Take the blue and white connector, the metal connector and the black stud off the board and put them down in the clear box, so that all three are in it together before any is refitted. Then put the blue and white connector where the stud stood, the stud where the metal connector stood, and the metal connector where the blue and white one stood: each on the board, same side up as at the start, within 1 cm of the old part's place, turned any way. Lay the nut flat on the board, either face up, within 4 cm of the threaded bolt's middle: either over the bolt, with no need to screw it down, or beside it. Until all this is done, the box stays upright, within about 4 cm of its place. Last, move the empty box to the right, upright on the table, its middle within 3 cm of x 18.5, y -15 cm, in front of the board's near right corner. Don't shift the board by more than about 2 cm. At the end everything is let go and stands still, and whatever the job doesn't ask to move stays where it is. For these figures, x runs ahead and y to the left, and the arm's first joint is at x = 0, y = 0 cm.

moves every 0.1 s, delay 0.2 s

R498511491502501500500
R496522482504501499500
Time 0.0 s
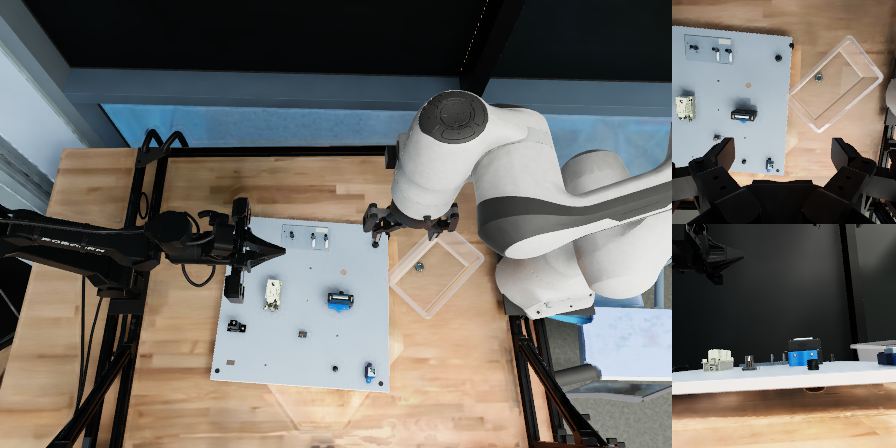C566 R533686326499600499600501502085e651602330

R495530475505501499500
R494527476505502500500
R494524479505502500494
R495525478505502499494
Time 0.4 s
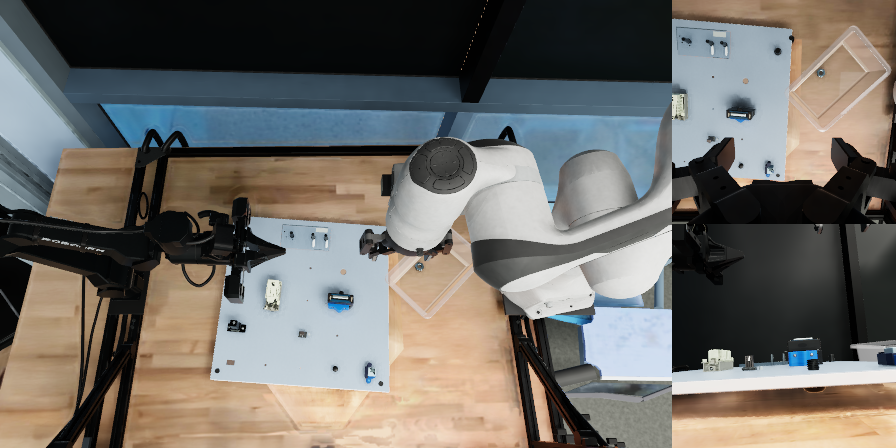C566 R532695319500600505600500500085e646600329

R494527478505502499489
R494526479505502500493
R494524478505502500489
R494525478505502500494
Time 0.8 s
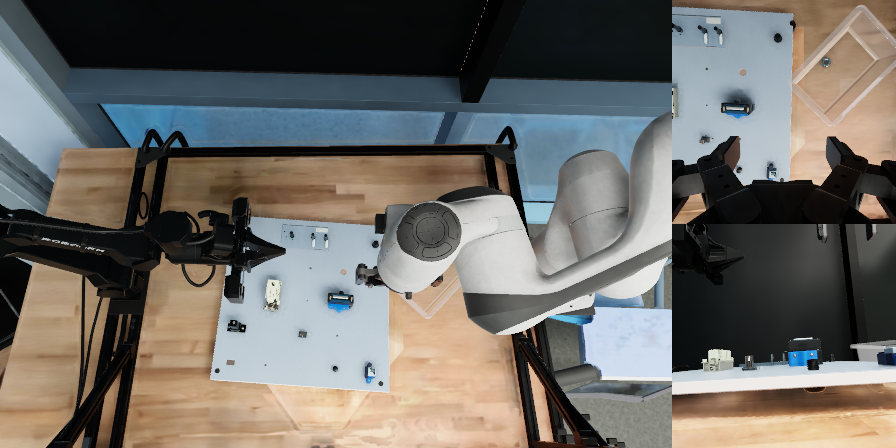C566 R530706310501599512600499497074e637596326

R493525478505502500488
R494526479505501500494
R494525479505501500488
R494526478505502500494
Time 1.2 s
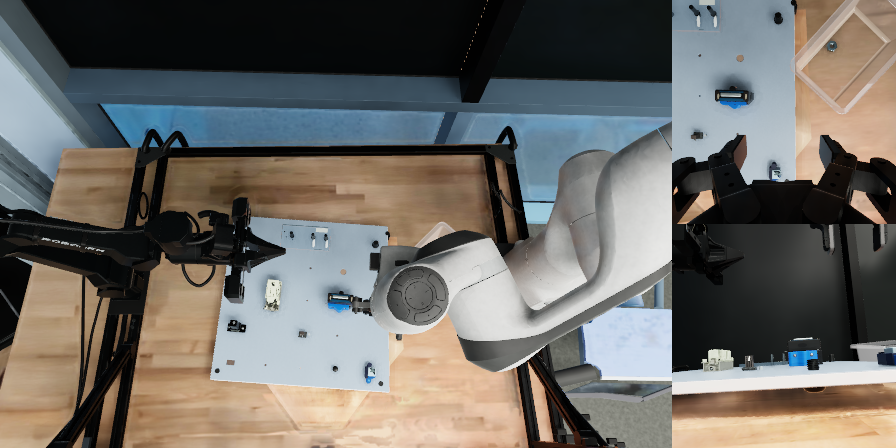C566 R528716300502598519600499495062e624594323

R493526478506502500489
R493526478506502500493
R493525478505502500487
R494525479504502500493
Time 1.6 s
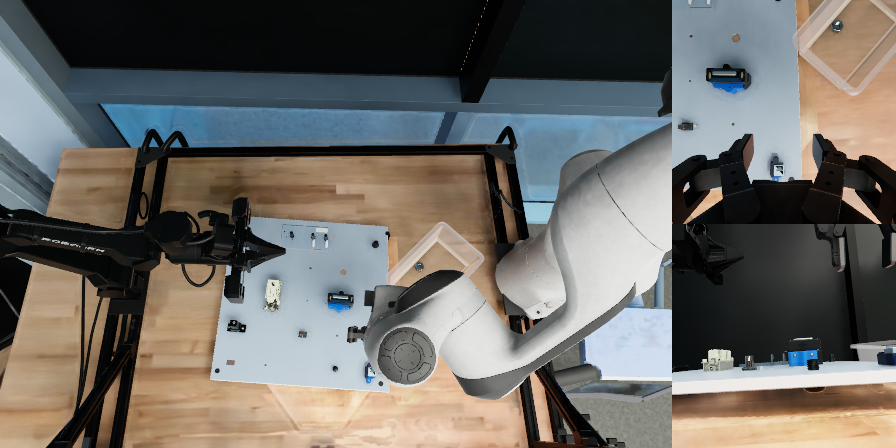C566 R526727291503596526600499493050e608595320

R496515488503501500495
R496512490503501500500
R497510490503501500500
R497515486503501499500
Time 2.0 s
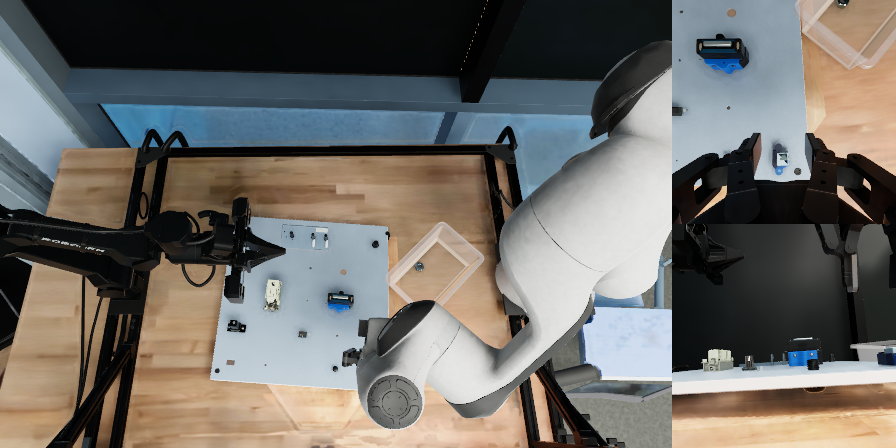C566 R524736284504595531600499490040e593598318

R497513490
R496508494502500500500
R498506495502500501500
R500506494
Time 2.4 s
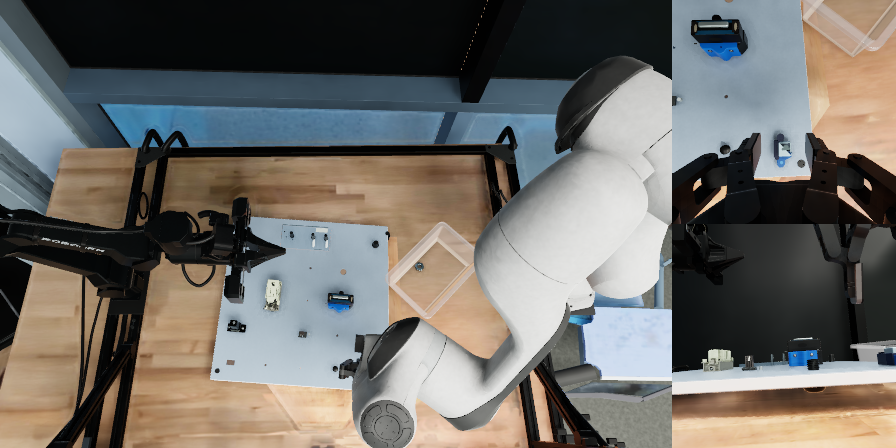C566 R523741280505594534599499489040e585600317

R499506495502501500500
R498506497
R497506495
R498506495501500500500
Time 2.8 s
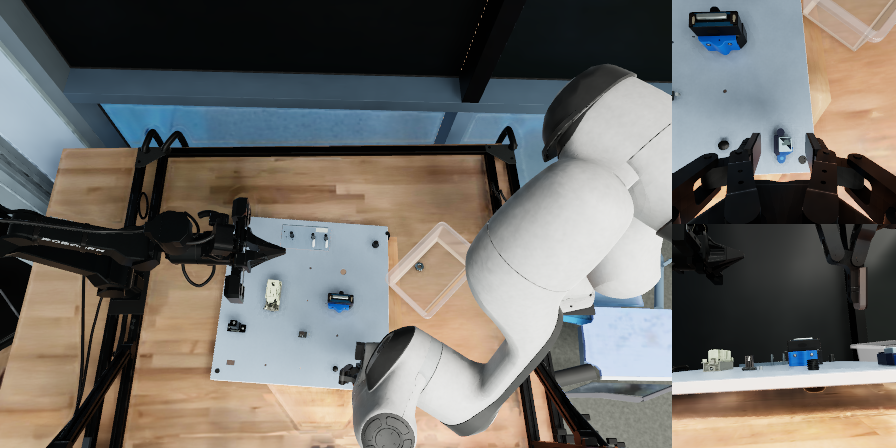C566 R523743278504593536599500489040e582602316

R499503498
hold
hold
hold
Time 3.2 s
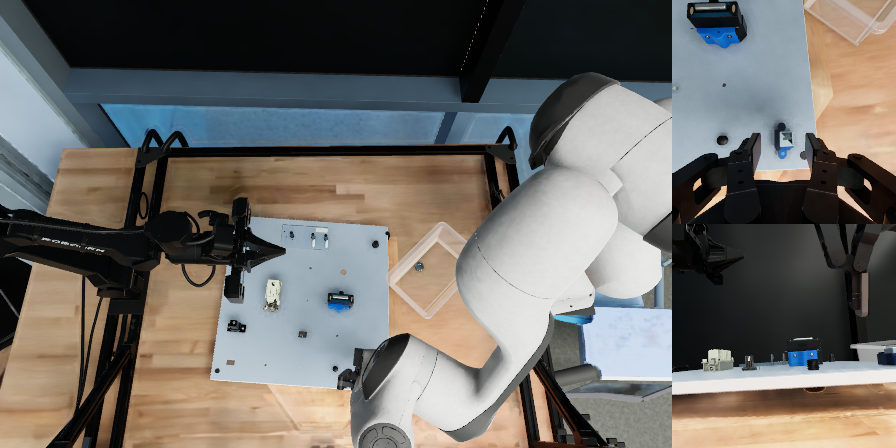C566 R523744276504593537599500489040e579604315

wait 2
R500509500
R500515499
R500519498
R499514498
R499508499
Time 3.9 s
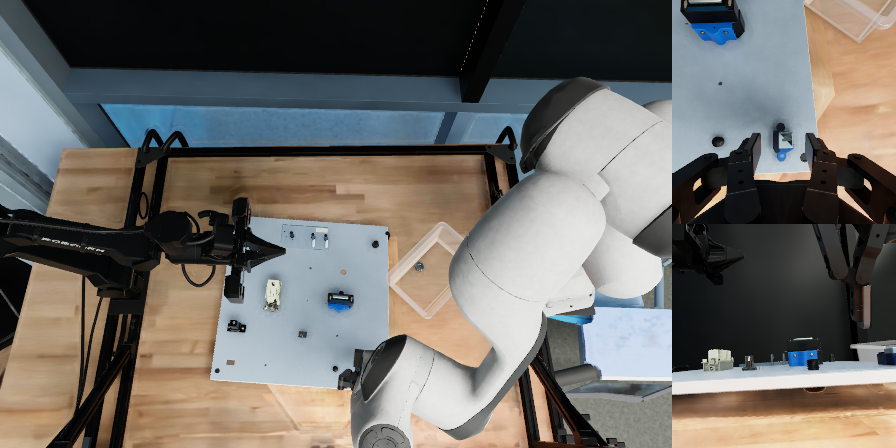C566 R523748276505593537599500489040e577605315

R500507499
R500508499
R499508499
R499508499
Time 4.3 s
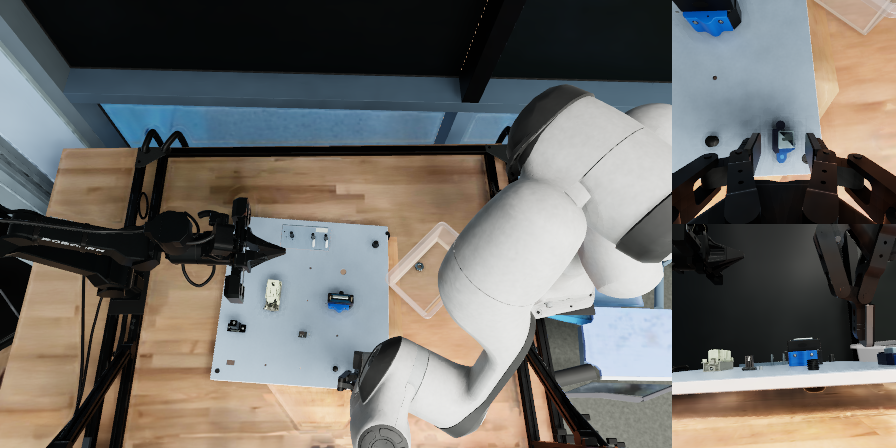C566 R523752276504593537599500489040e574607314

R500507499
R500505499
R500503499
R499501499500499500460
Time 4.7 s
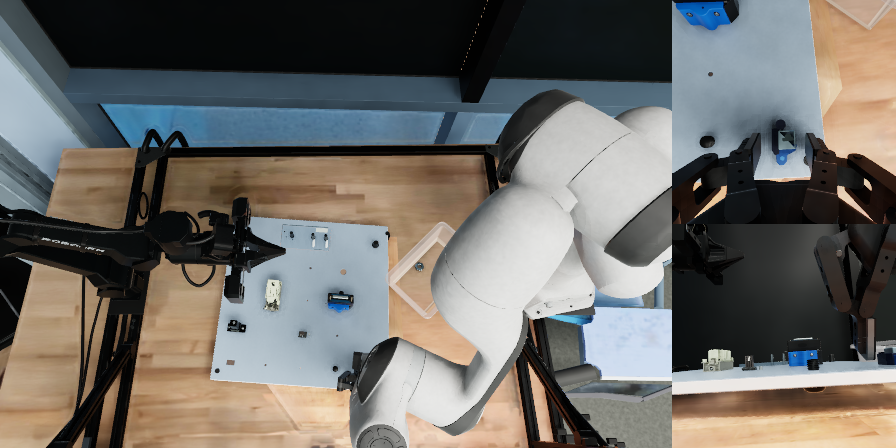C566 R523755276504593537599500489040e572608313

R500501499500499500460
R500501499500500500463
R500501500500501500473
R499501500500500500478
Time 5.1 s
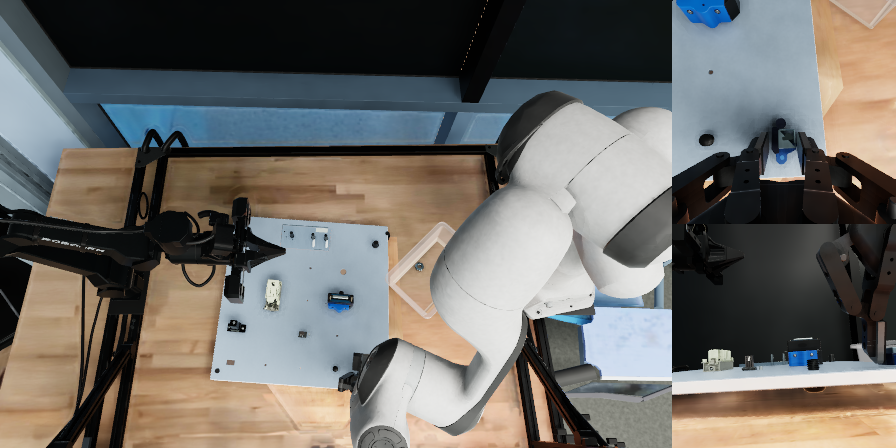C566 R523755276504593538599500489024e571608313

R499501500500500500478
R499493500500500500478
R499484500
R507477510498507501490
R515476519497514502490
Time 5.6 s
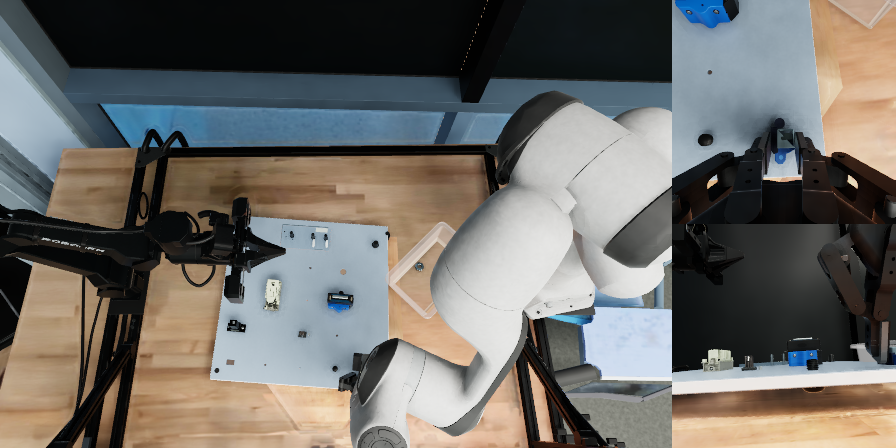C566 R523754276504593537599500489022e573607314

R523487527496517502490
R523493525496516502490
R522494525496516502490
R522493526497517502490
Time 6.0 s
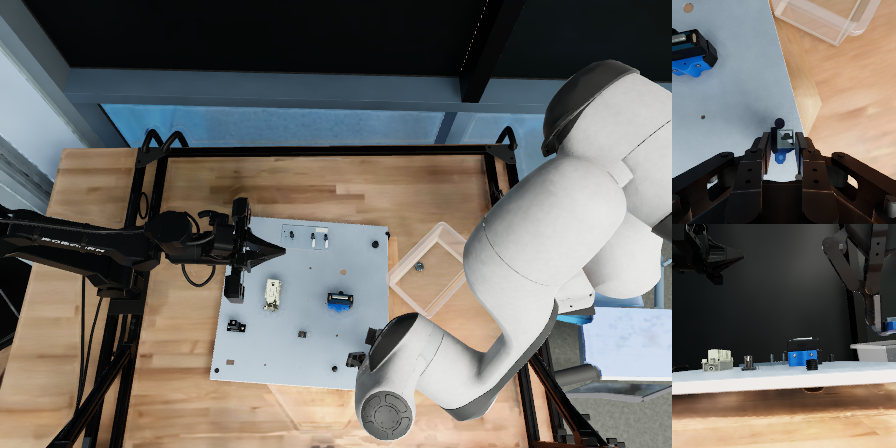C566 R528747284509594532595502468022e584601317

R522494526497517501490
R522495525497516501490
R521494525498516501490
R522493527498517500490
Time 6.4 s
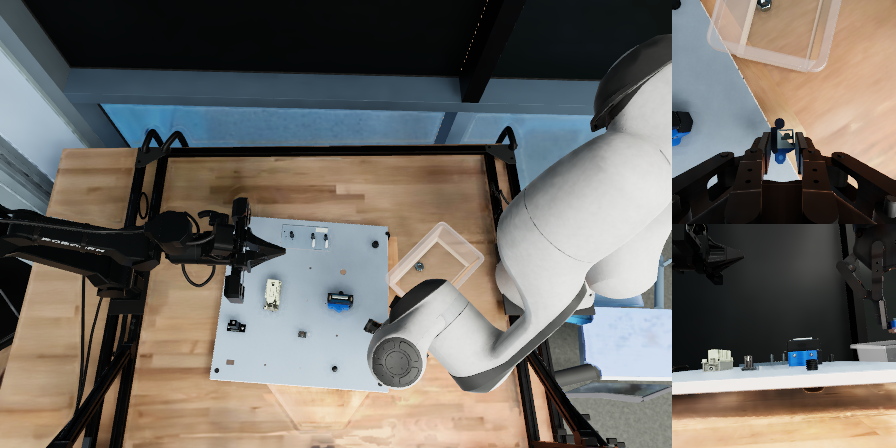C566 R537744295514596525583502445022e596597320

R521494526498517500490
R521494526498516500490
R522495526499516499490
R522496526499517499490
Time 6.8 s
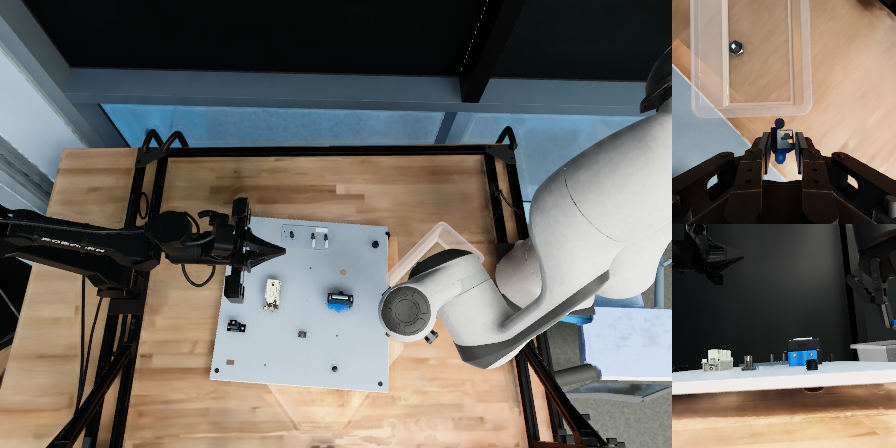C566 R545742306520596518566501425022e607594321

R520497526500517498490
R521498527500517498490
R521500526500517497490
R521501526500517497490
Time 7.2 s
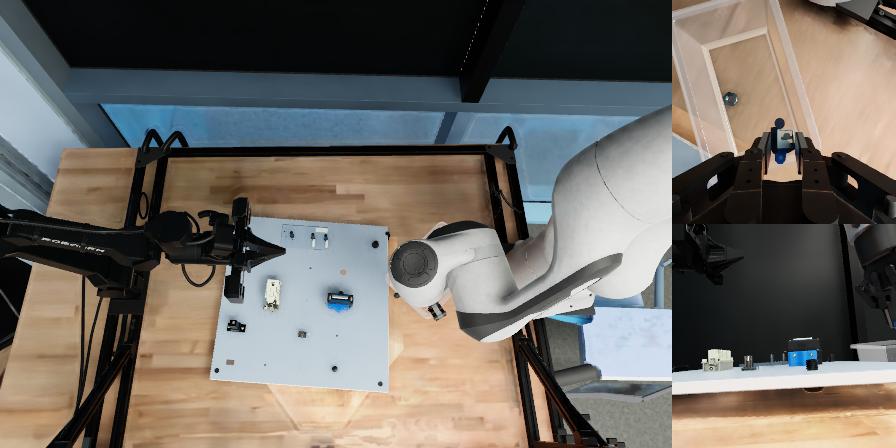C566 R554741317526596511544499410022e617594323

R521505526500516496490
R520507525501516496490
R519513524501516495490
R517518522501515495490
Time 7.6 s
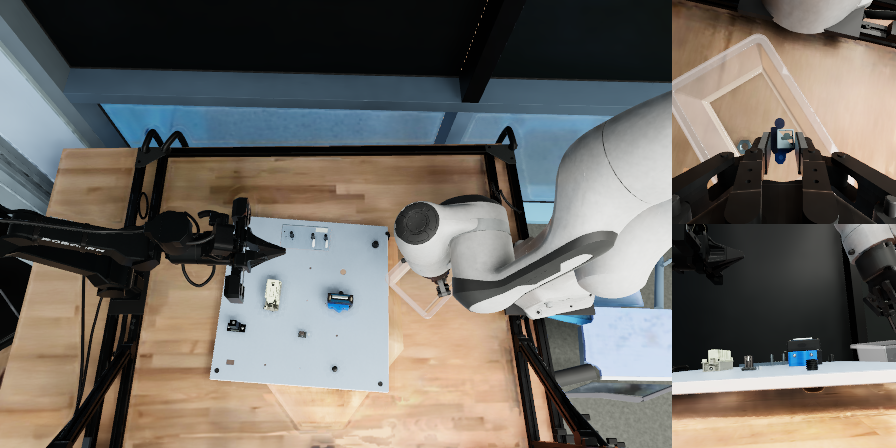C566 R562742327533594504519497402022e619594324

R512524518501514497490
R509524513502512499490
R506518507502508500490
R503514503501505500490
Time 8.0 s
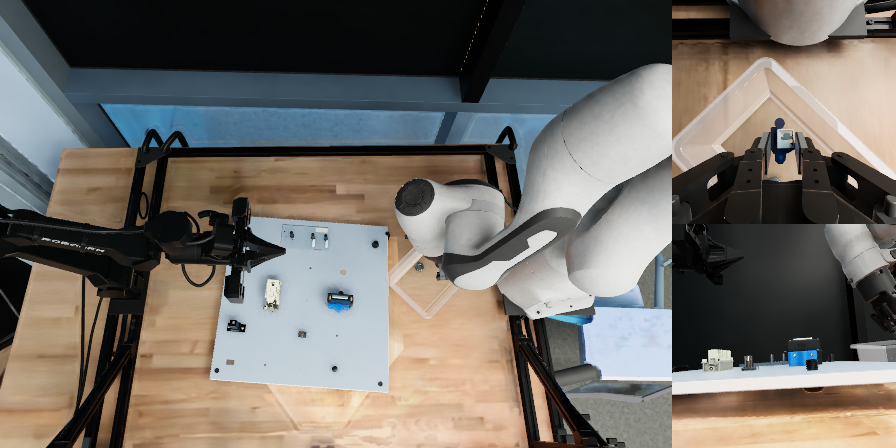C566 R568750336538592497496498400022e609594327

R502513502501505500490
R502513502501504500490
R501511502500503500490
R500507501500502500490
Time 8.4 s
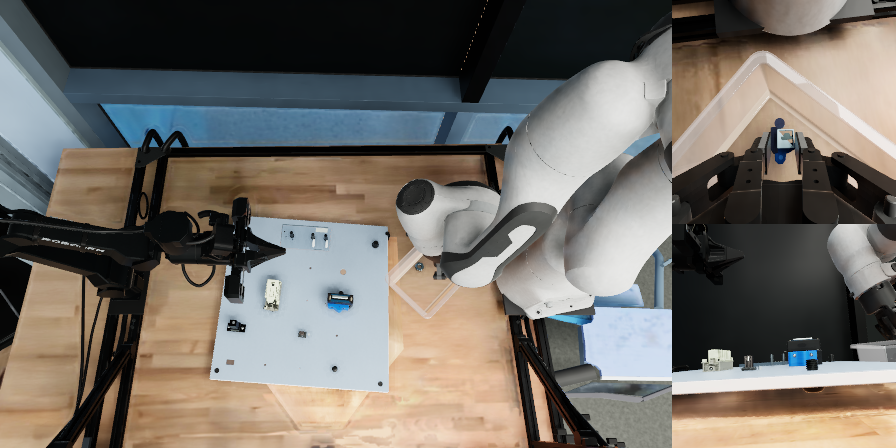C566 R570756337538592495487500401022e600595331

R501506500
R501507500
R501508500
R500507501
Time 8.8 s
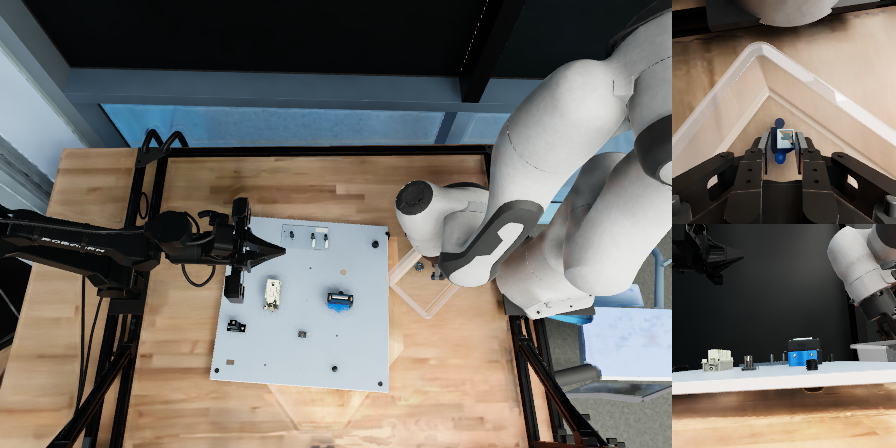C566 R570760337538592494484500401022e594596333

R500504501
hold
R501500500501500500515
R501500499501500500515
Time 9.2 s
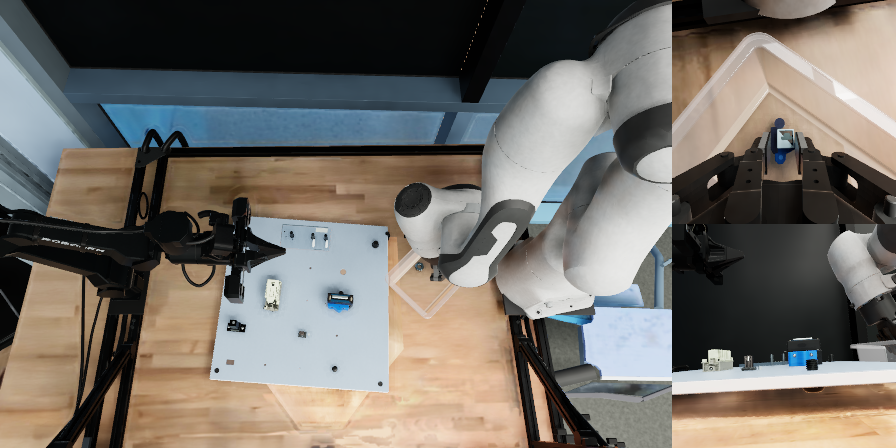C566 R570762338538592494484500401022e591598335

R501500499500500500515
R501500499500500500508
hold
hold
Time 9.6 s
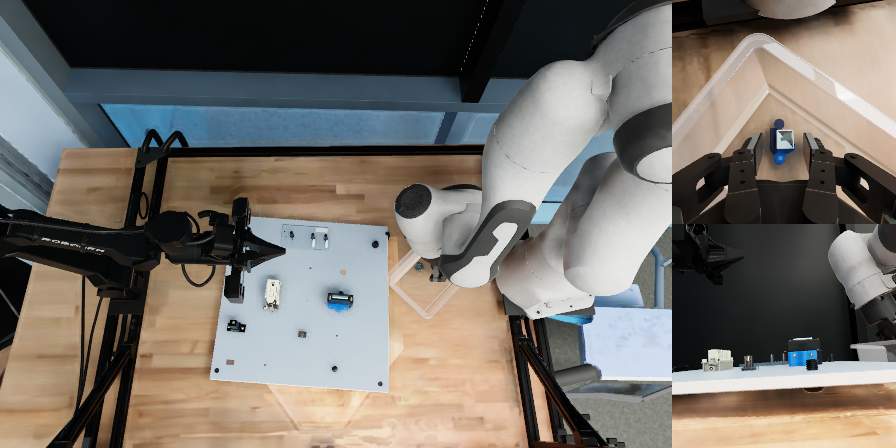C566 R570762338538592494484500401037e591598335

R500489500
R500478500
R490465495498494502500
R480462488497489503500
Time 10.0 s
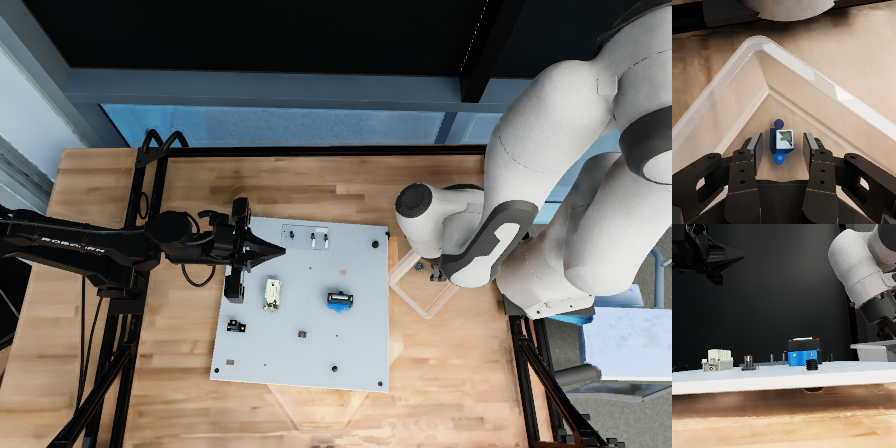C566 R570760338538592494484501401037e594597333

R473472483497487503500
R473483484497485503500
R473492486497485503500
R472492485497485503500
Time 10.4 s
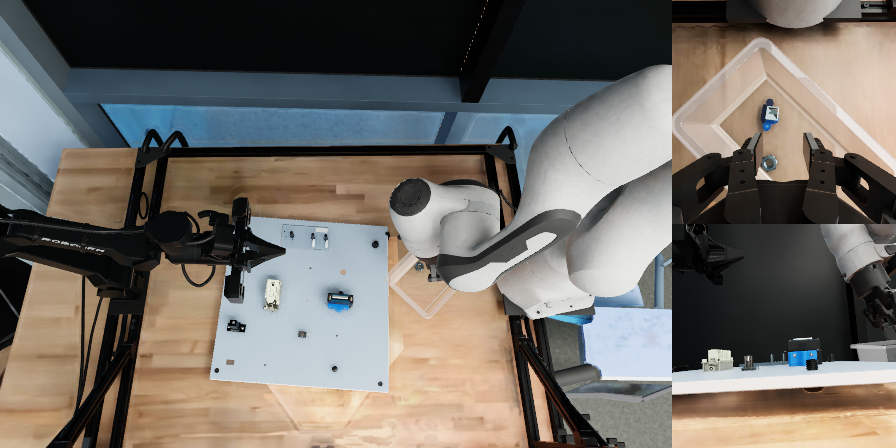C566 R561747333533594498501497400037e611594326

R470492484497484503500
R470493485497484503500
R470495486498484503500
R470495485499484503500
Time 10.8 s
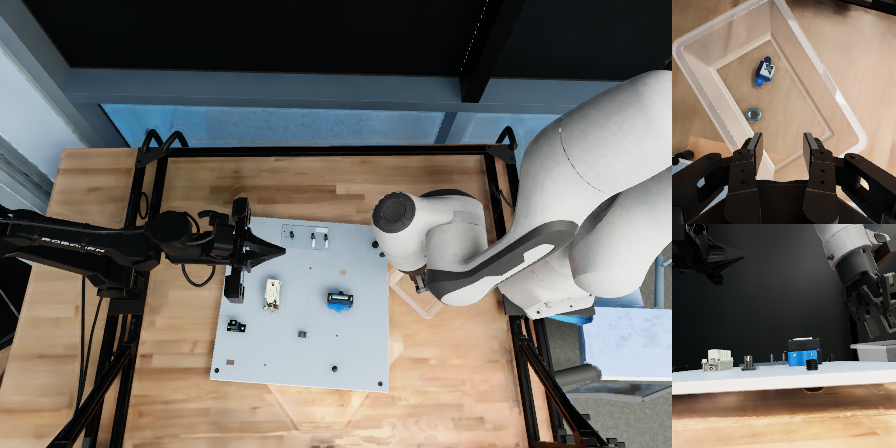C566 R548743327528596501526494404037e609594326

R470495484499484502496
R470495485499484502500
R469495486499484502500
R470495485499484502500
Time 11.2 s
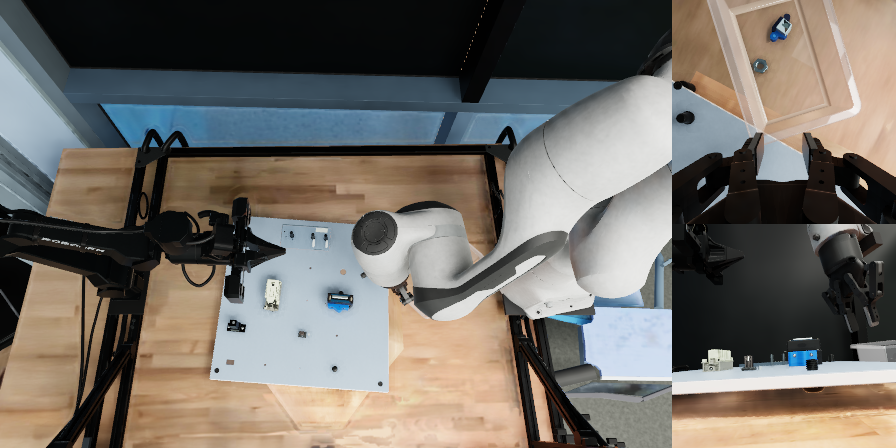C566 R536741320522597505549494413034e603595325

R470494485499484501500
R470494486500483501500
R469495486501483501500
R470495485501484502500
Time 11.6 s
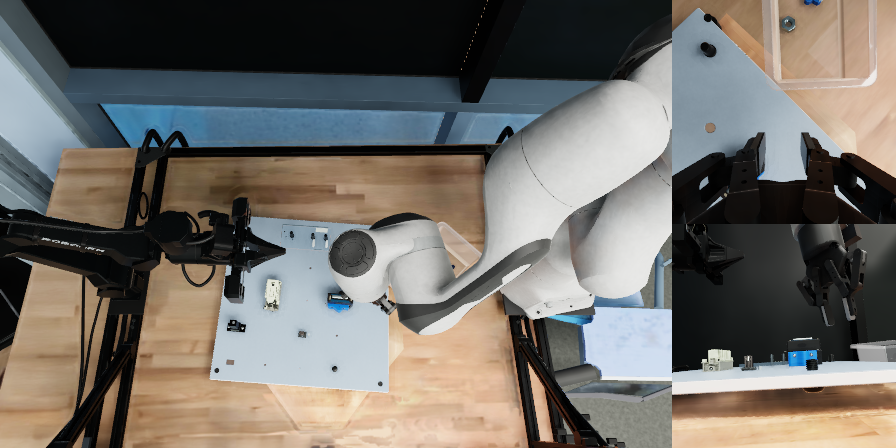C566 R523738314517598509570494428033e597596325

R470495485500484501500
R470494487501483501500
R469495486501484500495
R469495485502484500495
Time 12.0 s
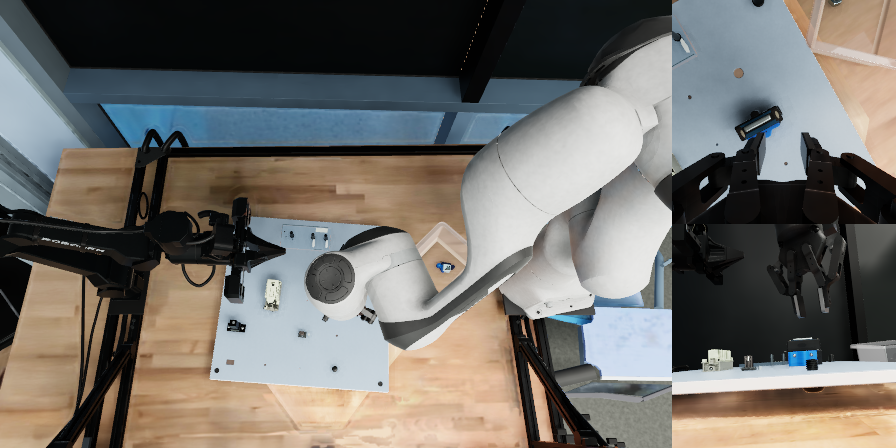C566 R510736308511598513586497449033e590598325

R469497486502483500500
R470499487502484501500
R483502492501491500500
R486507494501493500500
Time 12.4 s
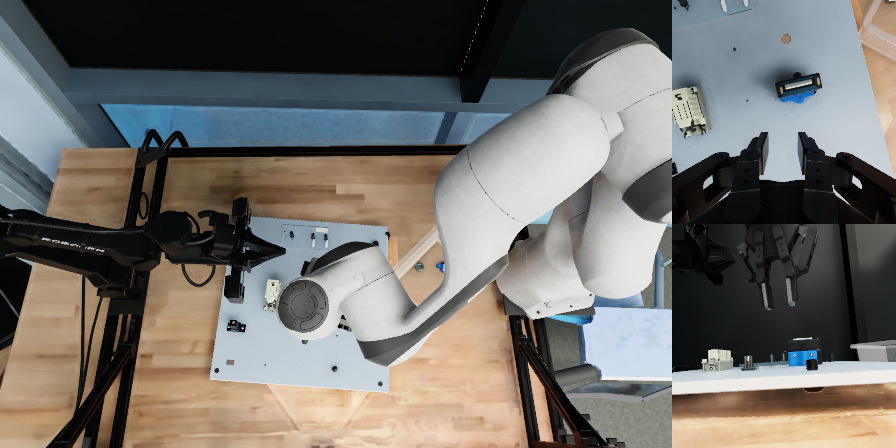C566 R497734301506598518596499472027e582601325

R486509495502492500500
R483510492501492500500
R488508495501494499500
R493507500
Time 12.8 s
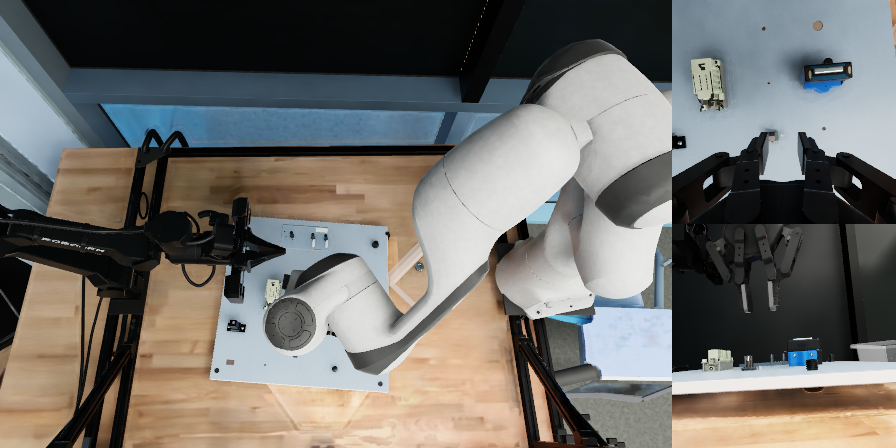C566 R490737298503598520599500484027e576604324

R497508501
R497509499501499500500
R496508499
R497507500
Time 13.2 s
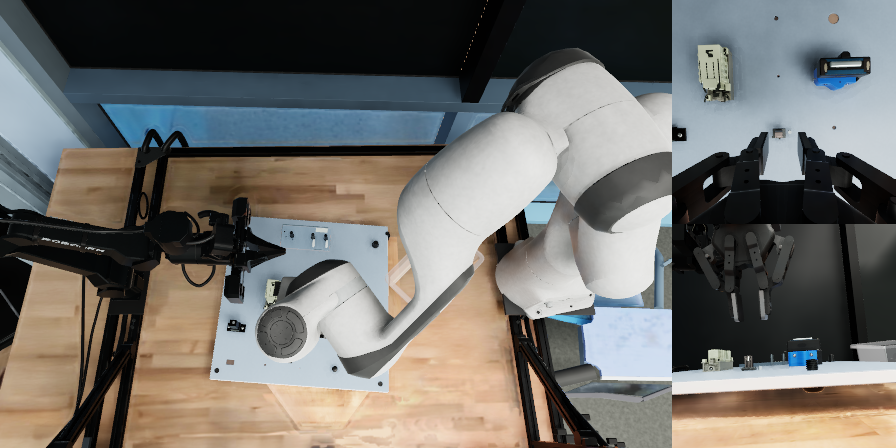C566 R488740297503598520599499489027e572607324

R497507501500499500500
R497508500
R498505500
R498502500
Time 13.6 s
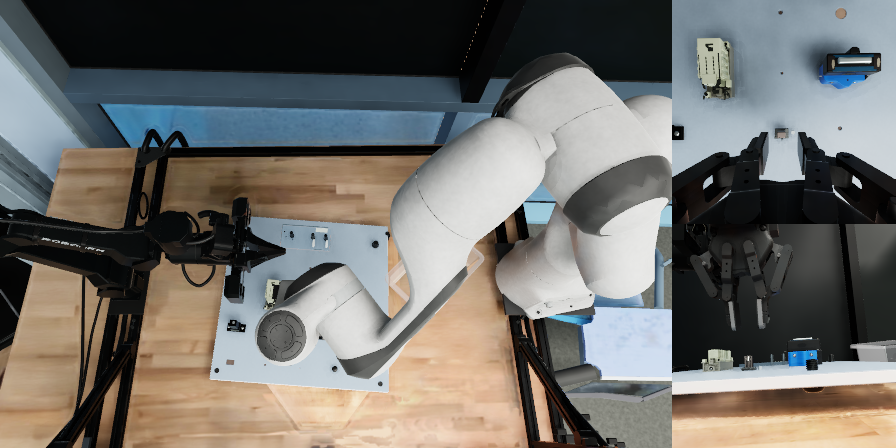C566 R487743297503598521599499490027e570608324

hold
hold
hold
hold
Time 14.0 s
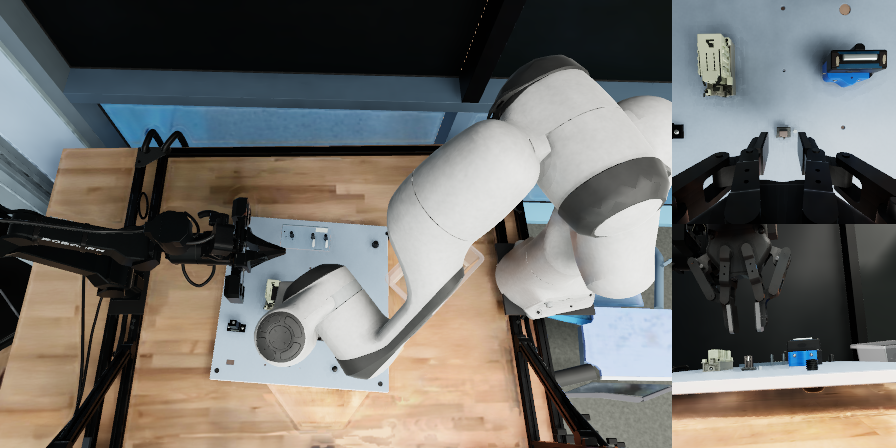C566 R487743296502598520600500490027e569609324

hold
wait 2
R500508500500499500500
R500515500
R500518499500498501500
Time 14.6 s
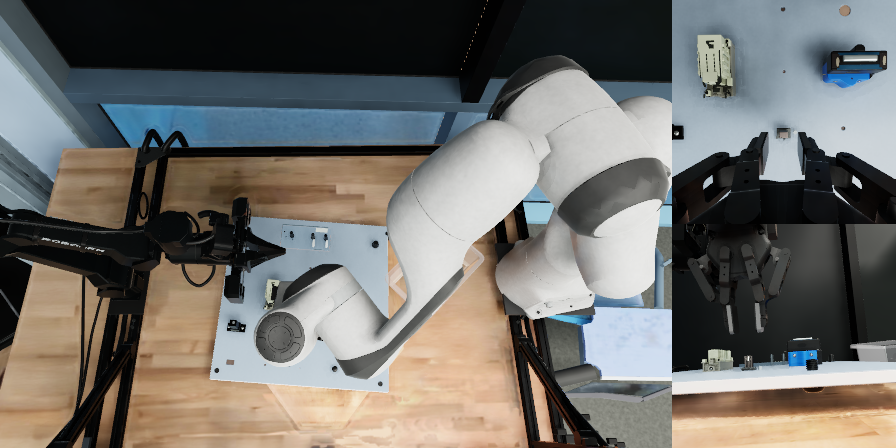C566 R487744296503598521600499490027e568609323

R499513500
R500506500
R500505500
R500507500
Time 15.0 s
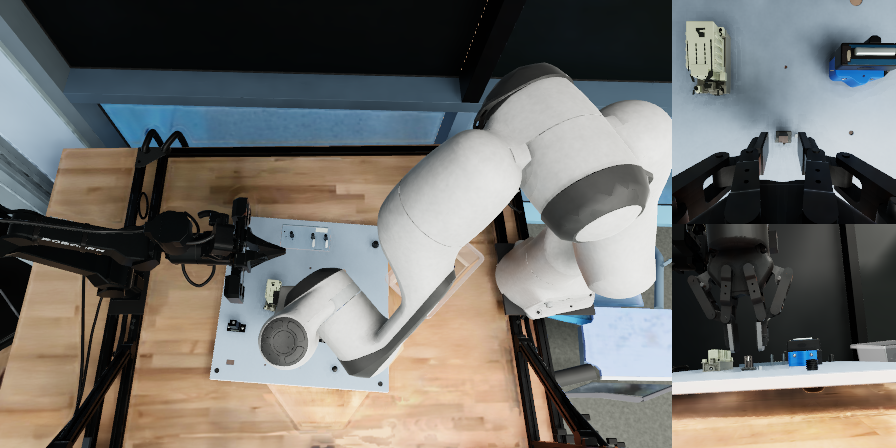C566 R487750296502598521600500492027e565611323

R500509499
R499508499
R499506500
R499503500500500500472
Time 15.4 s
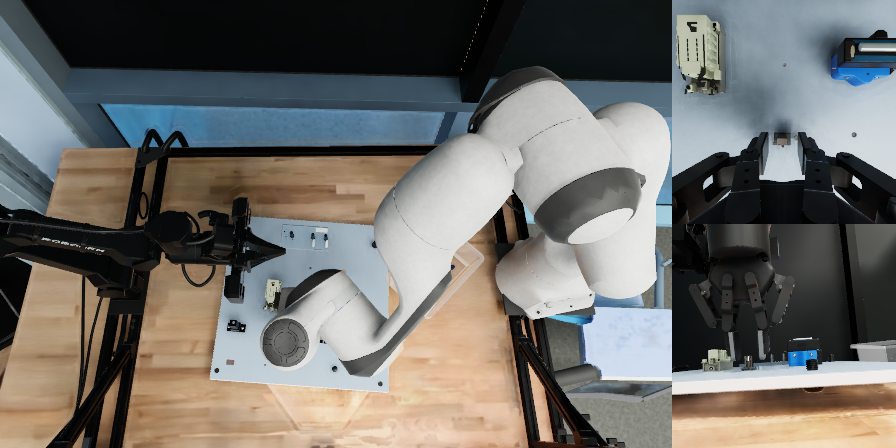C566 R487753296502598521600500492027e564612323

R500501500500500500472
R499500499500500500476
R500500500500500500486
R500500500499500500490
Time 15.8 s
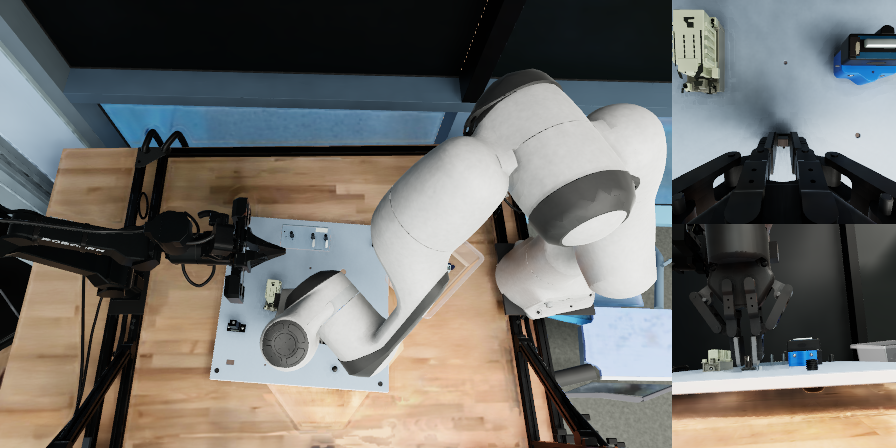C566 R487754296502598521600500492012e563613323

R500500500499500500490
R500492500499500500490
R500483500
R511469505500504500490
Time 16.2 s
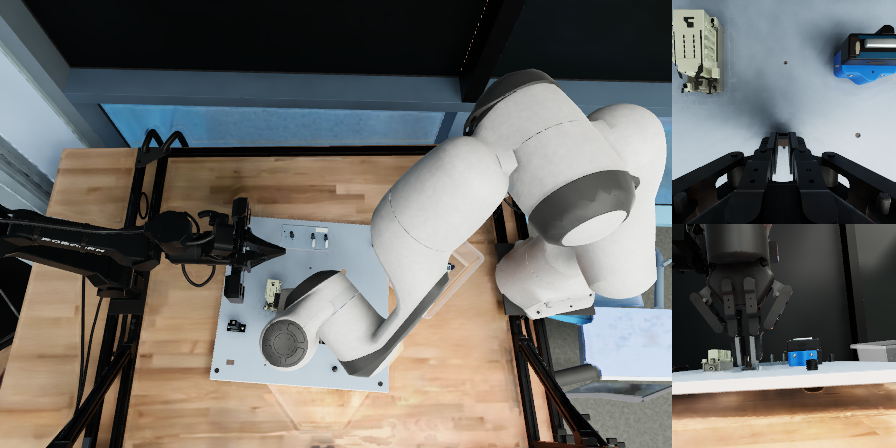C566 R487754296502598521600500492010e564612323

R523460509500509500490
R534471512499510500490
R533484512499509500490
R533494513499509499490
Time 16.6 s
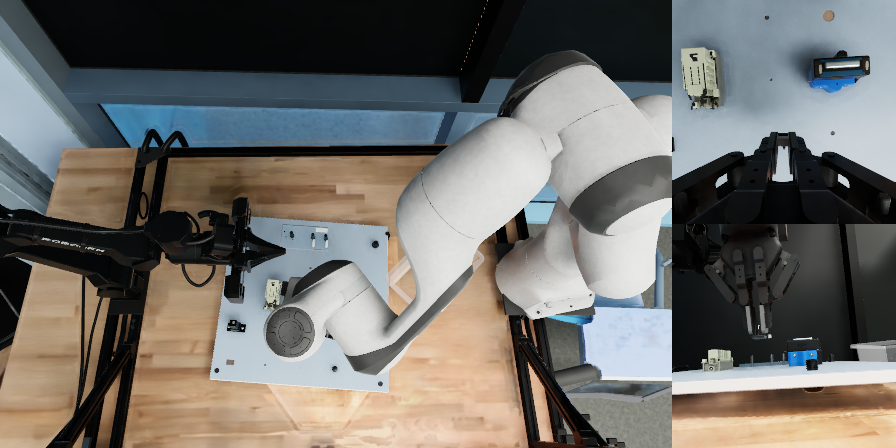C566 R492742299503598521599500484010e573606324

R532493512499509500490
R533491513499509501490
R534493512500509501490
R534495513500510500490
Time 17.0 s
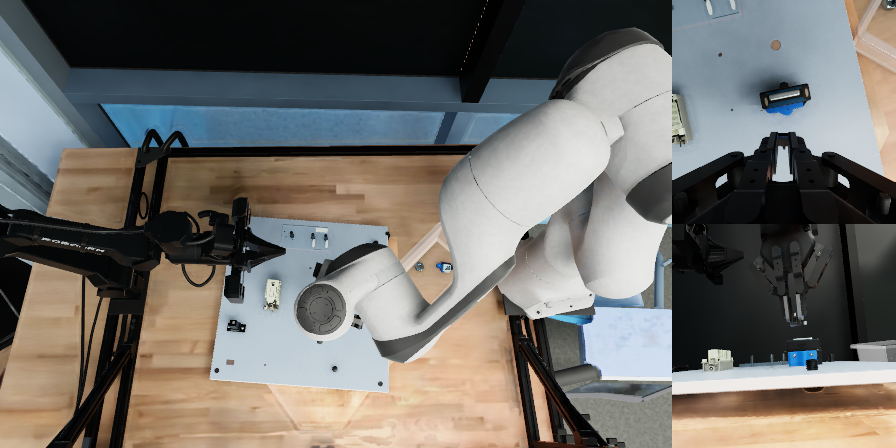C566 R505738304506598519595500470010e585600324

R533494513499510500490
R532494513499509500490
R533495513500509500490
R533498513500509500490
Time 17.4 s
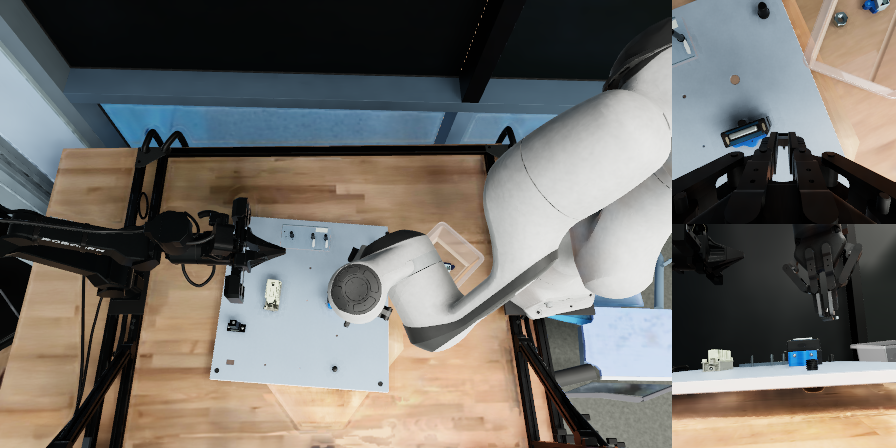C566 R519736310509598518590500457010e598596324

R534499513500509500490
R533503513500509500490
R533506512500509500490
R530512512500509500490
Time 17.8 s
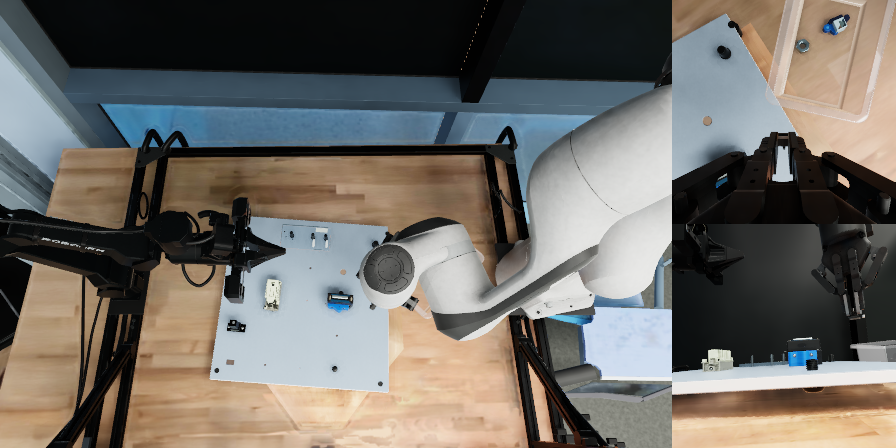C566 R533735316512598517583500444010e610594324

R529515512500509500490
R524522510500508500490
R520526509500508501490
R513529506500507501490
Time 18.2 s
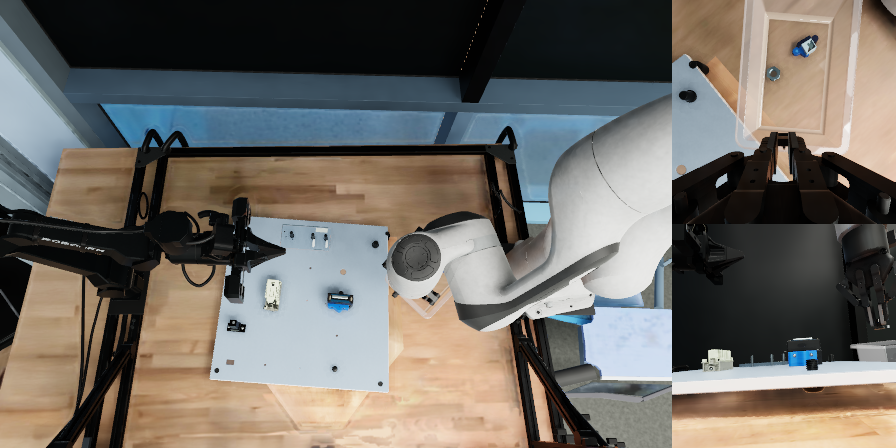C566 R545740320514598516575499434010e615594324

R508528504500505500490
R504522502501504500490
R501516501501503500490
R500513500501502500490
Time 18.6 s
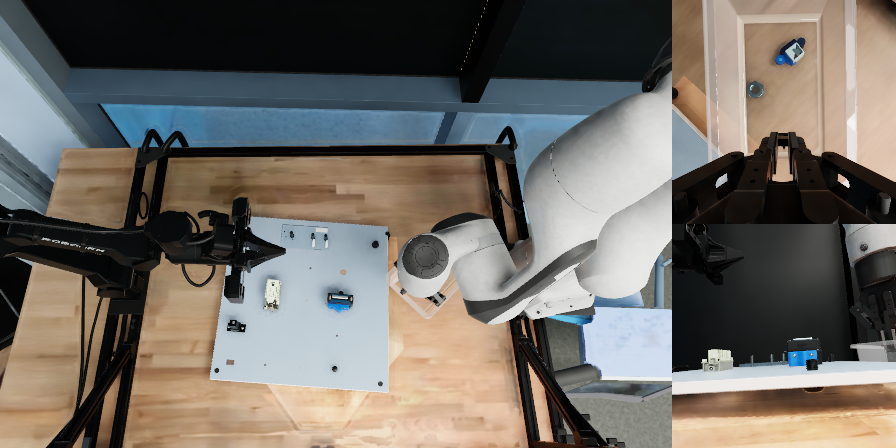C566 R551752323516598514568500427010e605594325

R500512500500502500490
R500510501
R500506501500502500490
R500505501
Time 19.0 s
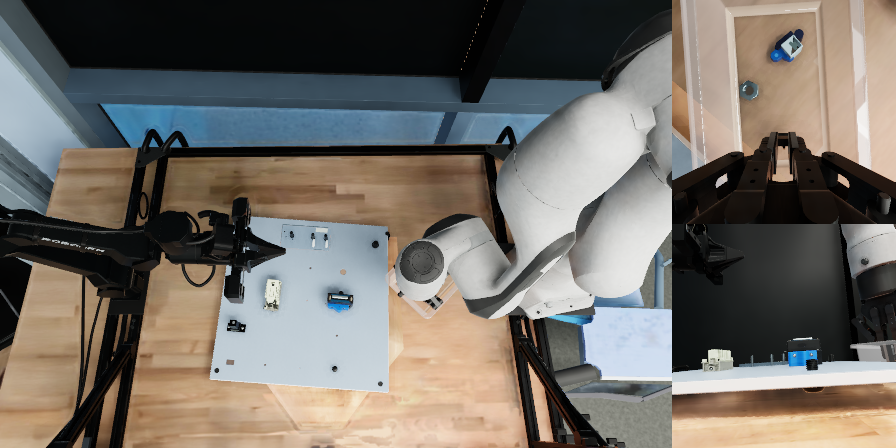C566 R551757323516598514566500425010e595596327

R500507500
R500508500
R500507500
R499504501
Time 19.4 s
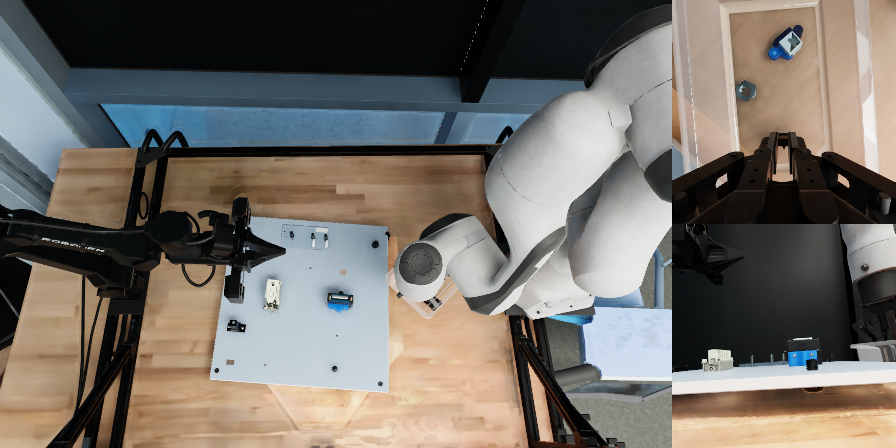C566 R552760323517598514565500424010e591597328

hold
R500500500500500500516
R500500500500500500516
R500500500500500500515
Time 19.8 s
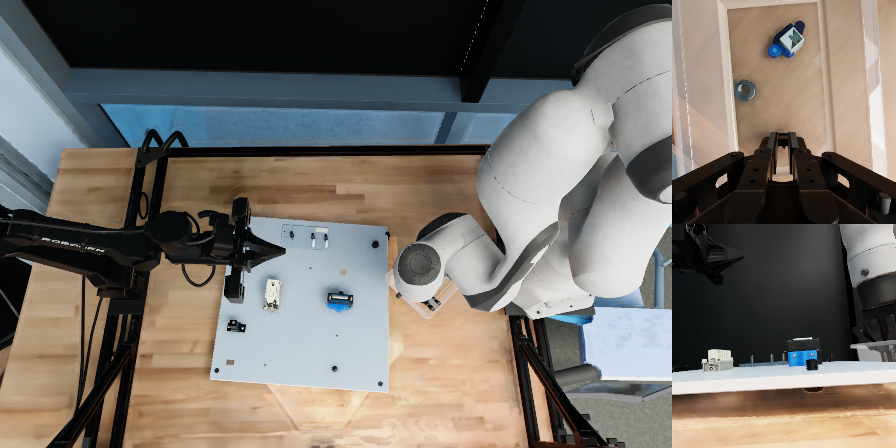C566 R551761323517598514565500424010e588598330

R500500500500500500507
hold
hold
R500489500
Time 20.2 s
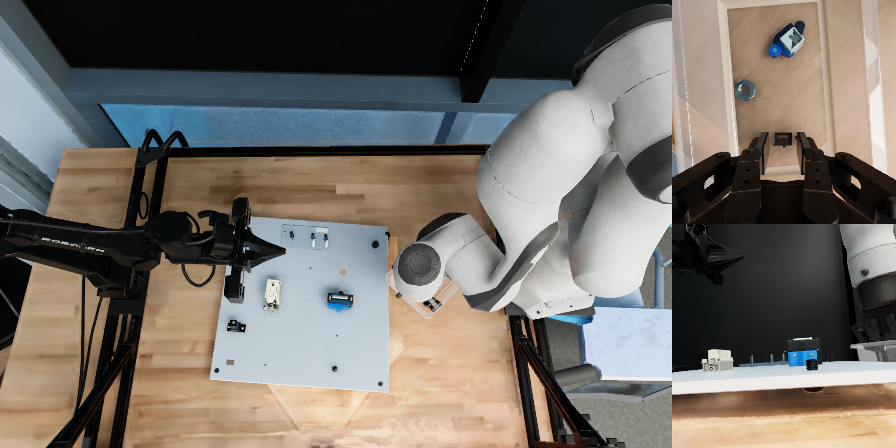C566 R551761323516598514565500424026e590598329

R500478500
R499462503500506500500
R498456505500513499500
R490462512499516498500
R482471520499517497500
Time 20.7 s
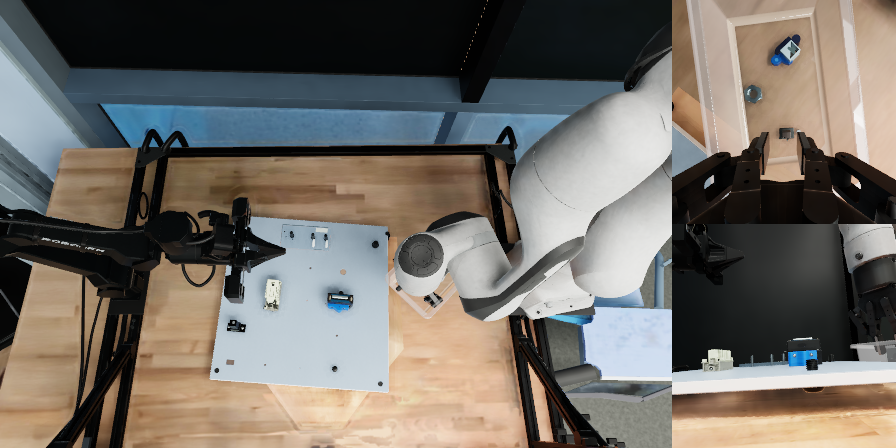C566 R550751324517598513559501419026e603595325

R478487526499517497500
R478495525500516497500
R479504523501516497500
R478506524501516497500
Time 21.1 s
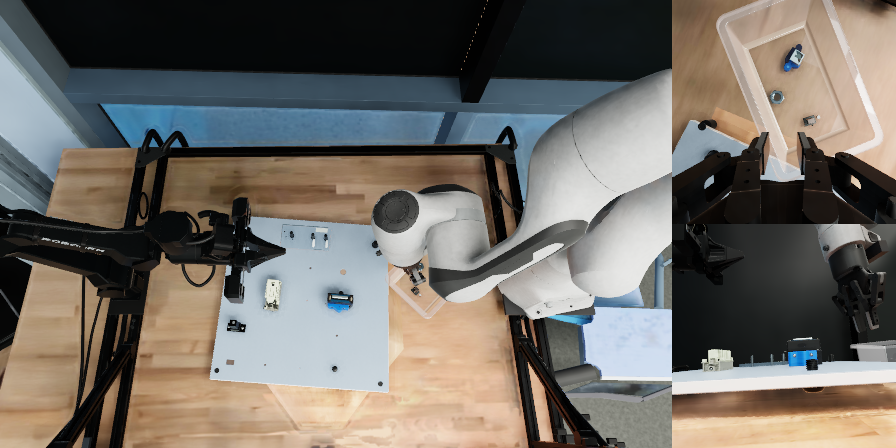C566 R543740332522597507536498407026e611594325

R486504515500508498500
R489503512501507498500
R490502511501509498500
R486503516501509497500
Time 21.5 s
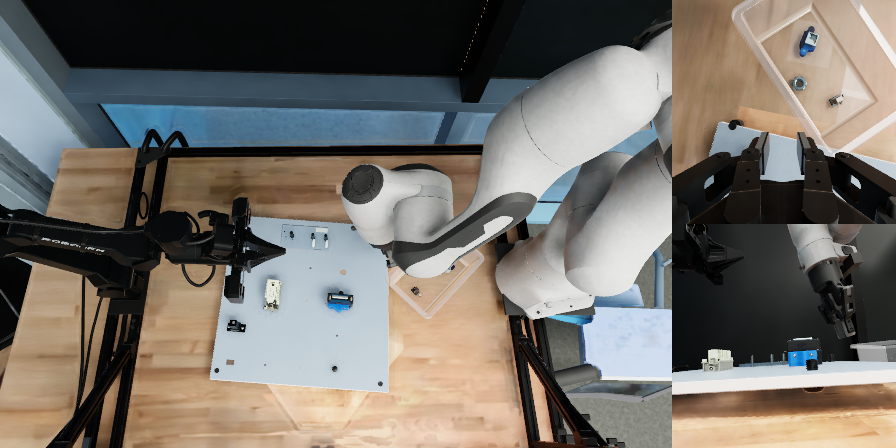C566 R536742341526596503518498402026e599595330

R490503512500506498500
R494502506501504499500
R496501505501504499500
R494502507500504499500
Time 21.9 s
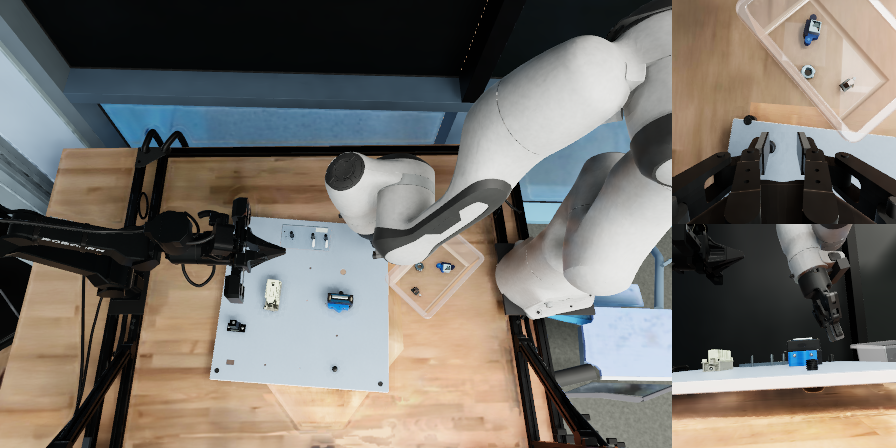C566 R531743345529596501507499400026e593597334

R494502508500504499500
R495502506500504499500
R496501505501503499500
R495501505500503499500
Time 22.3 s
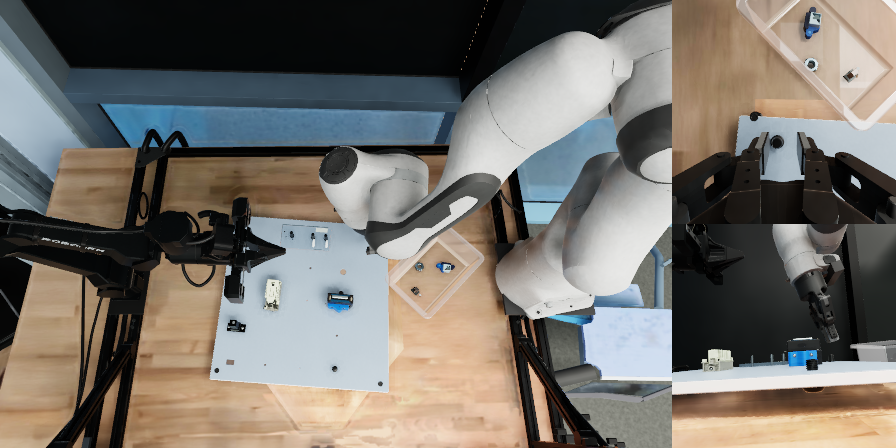C566 R529744348530595500501499400026e591597335

R496501505500503499500
R498501503
hold
hold
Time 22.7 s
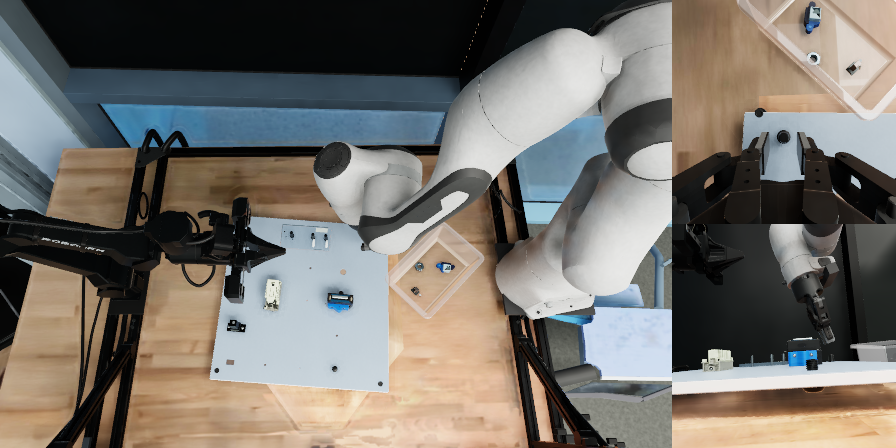C566 R528744350531595499497500400026e589598336

hold
R501508500
R501515500
R500518500
R500514501
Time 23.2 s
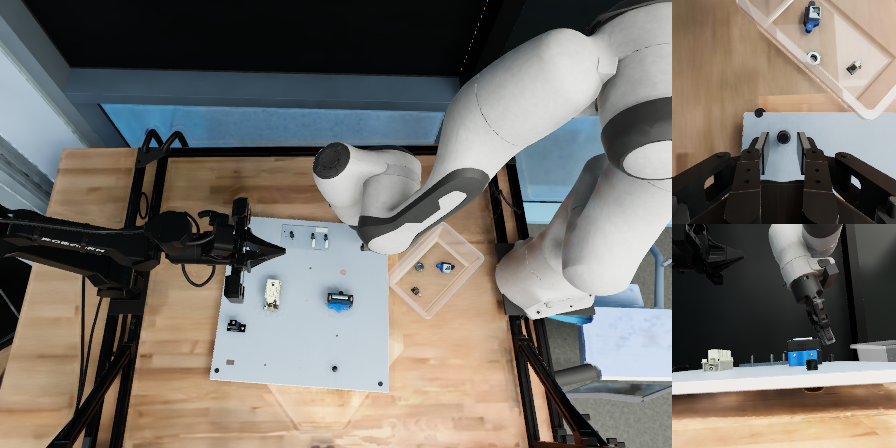C566 R528746350531595498496500400026e588599337

R499507501
R499506501
R499507501
R499508501
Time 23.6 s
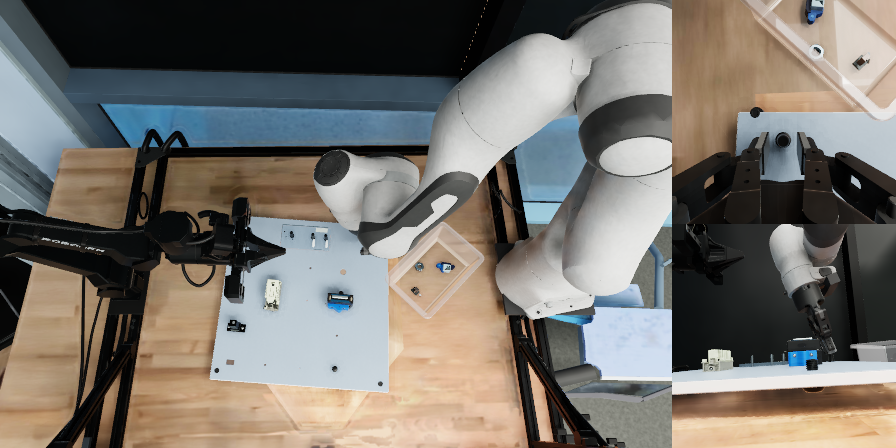C566 R528751349531595498496499400026e583601339

R499508501
R499507501
R499504501501500500474
R499502501501500500474
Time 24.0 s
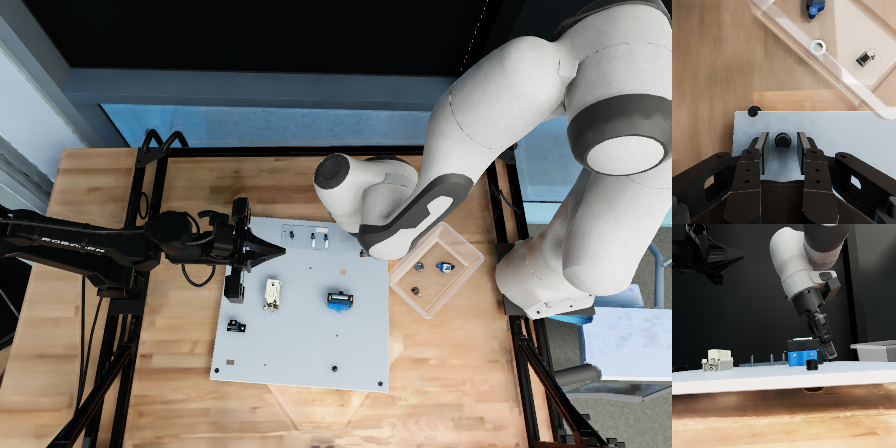C566 R528754349531595498496499400026e581602339

R499500500500499500478
R500500501500500500485
R500500501500500500485
R500500501500500500485
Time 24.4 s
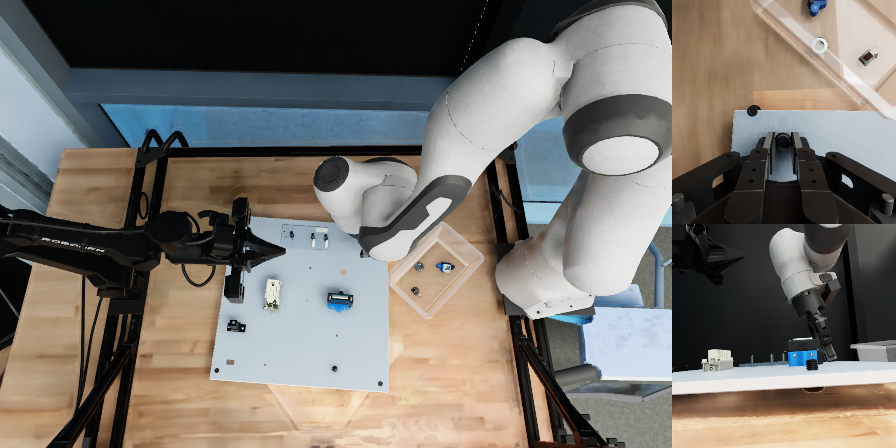C566 R528755350531595499497500400015e580602340

R500492501
R500483501
R514474491
R528471481
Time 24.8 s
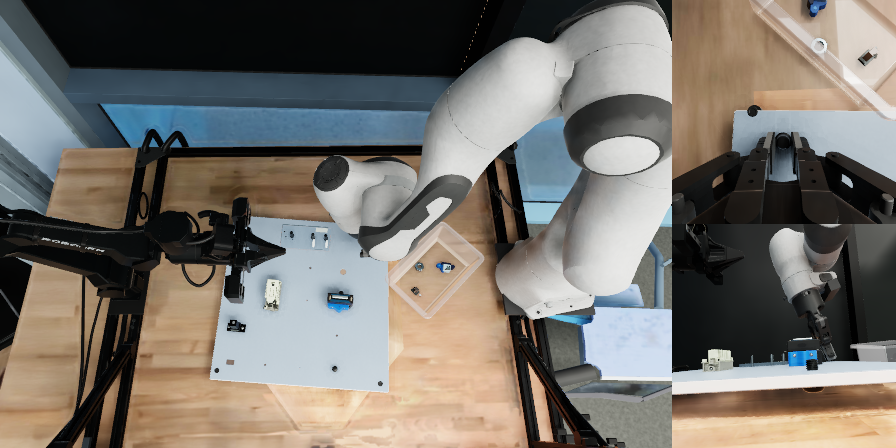C566 R528753350531595499497500400015e582601339

R536481475500498500490
R531487479
R528491482
R529491482
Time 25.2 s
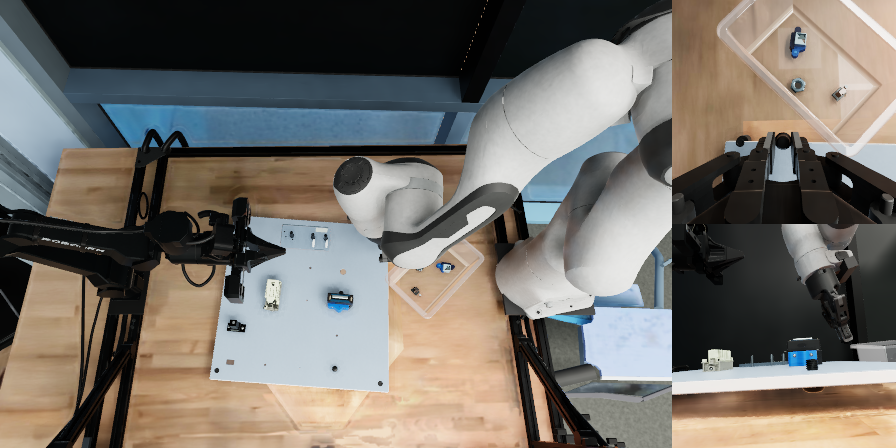C566 R538744343531595500498500400015e597596332

R530493480500499500490
R530497480
R527508481
R525516483500499501490
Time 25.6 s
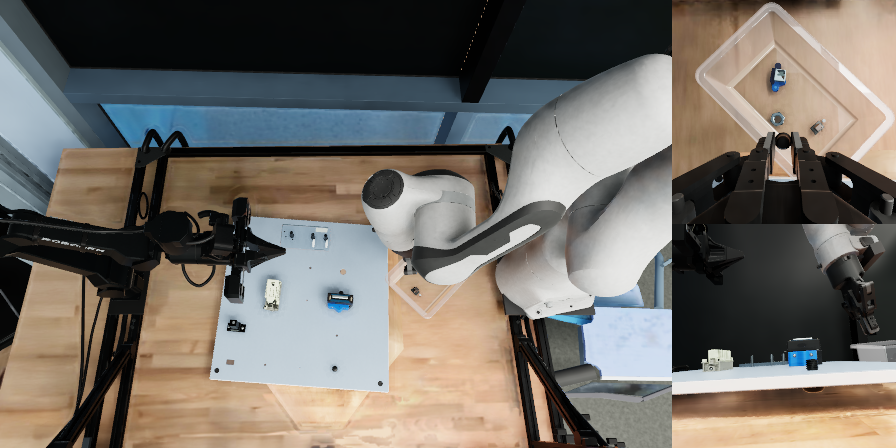C566 R550741335532595500499500400015e609594327

R518526488
R512528492
R505521496
R501516499
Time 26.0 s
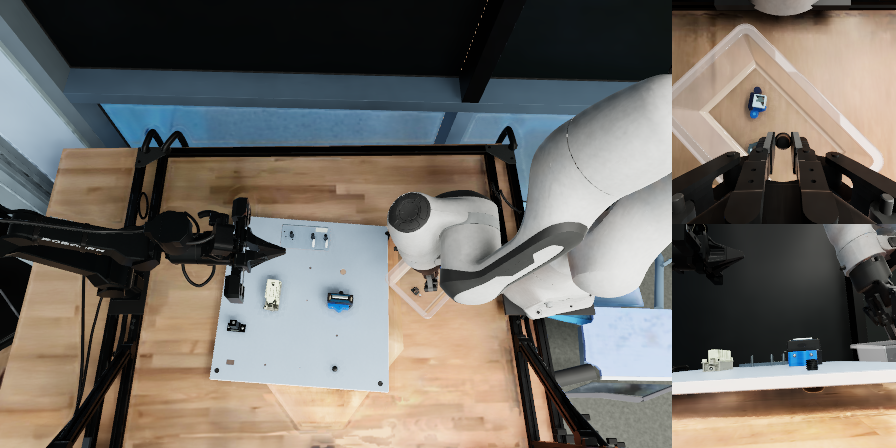C566 R559748329531595500500500400015e610594325

R500513500
R501516500
R501514500
R500509500
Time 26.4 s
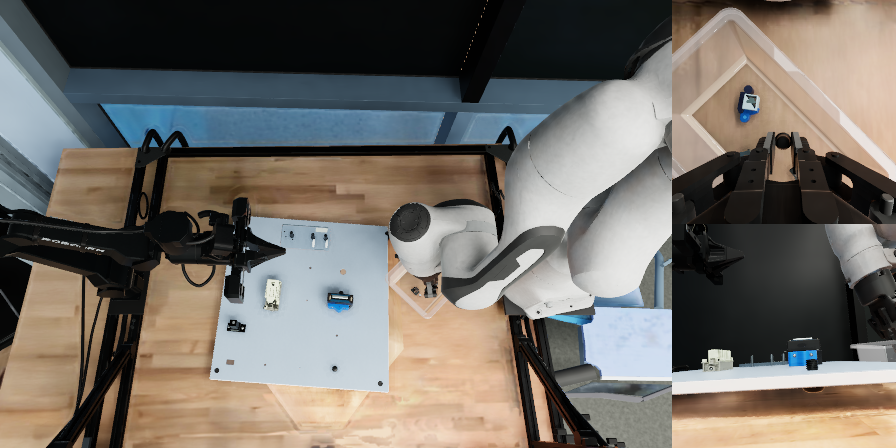C566 R560755328531595500500500400015e600595328

R500505500
R500506500
R499507500
R500508501
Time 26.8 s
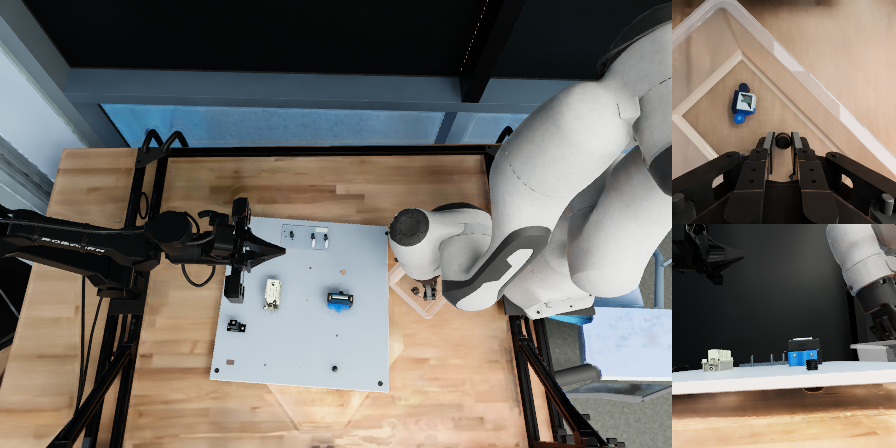C566 R561759328531595500500500400015e593597329

R500507501
R500504501
hold
R499500500500499500515
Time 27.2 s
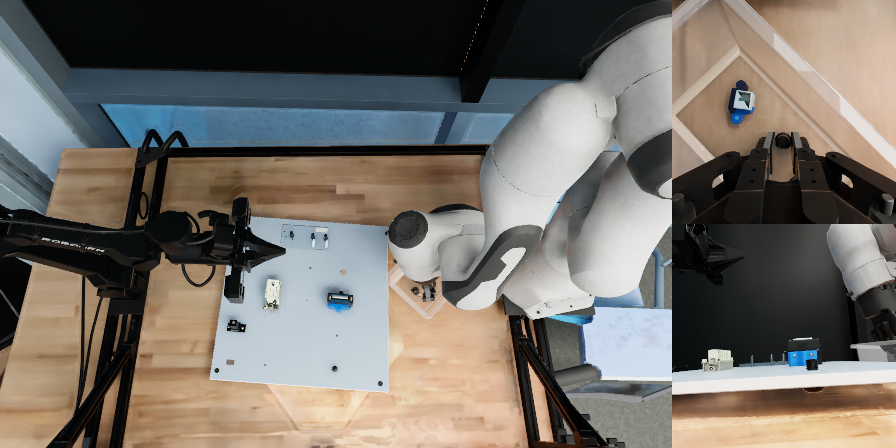C566 R561762328531595500500500400015e589598331

R500501500500499500515
R500501500500500500515
R500501500500500500507
hold
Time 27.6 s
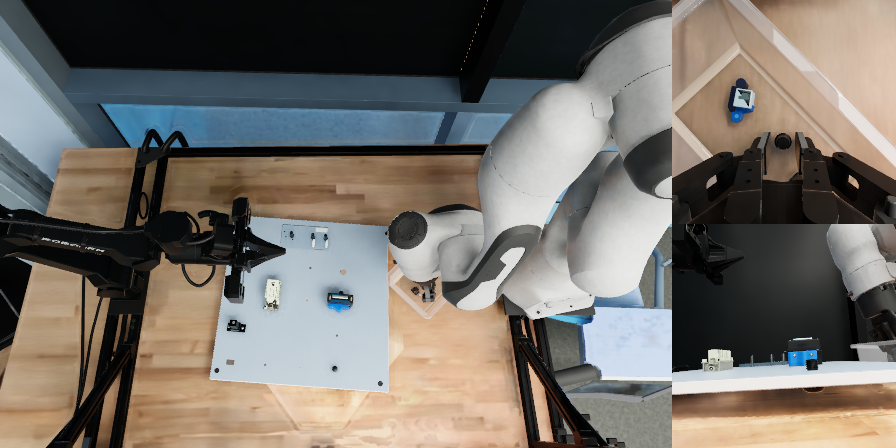C566 R561762328531595500501500400026e589598331

hold
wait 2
R500489500
R500478500
R508473508500504498500
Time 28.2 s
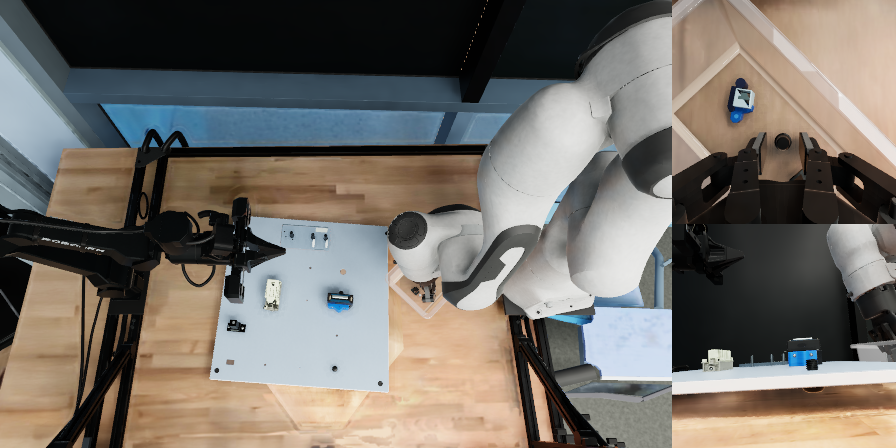C566 R560762328531595500501500400030e590598331

R516478514500508496500
R517490517499508496507
R510496513499506497507
R508498508500504498500
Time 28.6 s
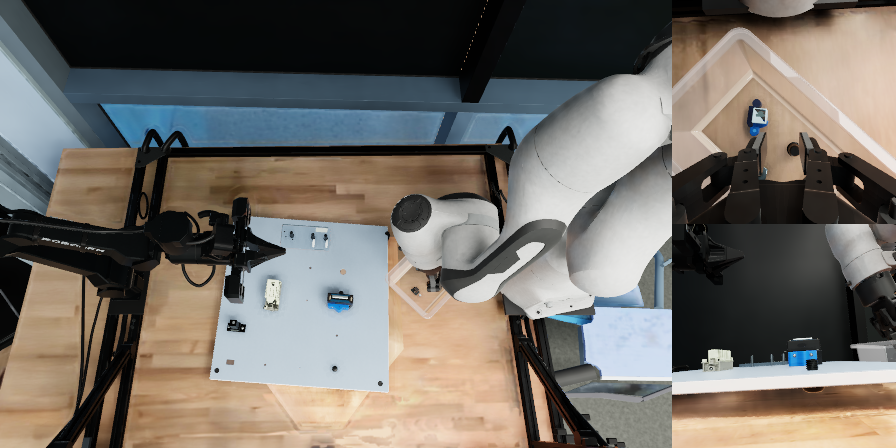C566 R564753332534594498493500400031e603594328

R505498505
R505498505500502499500
R506498505
R506498506500503499500
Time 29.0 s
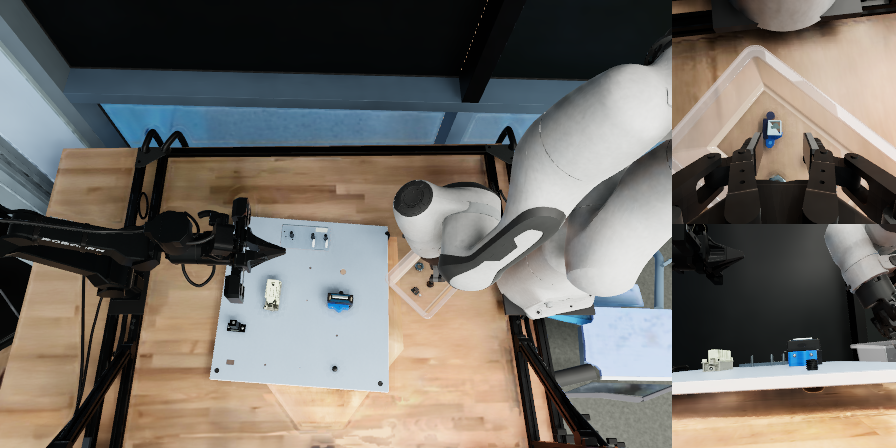C566 R567753335536593495488500401037e605594328

R505498505
R505498505500502499500
R505498504
R503498503
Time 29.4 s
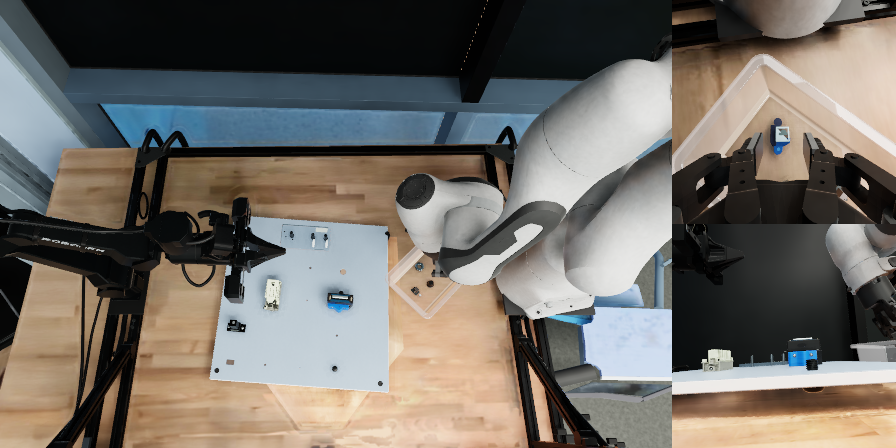C566 R569752337537593494484500401037e606594329

hold
hold
hold
hold
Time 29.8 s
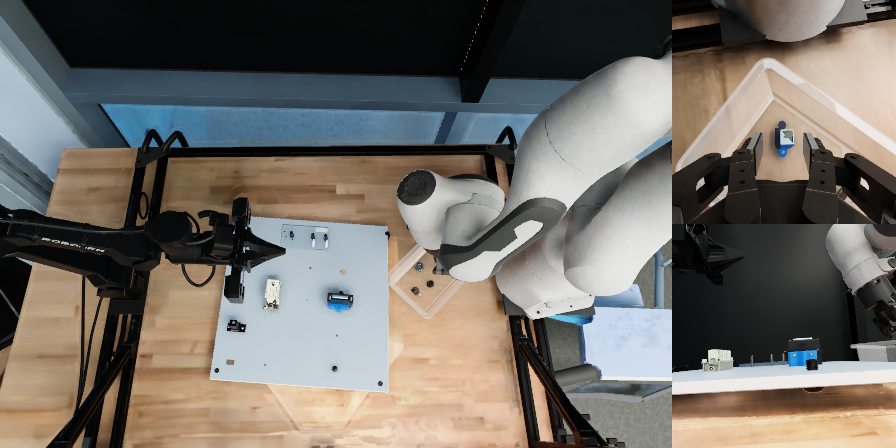C566 R569752338538592493484500401037e606594329

R501508499
R501515499500501500500
R500519499
R498514501
R497508501
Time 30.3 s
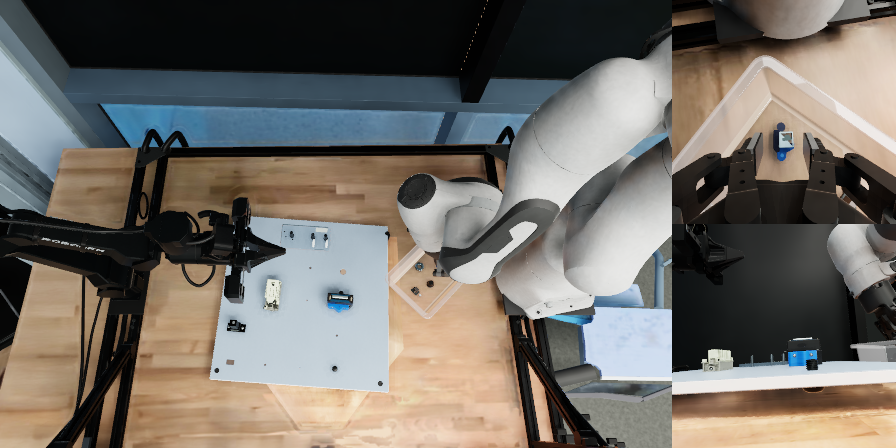C566 R570756338538592493483500401037e602595331

R499507501
R500508500
R500508501
R499508501
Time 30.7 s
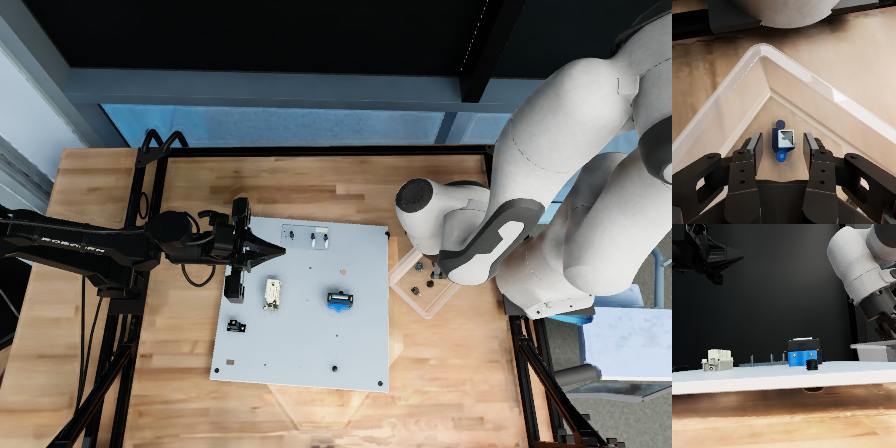C566 R570759338538592493483500401037e595596333

R499508501
R499505500
R499502500
R499500501501501501463
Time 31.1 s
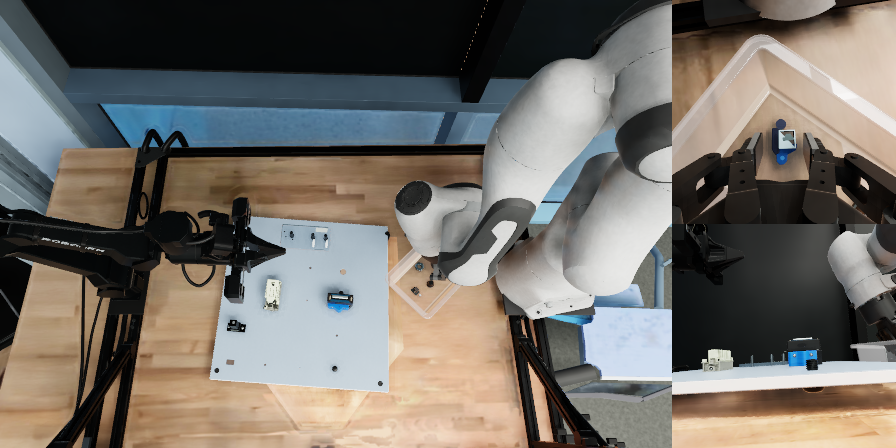C566 R570762338538592493483500401037e591597335

R499501500500501501463
R500501500500500500467
R500500500500500500476
R500500500500500500478
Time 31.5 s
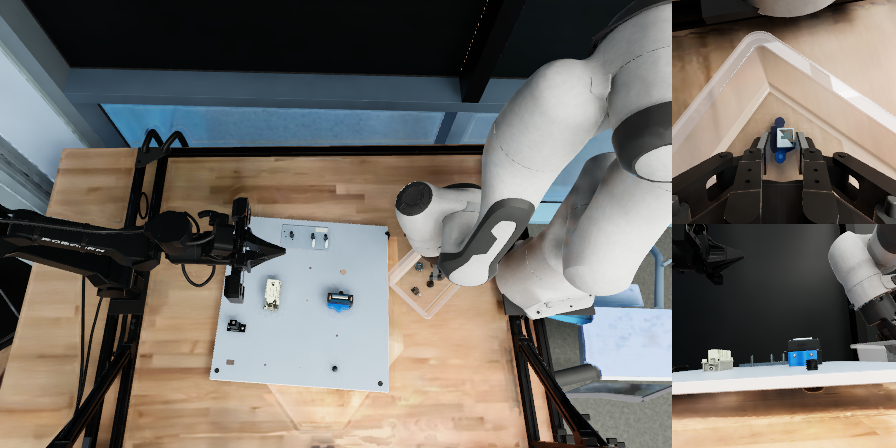C566 R570762338537593493483500402023e591598335

R500501500500500500478
R500501500500500500478
R500492500
R500483500
R497467501
R494458501
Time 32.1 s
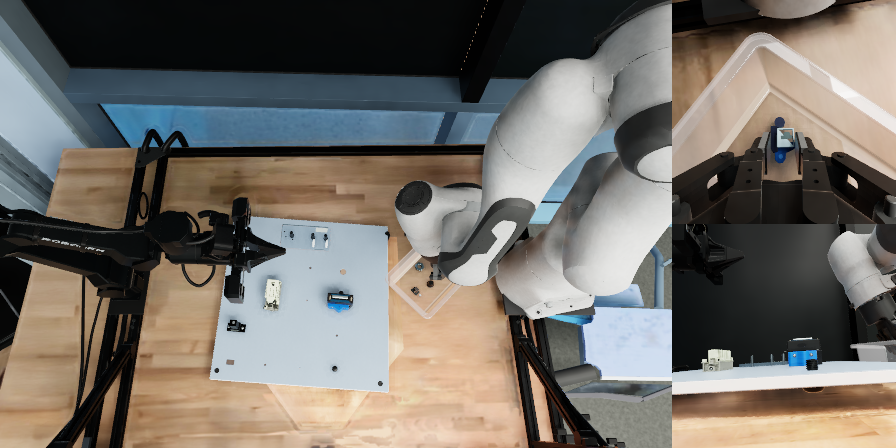C566 R570761338537593493482500402022e594597334

R483460503
R474467505
R469482507
R470490508
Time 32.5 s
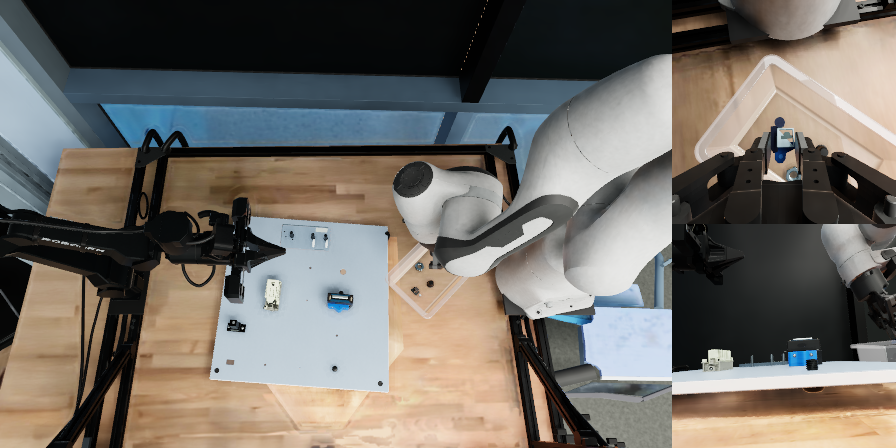C566 R564745340537593494483500402022e612594327

R472498508
R470499508
R470501508
R470502509
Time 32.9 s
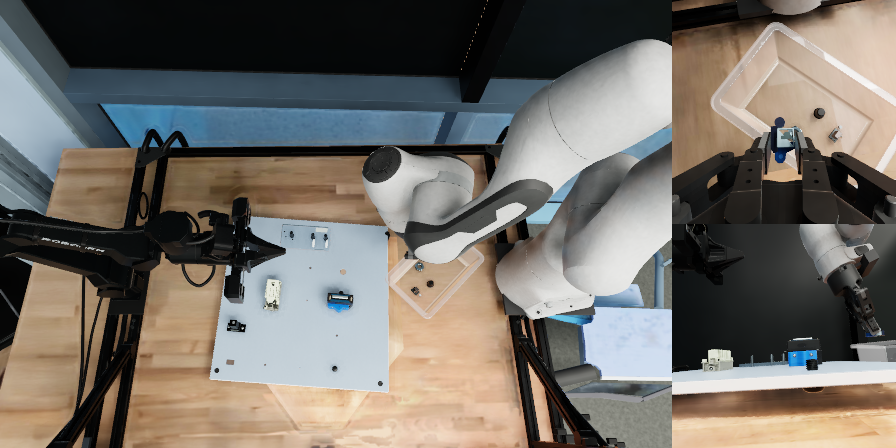C566 R551741343537593493483500402022e606594330

R470505508
R470505508
R472509507
R476511506
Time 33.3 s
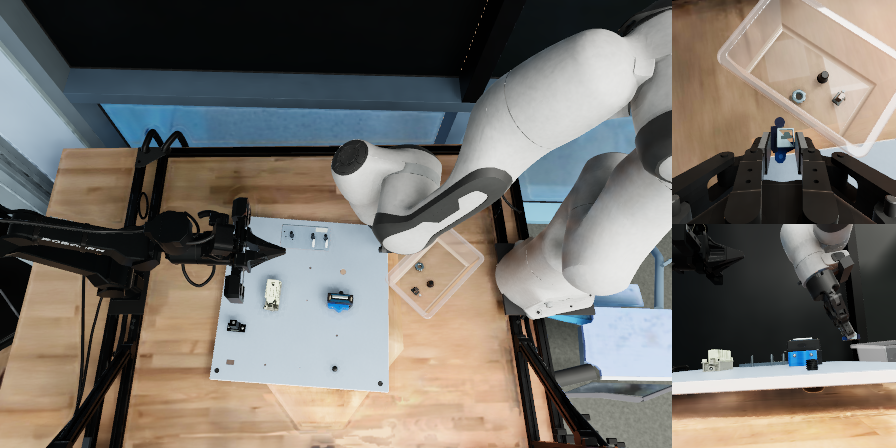C566 R538743347537593493483500402022e594597334

R484509504
R490510502
R494511501
R495513501
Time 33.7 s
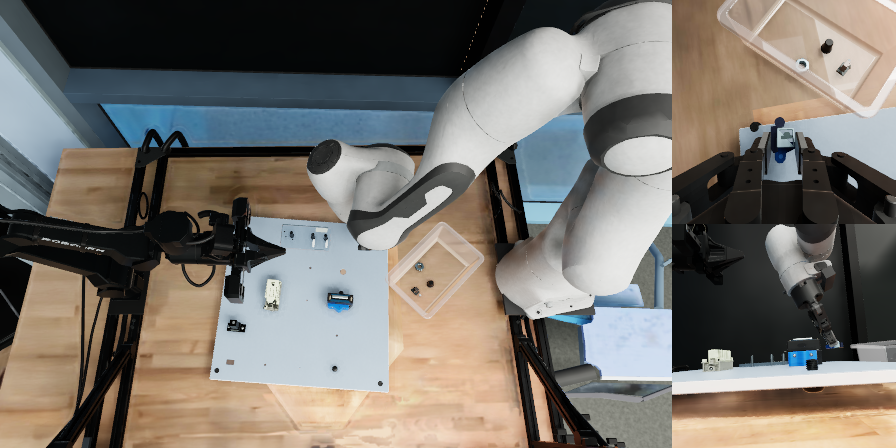C566 R530747349537592493482500402022e584600339

R495510501
R496506500
R497506499
R499507499
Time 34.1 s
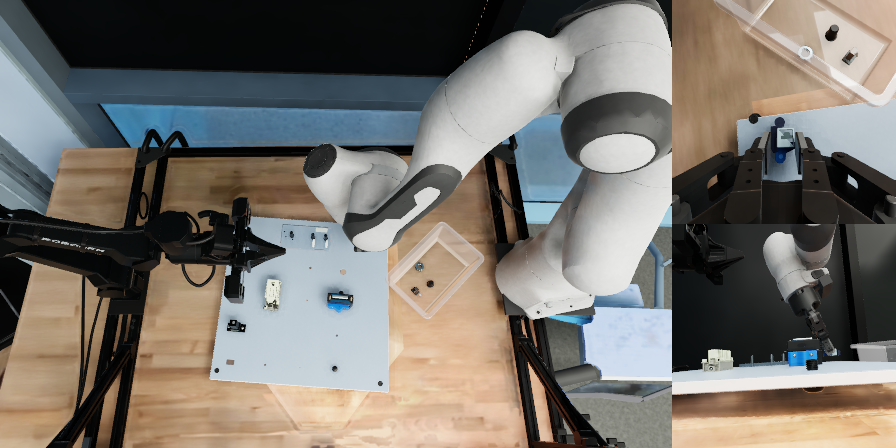C566 R528751350537592493482500402022e580602340

R500508500
R500506500
R499503499
R499501498
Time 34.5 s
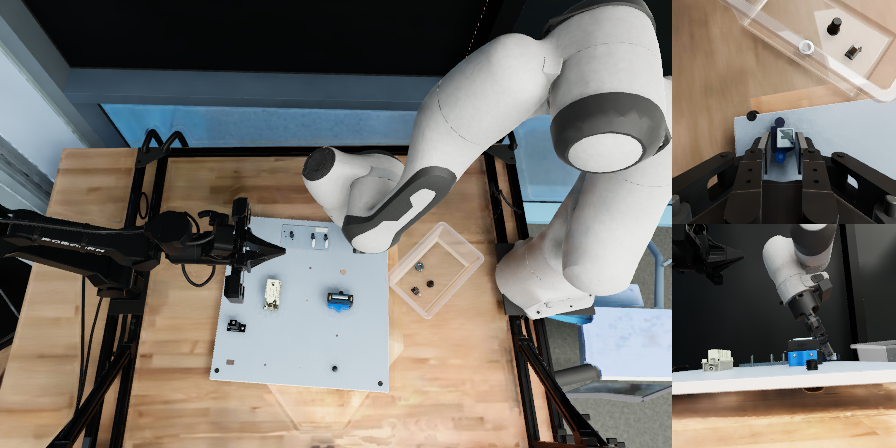C566 R528754350537592493482500402022e578604341

R499500499500500500515
R500500499500500500515
R500500499500500500515
R500500499500500500508
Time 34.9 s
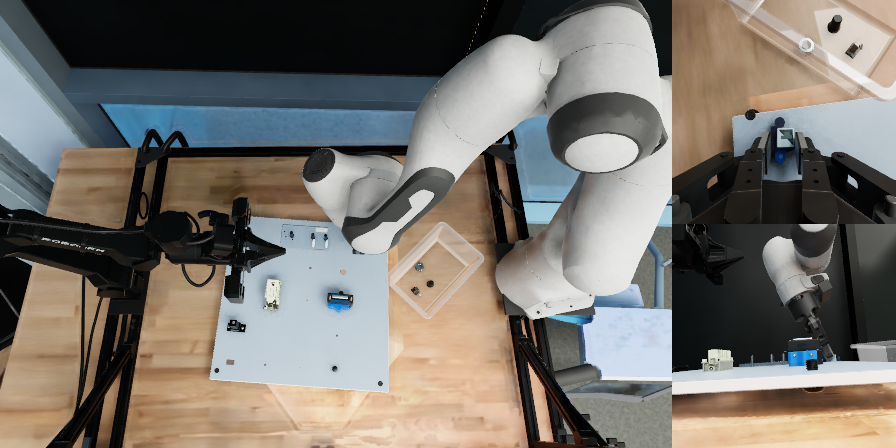C566 R527755350537593493482500402025e577604341

hold
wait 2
R500489500
R500478500
R514470490500498501500
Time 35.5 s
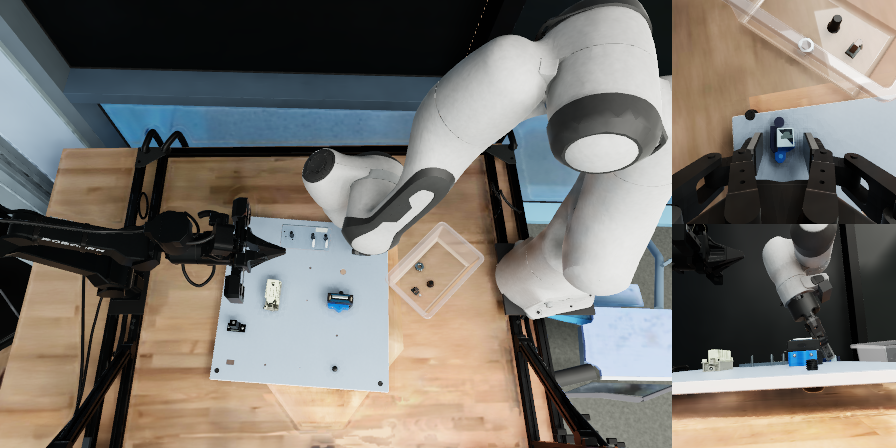C566 R527754350537593493482500402037e579603341

R528471480500496502500
R536485476500496502500
R531493480500497502500
R527499483500497502500
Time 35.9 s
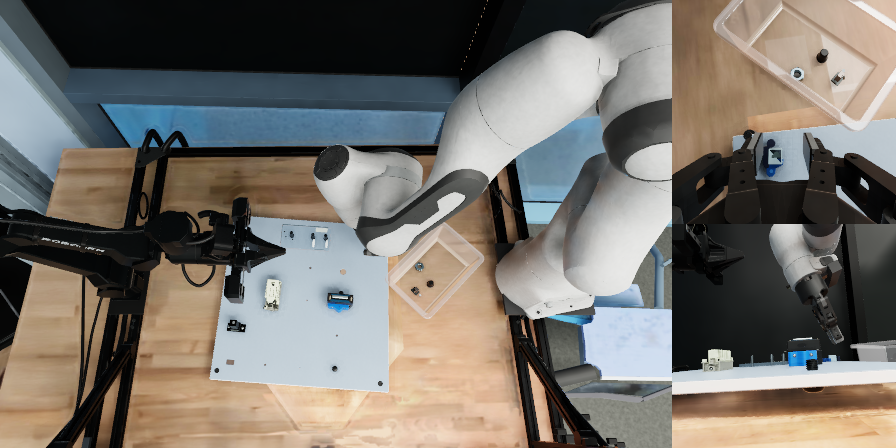C566 R534744345536593495486500401037e590598335

R528499481500497502500
R530498479500497502494
R529499480500497502494
R516500489500498502494
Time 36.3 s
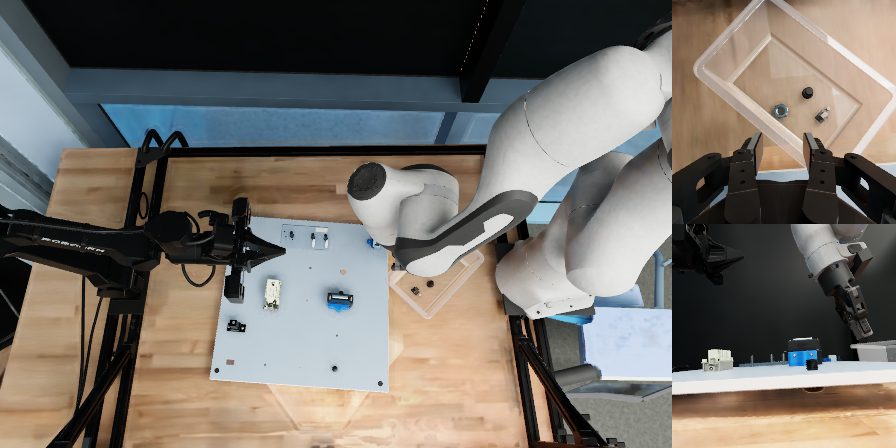C566 R547743337534594497491500400037e602595330

R513504491
R514506491500499501500
R517507488
R511504492
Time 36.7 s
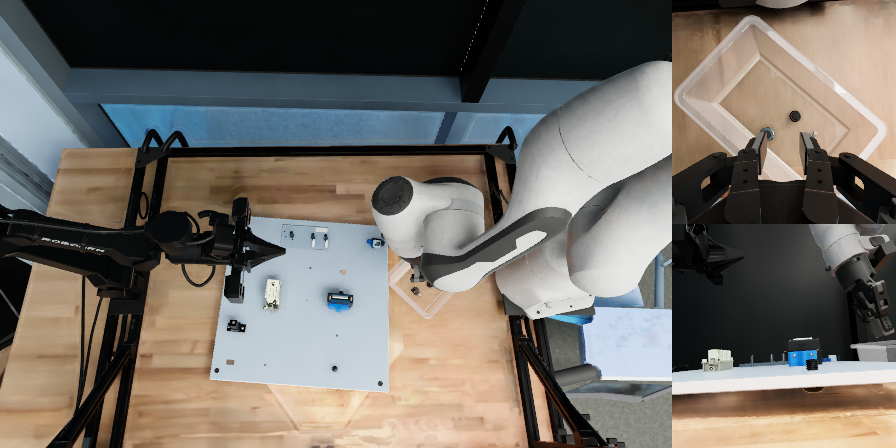C566 R554744332533594497493500400030e610594326

R504505497500499501500
R502508499
R504511498
R503509498
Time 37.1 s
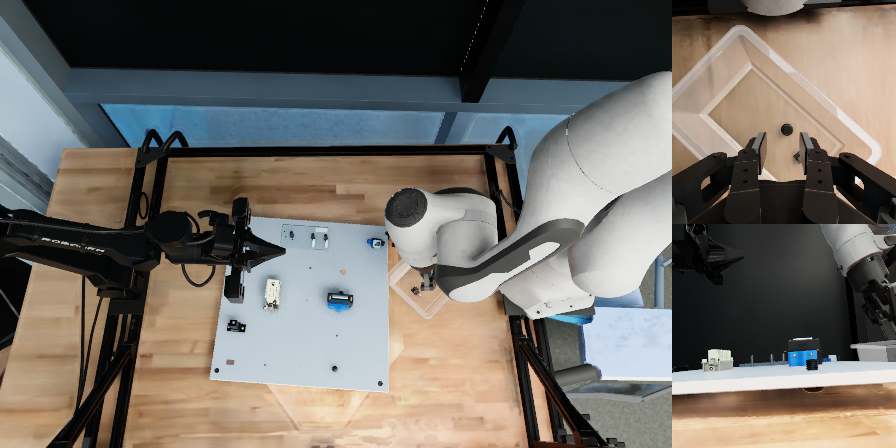C566 R558746329532595498495500400030e611594325

R502507498500499500500
R502506498
R503507498
R502506499500499501500
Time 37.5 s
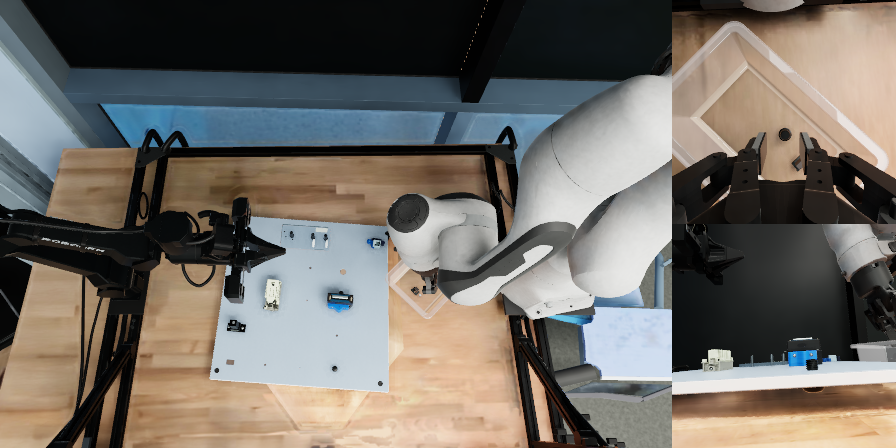C566 R560750328532595498495500400030e607594326

R501504499
hold
hold
hold
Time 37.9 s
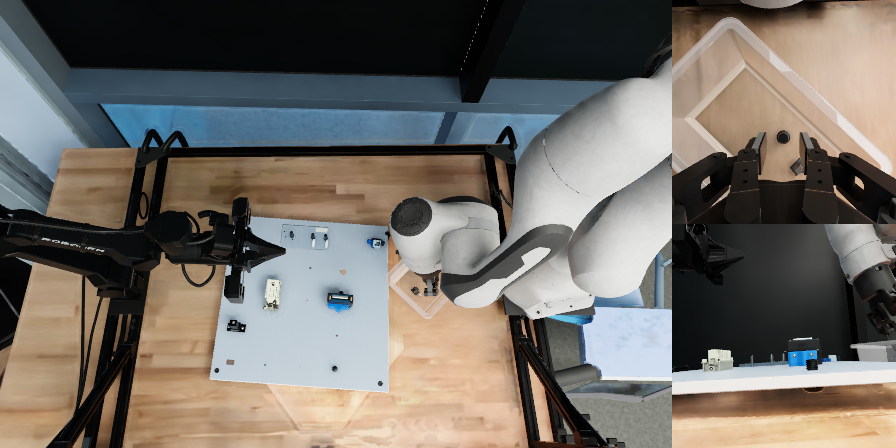C566 R560752328531595498496500400030e605594327

R500508500
R500515500
R500518501
R499513501
R499507501
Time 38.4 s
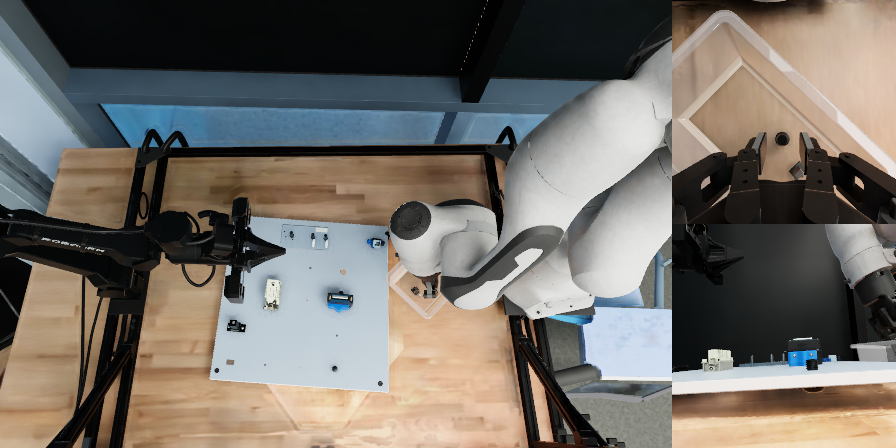C566 R561756327531595498497499400030e600595328

R499506501
R500507501
R500508501
R500508501
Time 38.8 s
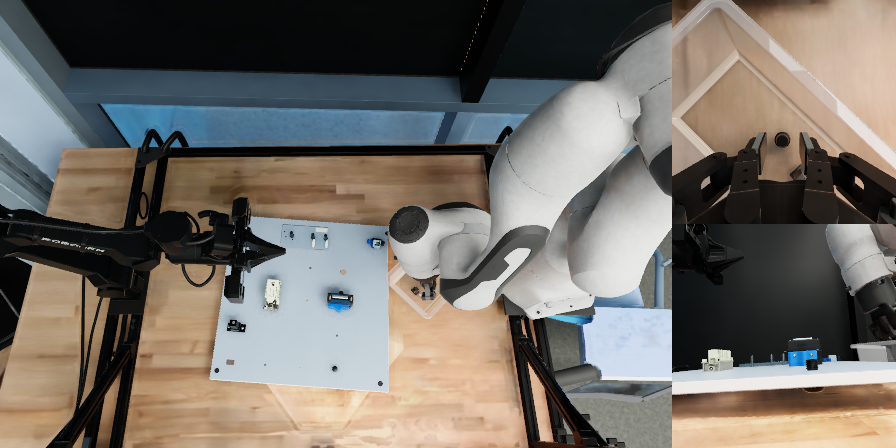C566 R560759328531595499497500400030e593597329

R499507501
R499504501501500500469
R499501501501500500469
R500500501500500500473
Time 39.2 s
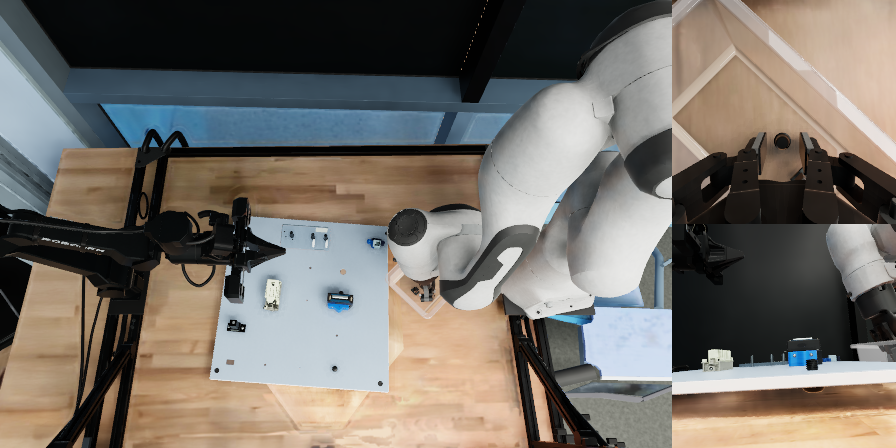C566 R560762328531595499497500400029e589598331

R500500501500500500483
R500500501500500500485
R500500500500500500485
R500500500500500500485
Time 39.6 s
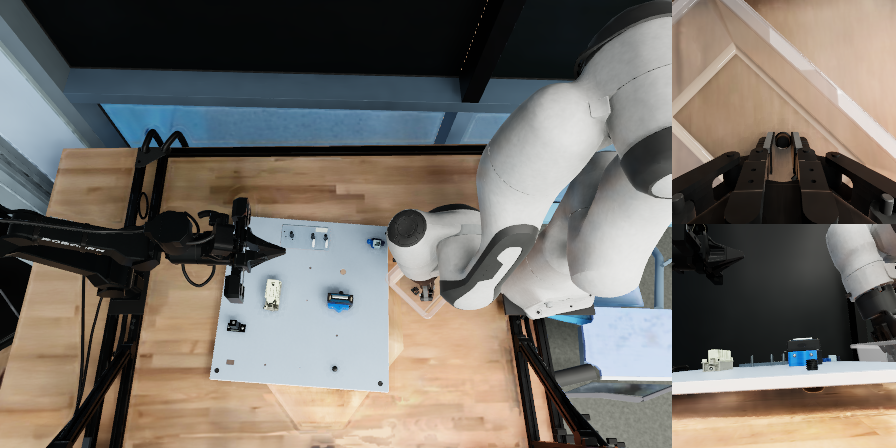C566 R560762328531595499497500400015e590598331

R500491500
R500483500
R495467497500496500490
R491459494500492501490
R480462489500490501490
R473470487499489501490
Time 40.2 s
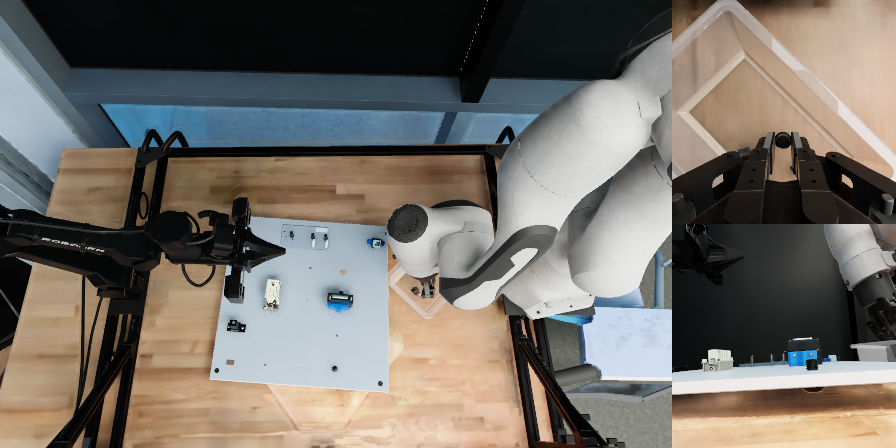C566 R558753327530595500501500400015e599595328

R470483486499491500490
R472488488500492500490
R473494488500491499490
R472495487500491500490
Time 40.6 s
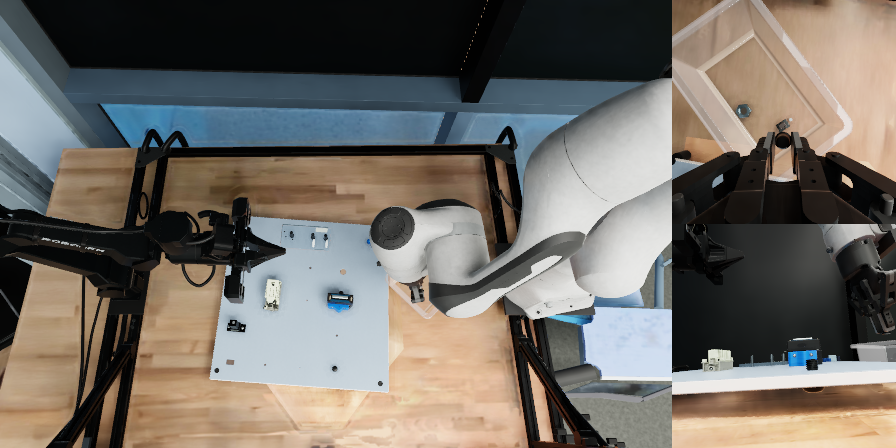C566 R547742322528596504516500401015e609594324

R470496487500492500490
R471497487500491500490
R471499487500491499490
R470499488501491499490
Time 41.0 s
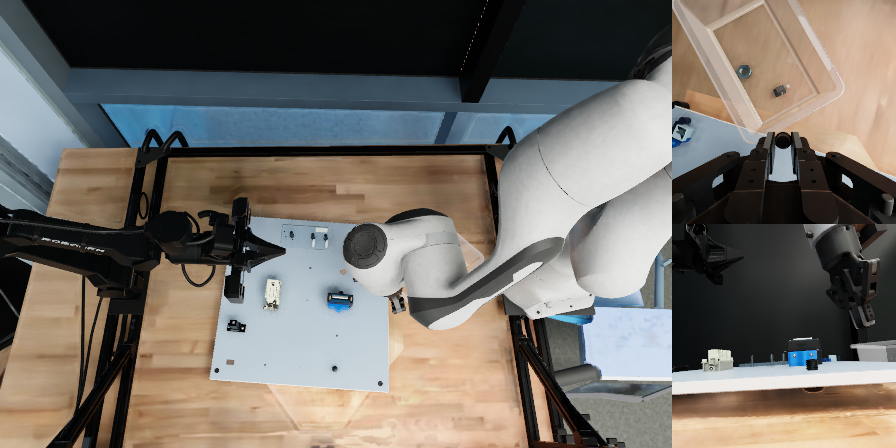C566 R535740317526596508529500404015e601595325

R470500488501491499490
R471499486501492500490
R471500486500492500490
R471500487500491500490
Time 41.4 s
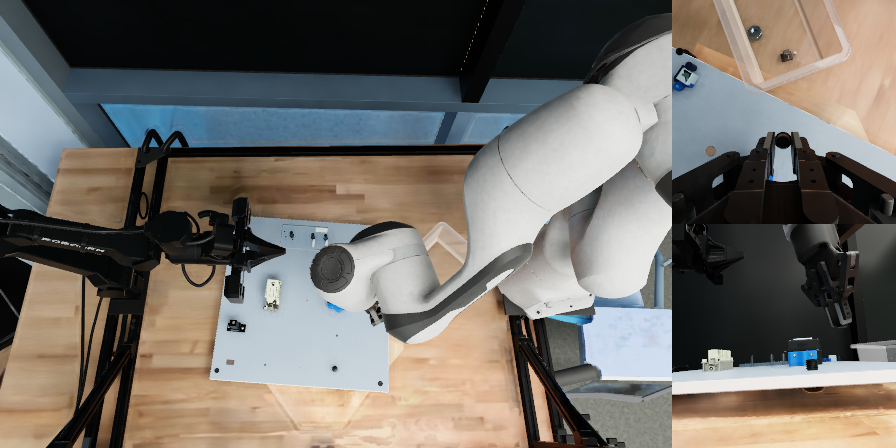C566 R522740312526596512542500409015e590598326

R470500487500491499490
R470500487501491499490
R470501487501491499490
R471502487501492499490
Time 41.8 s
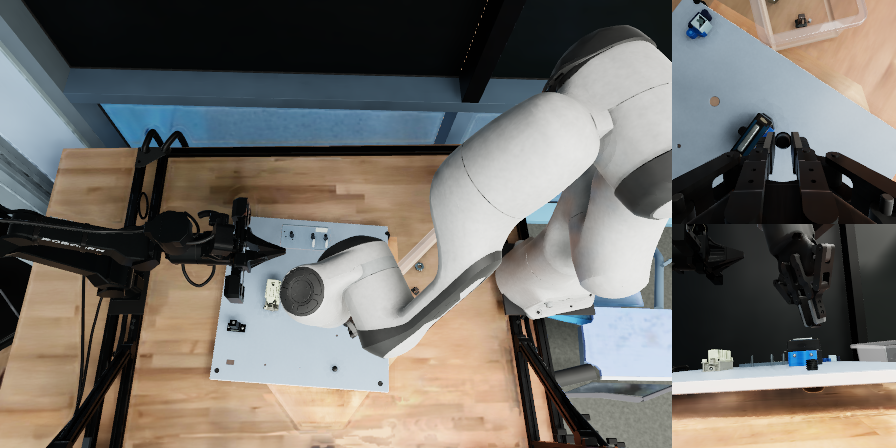C566 R510740306524596515553500415015e581602326

R471504488501492499490
R470506488501491499490
R472511488501491499490
R476513490501493499490
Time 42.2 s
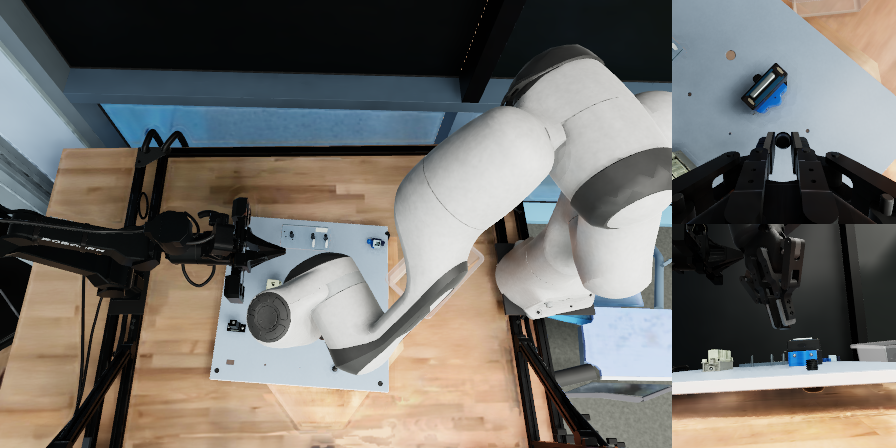C566 R497741301522596519564501423015e571607325

R485510494500496499490
R492510497500497499490
R495511498500496499490
R495513497501496500490
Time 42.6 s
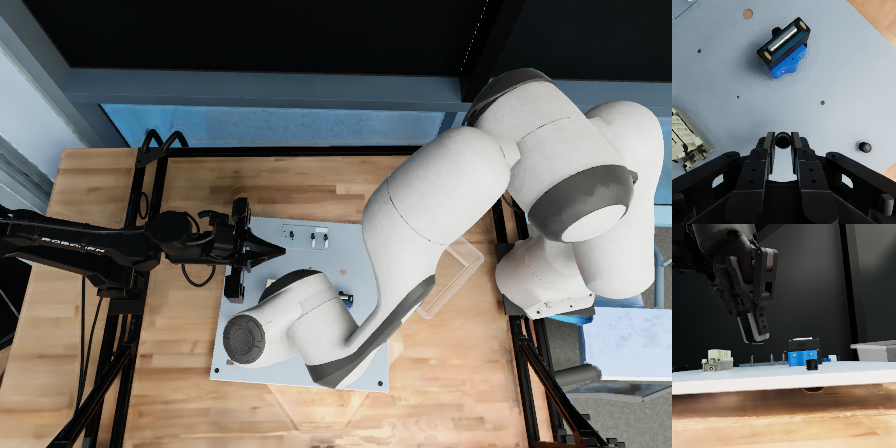C566 R489746297521595521571500429015e562614324

R494511498
R496507499500499500490
R497504499
R498505499
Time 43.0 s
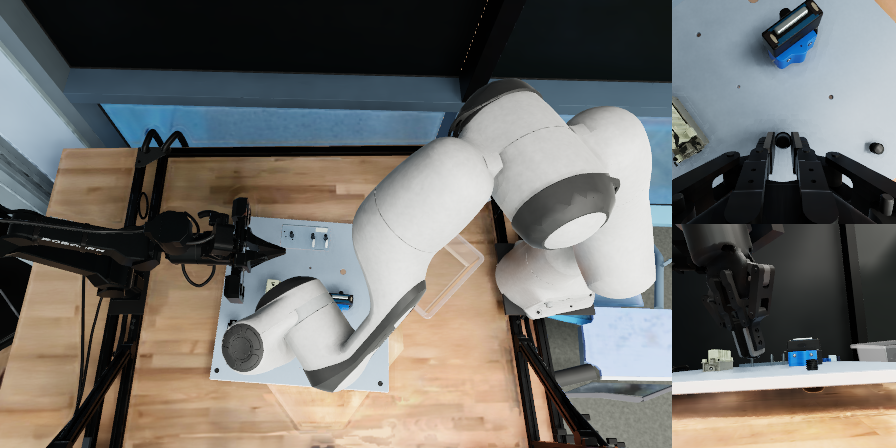C566 R488751296521595523574500432015e559617323

R499505499
R500507500
R499507500
R499504500
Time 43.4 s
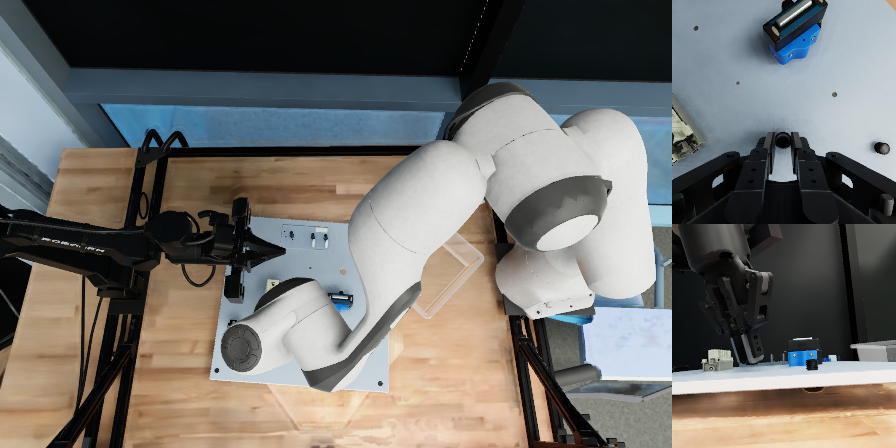C566 R487754296521595523574500433015e557618323

hold
R499500499500499500515
R499500499500499500515
R500500499500500500515
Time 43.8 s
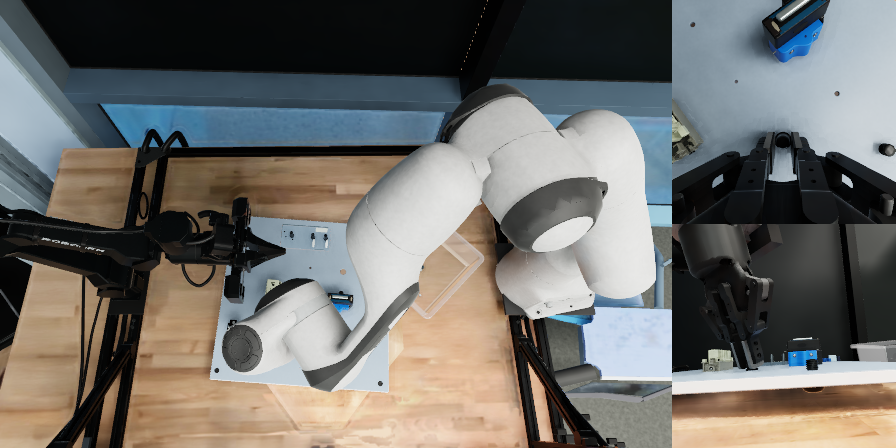C566 R487755297521595523574500433015e557619323

R500500500500500500507
hold
hold
R500489500
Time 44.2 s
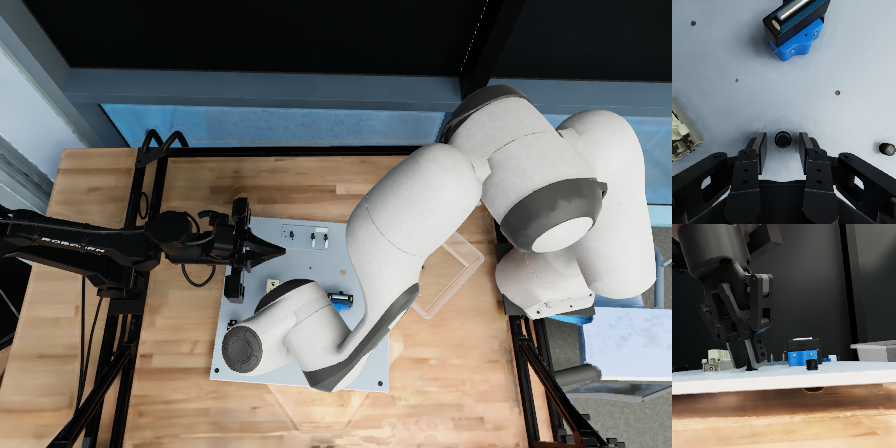C566 R487755296521595523574500433030e557619323

R500478500
R513467505500501501500
R526465510499502501500
R535479514
R531490513498501501500
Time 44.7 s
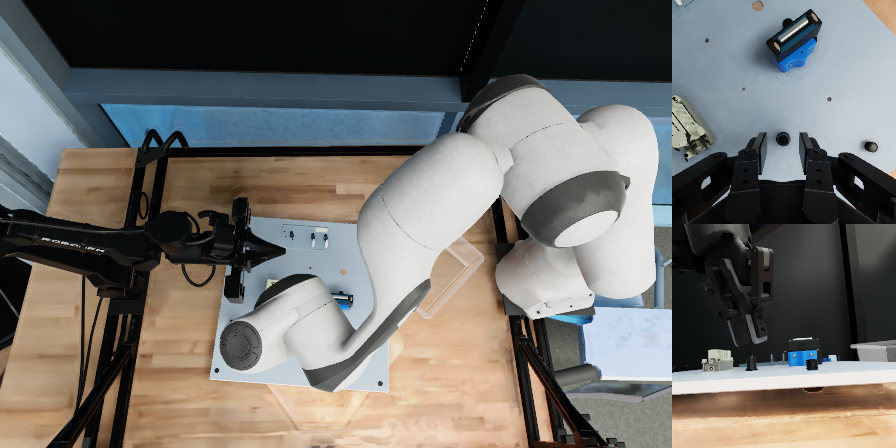C566 R489746297521595523574501432030e562614323

R530499511498502501500
R531499512
R531497513499501502500
R531499512498502502500
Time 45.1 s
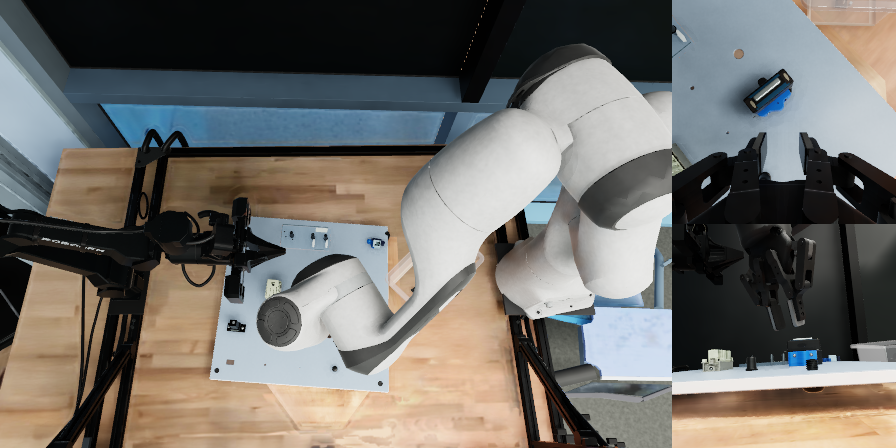C566 R502741303520596521572500431030e575605325

R531500512
R531500513499501501500
R530500512499502501500
R531500512
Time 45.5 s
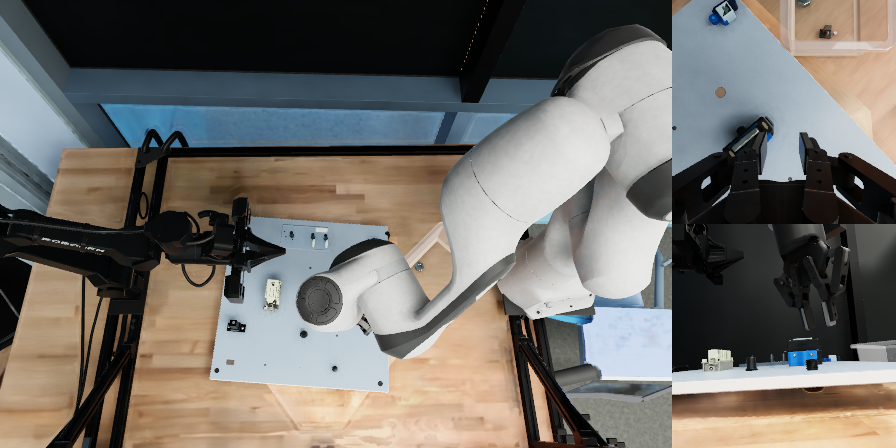C566 R515741308519596519571500429030e585600325

R531500513498501502500
R530500513498502502500
R532500514
R530500513499501501500
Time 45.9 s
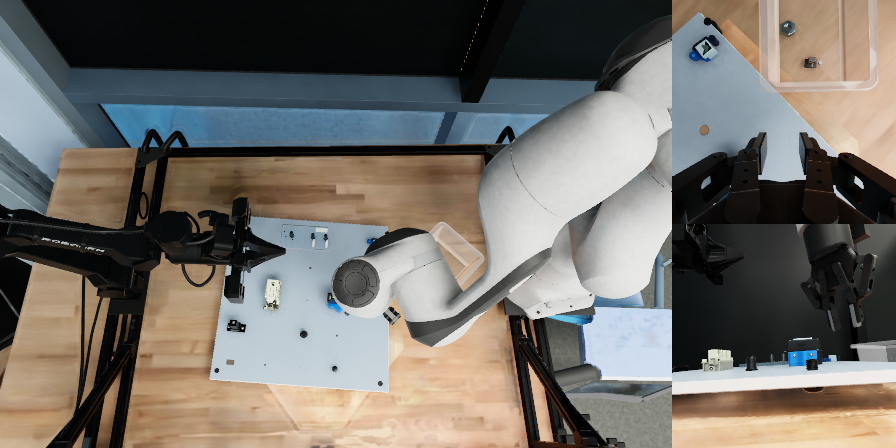C566 R528741313518597517569500427030e596596325

R529501512
R530502513499502502500
R518501508
R514504506
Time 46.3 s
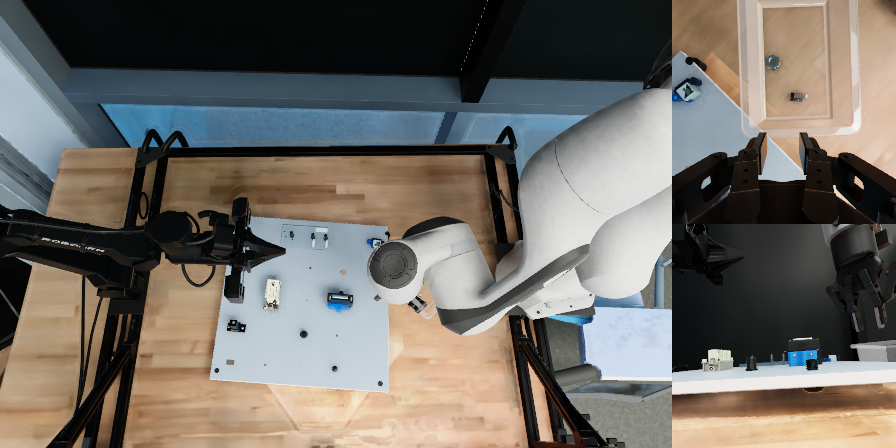C566 R541742319517597516567500426030e607594324

R513507505
R517510507499501500500
R511506505
R505505503
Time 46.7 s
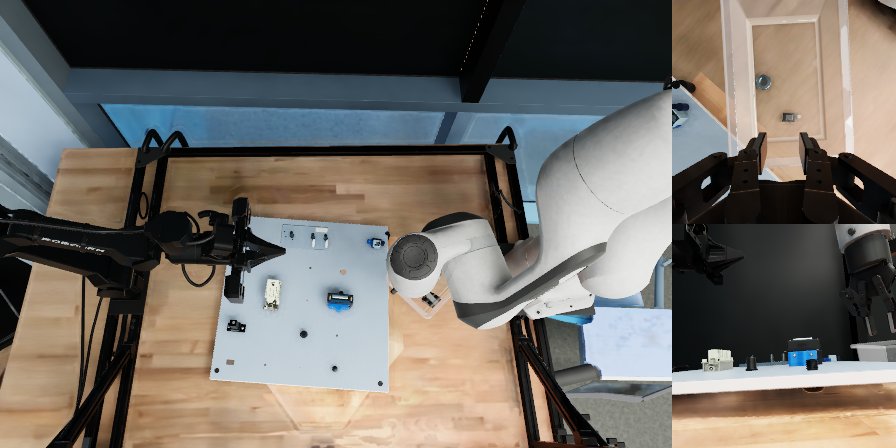C566 R547744322517597515566500425030e611594324

R502507501
R503510502499501501500
R503509502
R503507502
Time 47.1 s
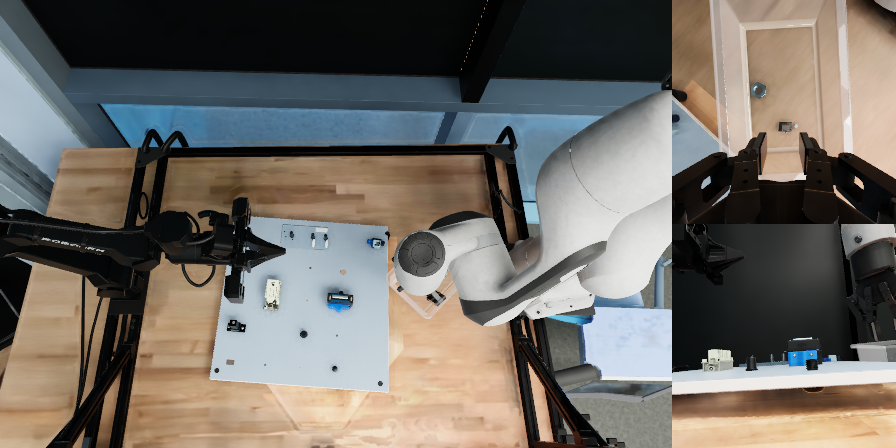C566 R550747323517598514566500425030e611594324

R502506501
R502507501
R502505501
R501502501
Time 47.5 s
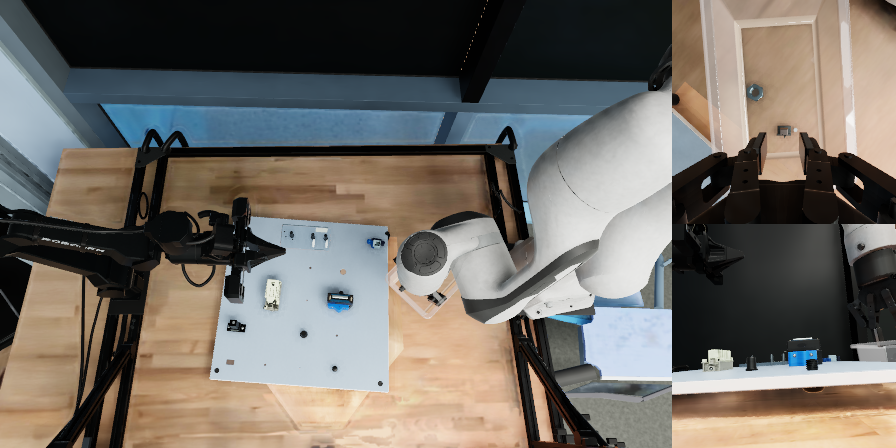C566 R551750323516598513565500424030e607594324

hold
hold
hold
R500509500
R500515500
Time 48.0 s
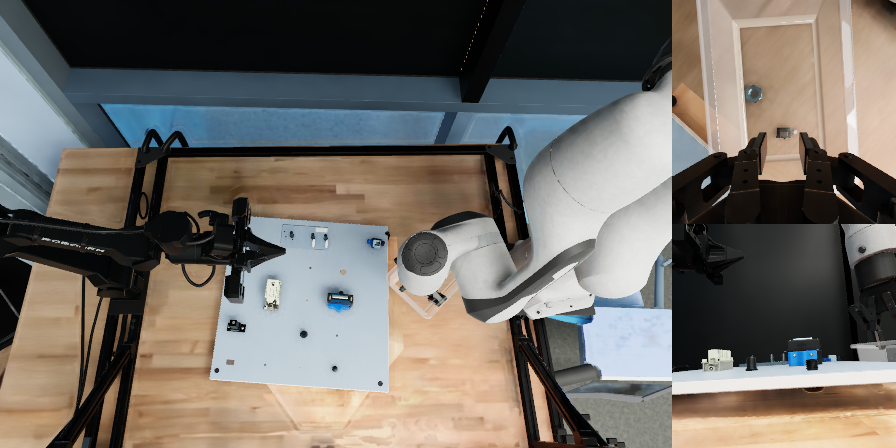C566 R551751323516598513565500424030e605594325

R500519500
R498514500
R498508500
R500506500
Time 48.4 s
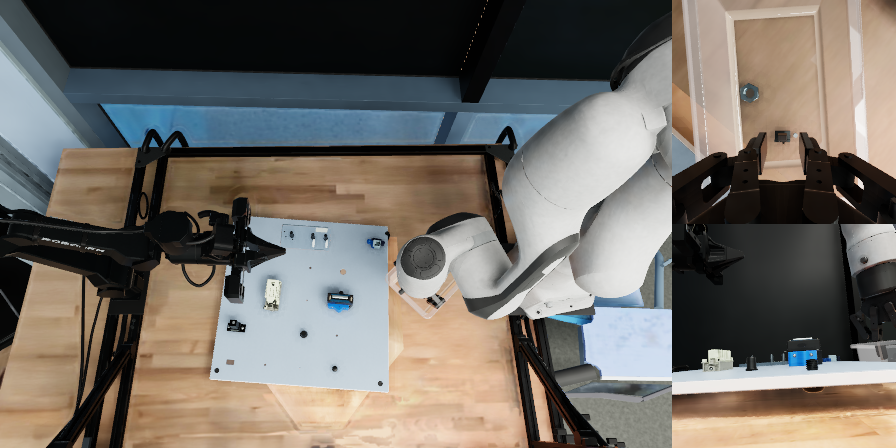C566 R551756323516598513565500424030e597596327

R500507501
R500508501
R499508500
R499507500
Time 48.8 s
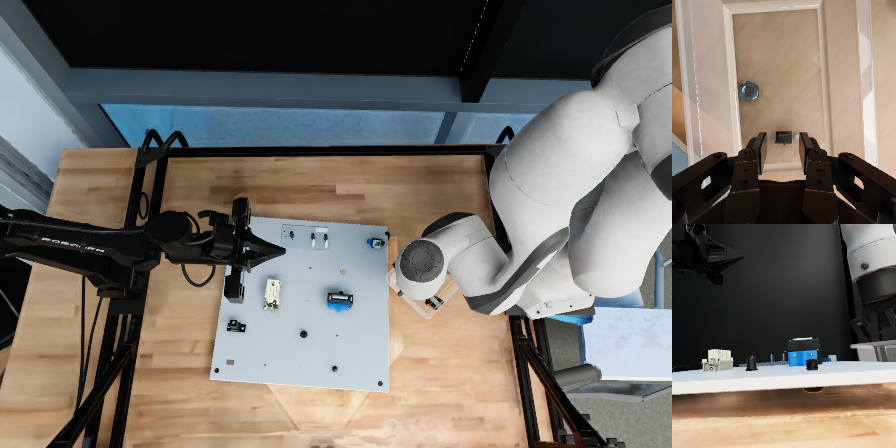C566 R551759323516598514565500424030e592597328

R499504500500500500470
R500503500500500500470
R500501500500500500474
R500500500500500500484
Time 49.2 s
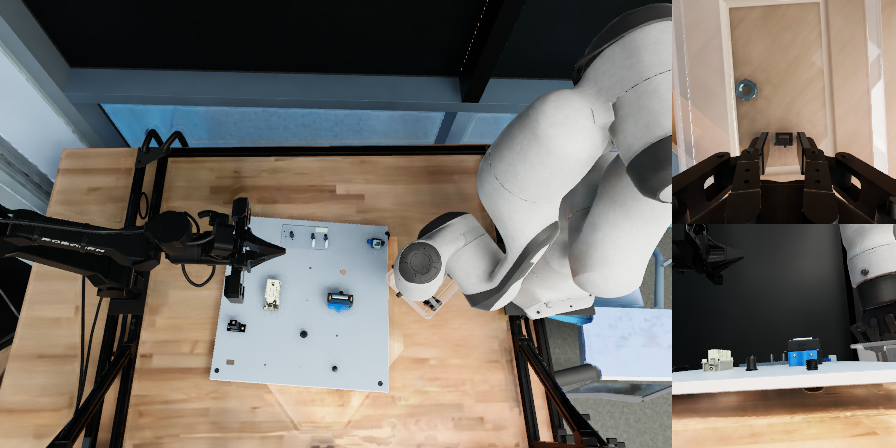C566 R551761323516598514565500424021e588598330

R500500500500500500490
R500500500500500500490
R500492500500500500490
R500483500
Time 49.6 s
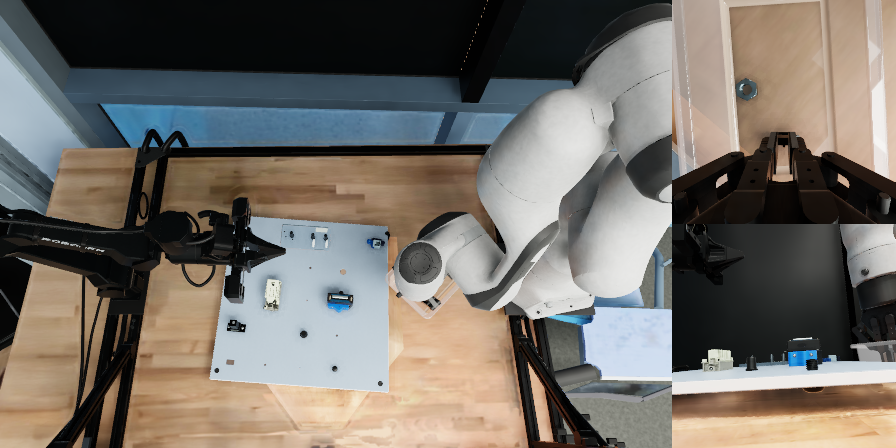C566 R551761323516598514565500424010e590598329

R500466499
R500455496
R495453487
R490457480
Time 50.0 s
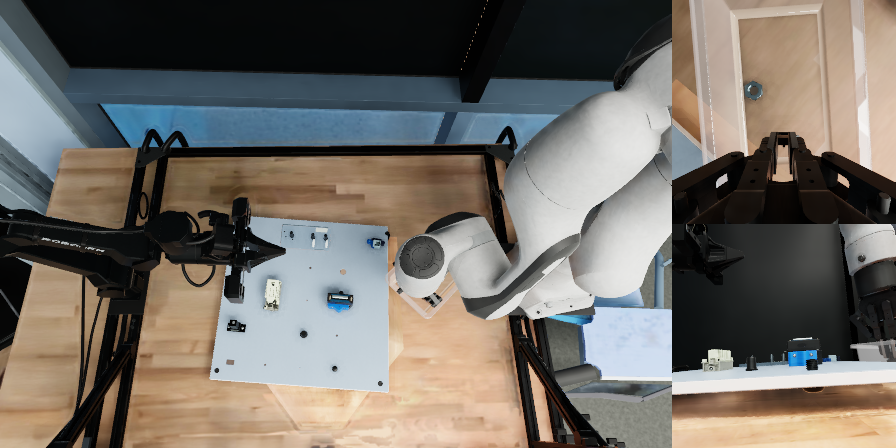C566 R550752323515598514565500424010e601595326

R486473476
R484484474
R484497472
R483502470
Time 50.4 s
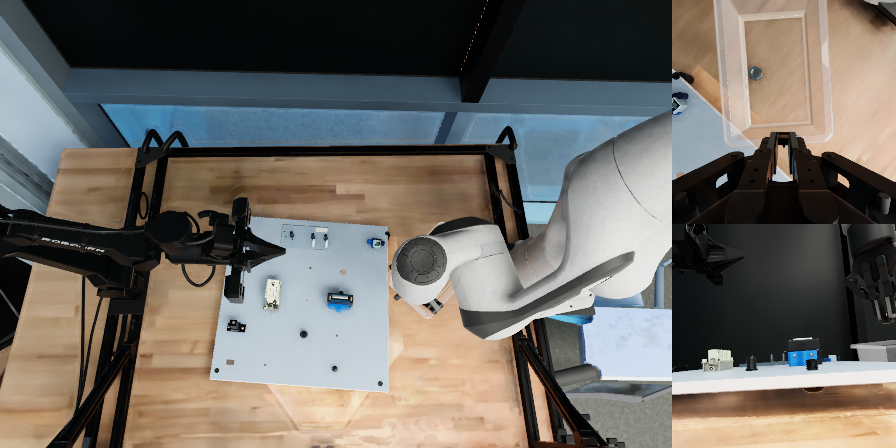C566 R545737315515598514566500425010e619594322

R482506471
R481508472
R481511472
R482512472
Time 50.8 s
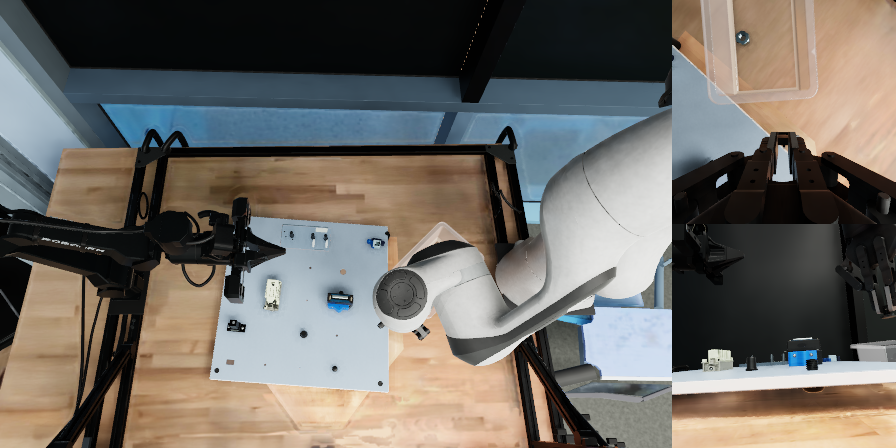C566 R538738302516598513565500424010e609594321

R482512473
R482511473
R482511473
R483510475
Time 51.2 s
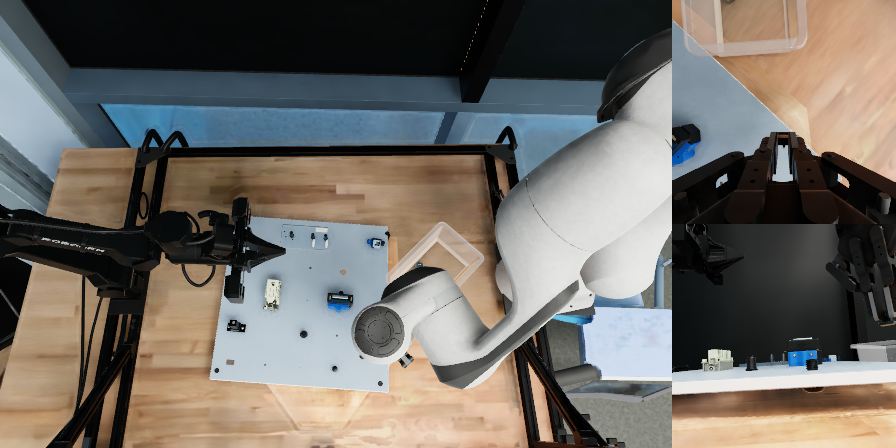C566 R531743290516598513565500424010e594597321

R489507484
R492507490
R494509492
R493510490
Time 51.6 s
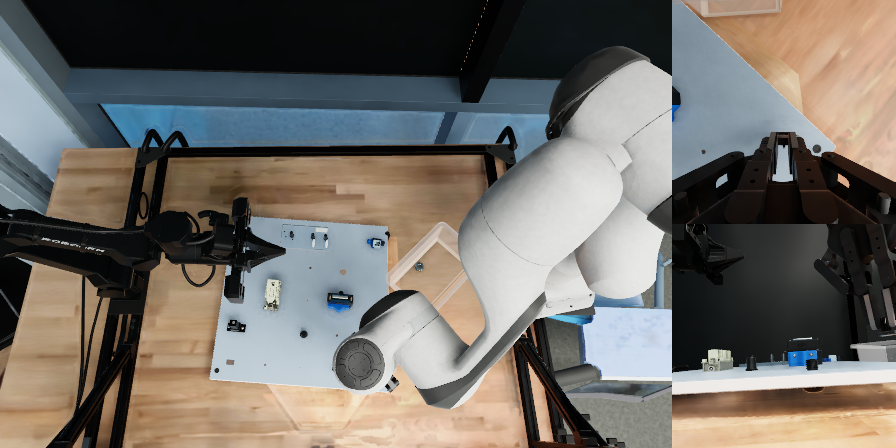C566 R525747281516598513565500424010e583601320

R494509492
R495505495
R497503497
R498505498
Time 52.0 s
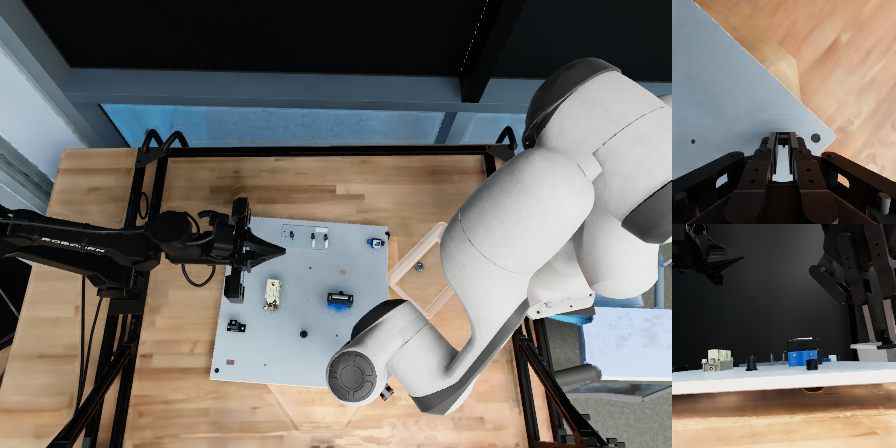C566 R522750278516598513565500424010e578604319

R499506500
R499508500
R499507499
R499503499
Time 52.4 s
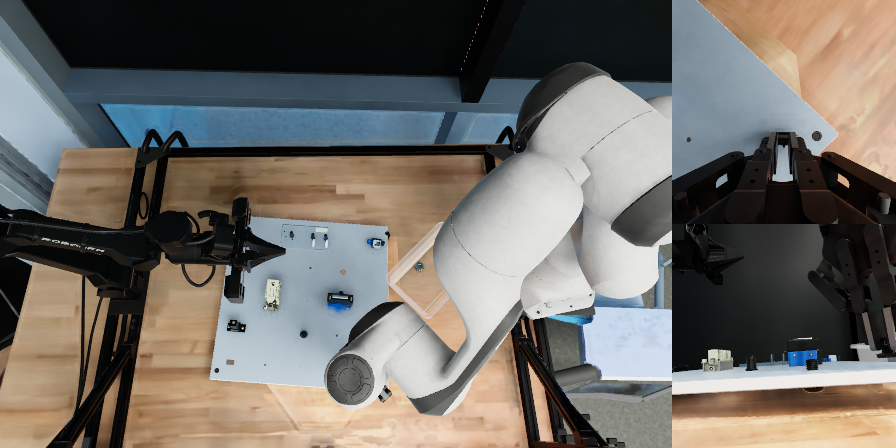C566 R522752278516598514565500424010e575605319

hold
R500500501500500500516
R500500501500500500516
R500500500500500500516
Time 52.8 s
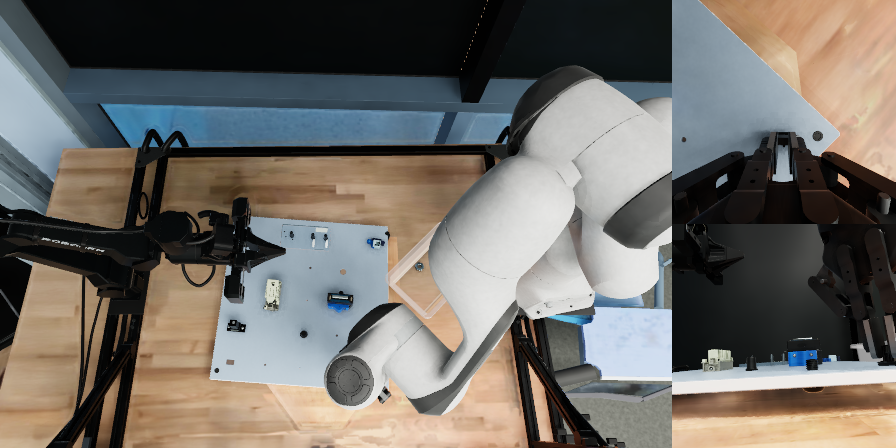C566 R522754277516598513565500424010e574606318

R500500500500500500507
hold
hold
R500489500
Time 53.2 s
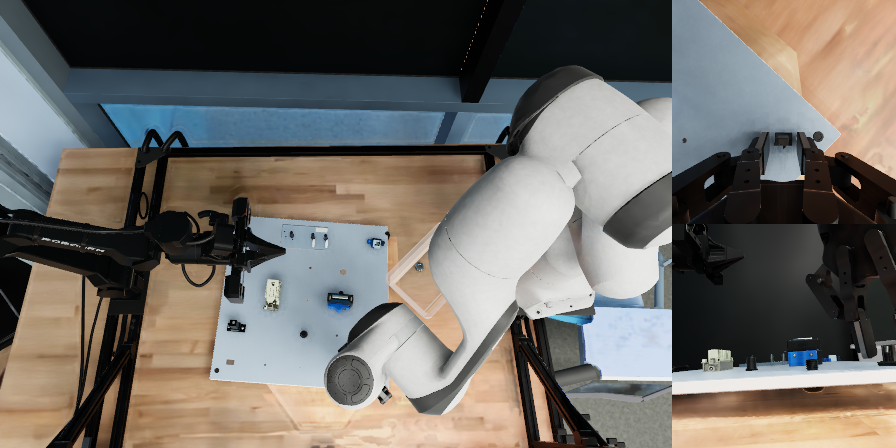C566 R522754277516598514565500424026e575605318

R500478500
R506475510498492499500
R513482520496485497500
R517494528495484497500
R514497526495483497500
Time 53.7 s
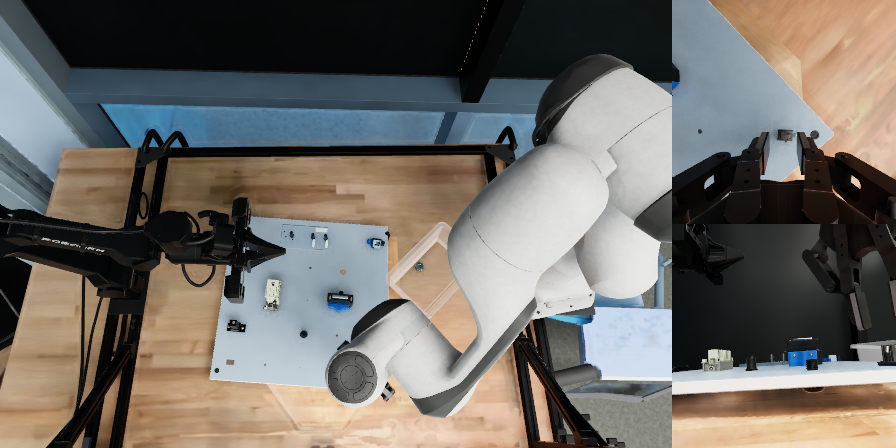C566 R523746279516598513572498430026e581602319

R515498524495483498500
R515498524495483498500
R515498526495483498500
R516498525495483497500
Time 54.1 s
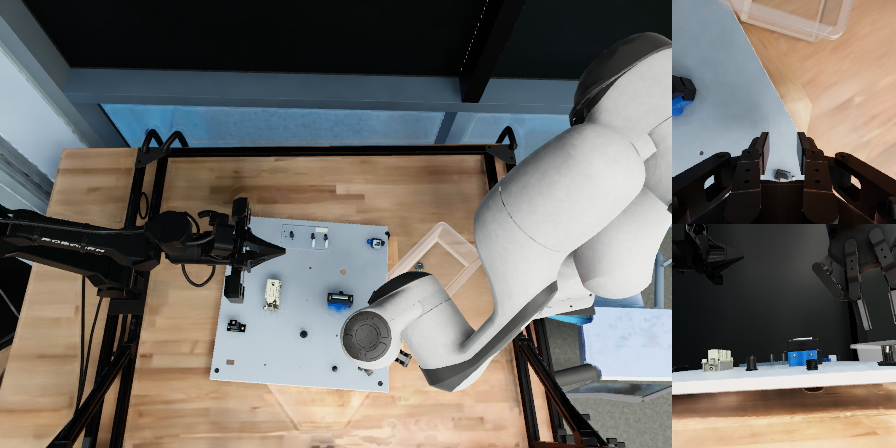C566 R529745291517598511587491452026e590598321

R514498525495483498500
R514498526495483498500
R515499526495484498500
R515499525495484498500
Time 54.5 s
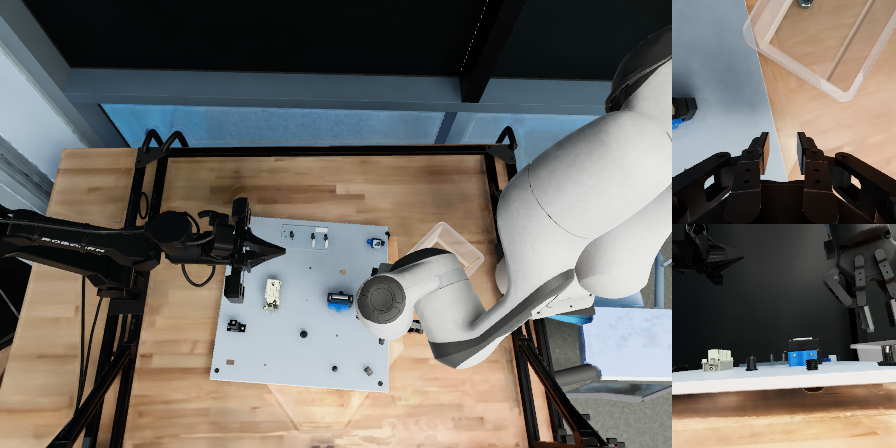C566 R535744301518598509596485478026e598596322

R514498525495483499500
R515498525495483499500
R515498525495483499505
R514499526495483498505
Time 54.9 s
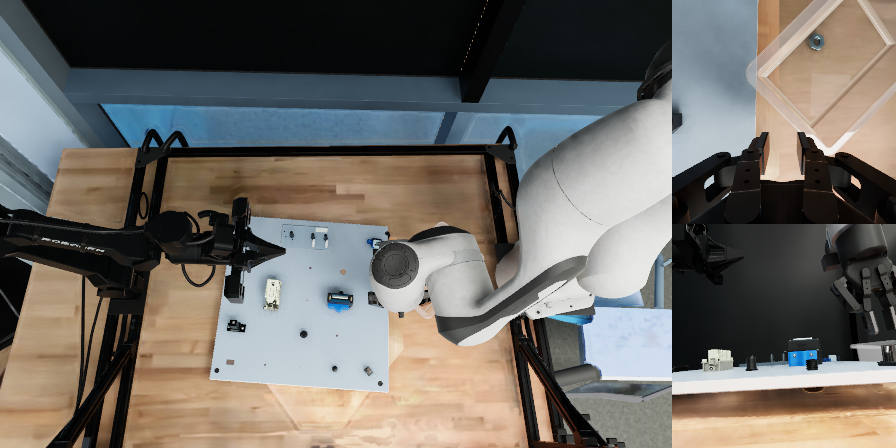C566 R541744312518598507598481504026e606594323

R514499526495484499500
R514498526494484499500
R515499526494483499500
R515501525495483499500
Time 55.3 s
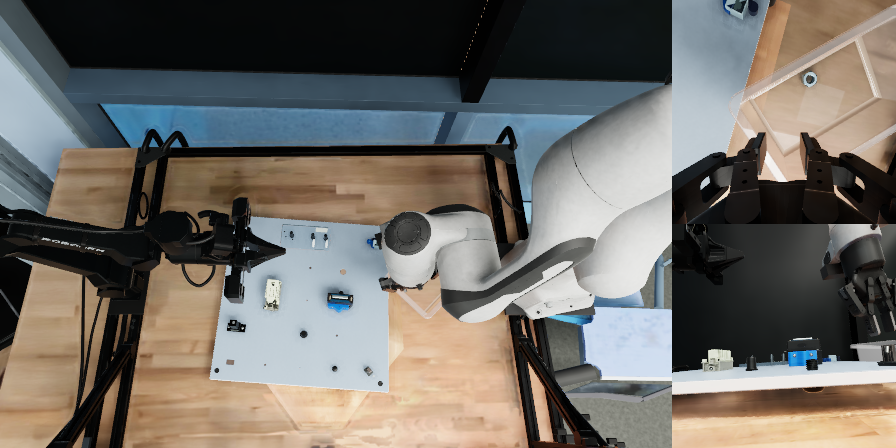C566 R547743323519598504593480531031e612594324

R509501515498491499500
R506504512498492500500
R506506512497489499500
R509509516496491499500
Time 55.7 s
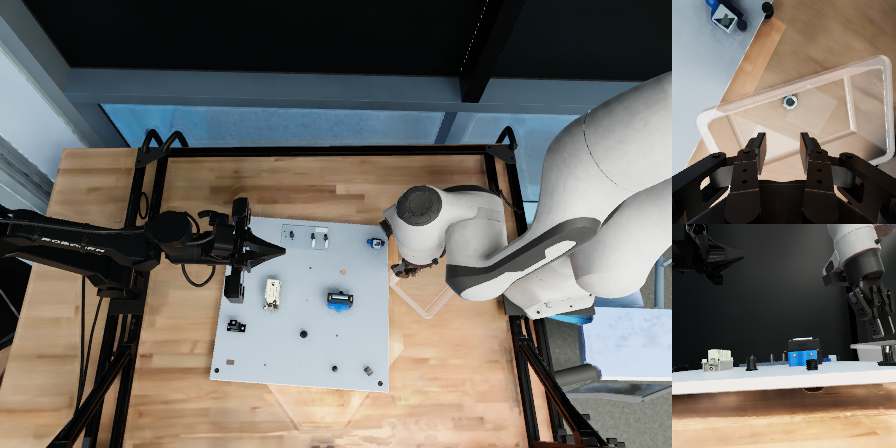C566 R552744331520598502585482550031e616594326

R505506510498494500500
R501506504499496500500
R501508501499496500500
R501510503498496500500
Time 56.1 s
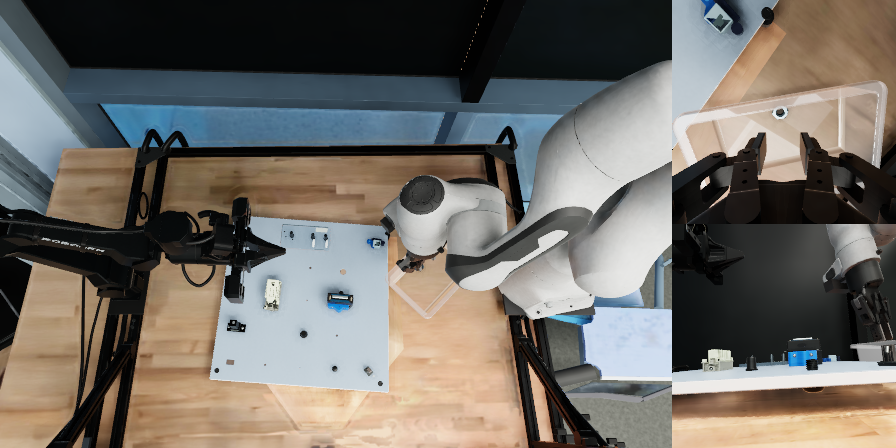C566 R555746336520598501578483560031e614594327

R501508504499496500500
R502506504499496500500
R501507502499497500500
R502508503499497500500
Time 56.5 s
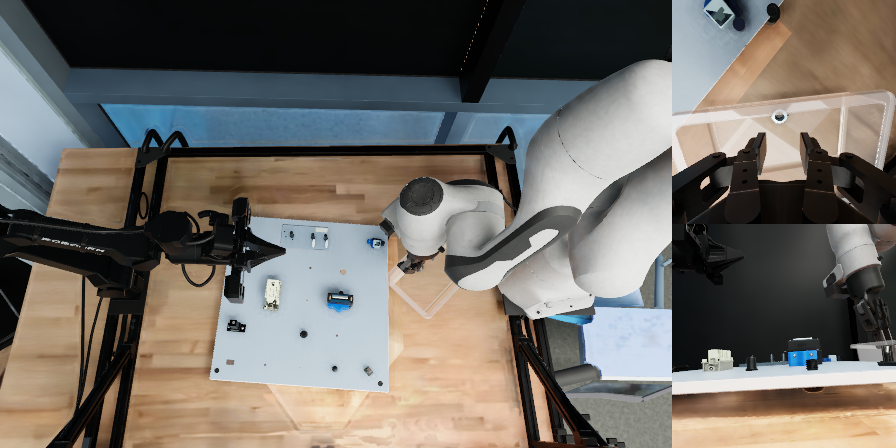C566 R555749337520598501574484566031e609594329

R501505502
R500501502
hold
hold
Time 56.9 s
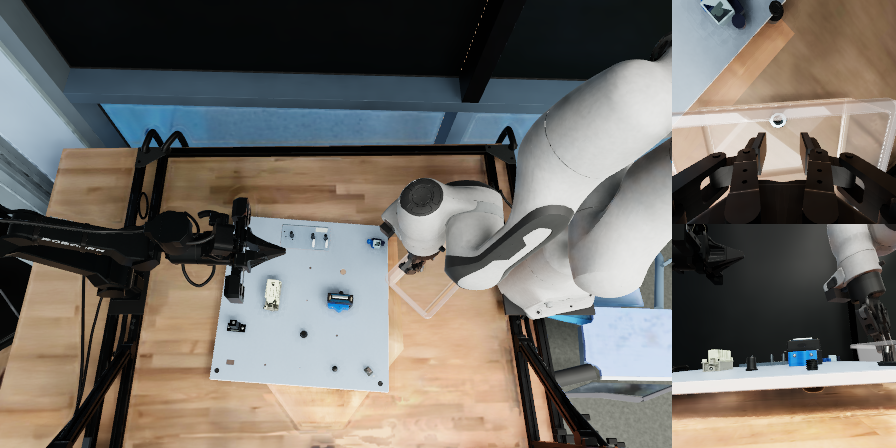C566 R556752337520598500572485568031e606594330

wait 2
R501507499
R502513498500500501500
R501518498500500502500
R500515499
R499511499500500502500
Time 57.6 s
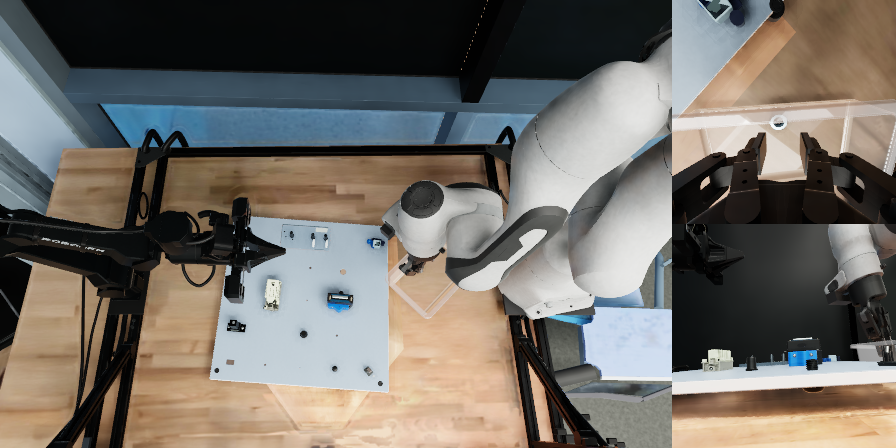C566 R556755337520598500571486568031e602595330

R499509499
R500509499
R500508500
R499508500500501501500
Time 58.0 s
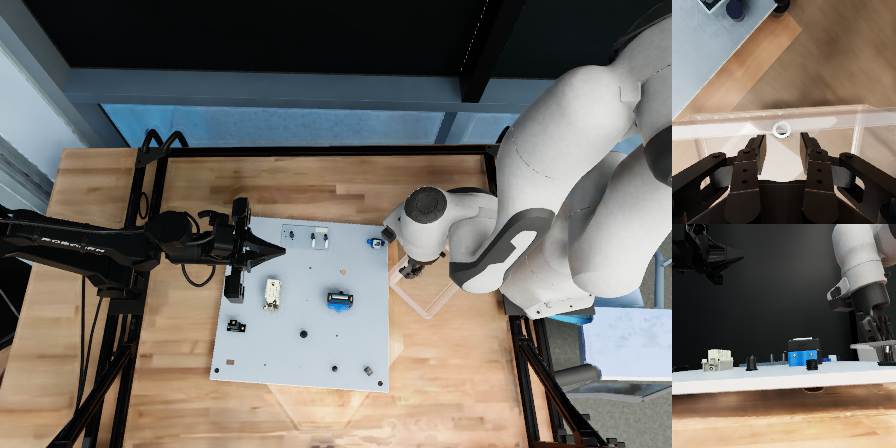C566 R556759337517598500572487569031e595596332

R499508500
R500506500500500501469
R499502500500500501469
R499500499500500501473
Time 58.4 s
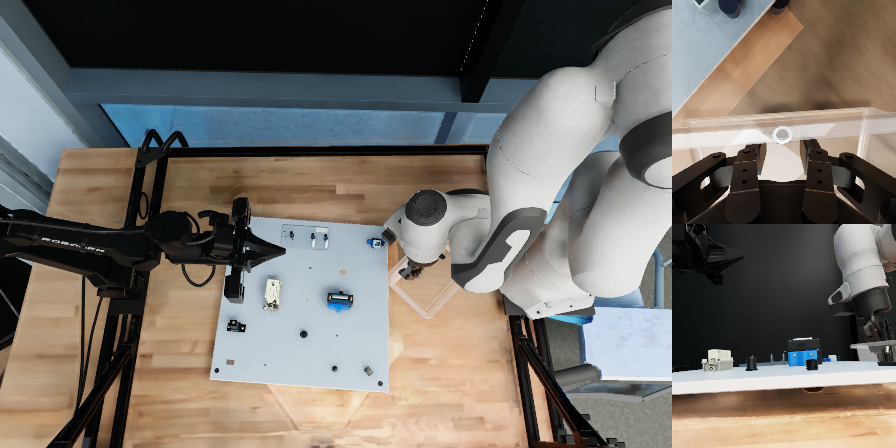C566 R556762337517599500572488568029e591597334

R500501499500500500479
R500501499500500500479
R500501499500500500479
hold
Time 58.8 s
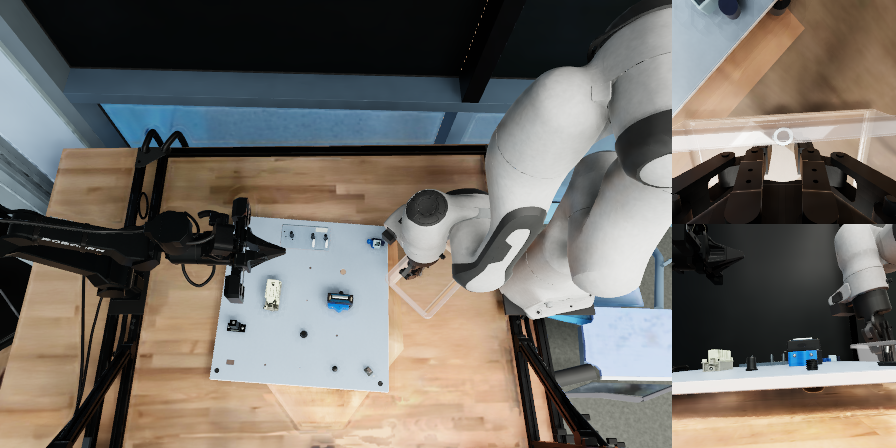C566 R556762337516599500572488568021e591597333

R500492499500500499490
R500484500500500498490
R494468495500501497490
R489460490500502498490
R481464479
R477473474500502500490
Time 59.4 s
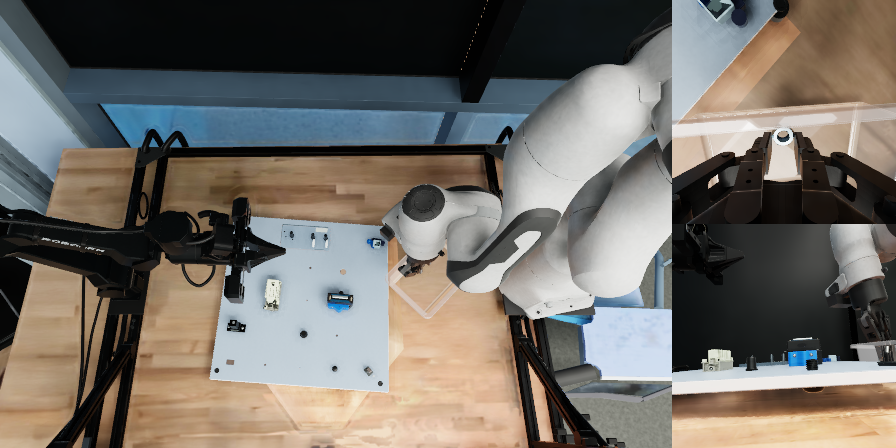C566 R554754336518598500573486567021e601595330

R477485474500503500490
R479487477
R480490479500502500490
R479491478
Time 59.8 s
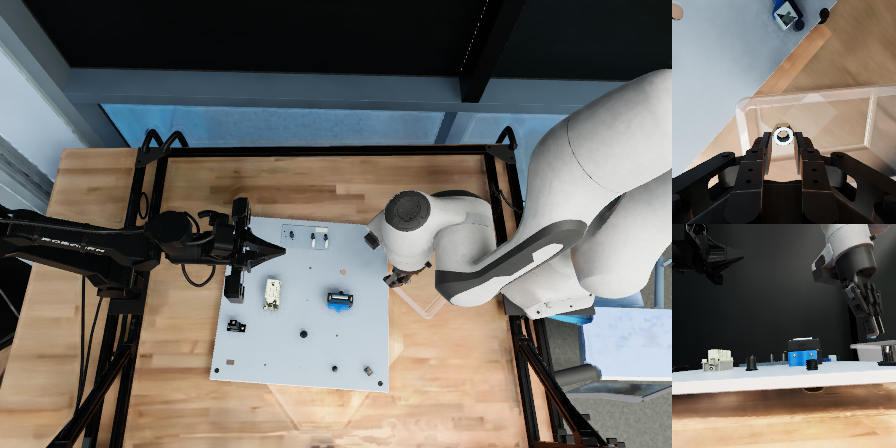C566 R545743326518598500574486566021e611594326

R478493477499502500490
R478493477
R478493478500502500490
R479492478
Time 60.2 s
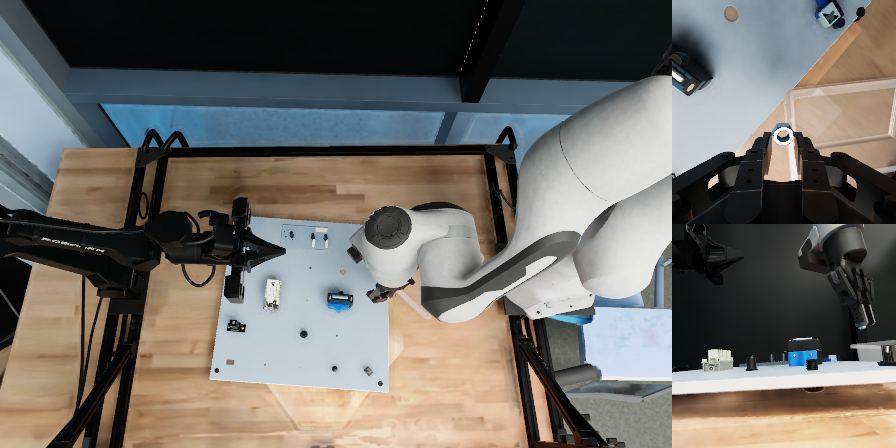C566 R536739317517599500576487564021e607594325

R479493478500502500490
R478494478
R477495478500502499490
R478496477
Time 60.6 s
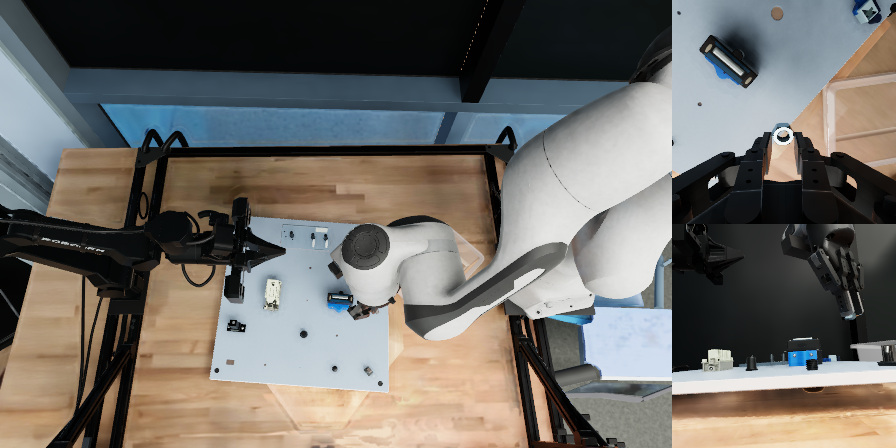C566 R526736308516599499578488561021e602595325

R477497478500502500490
R478499478
R478502478500502500490
R478504478
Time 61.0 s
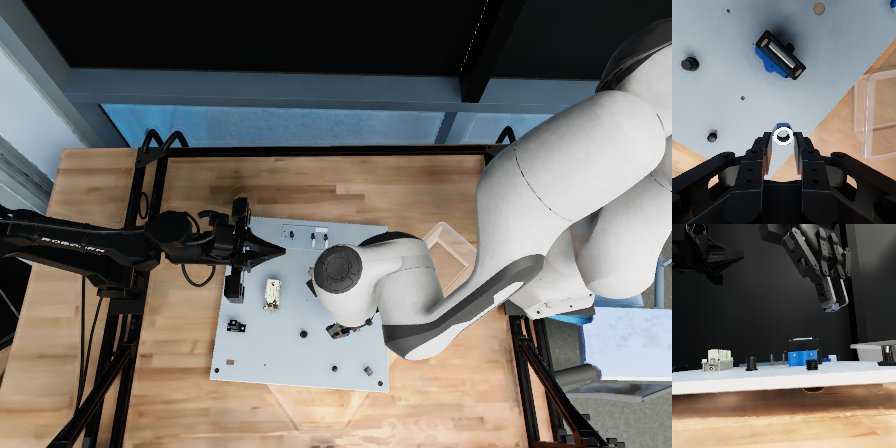C566 R517735298516599498580488559021e593597324

R478509479500501499490
R479513480501502499490
R483520484
R487522488500501501490
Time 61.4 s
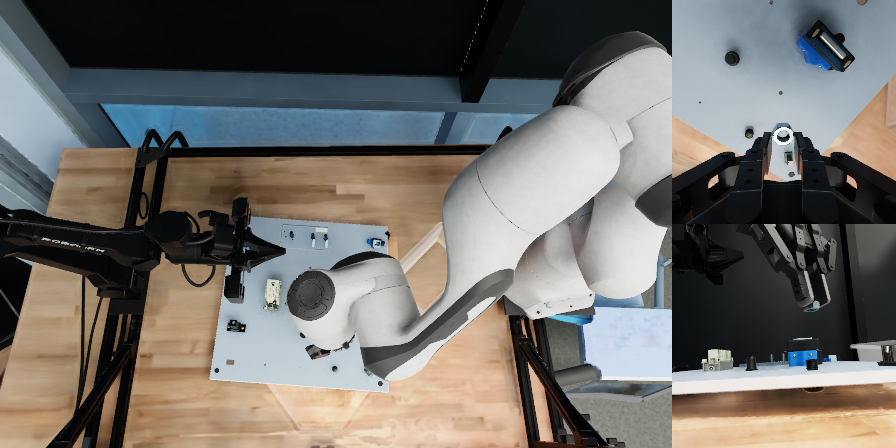C566 R507738289516599498581488557021e583601323

R492516494
R495513498
R497511498
R498514498500501500490
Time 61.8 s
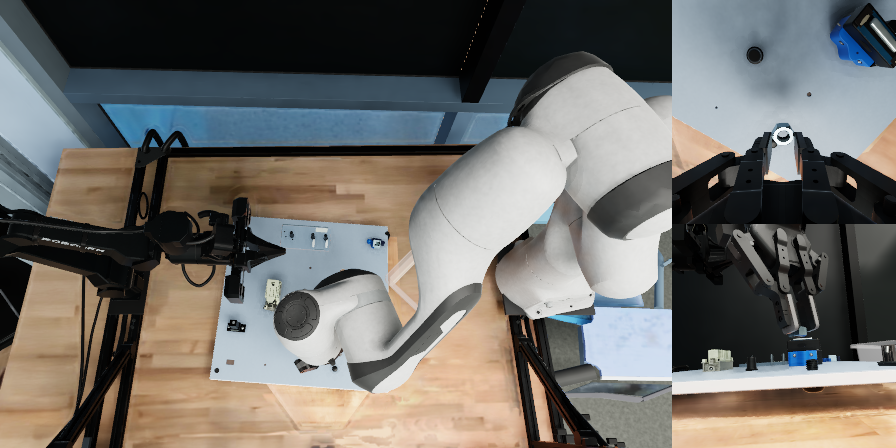C566 R503746284516599498582488556021e573606321

R498512499
R498507500
R498503499
R499504499
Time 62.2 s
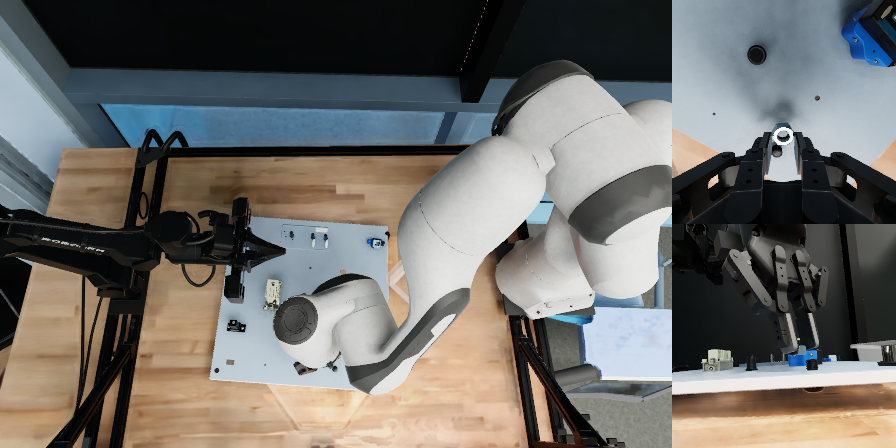C566 R502751284516599497583488555021e570608321

R499506500
R499507501
R499506500
R499503500
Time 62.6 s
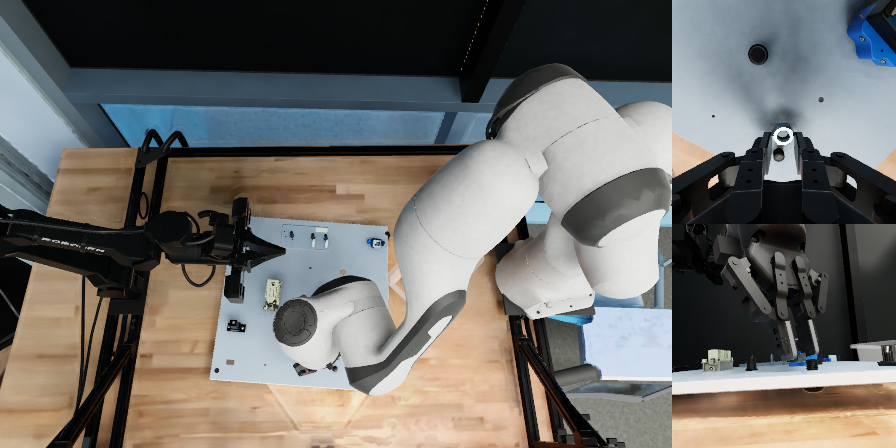C566 R502753284516599497583488555021e568609321

hold
R499500500500500500514
R499500500500500500512
R499500500500500500512
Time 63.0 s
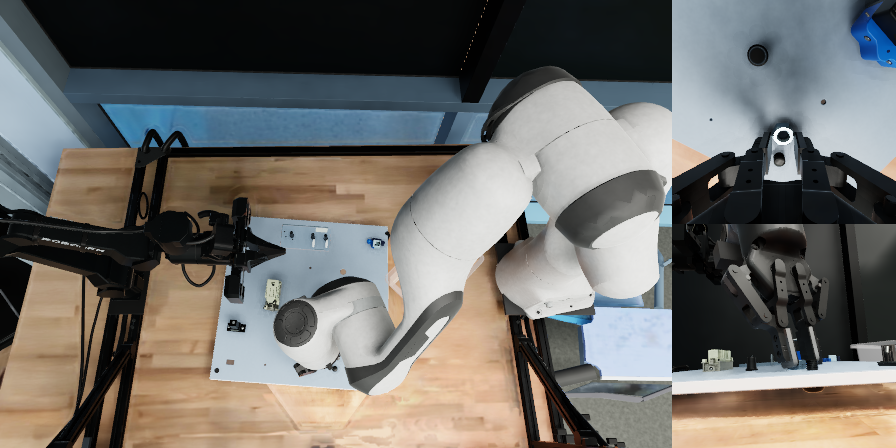C566 R502755284516599497583488555021e567610321

R500500500500500500505
hold
hold
R500489500
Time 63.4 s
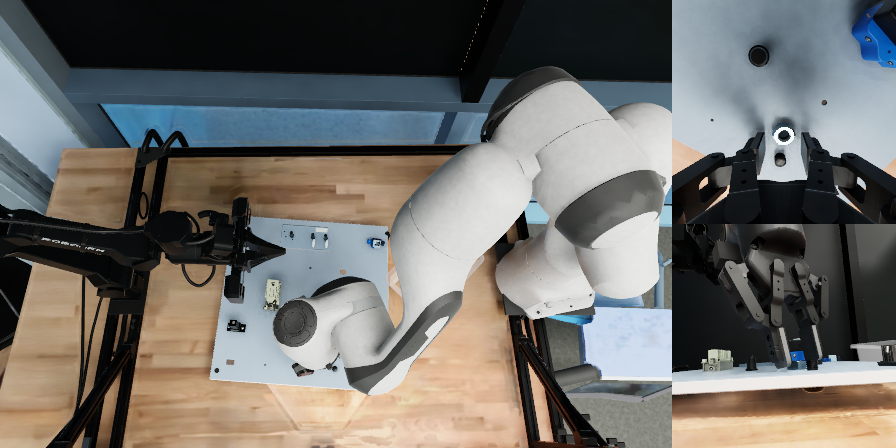C566 R502755284516599497583488555033e568609321

R500478500
R507465508502508500500
R516462517503516499500
R523474525503517500500
R523486526502516500500
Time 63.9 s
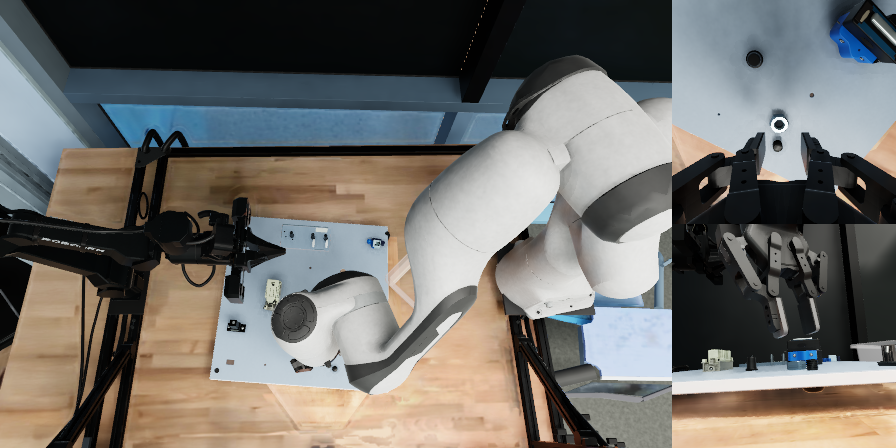C566 R503745286516599498587487547033e574605321

R523496526502516500500
R522497527502516500500
R522497527502516501500
R523499527502516501500
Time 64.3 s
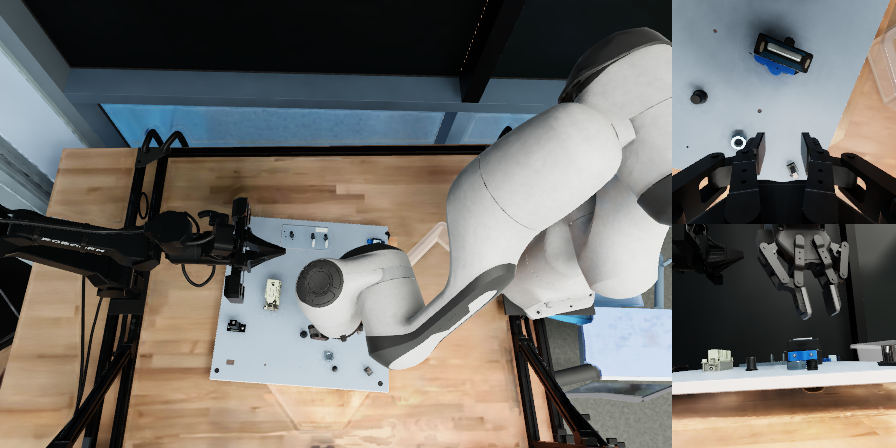C566 R512739297516599498596485523033e587599323

R523502527503516500500
R523502527503516500500
R522501526502516501500
R523501527502516501500
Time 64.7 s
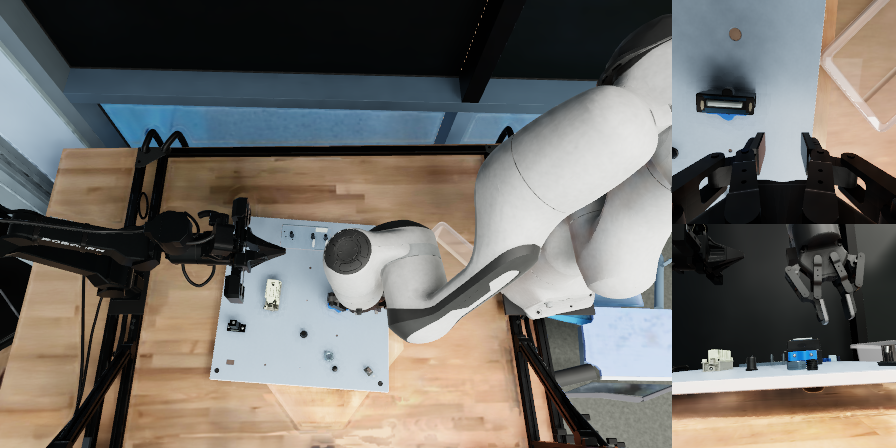C566 R522740308516599498599484498033e596596325

R523502527503516500500
R522502527503516500500
R522501527503515501500
R523501528502515501500
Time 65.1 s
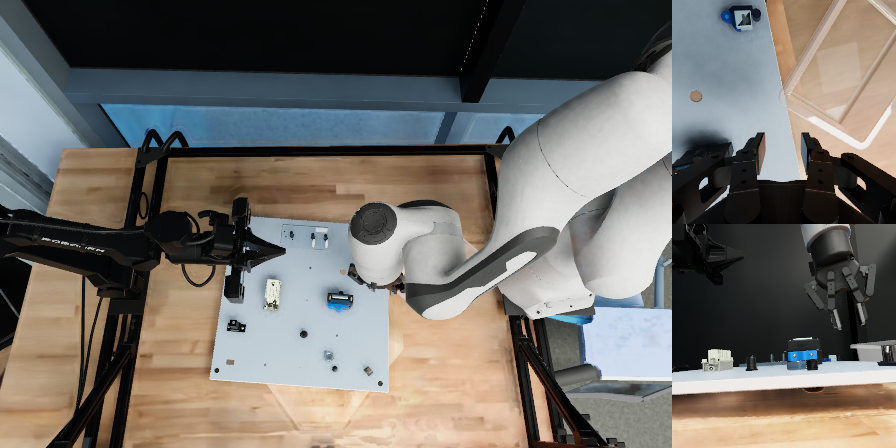C566 R531740320515599498595485473033e604594327

R523502528503516501500
R521502526503516500500
R513501516502509500500
R510500513501507501500
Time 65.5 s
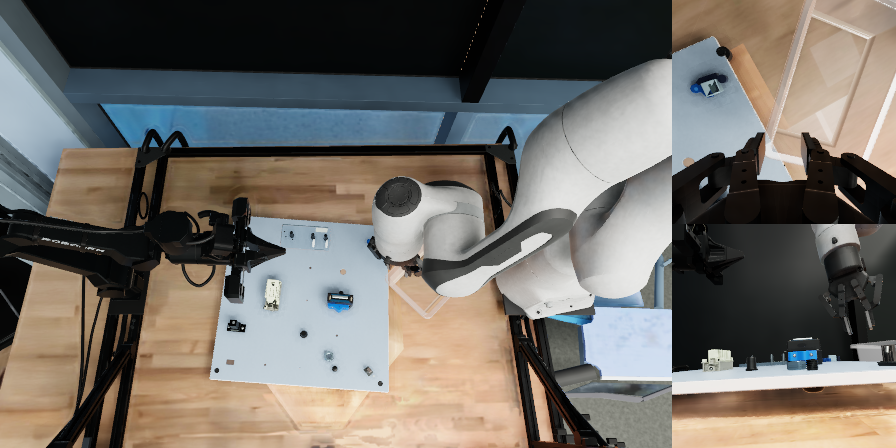C566 R540741331515599498586487451033e611594328

R510500514501508501500
R514501516501508500500
R510501512501506500500
R507500508501505500500
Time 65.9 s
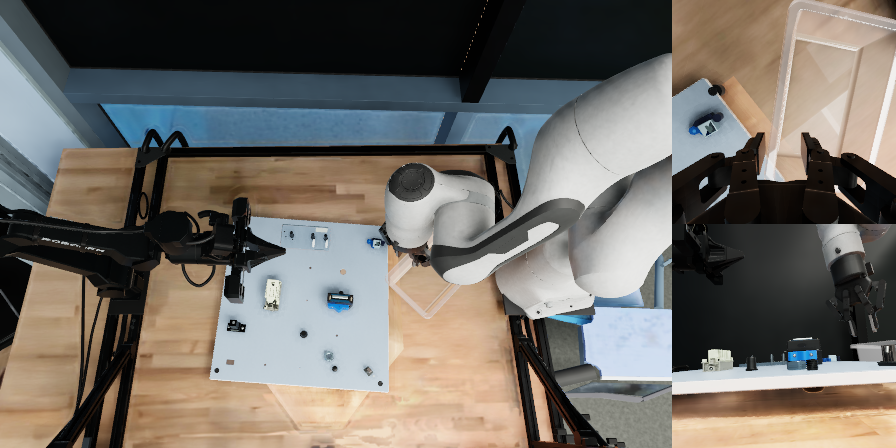C566 R545742337514599498579488440033e614593328

R506500508501505501500
R506500508501504501500
R506500506501503500500
R506500506501503500500
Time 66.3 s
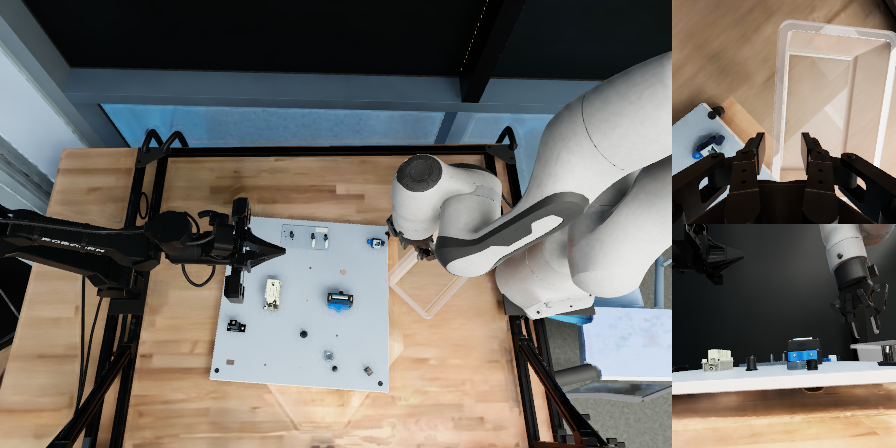C566 R548742341514599498574488434033e617593328

R505500506501503500500
R505500506501503500500
R503500503
hold
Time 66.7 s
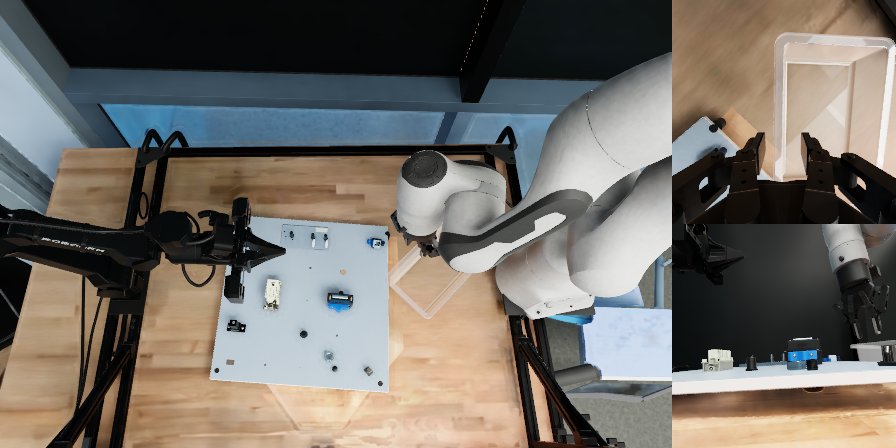C566 R550742343514599499571489430033e618594327

hold
hold
R501509500
R501517501
R500521501500501500500
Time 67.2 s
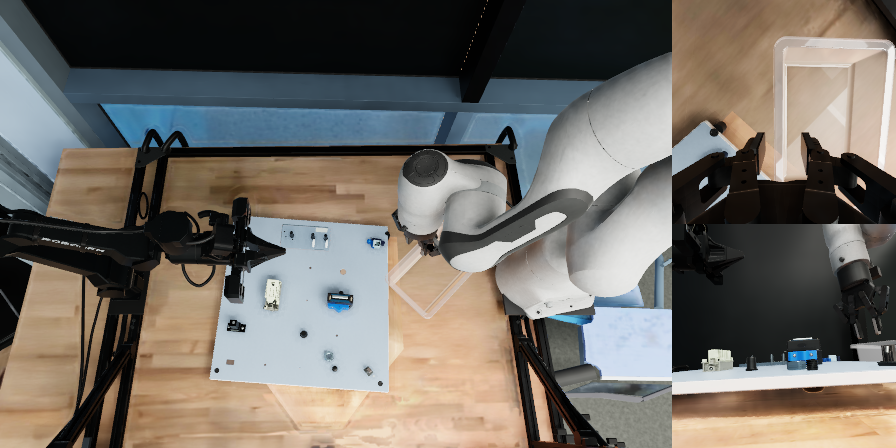C566 R551742344514599499570489430033e617594327

R499516501
R498510501
R499506500
R499506500
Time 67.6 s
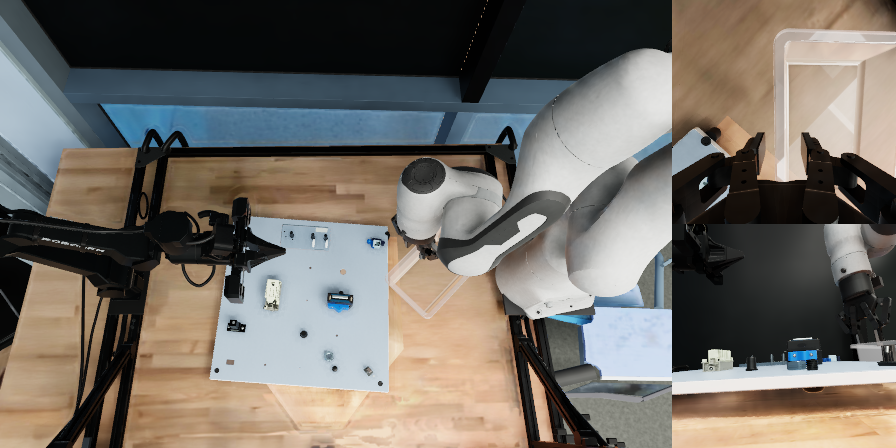C566 R551749344514599499570489429033e608594330

R499507500
R499508501
R500509501
R499507501
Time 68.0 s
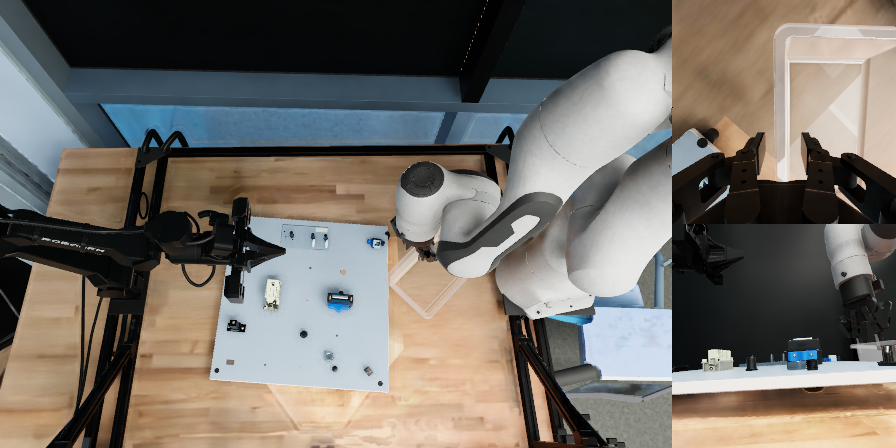C566 R551752344514599499570489429033e604594331

R499505500500500500467
R499502500500501500467
R499500500500501500471
R500500500500500500481
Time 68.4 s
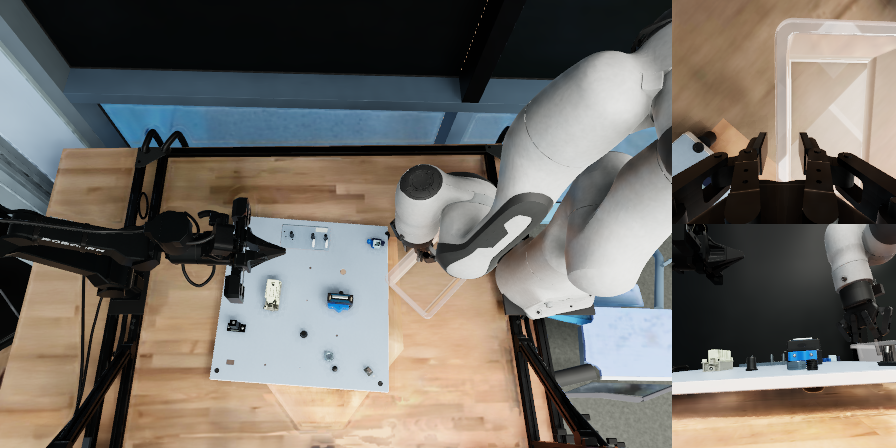C566 R551754344514599499569489429024e600595332

R500500500500500500488
R500500500500500500488
R500492500500500500488
R500483500
R501481508500493500490
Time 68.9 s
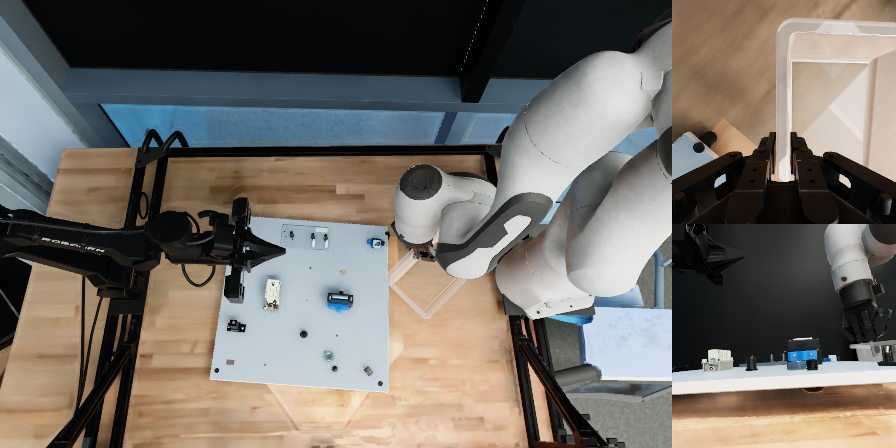C566 R551754344514599499569490429012e602595332

R502486514500486501490
R504496521500485500490
R503498523500485500490
R502499522500485500490
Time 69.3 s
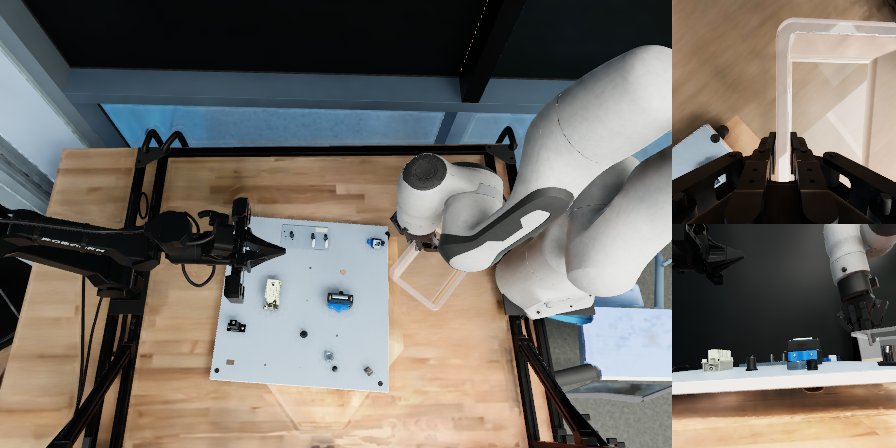C566 R551748348513599501578490439012e610594330

R501500522500485500490
R502502522500485500490
R501502522500485500490
R501503522500485500490
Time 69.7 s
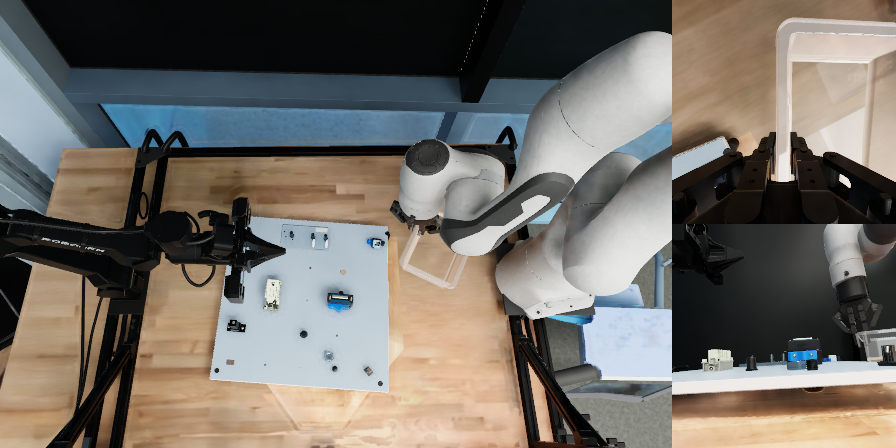C566 R552747357513599504590490459012e610594332

R501503520500486500490
R501503513500491500490
R501505509500493500490
R500507508500492500490
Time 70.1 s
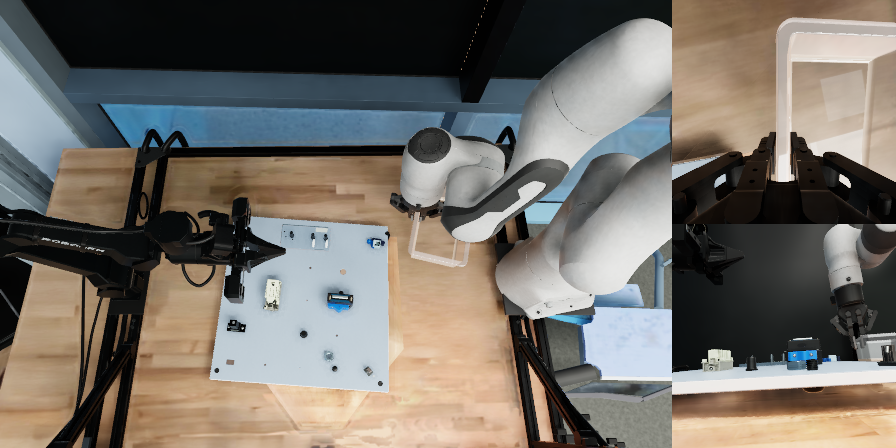C566 R553748365512599506597490478012e608594335

R501508509500493500490
R500506508500495500490
R499505504
R500507502
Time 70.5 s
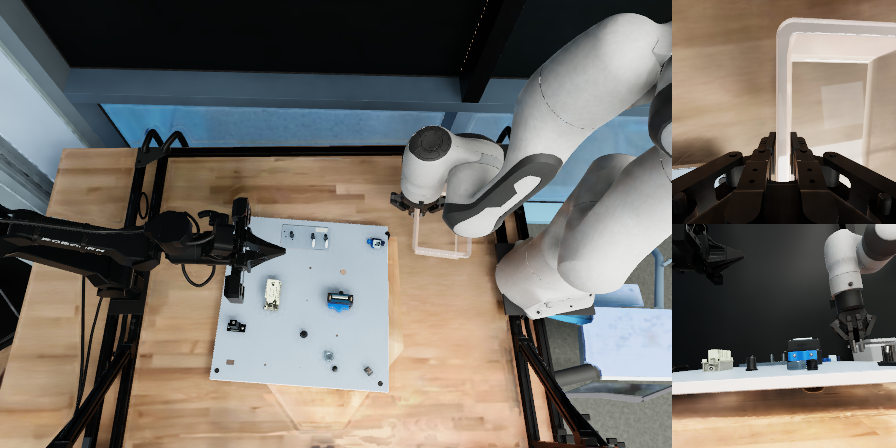C566 R553751368511599507599490488012e604595337

R500508501
R500507501
R499504501
R500502501
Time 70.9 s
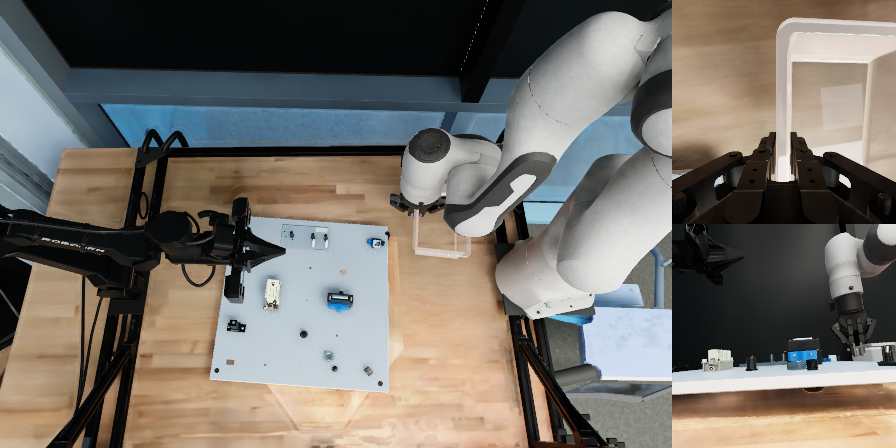C566 R553753368511599508599490490012e601595339

R500501501500500500524
R500501501500500500524
R500501501500500500523
R500501501500500500514
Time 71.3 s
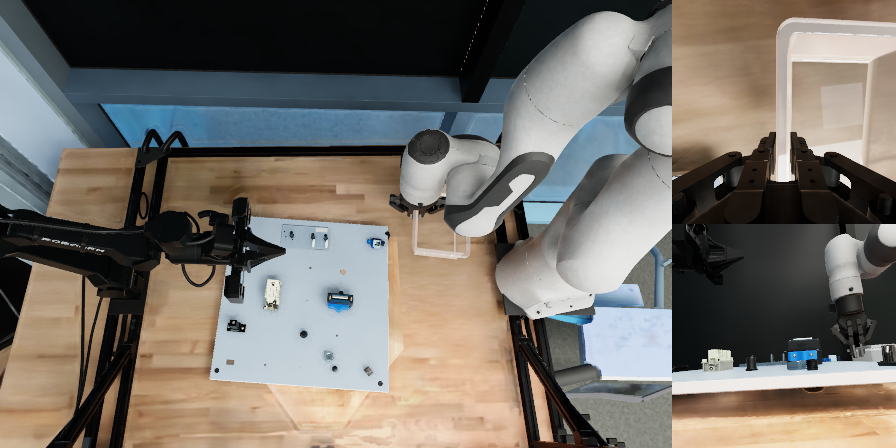C566 R553754368511599508599490490017e600596340

R499500500500500500505
hold
hold
R499486498
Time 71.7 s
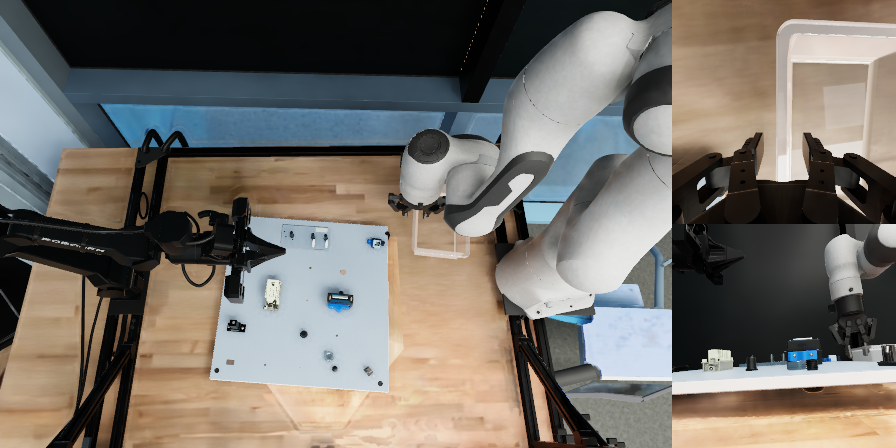C566 R553754369511599508599490490036e601595339

R497473497
R496459496
R497458495
R498461495500500499540
R497461496500500499540
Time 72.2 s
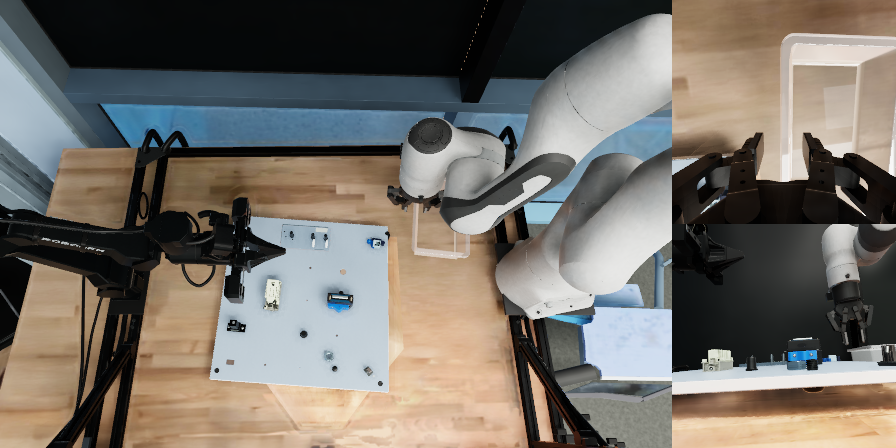C566 R551742368511599508599490490036e614594332

R499477497500500500540
R500493498499500500536
R502505498499500500527
R500502500499499500518
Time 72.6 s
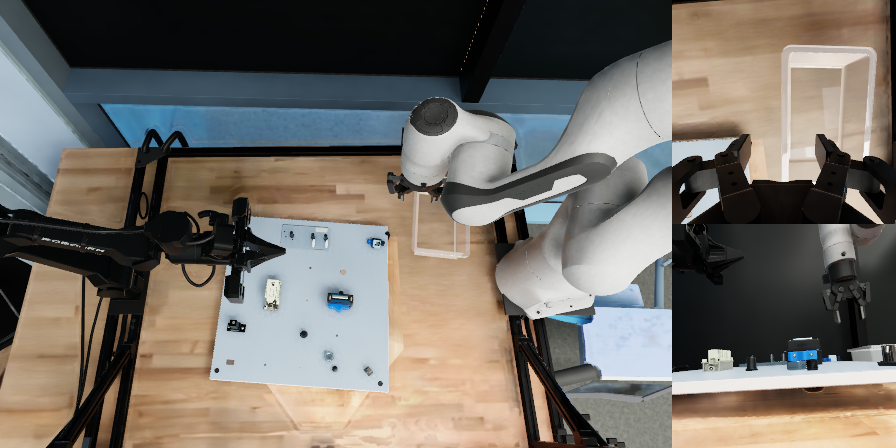C566 R550730367511599509599490489062e629595326

R500499500500499500509
hold
hold
hold
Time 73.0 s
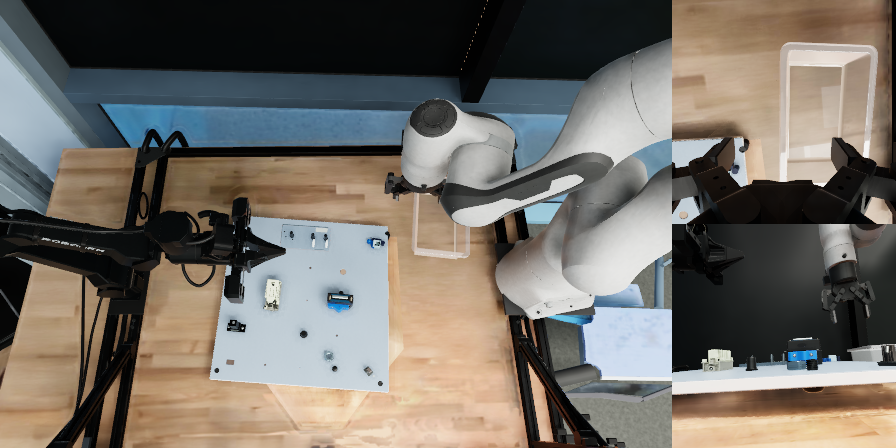C566 R550731367511599508599490490085e628594326

hold
hold
hold
hold
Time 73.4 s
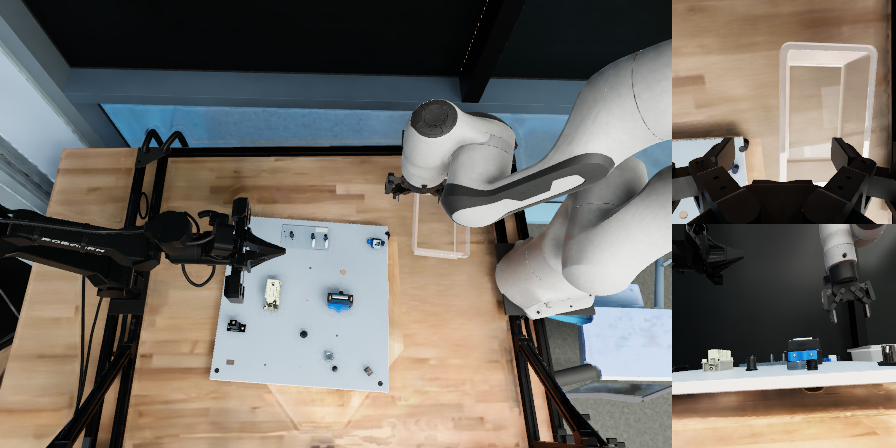C566 R550731366511599508599490490085e628594326

hold
hold
hold
hold
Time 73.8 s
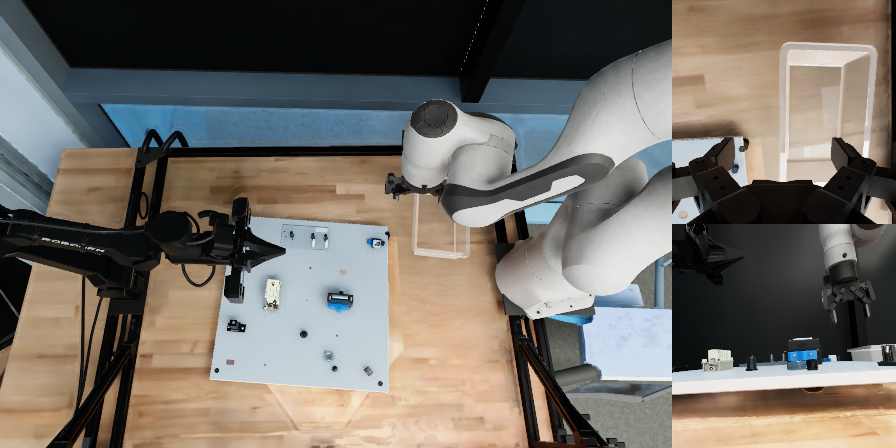C566 R550731366511599508599490490085e628594326

hold
hold
hold
hold
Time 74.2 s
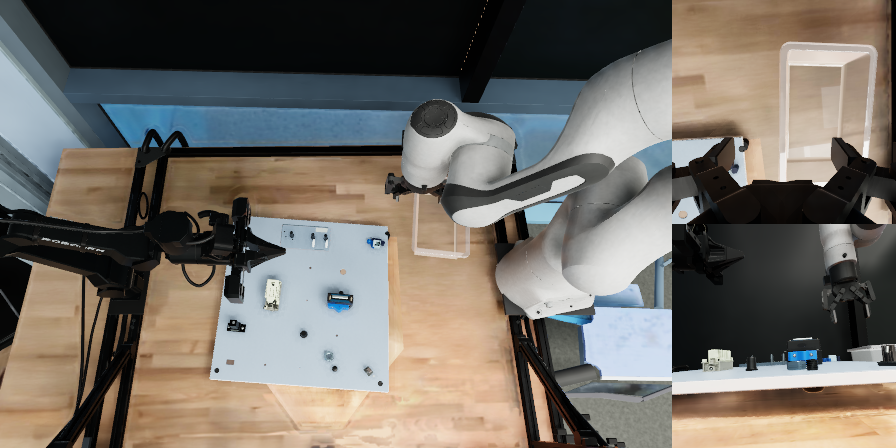C566 R550731366511599508599490490085e628594326

hold
hold
hold
hold
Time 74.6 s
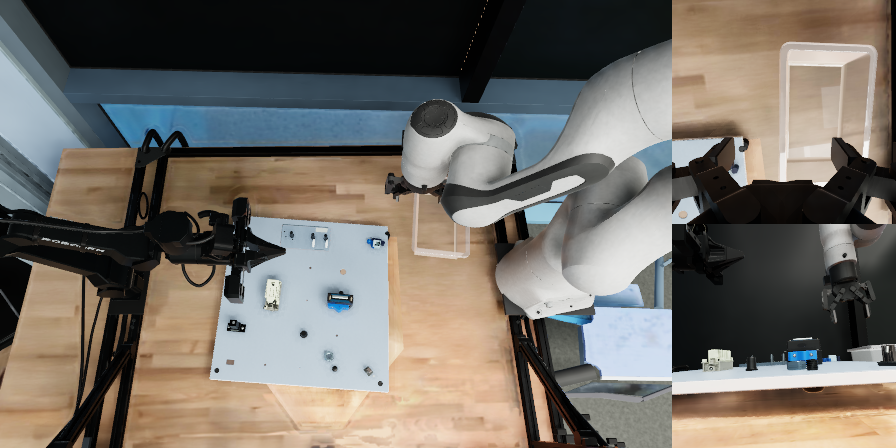C566 R550731366511599508599490490085e628594326

done
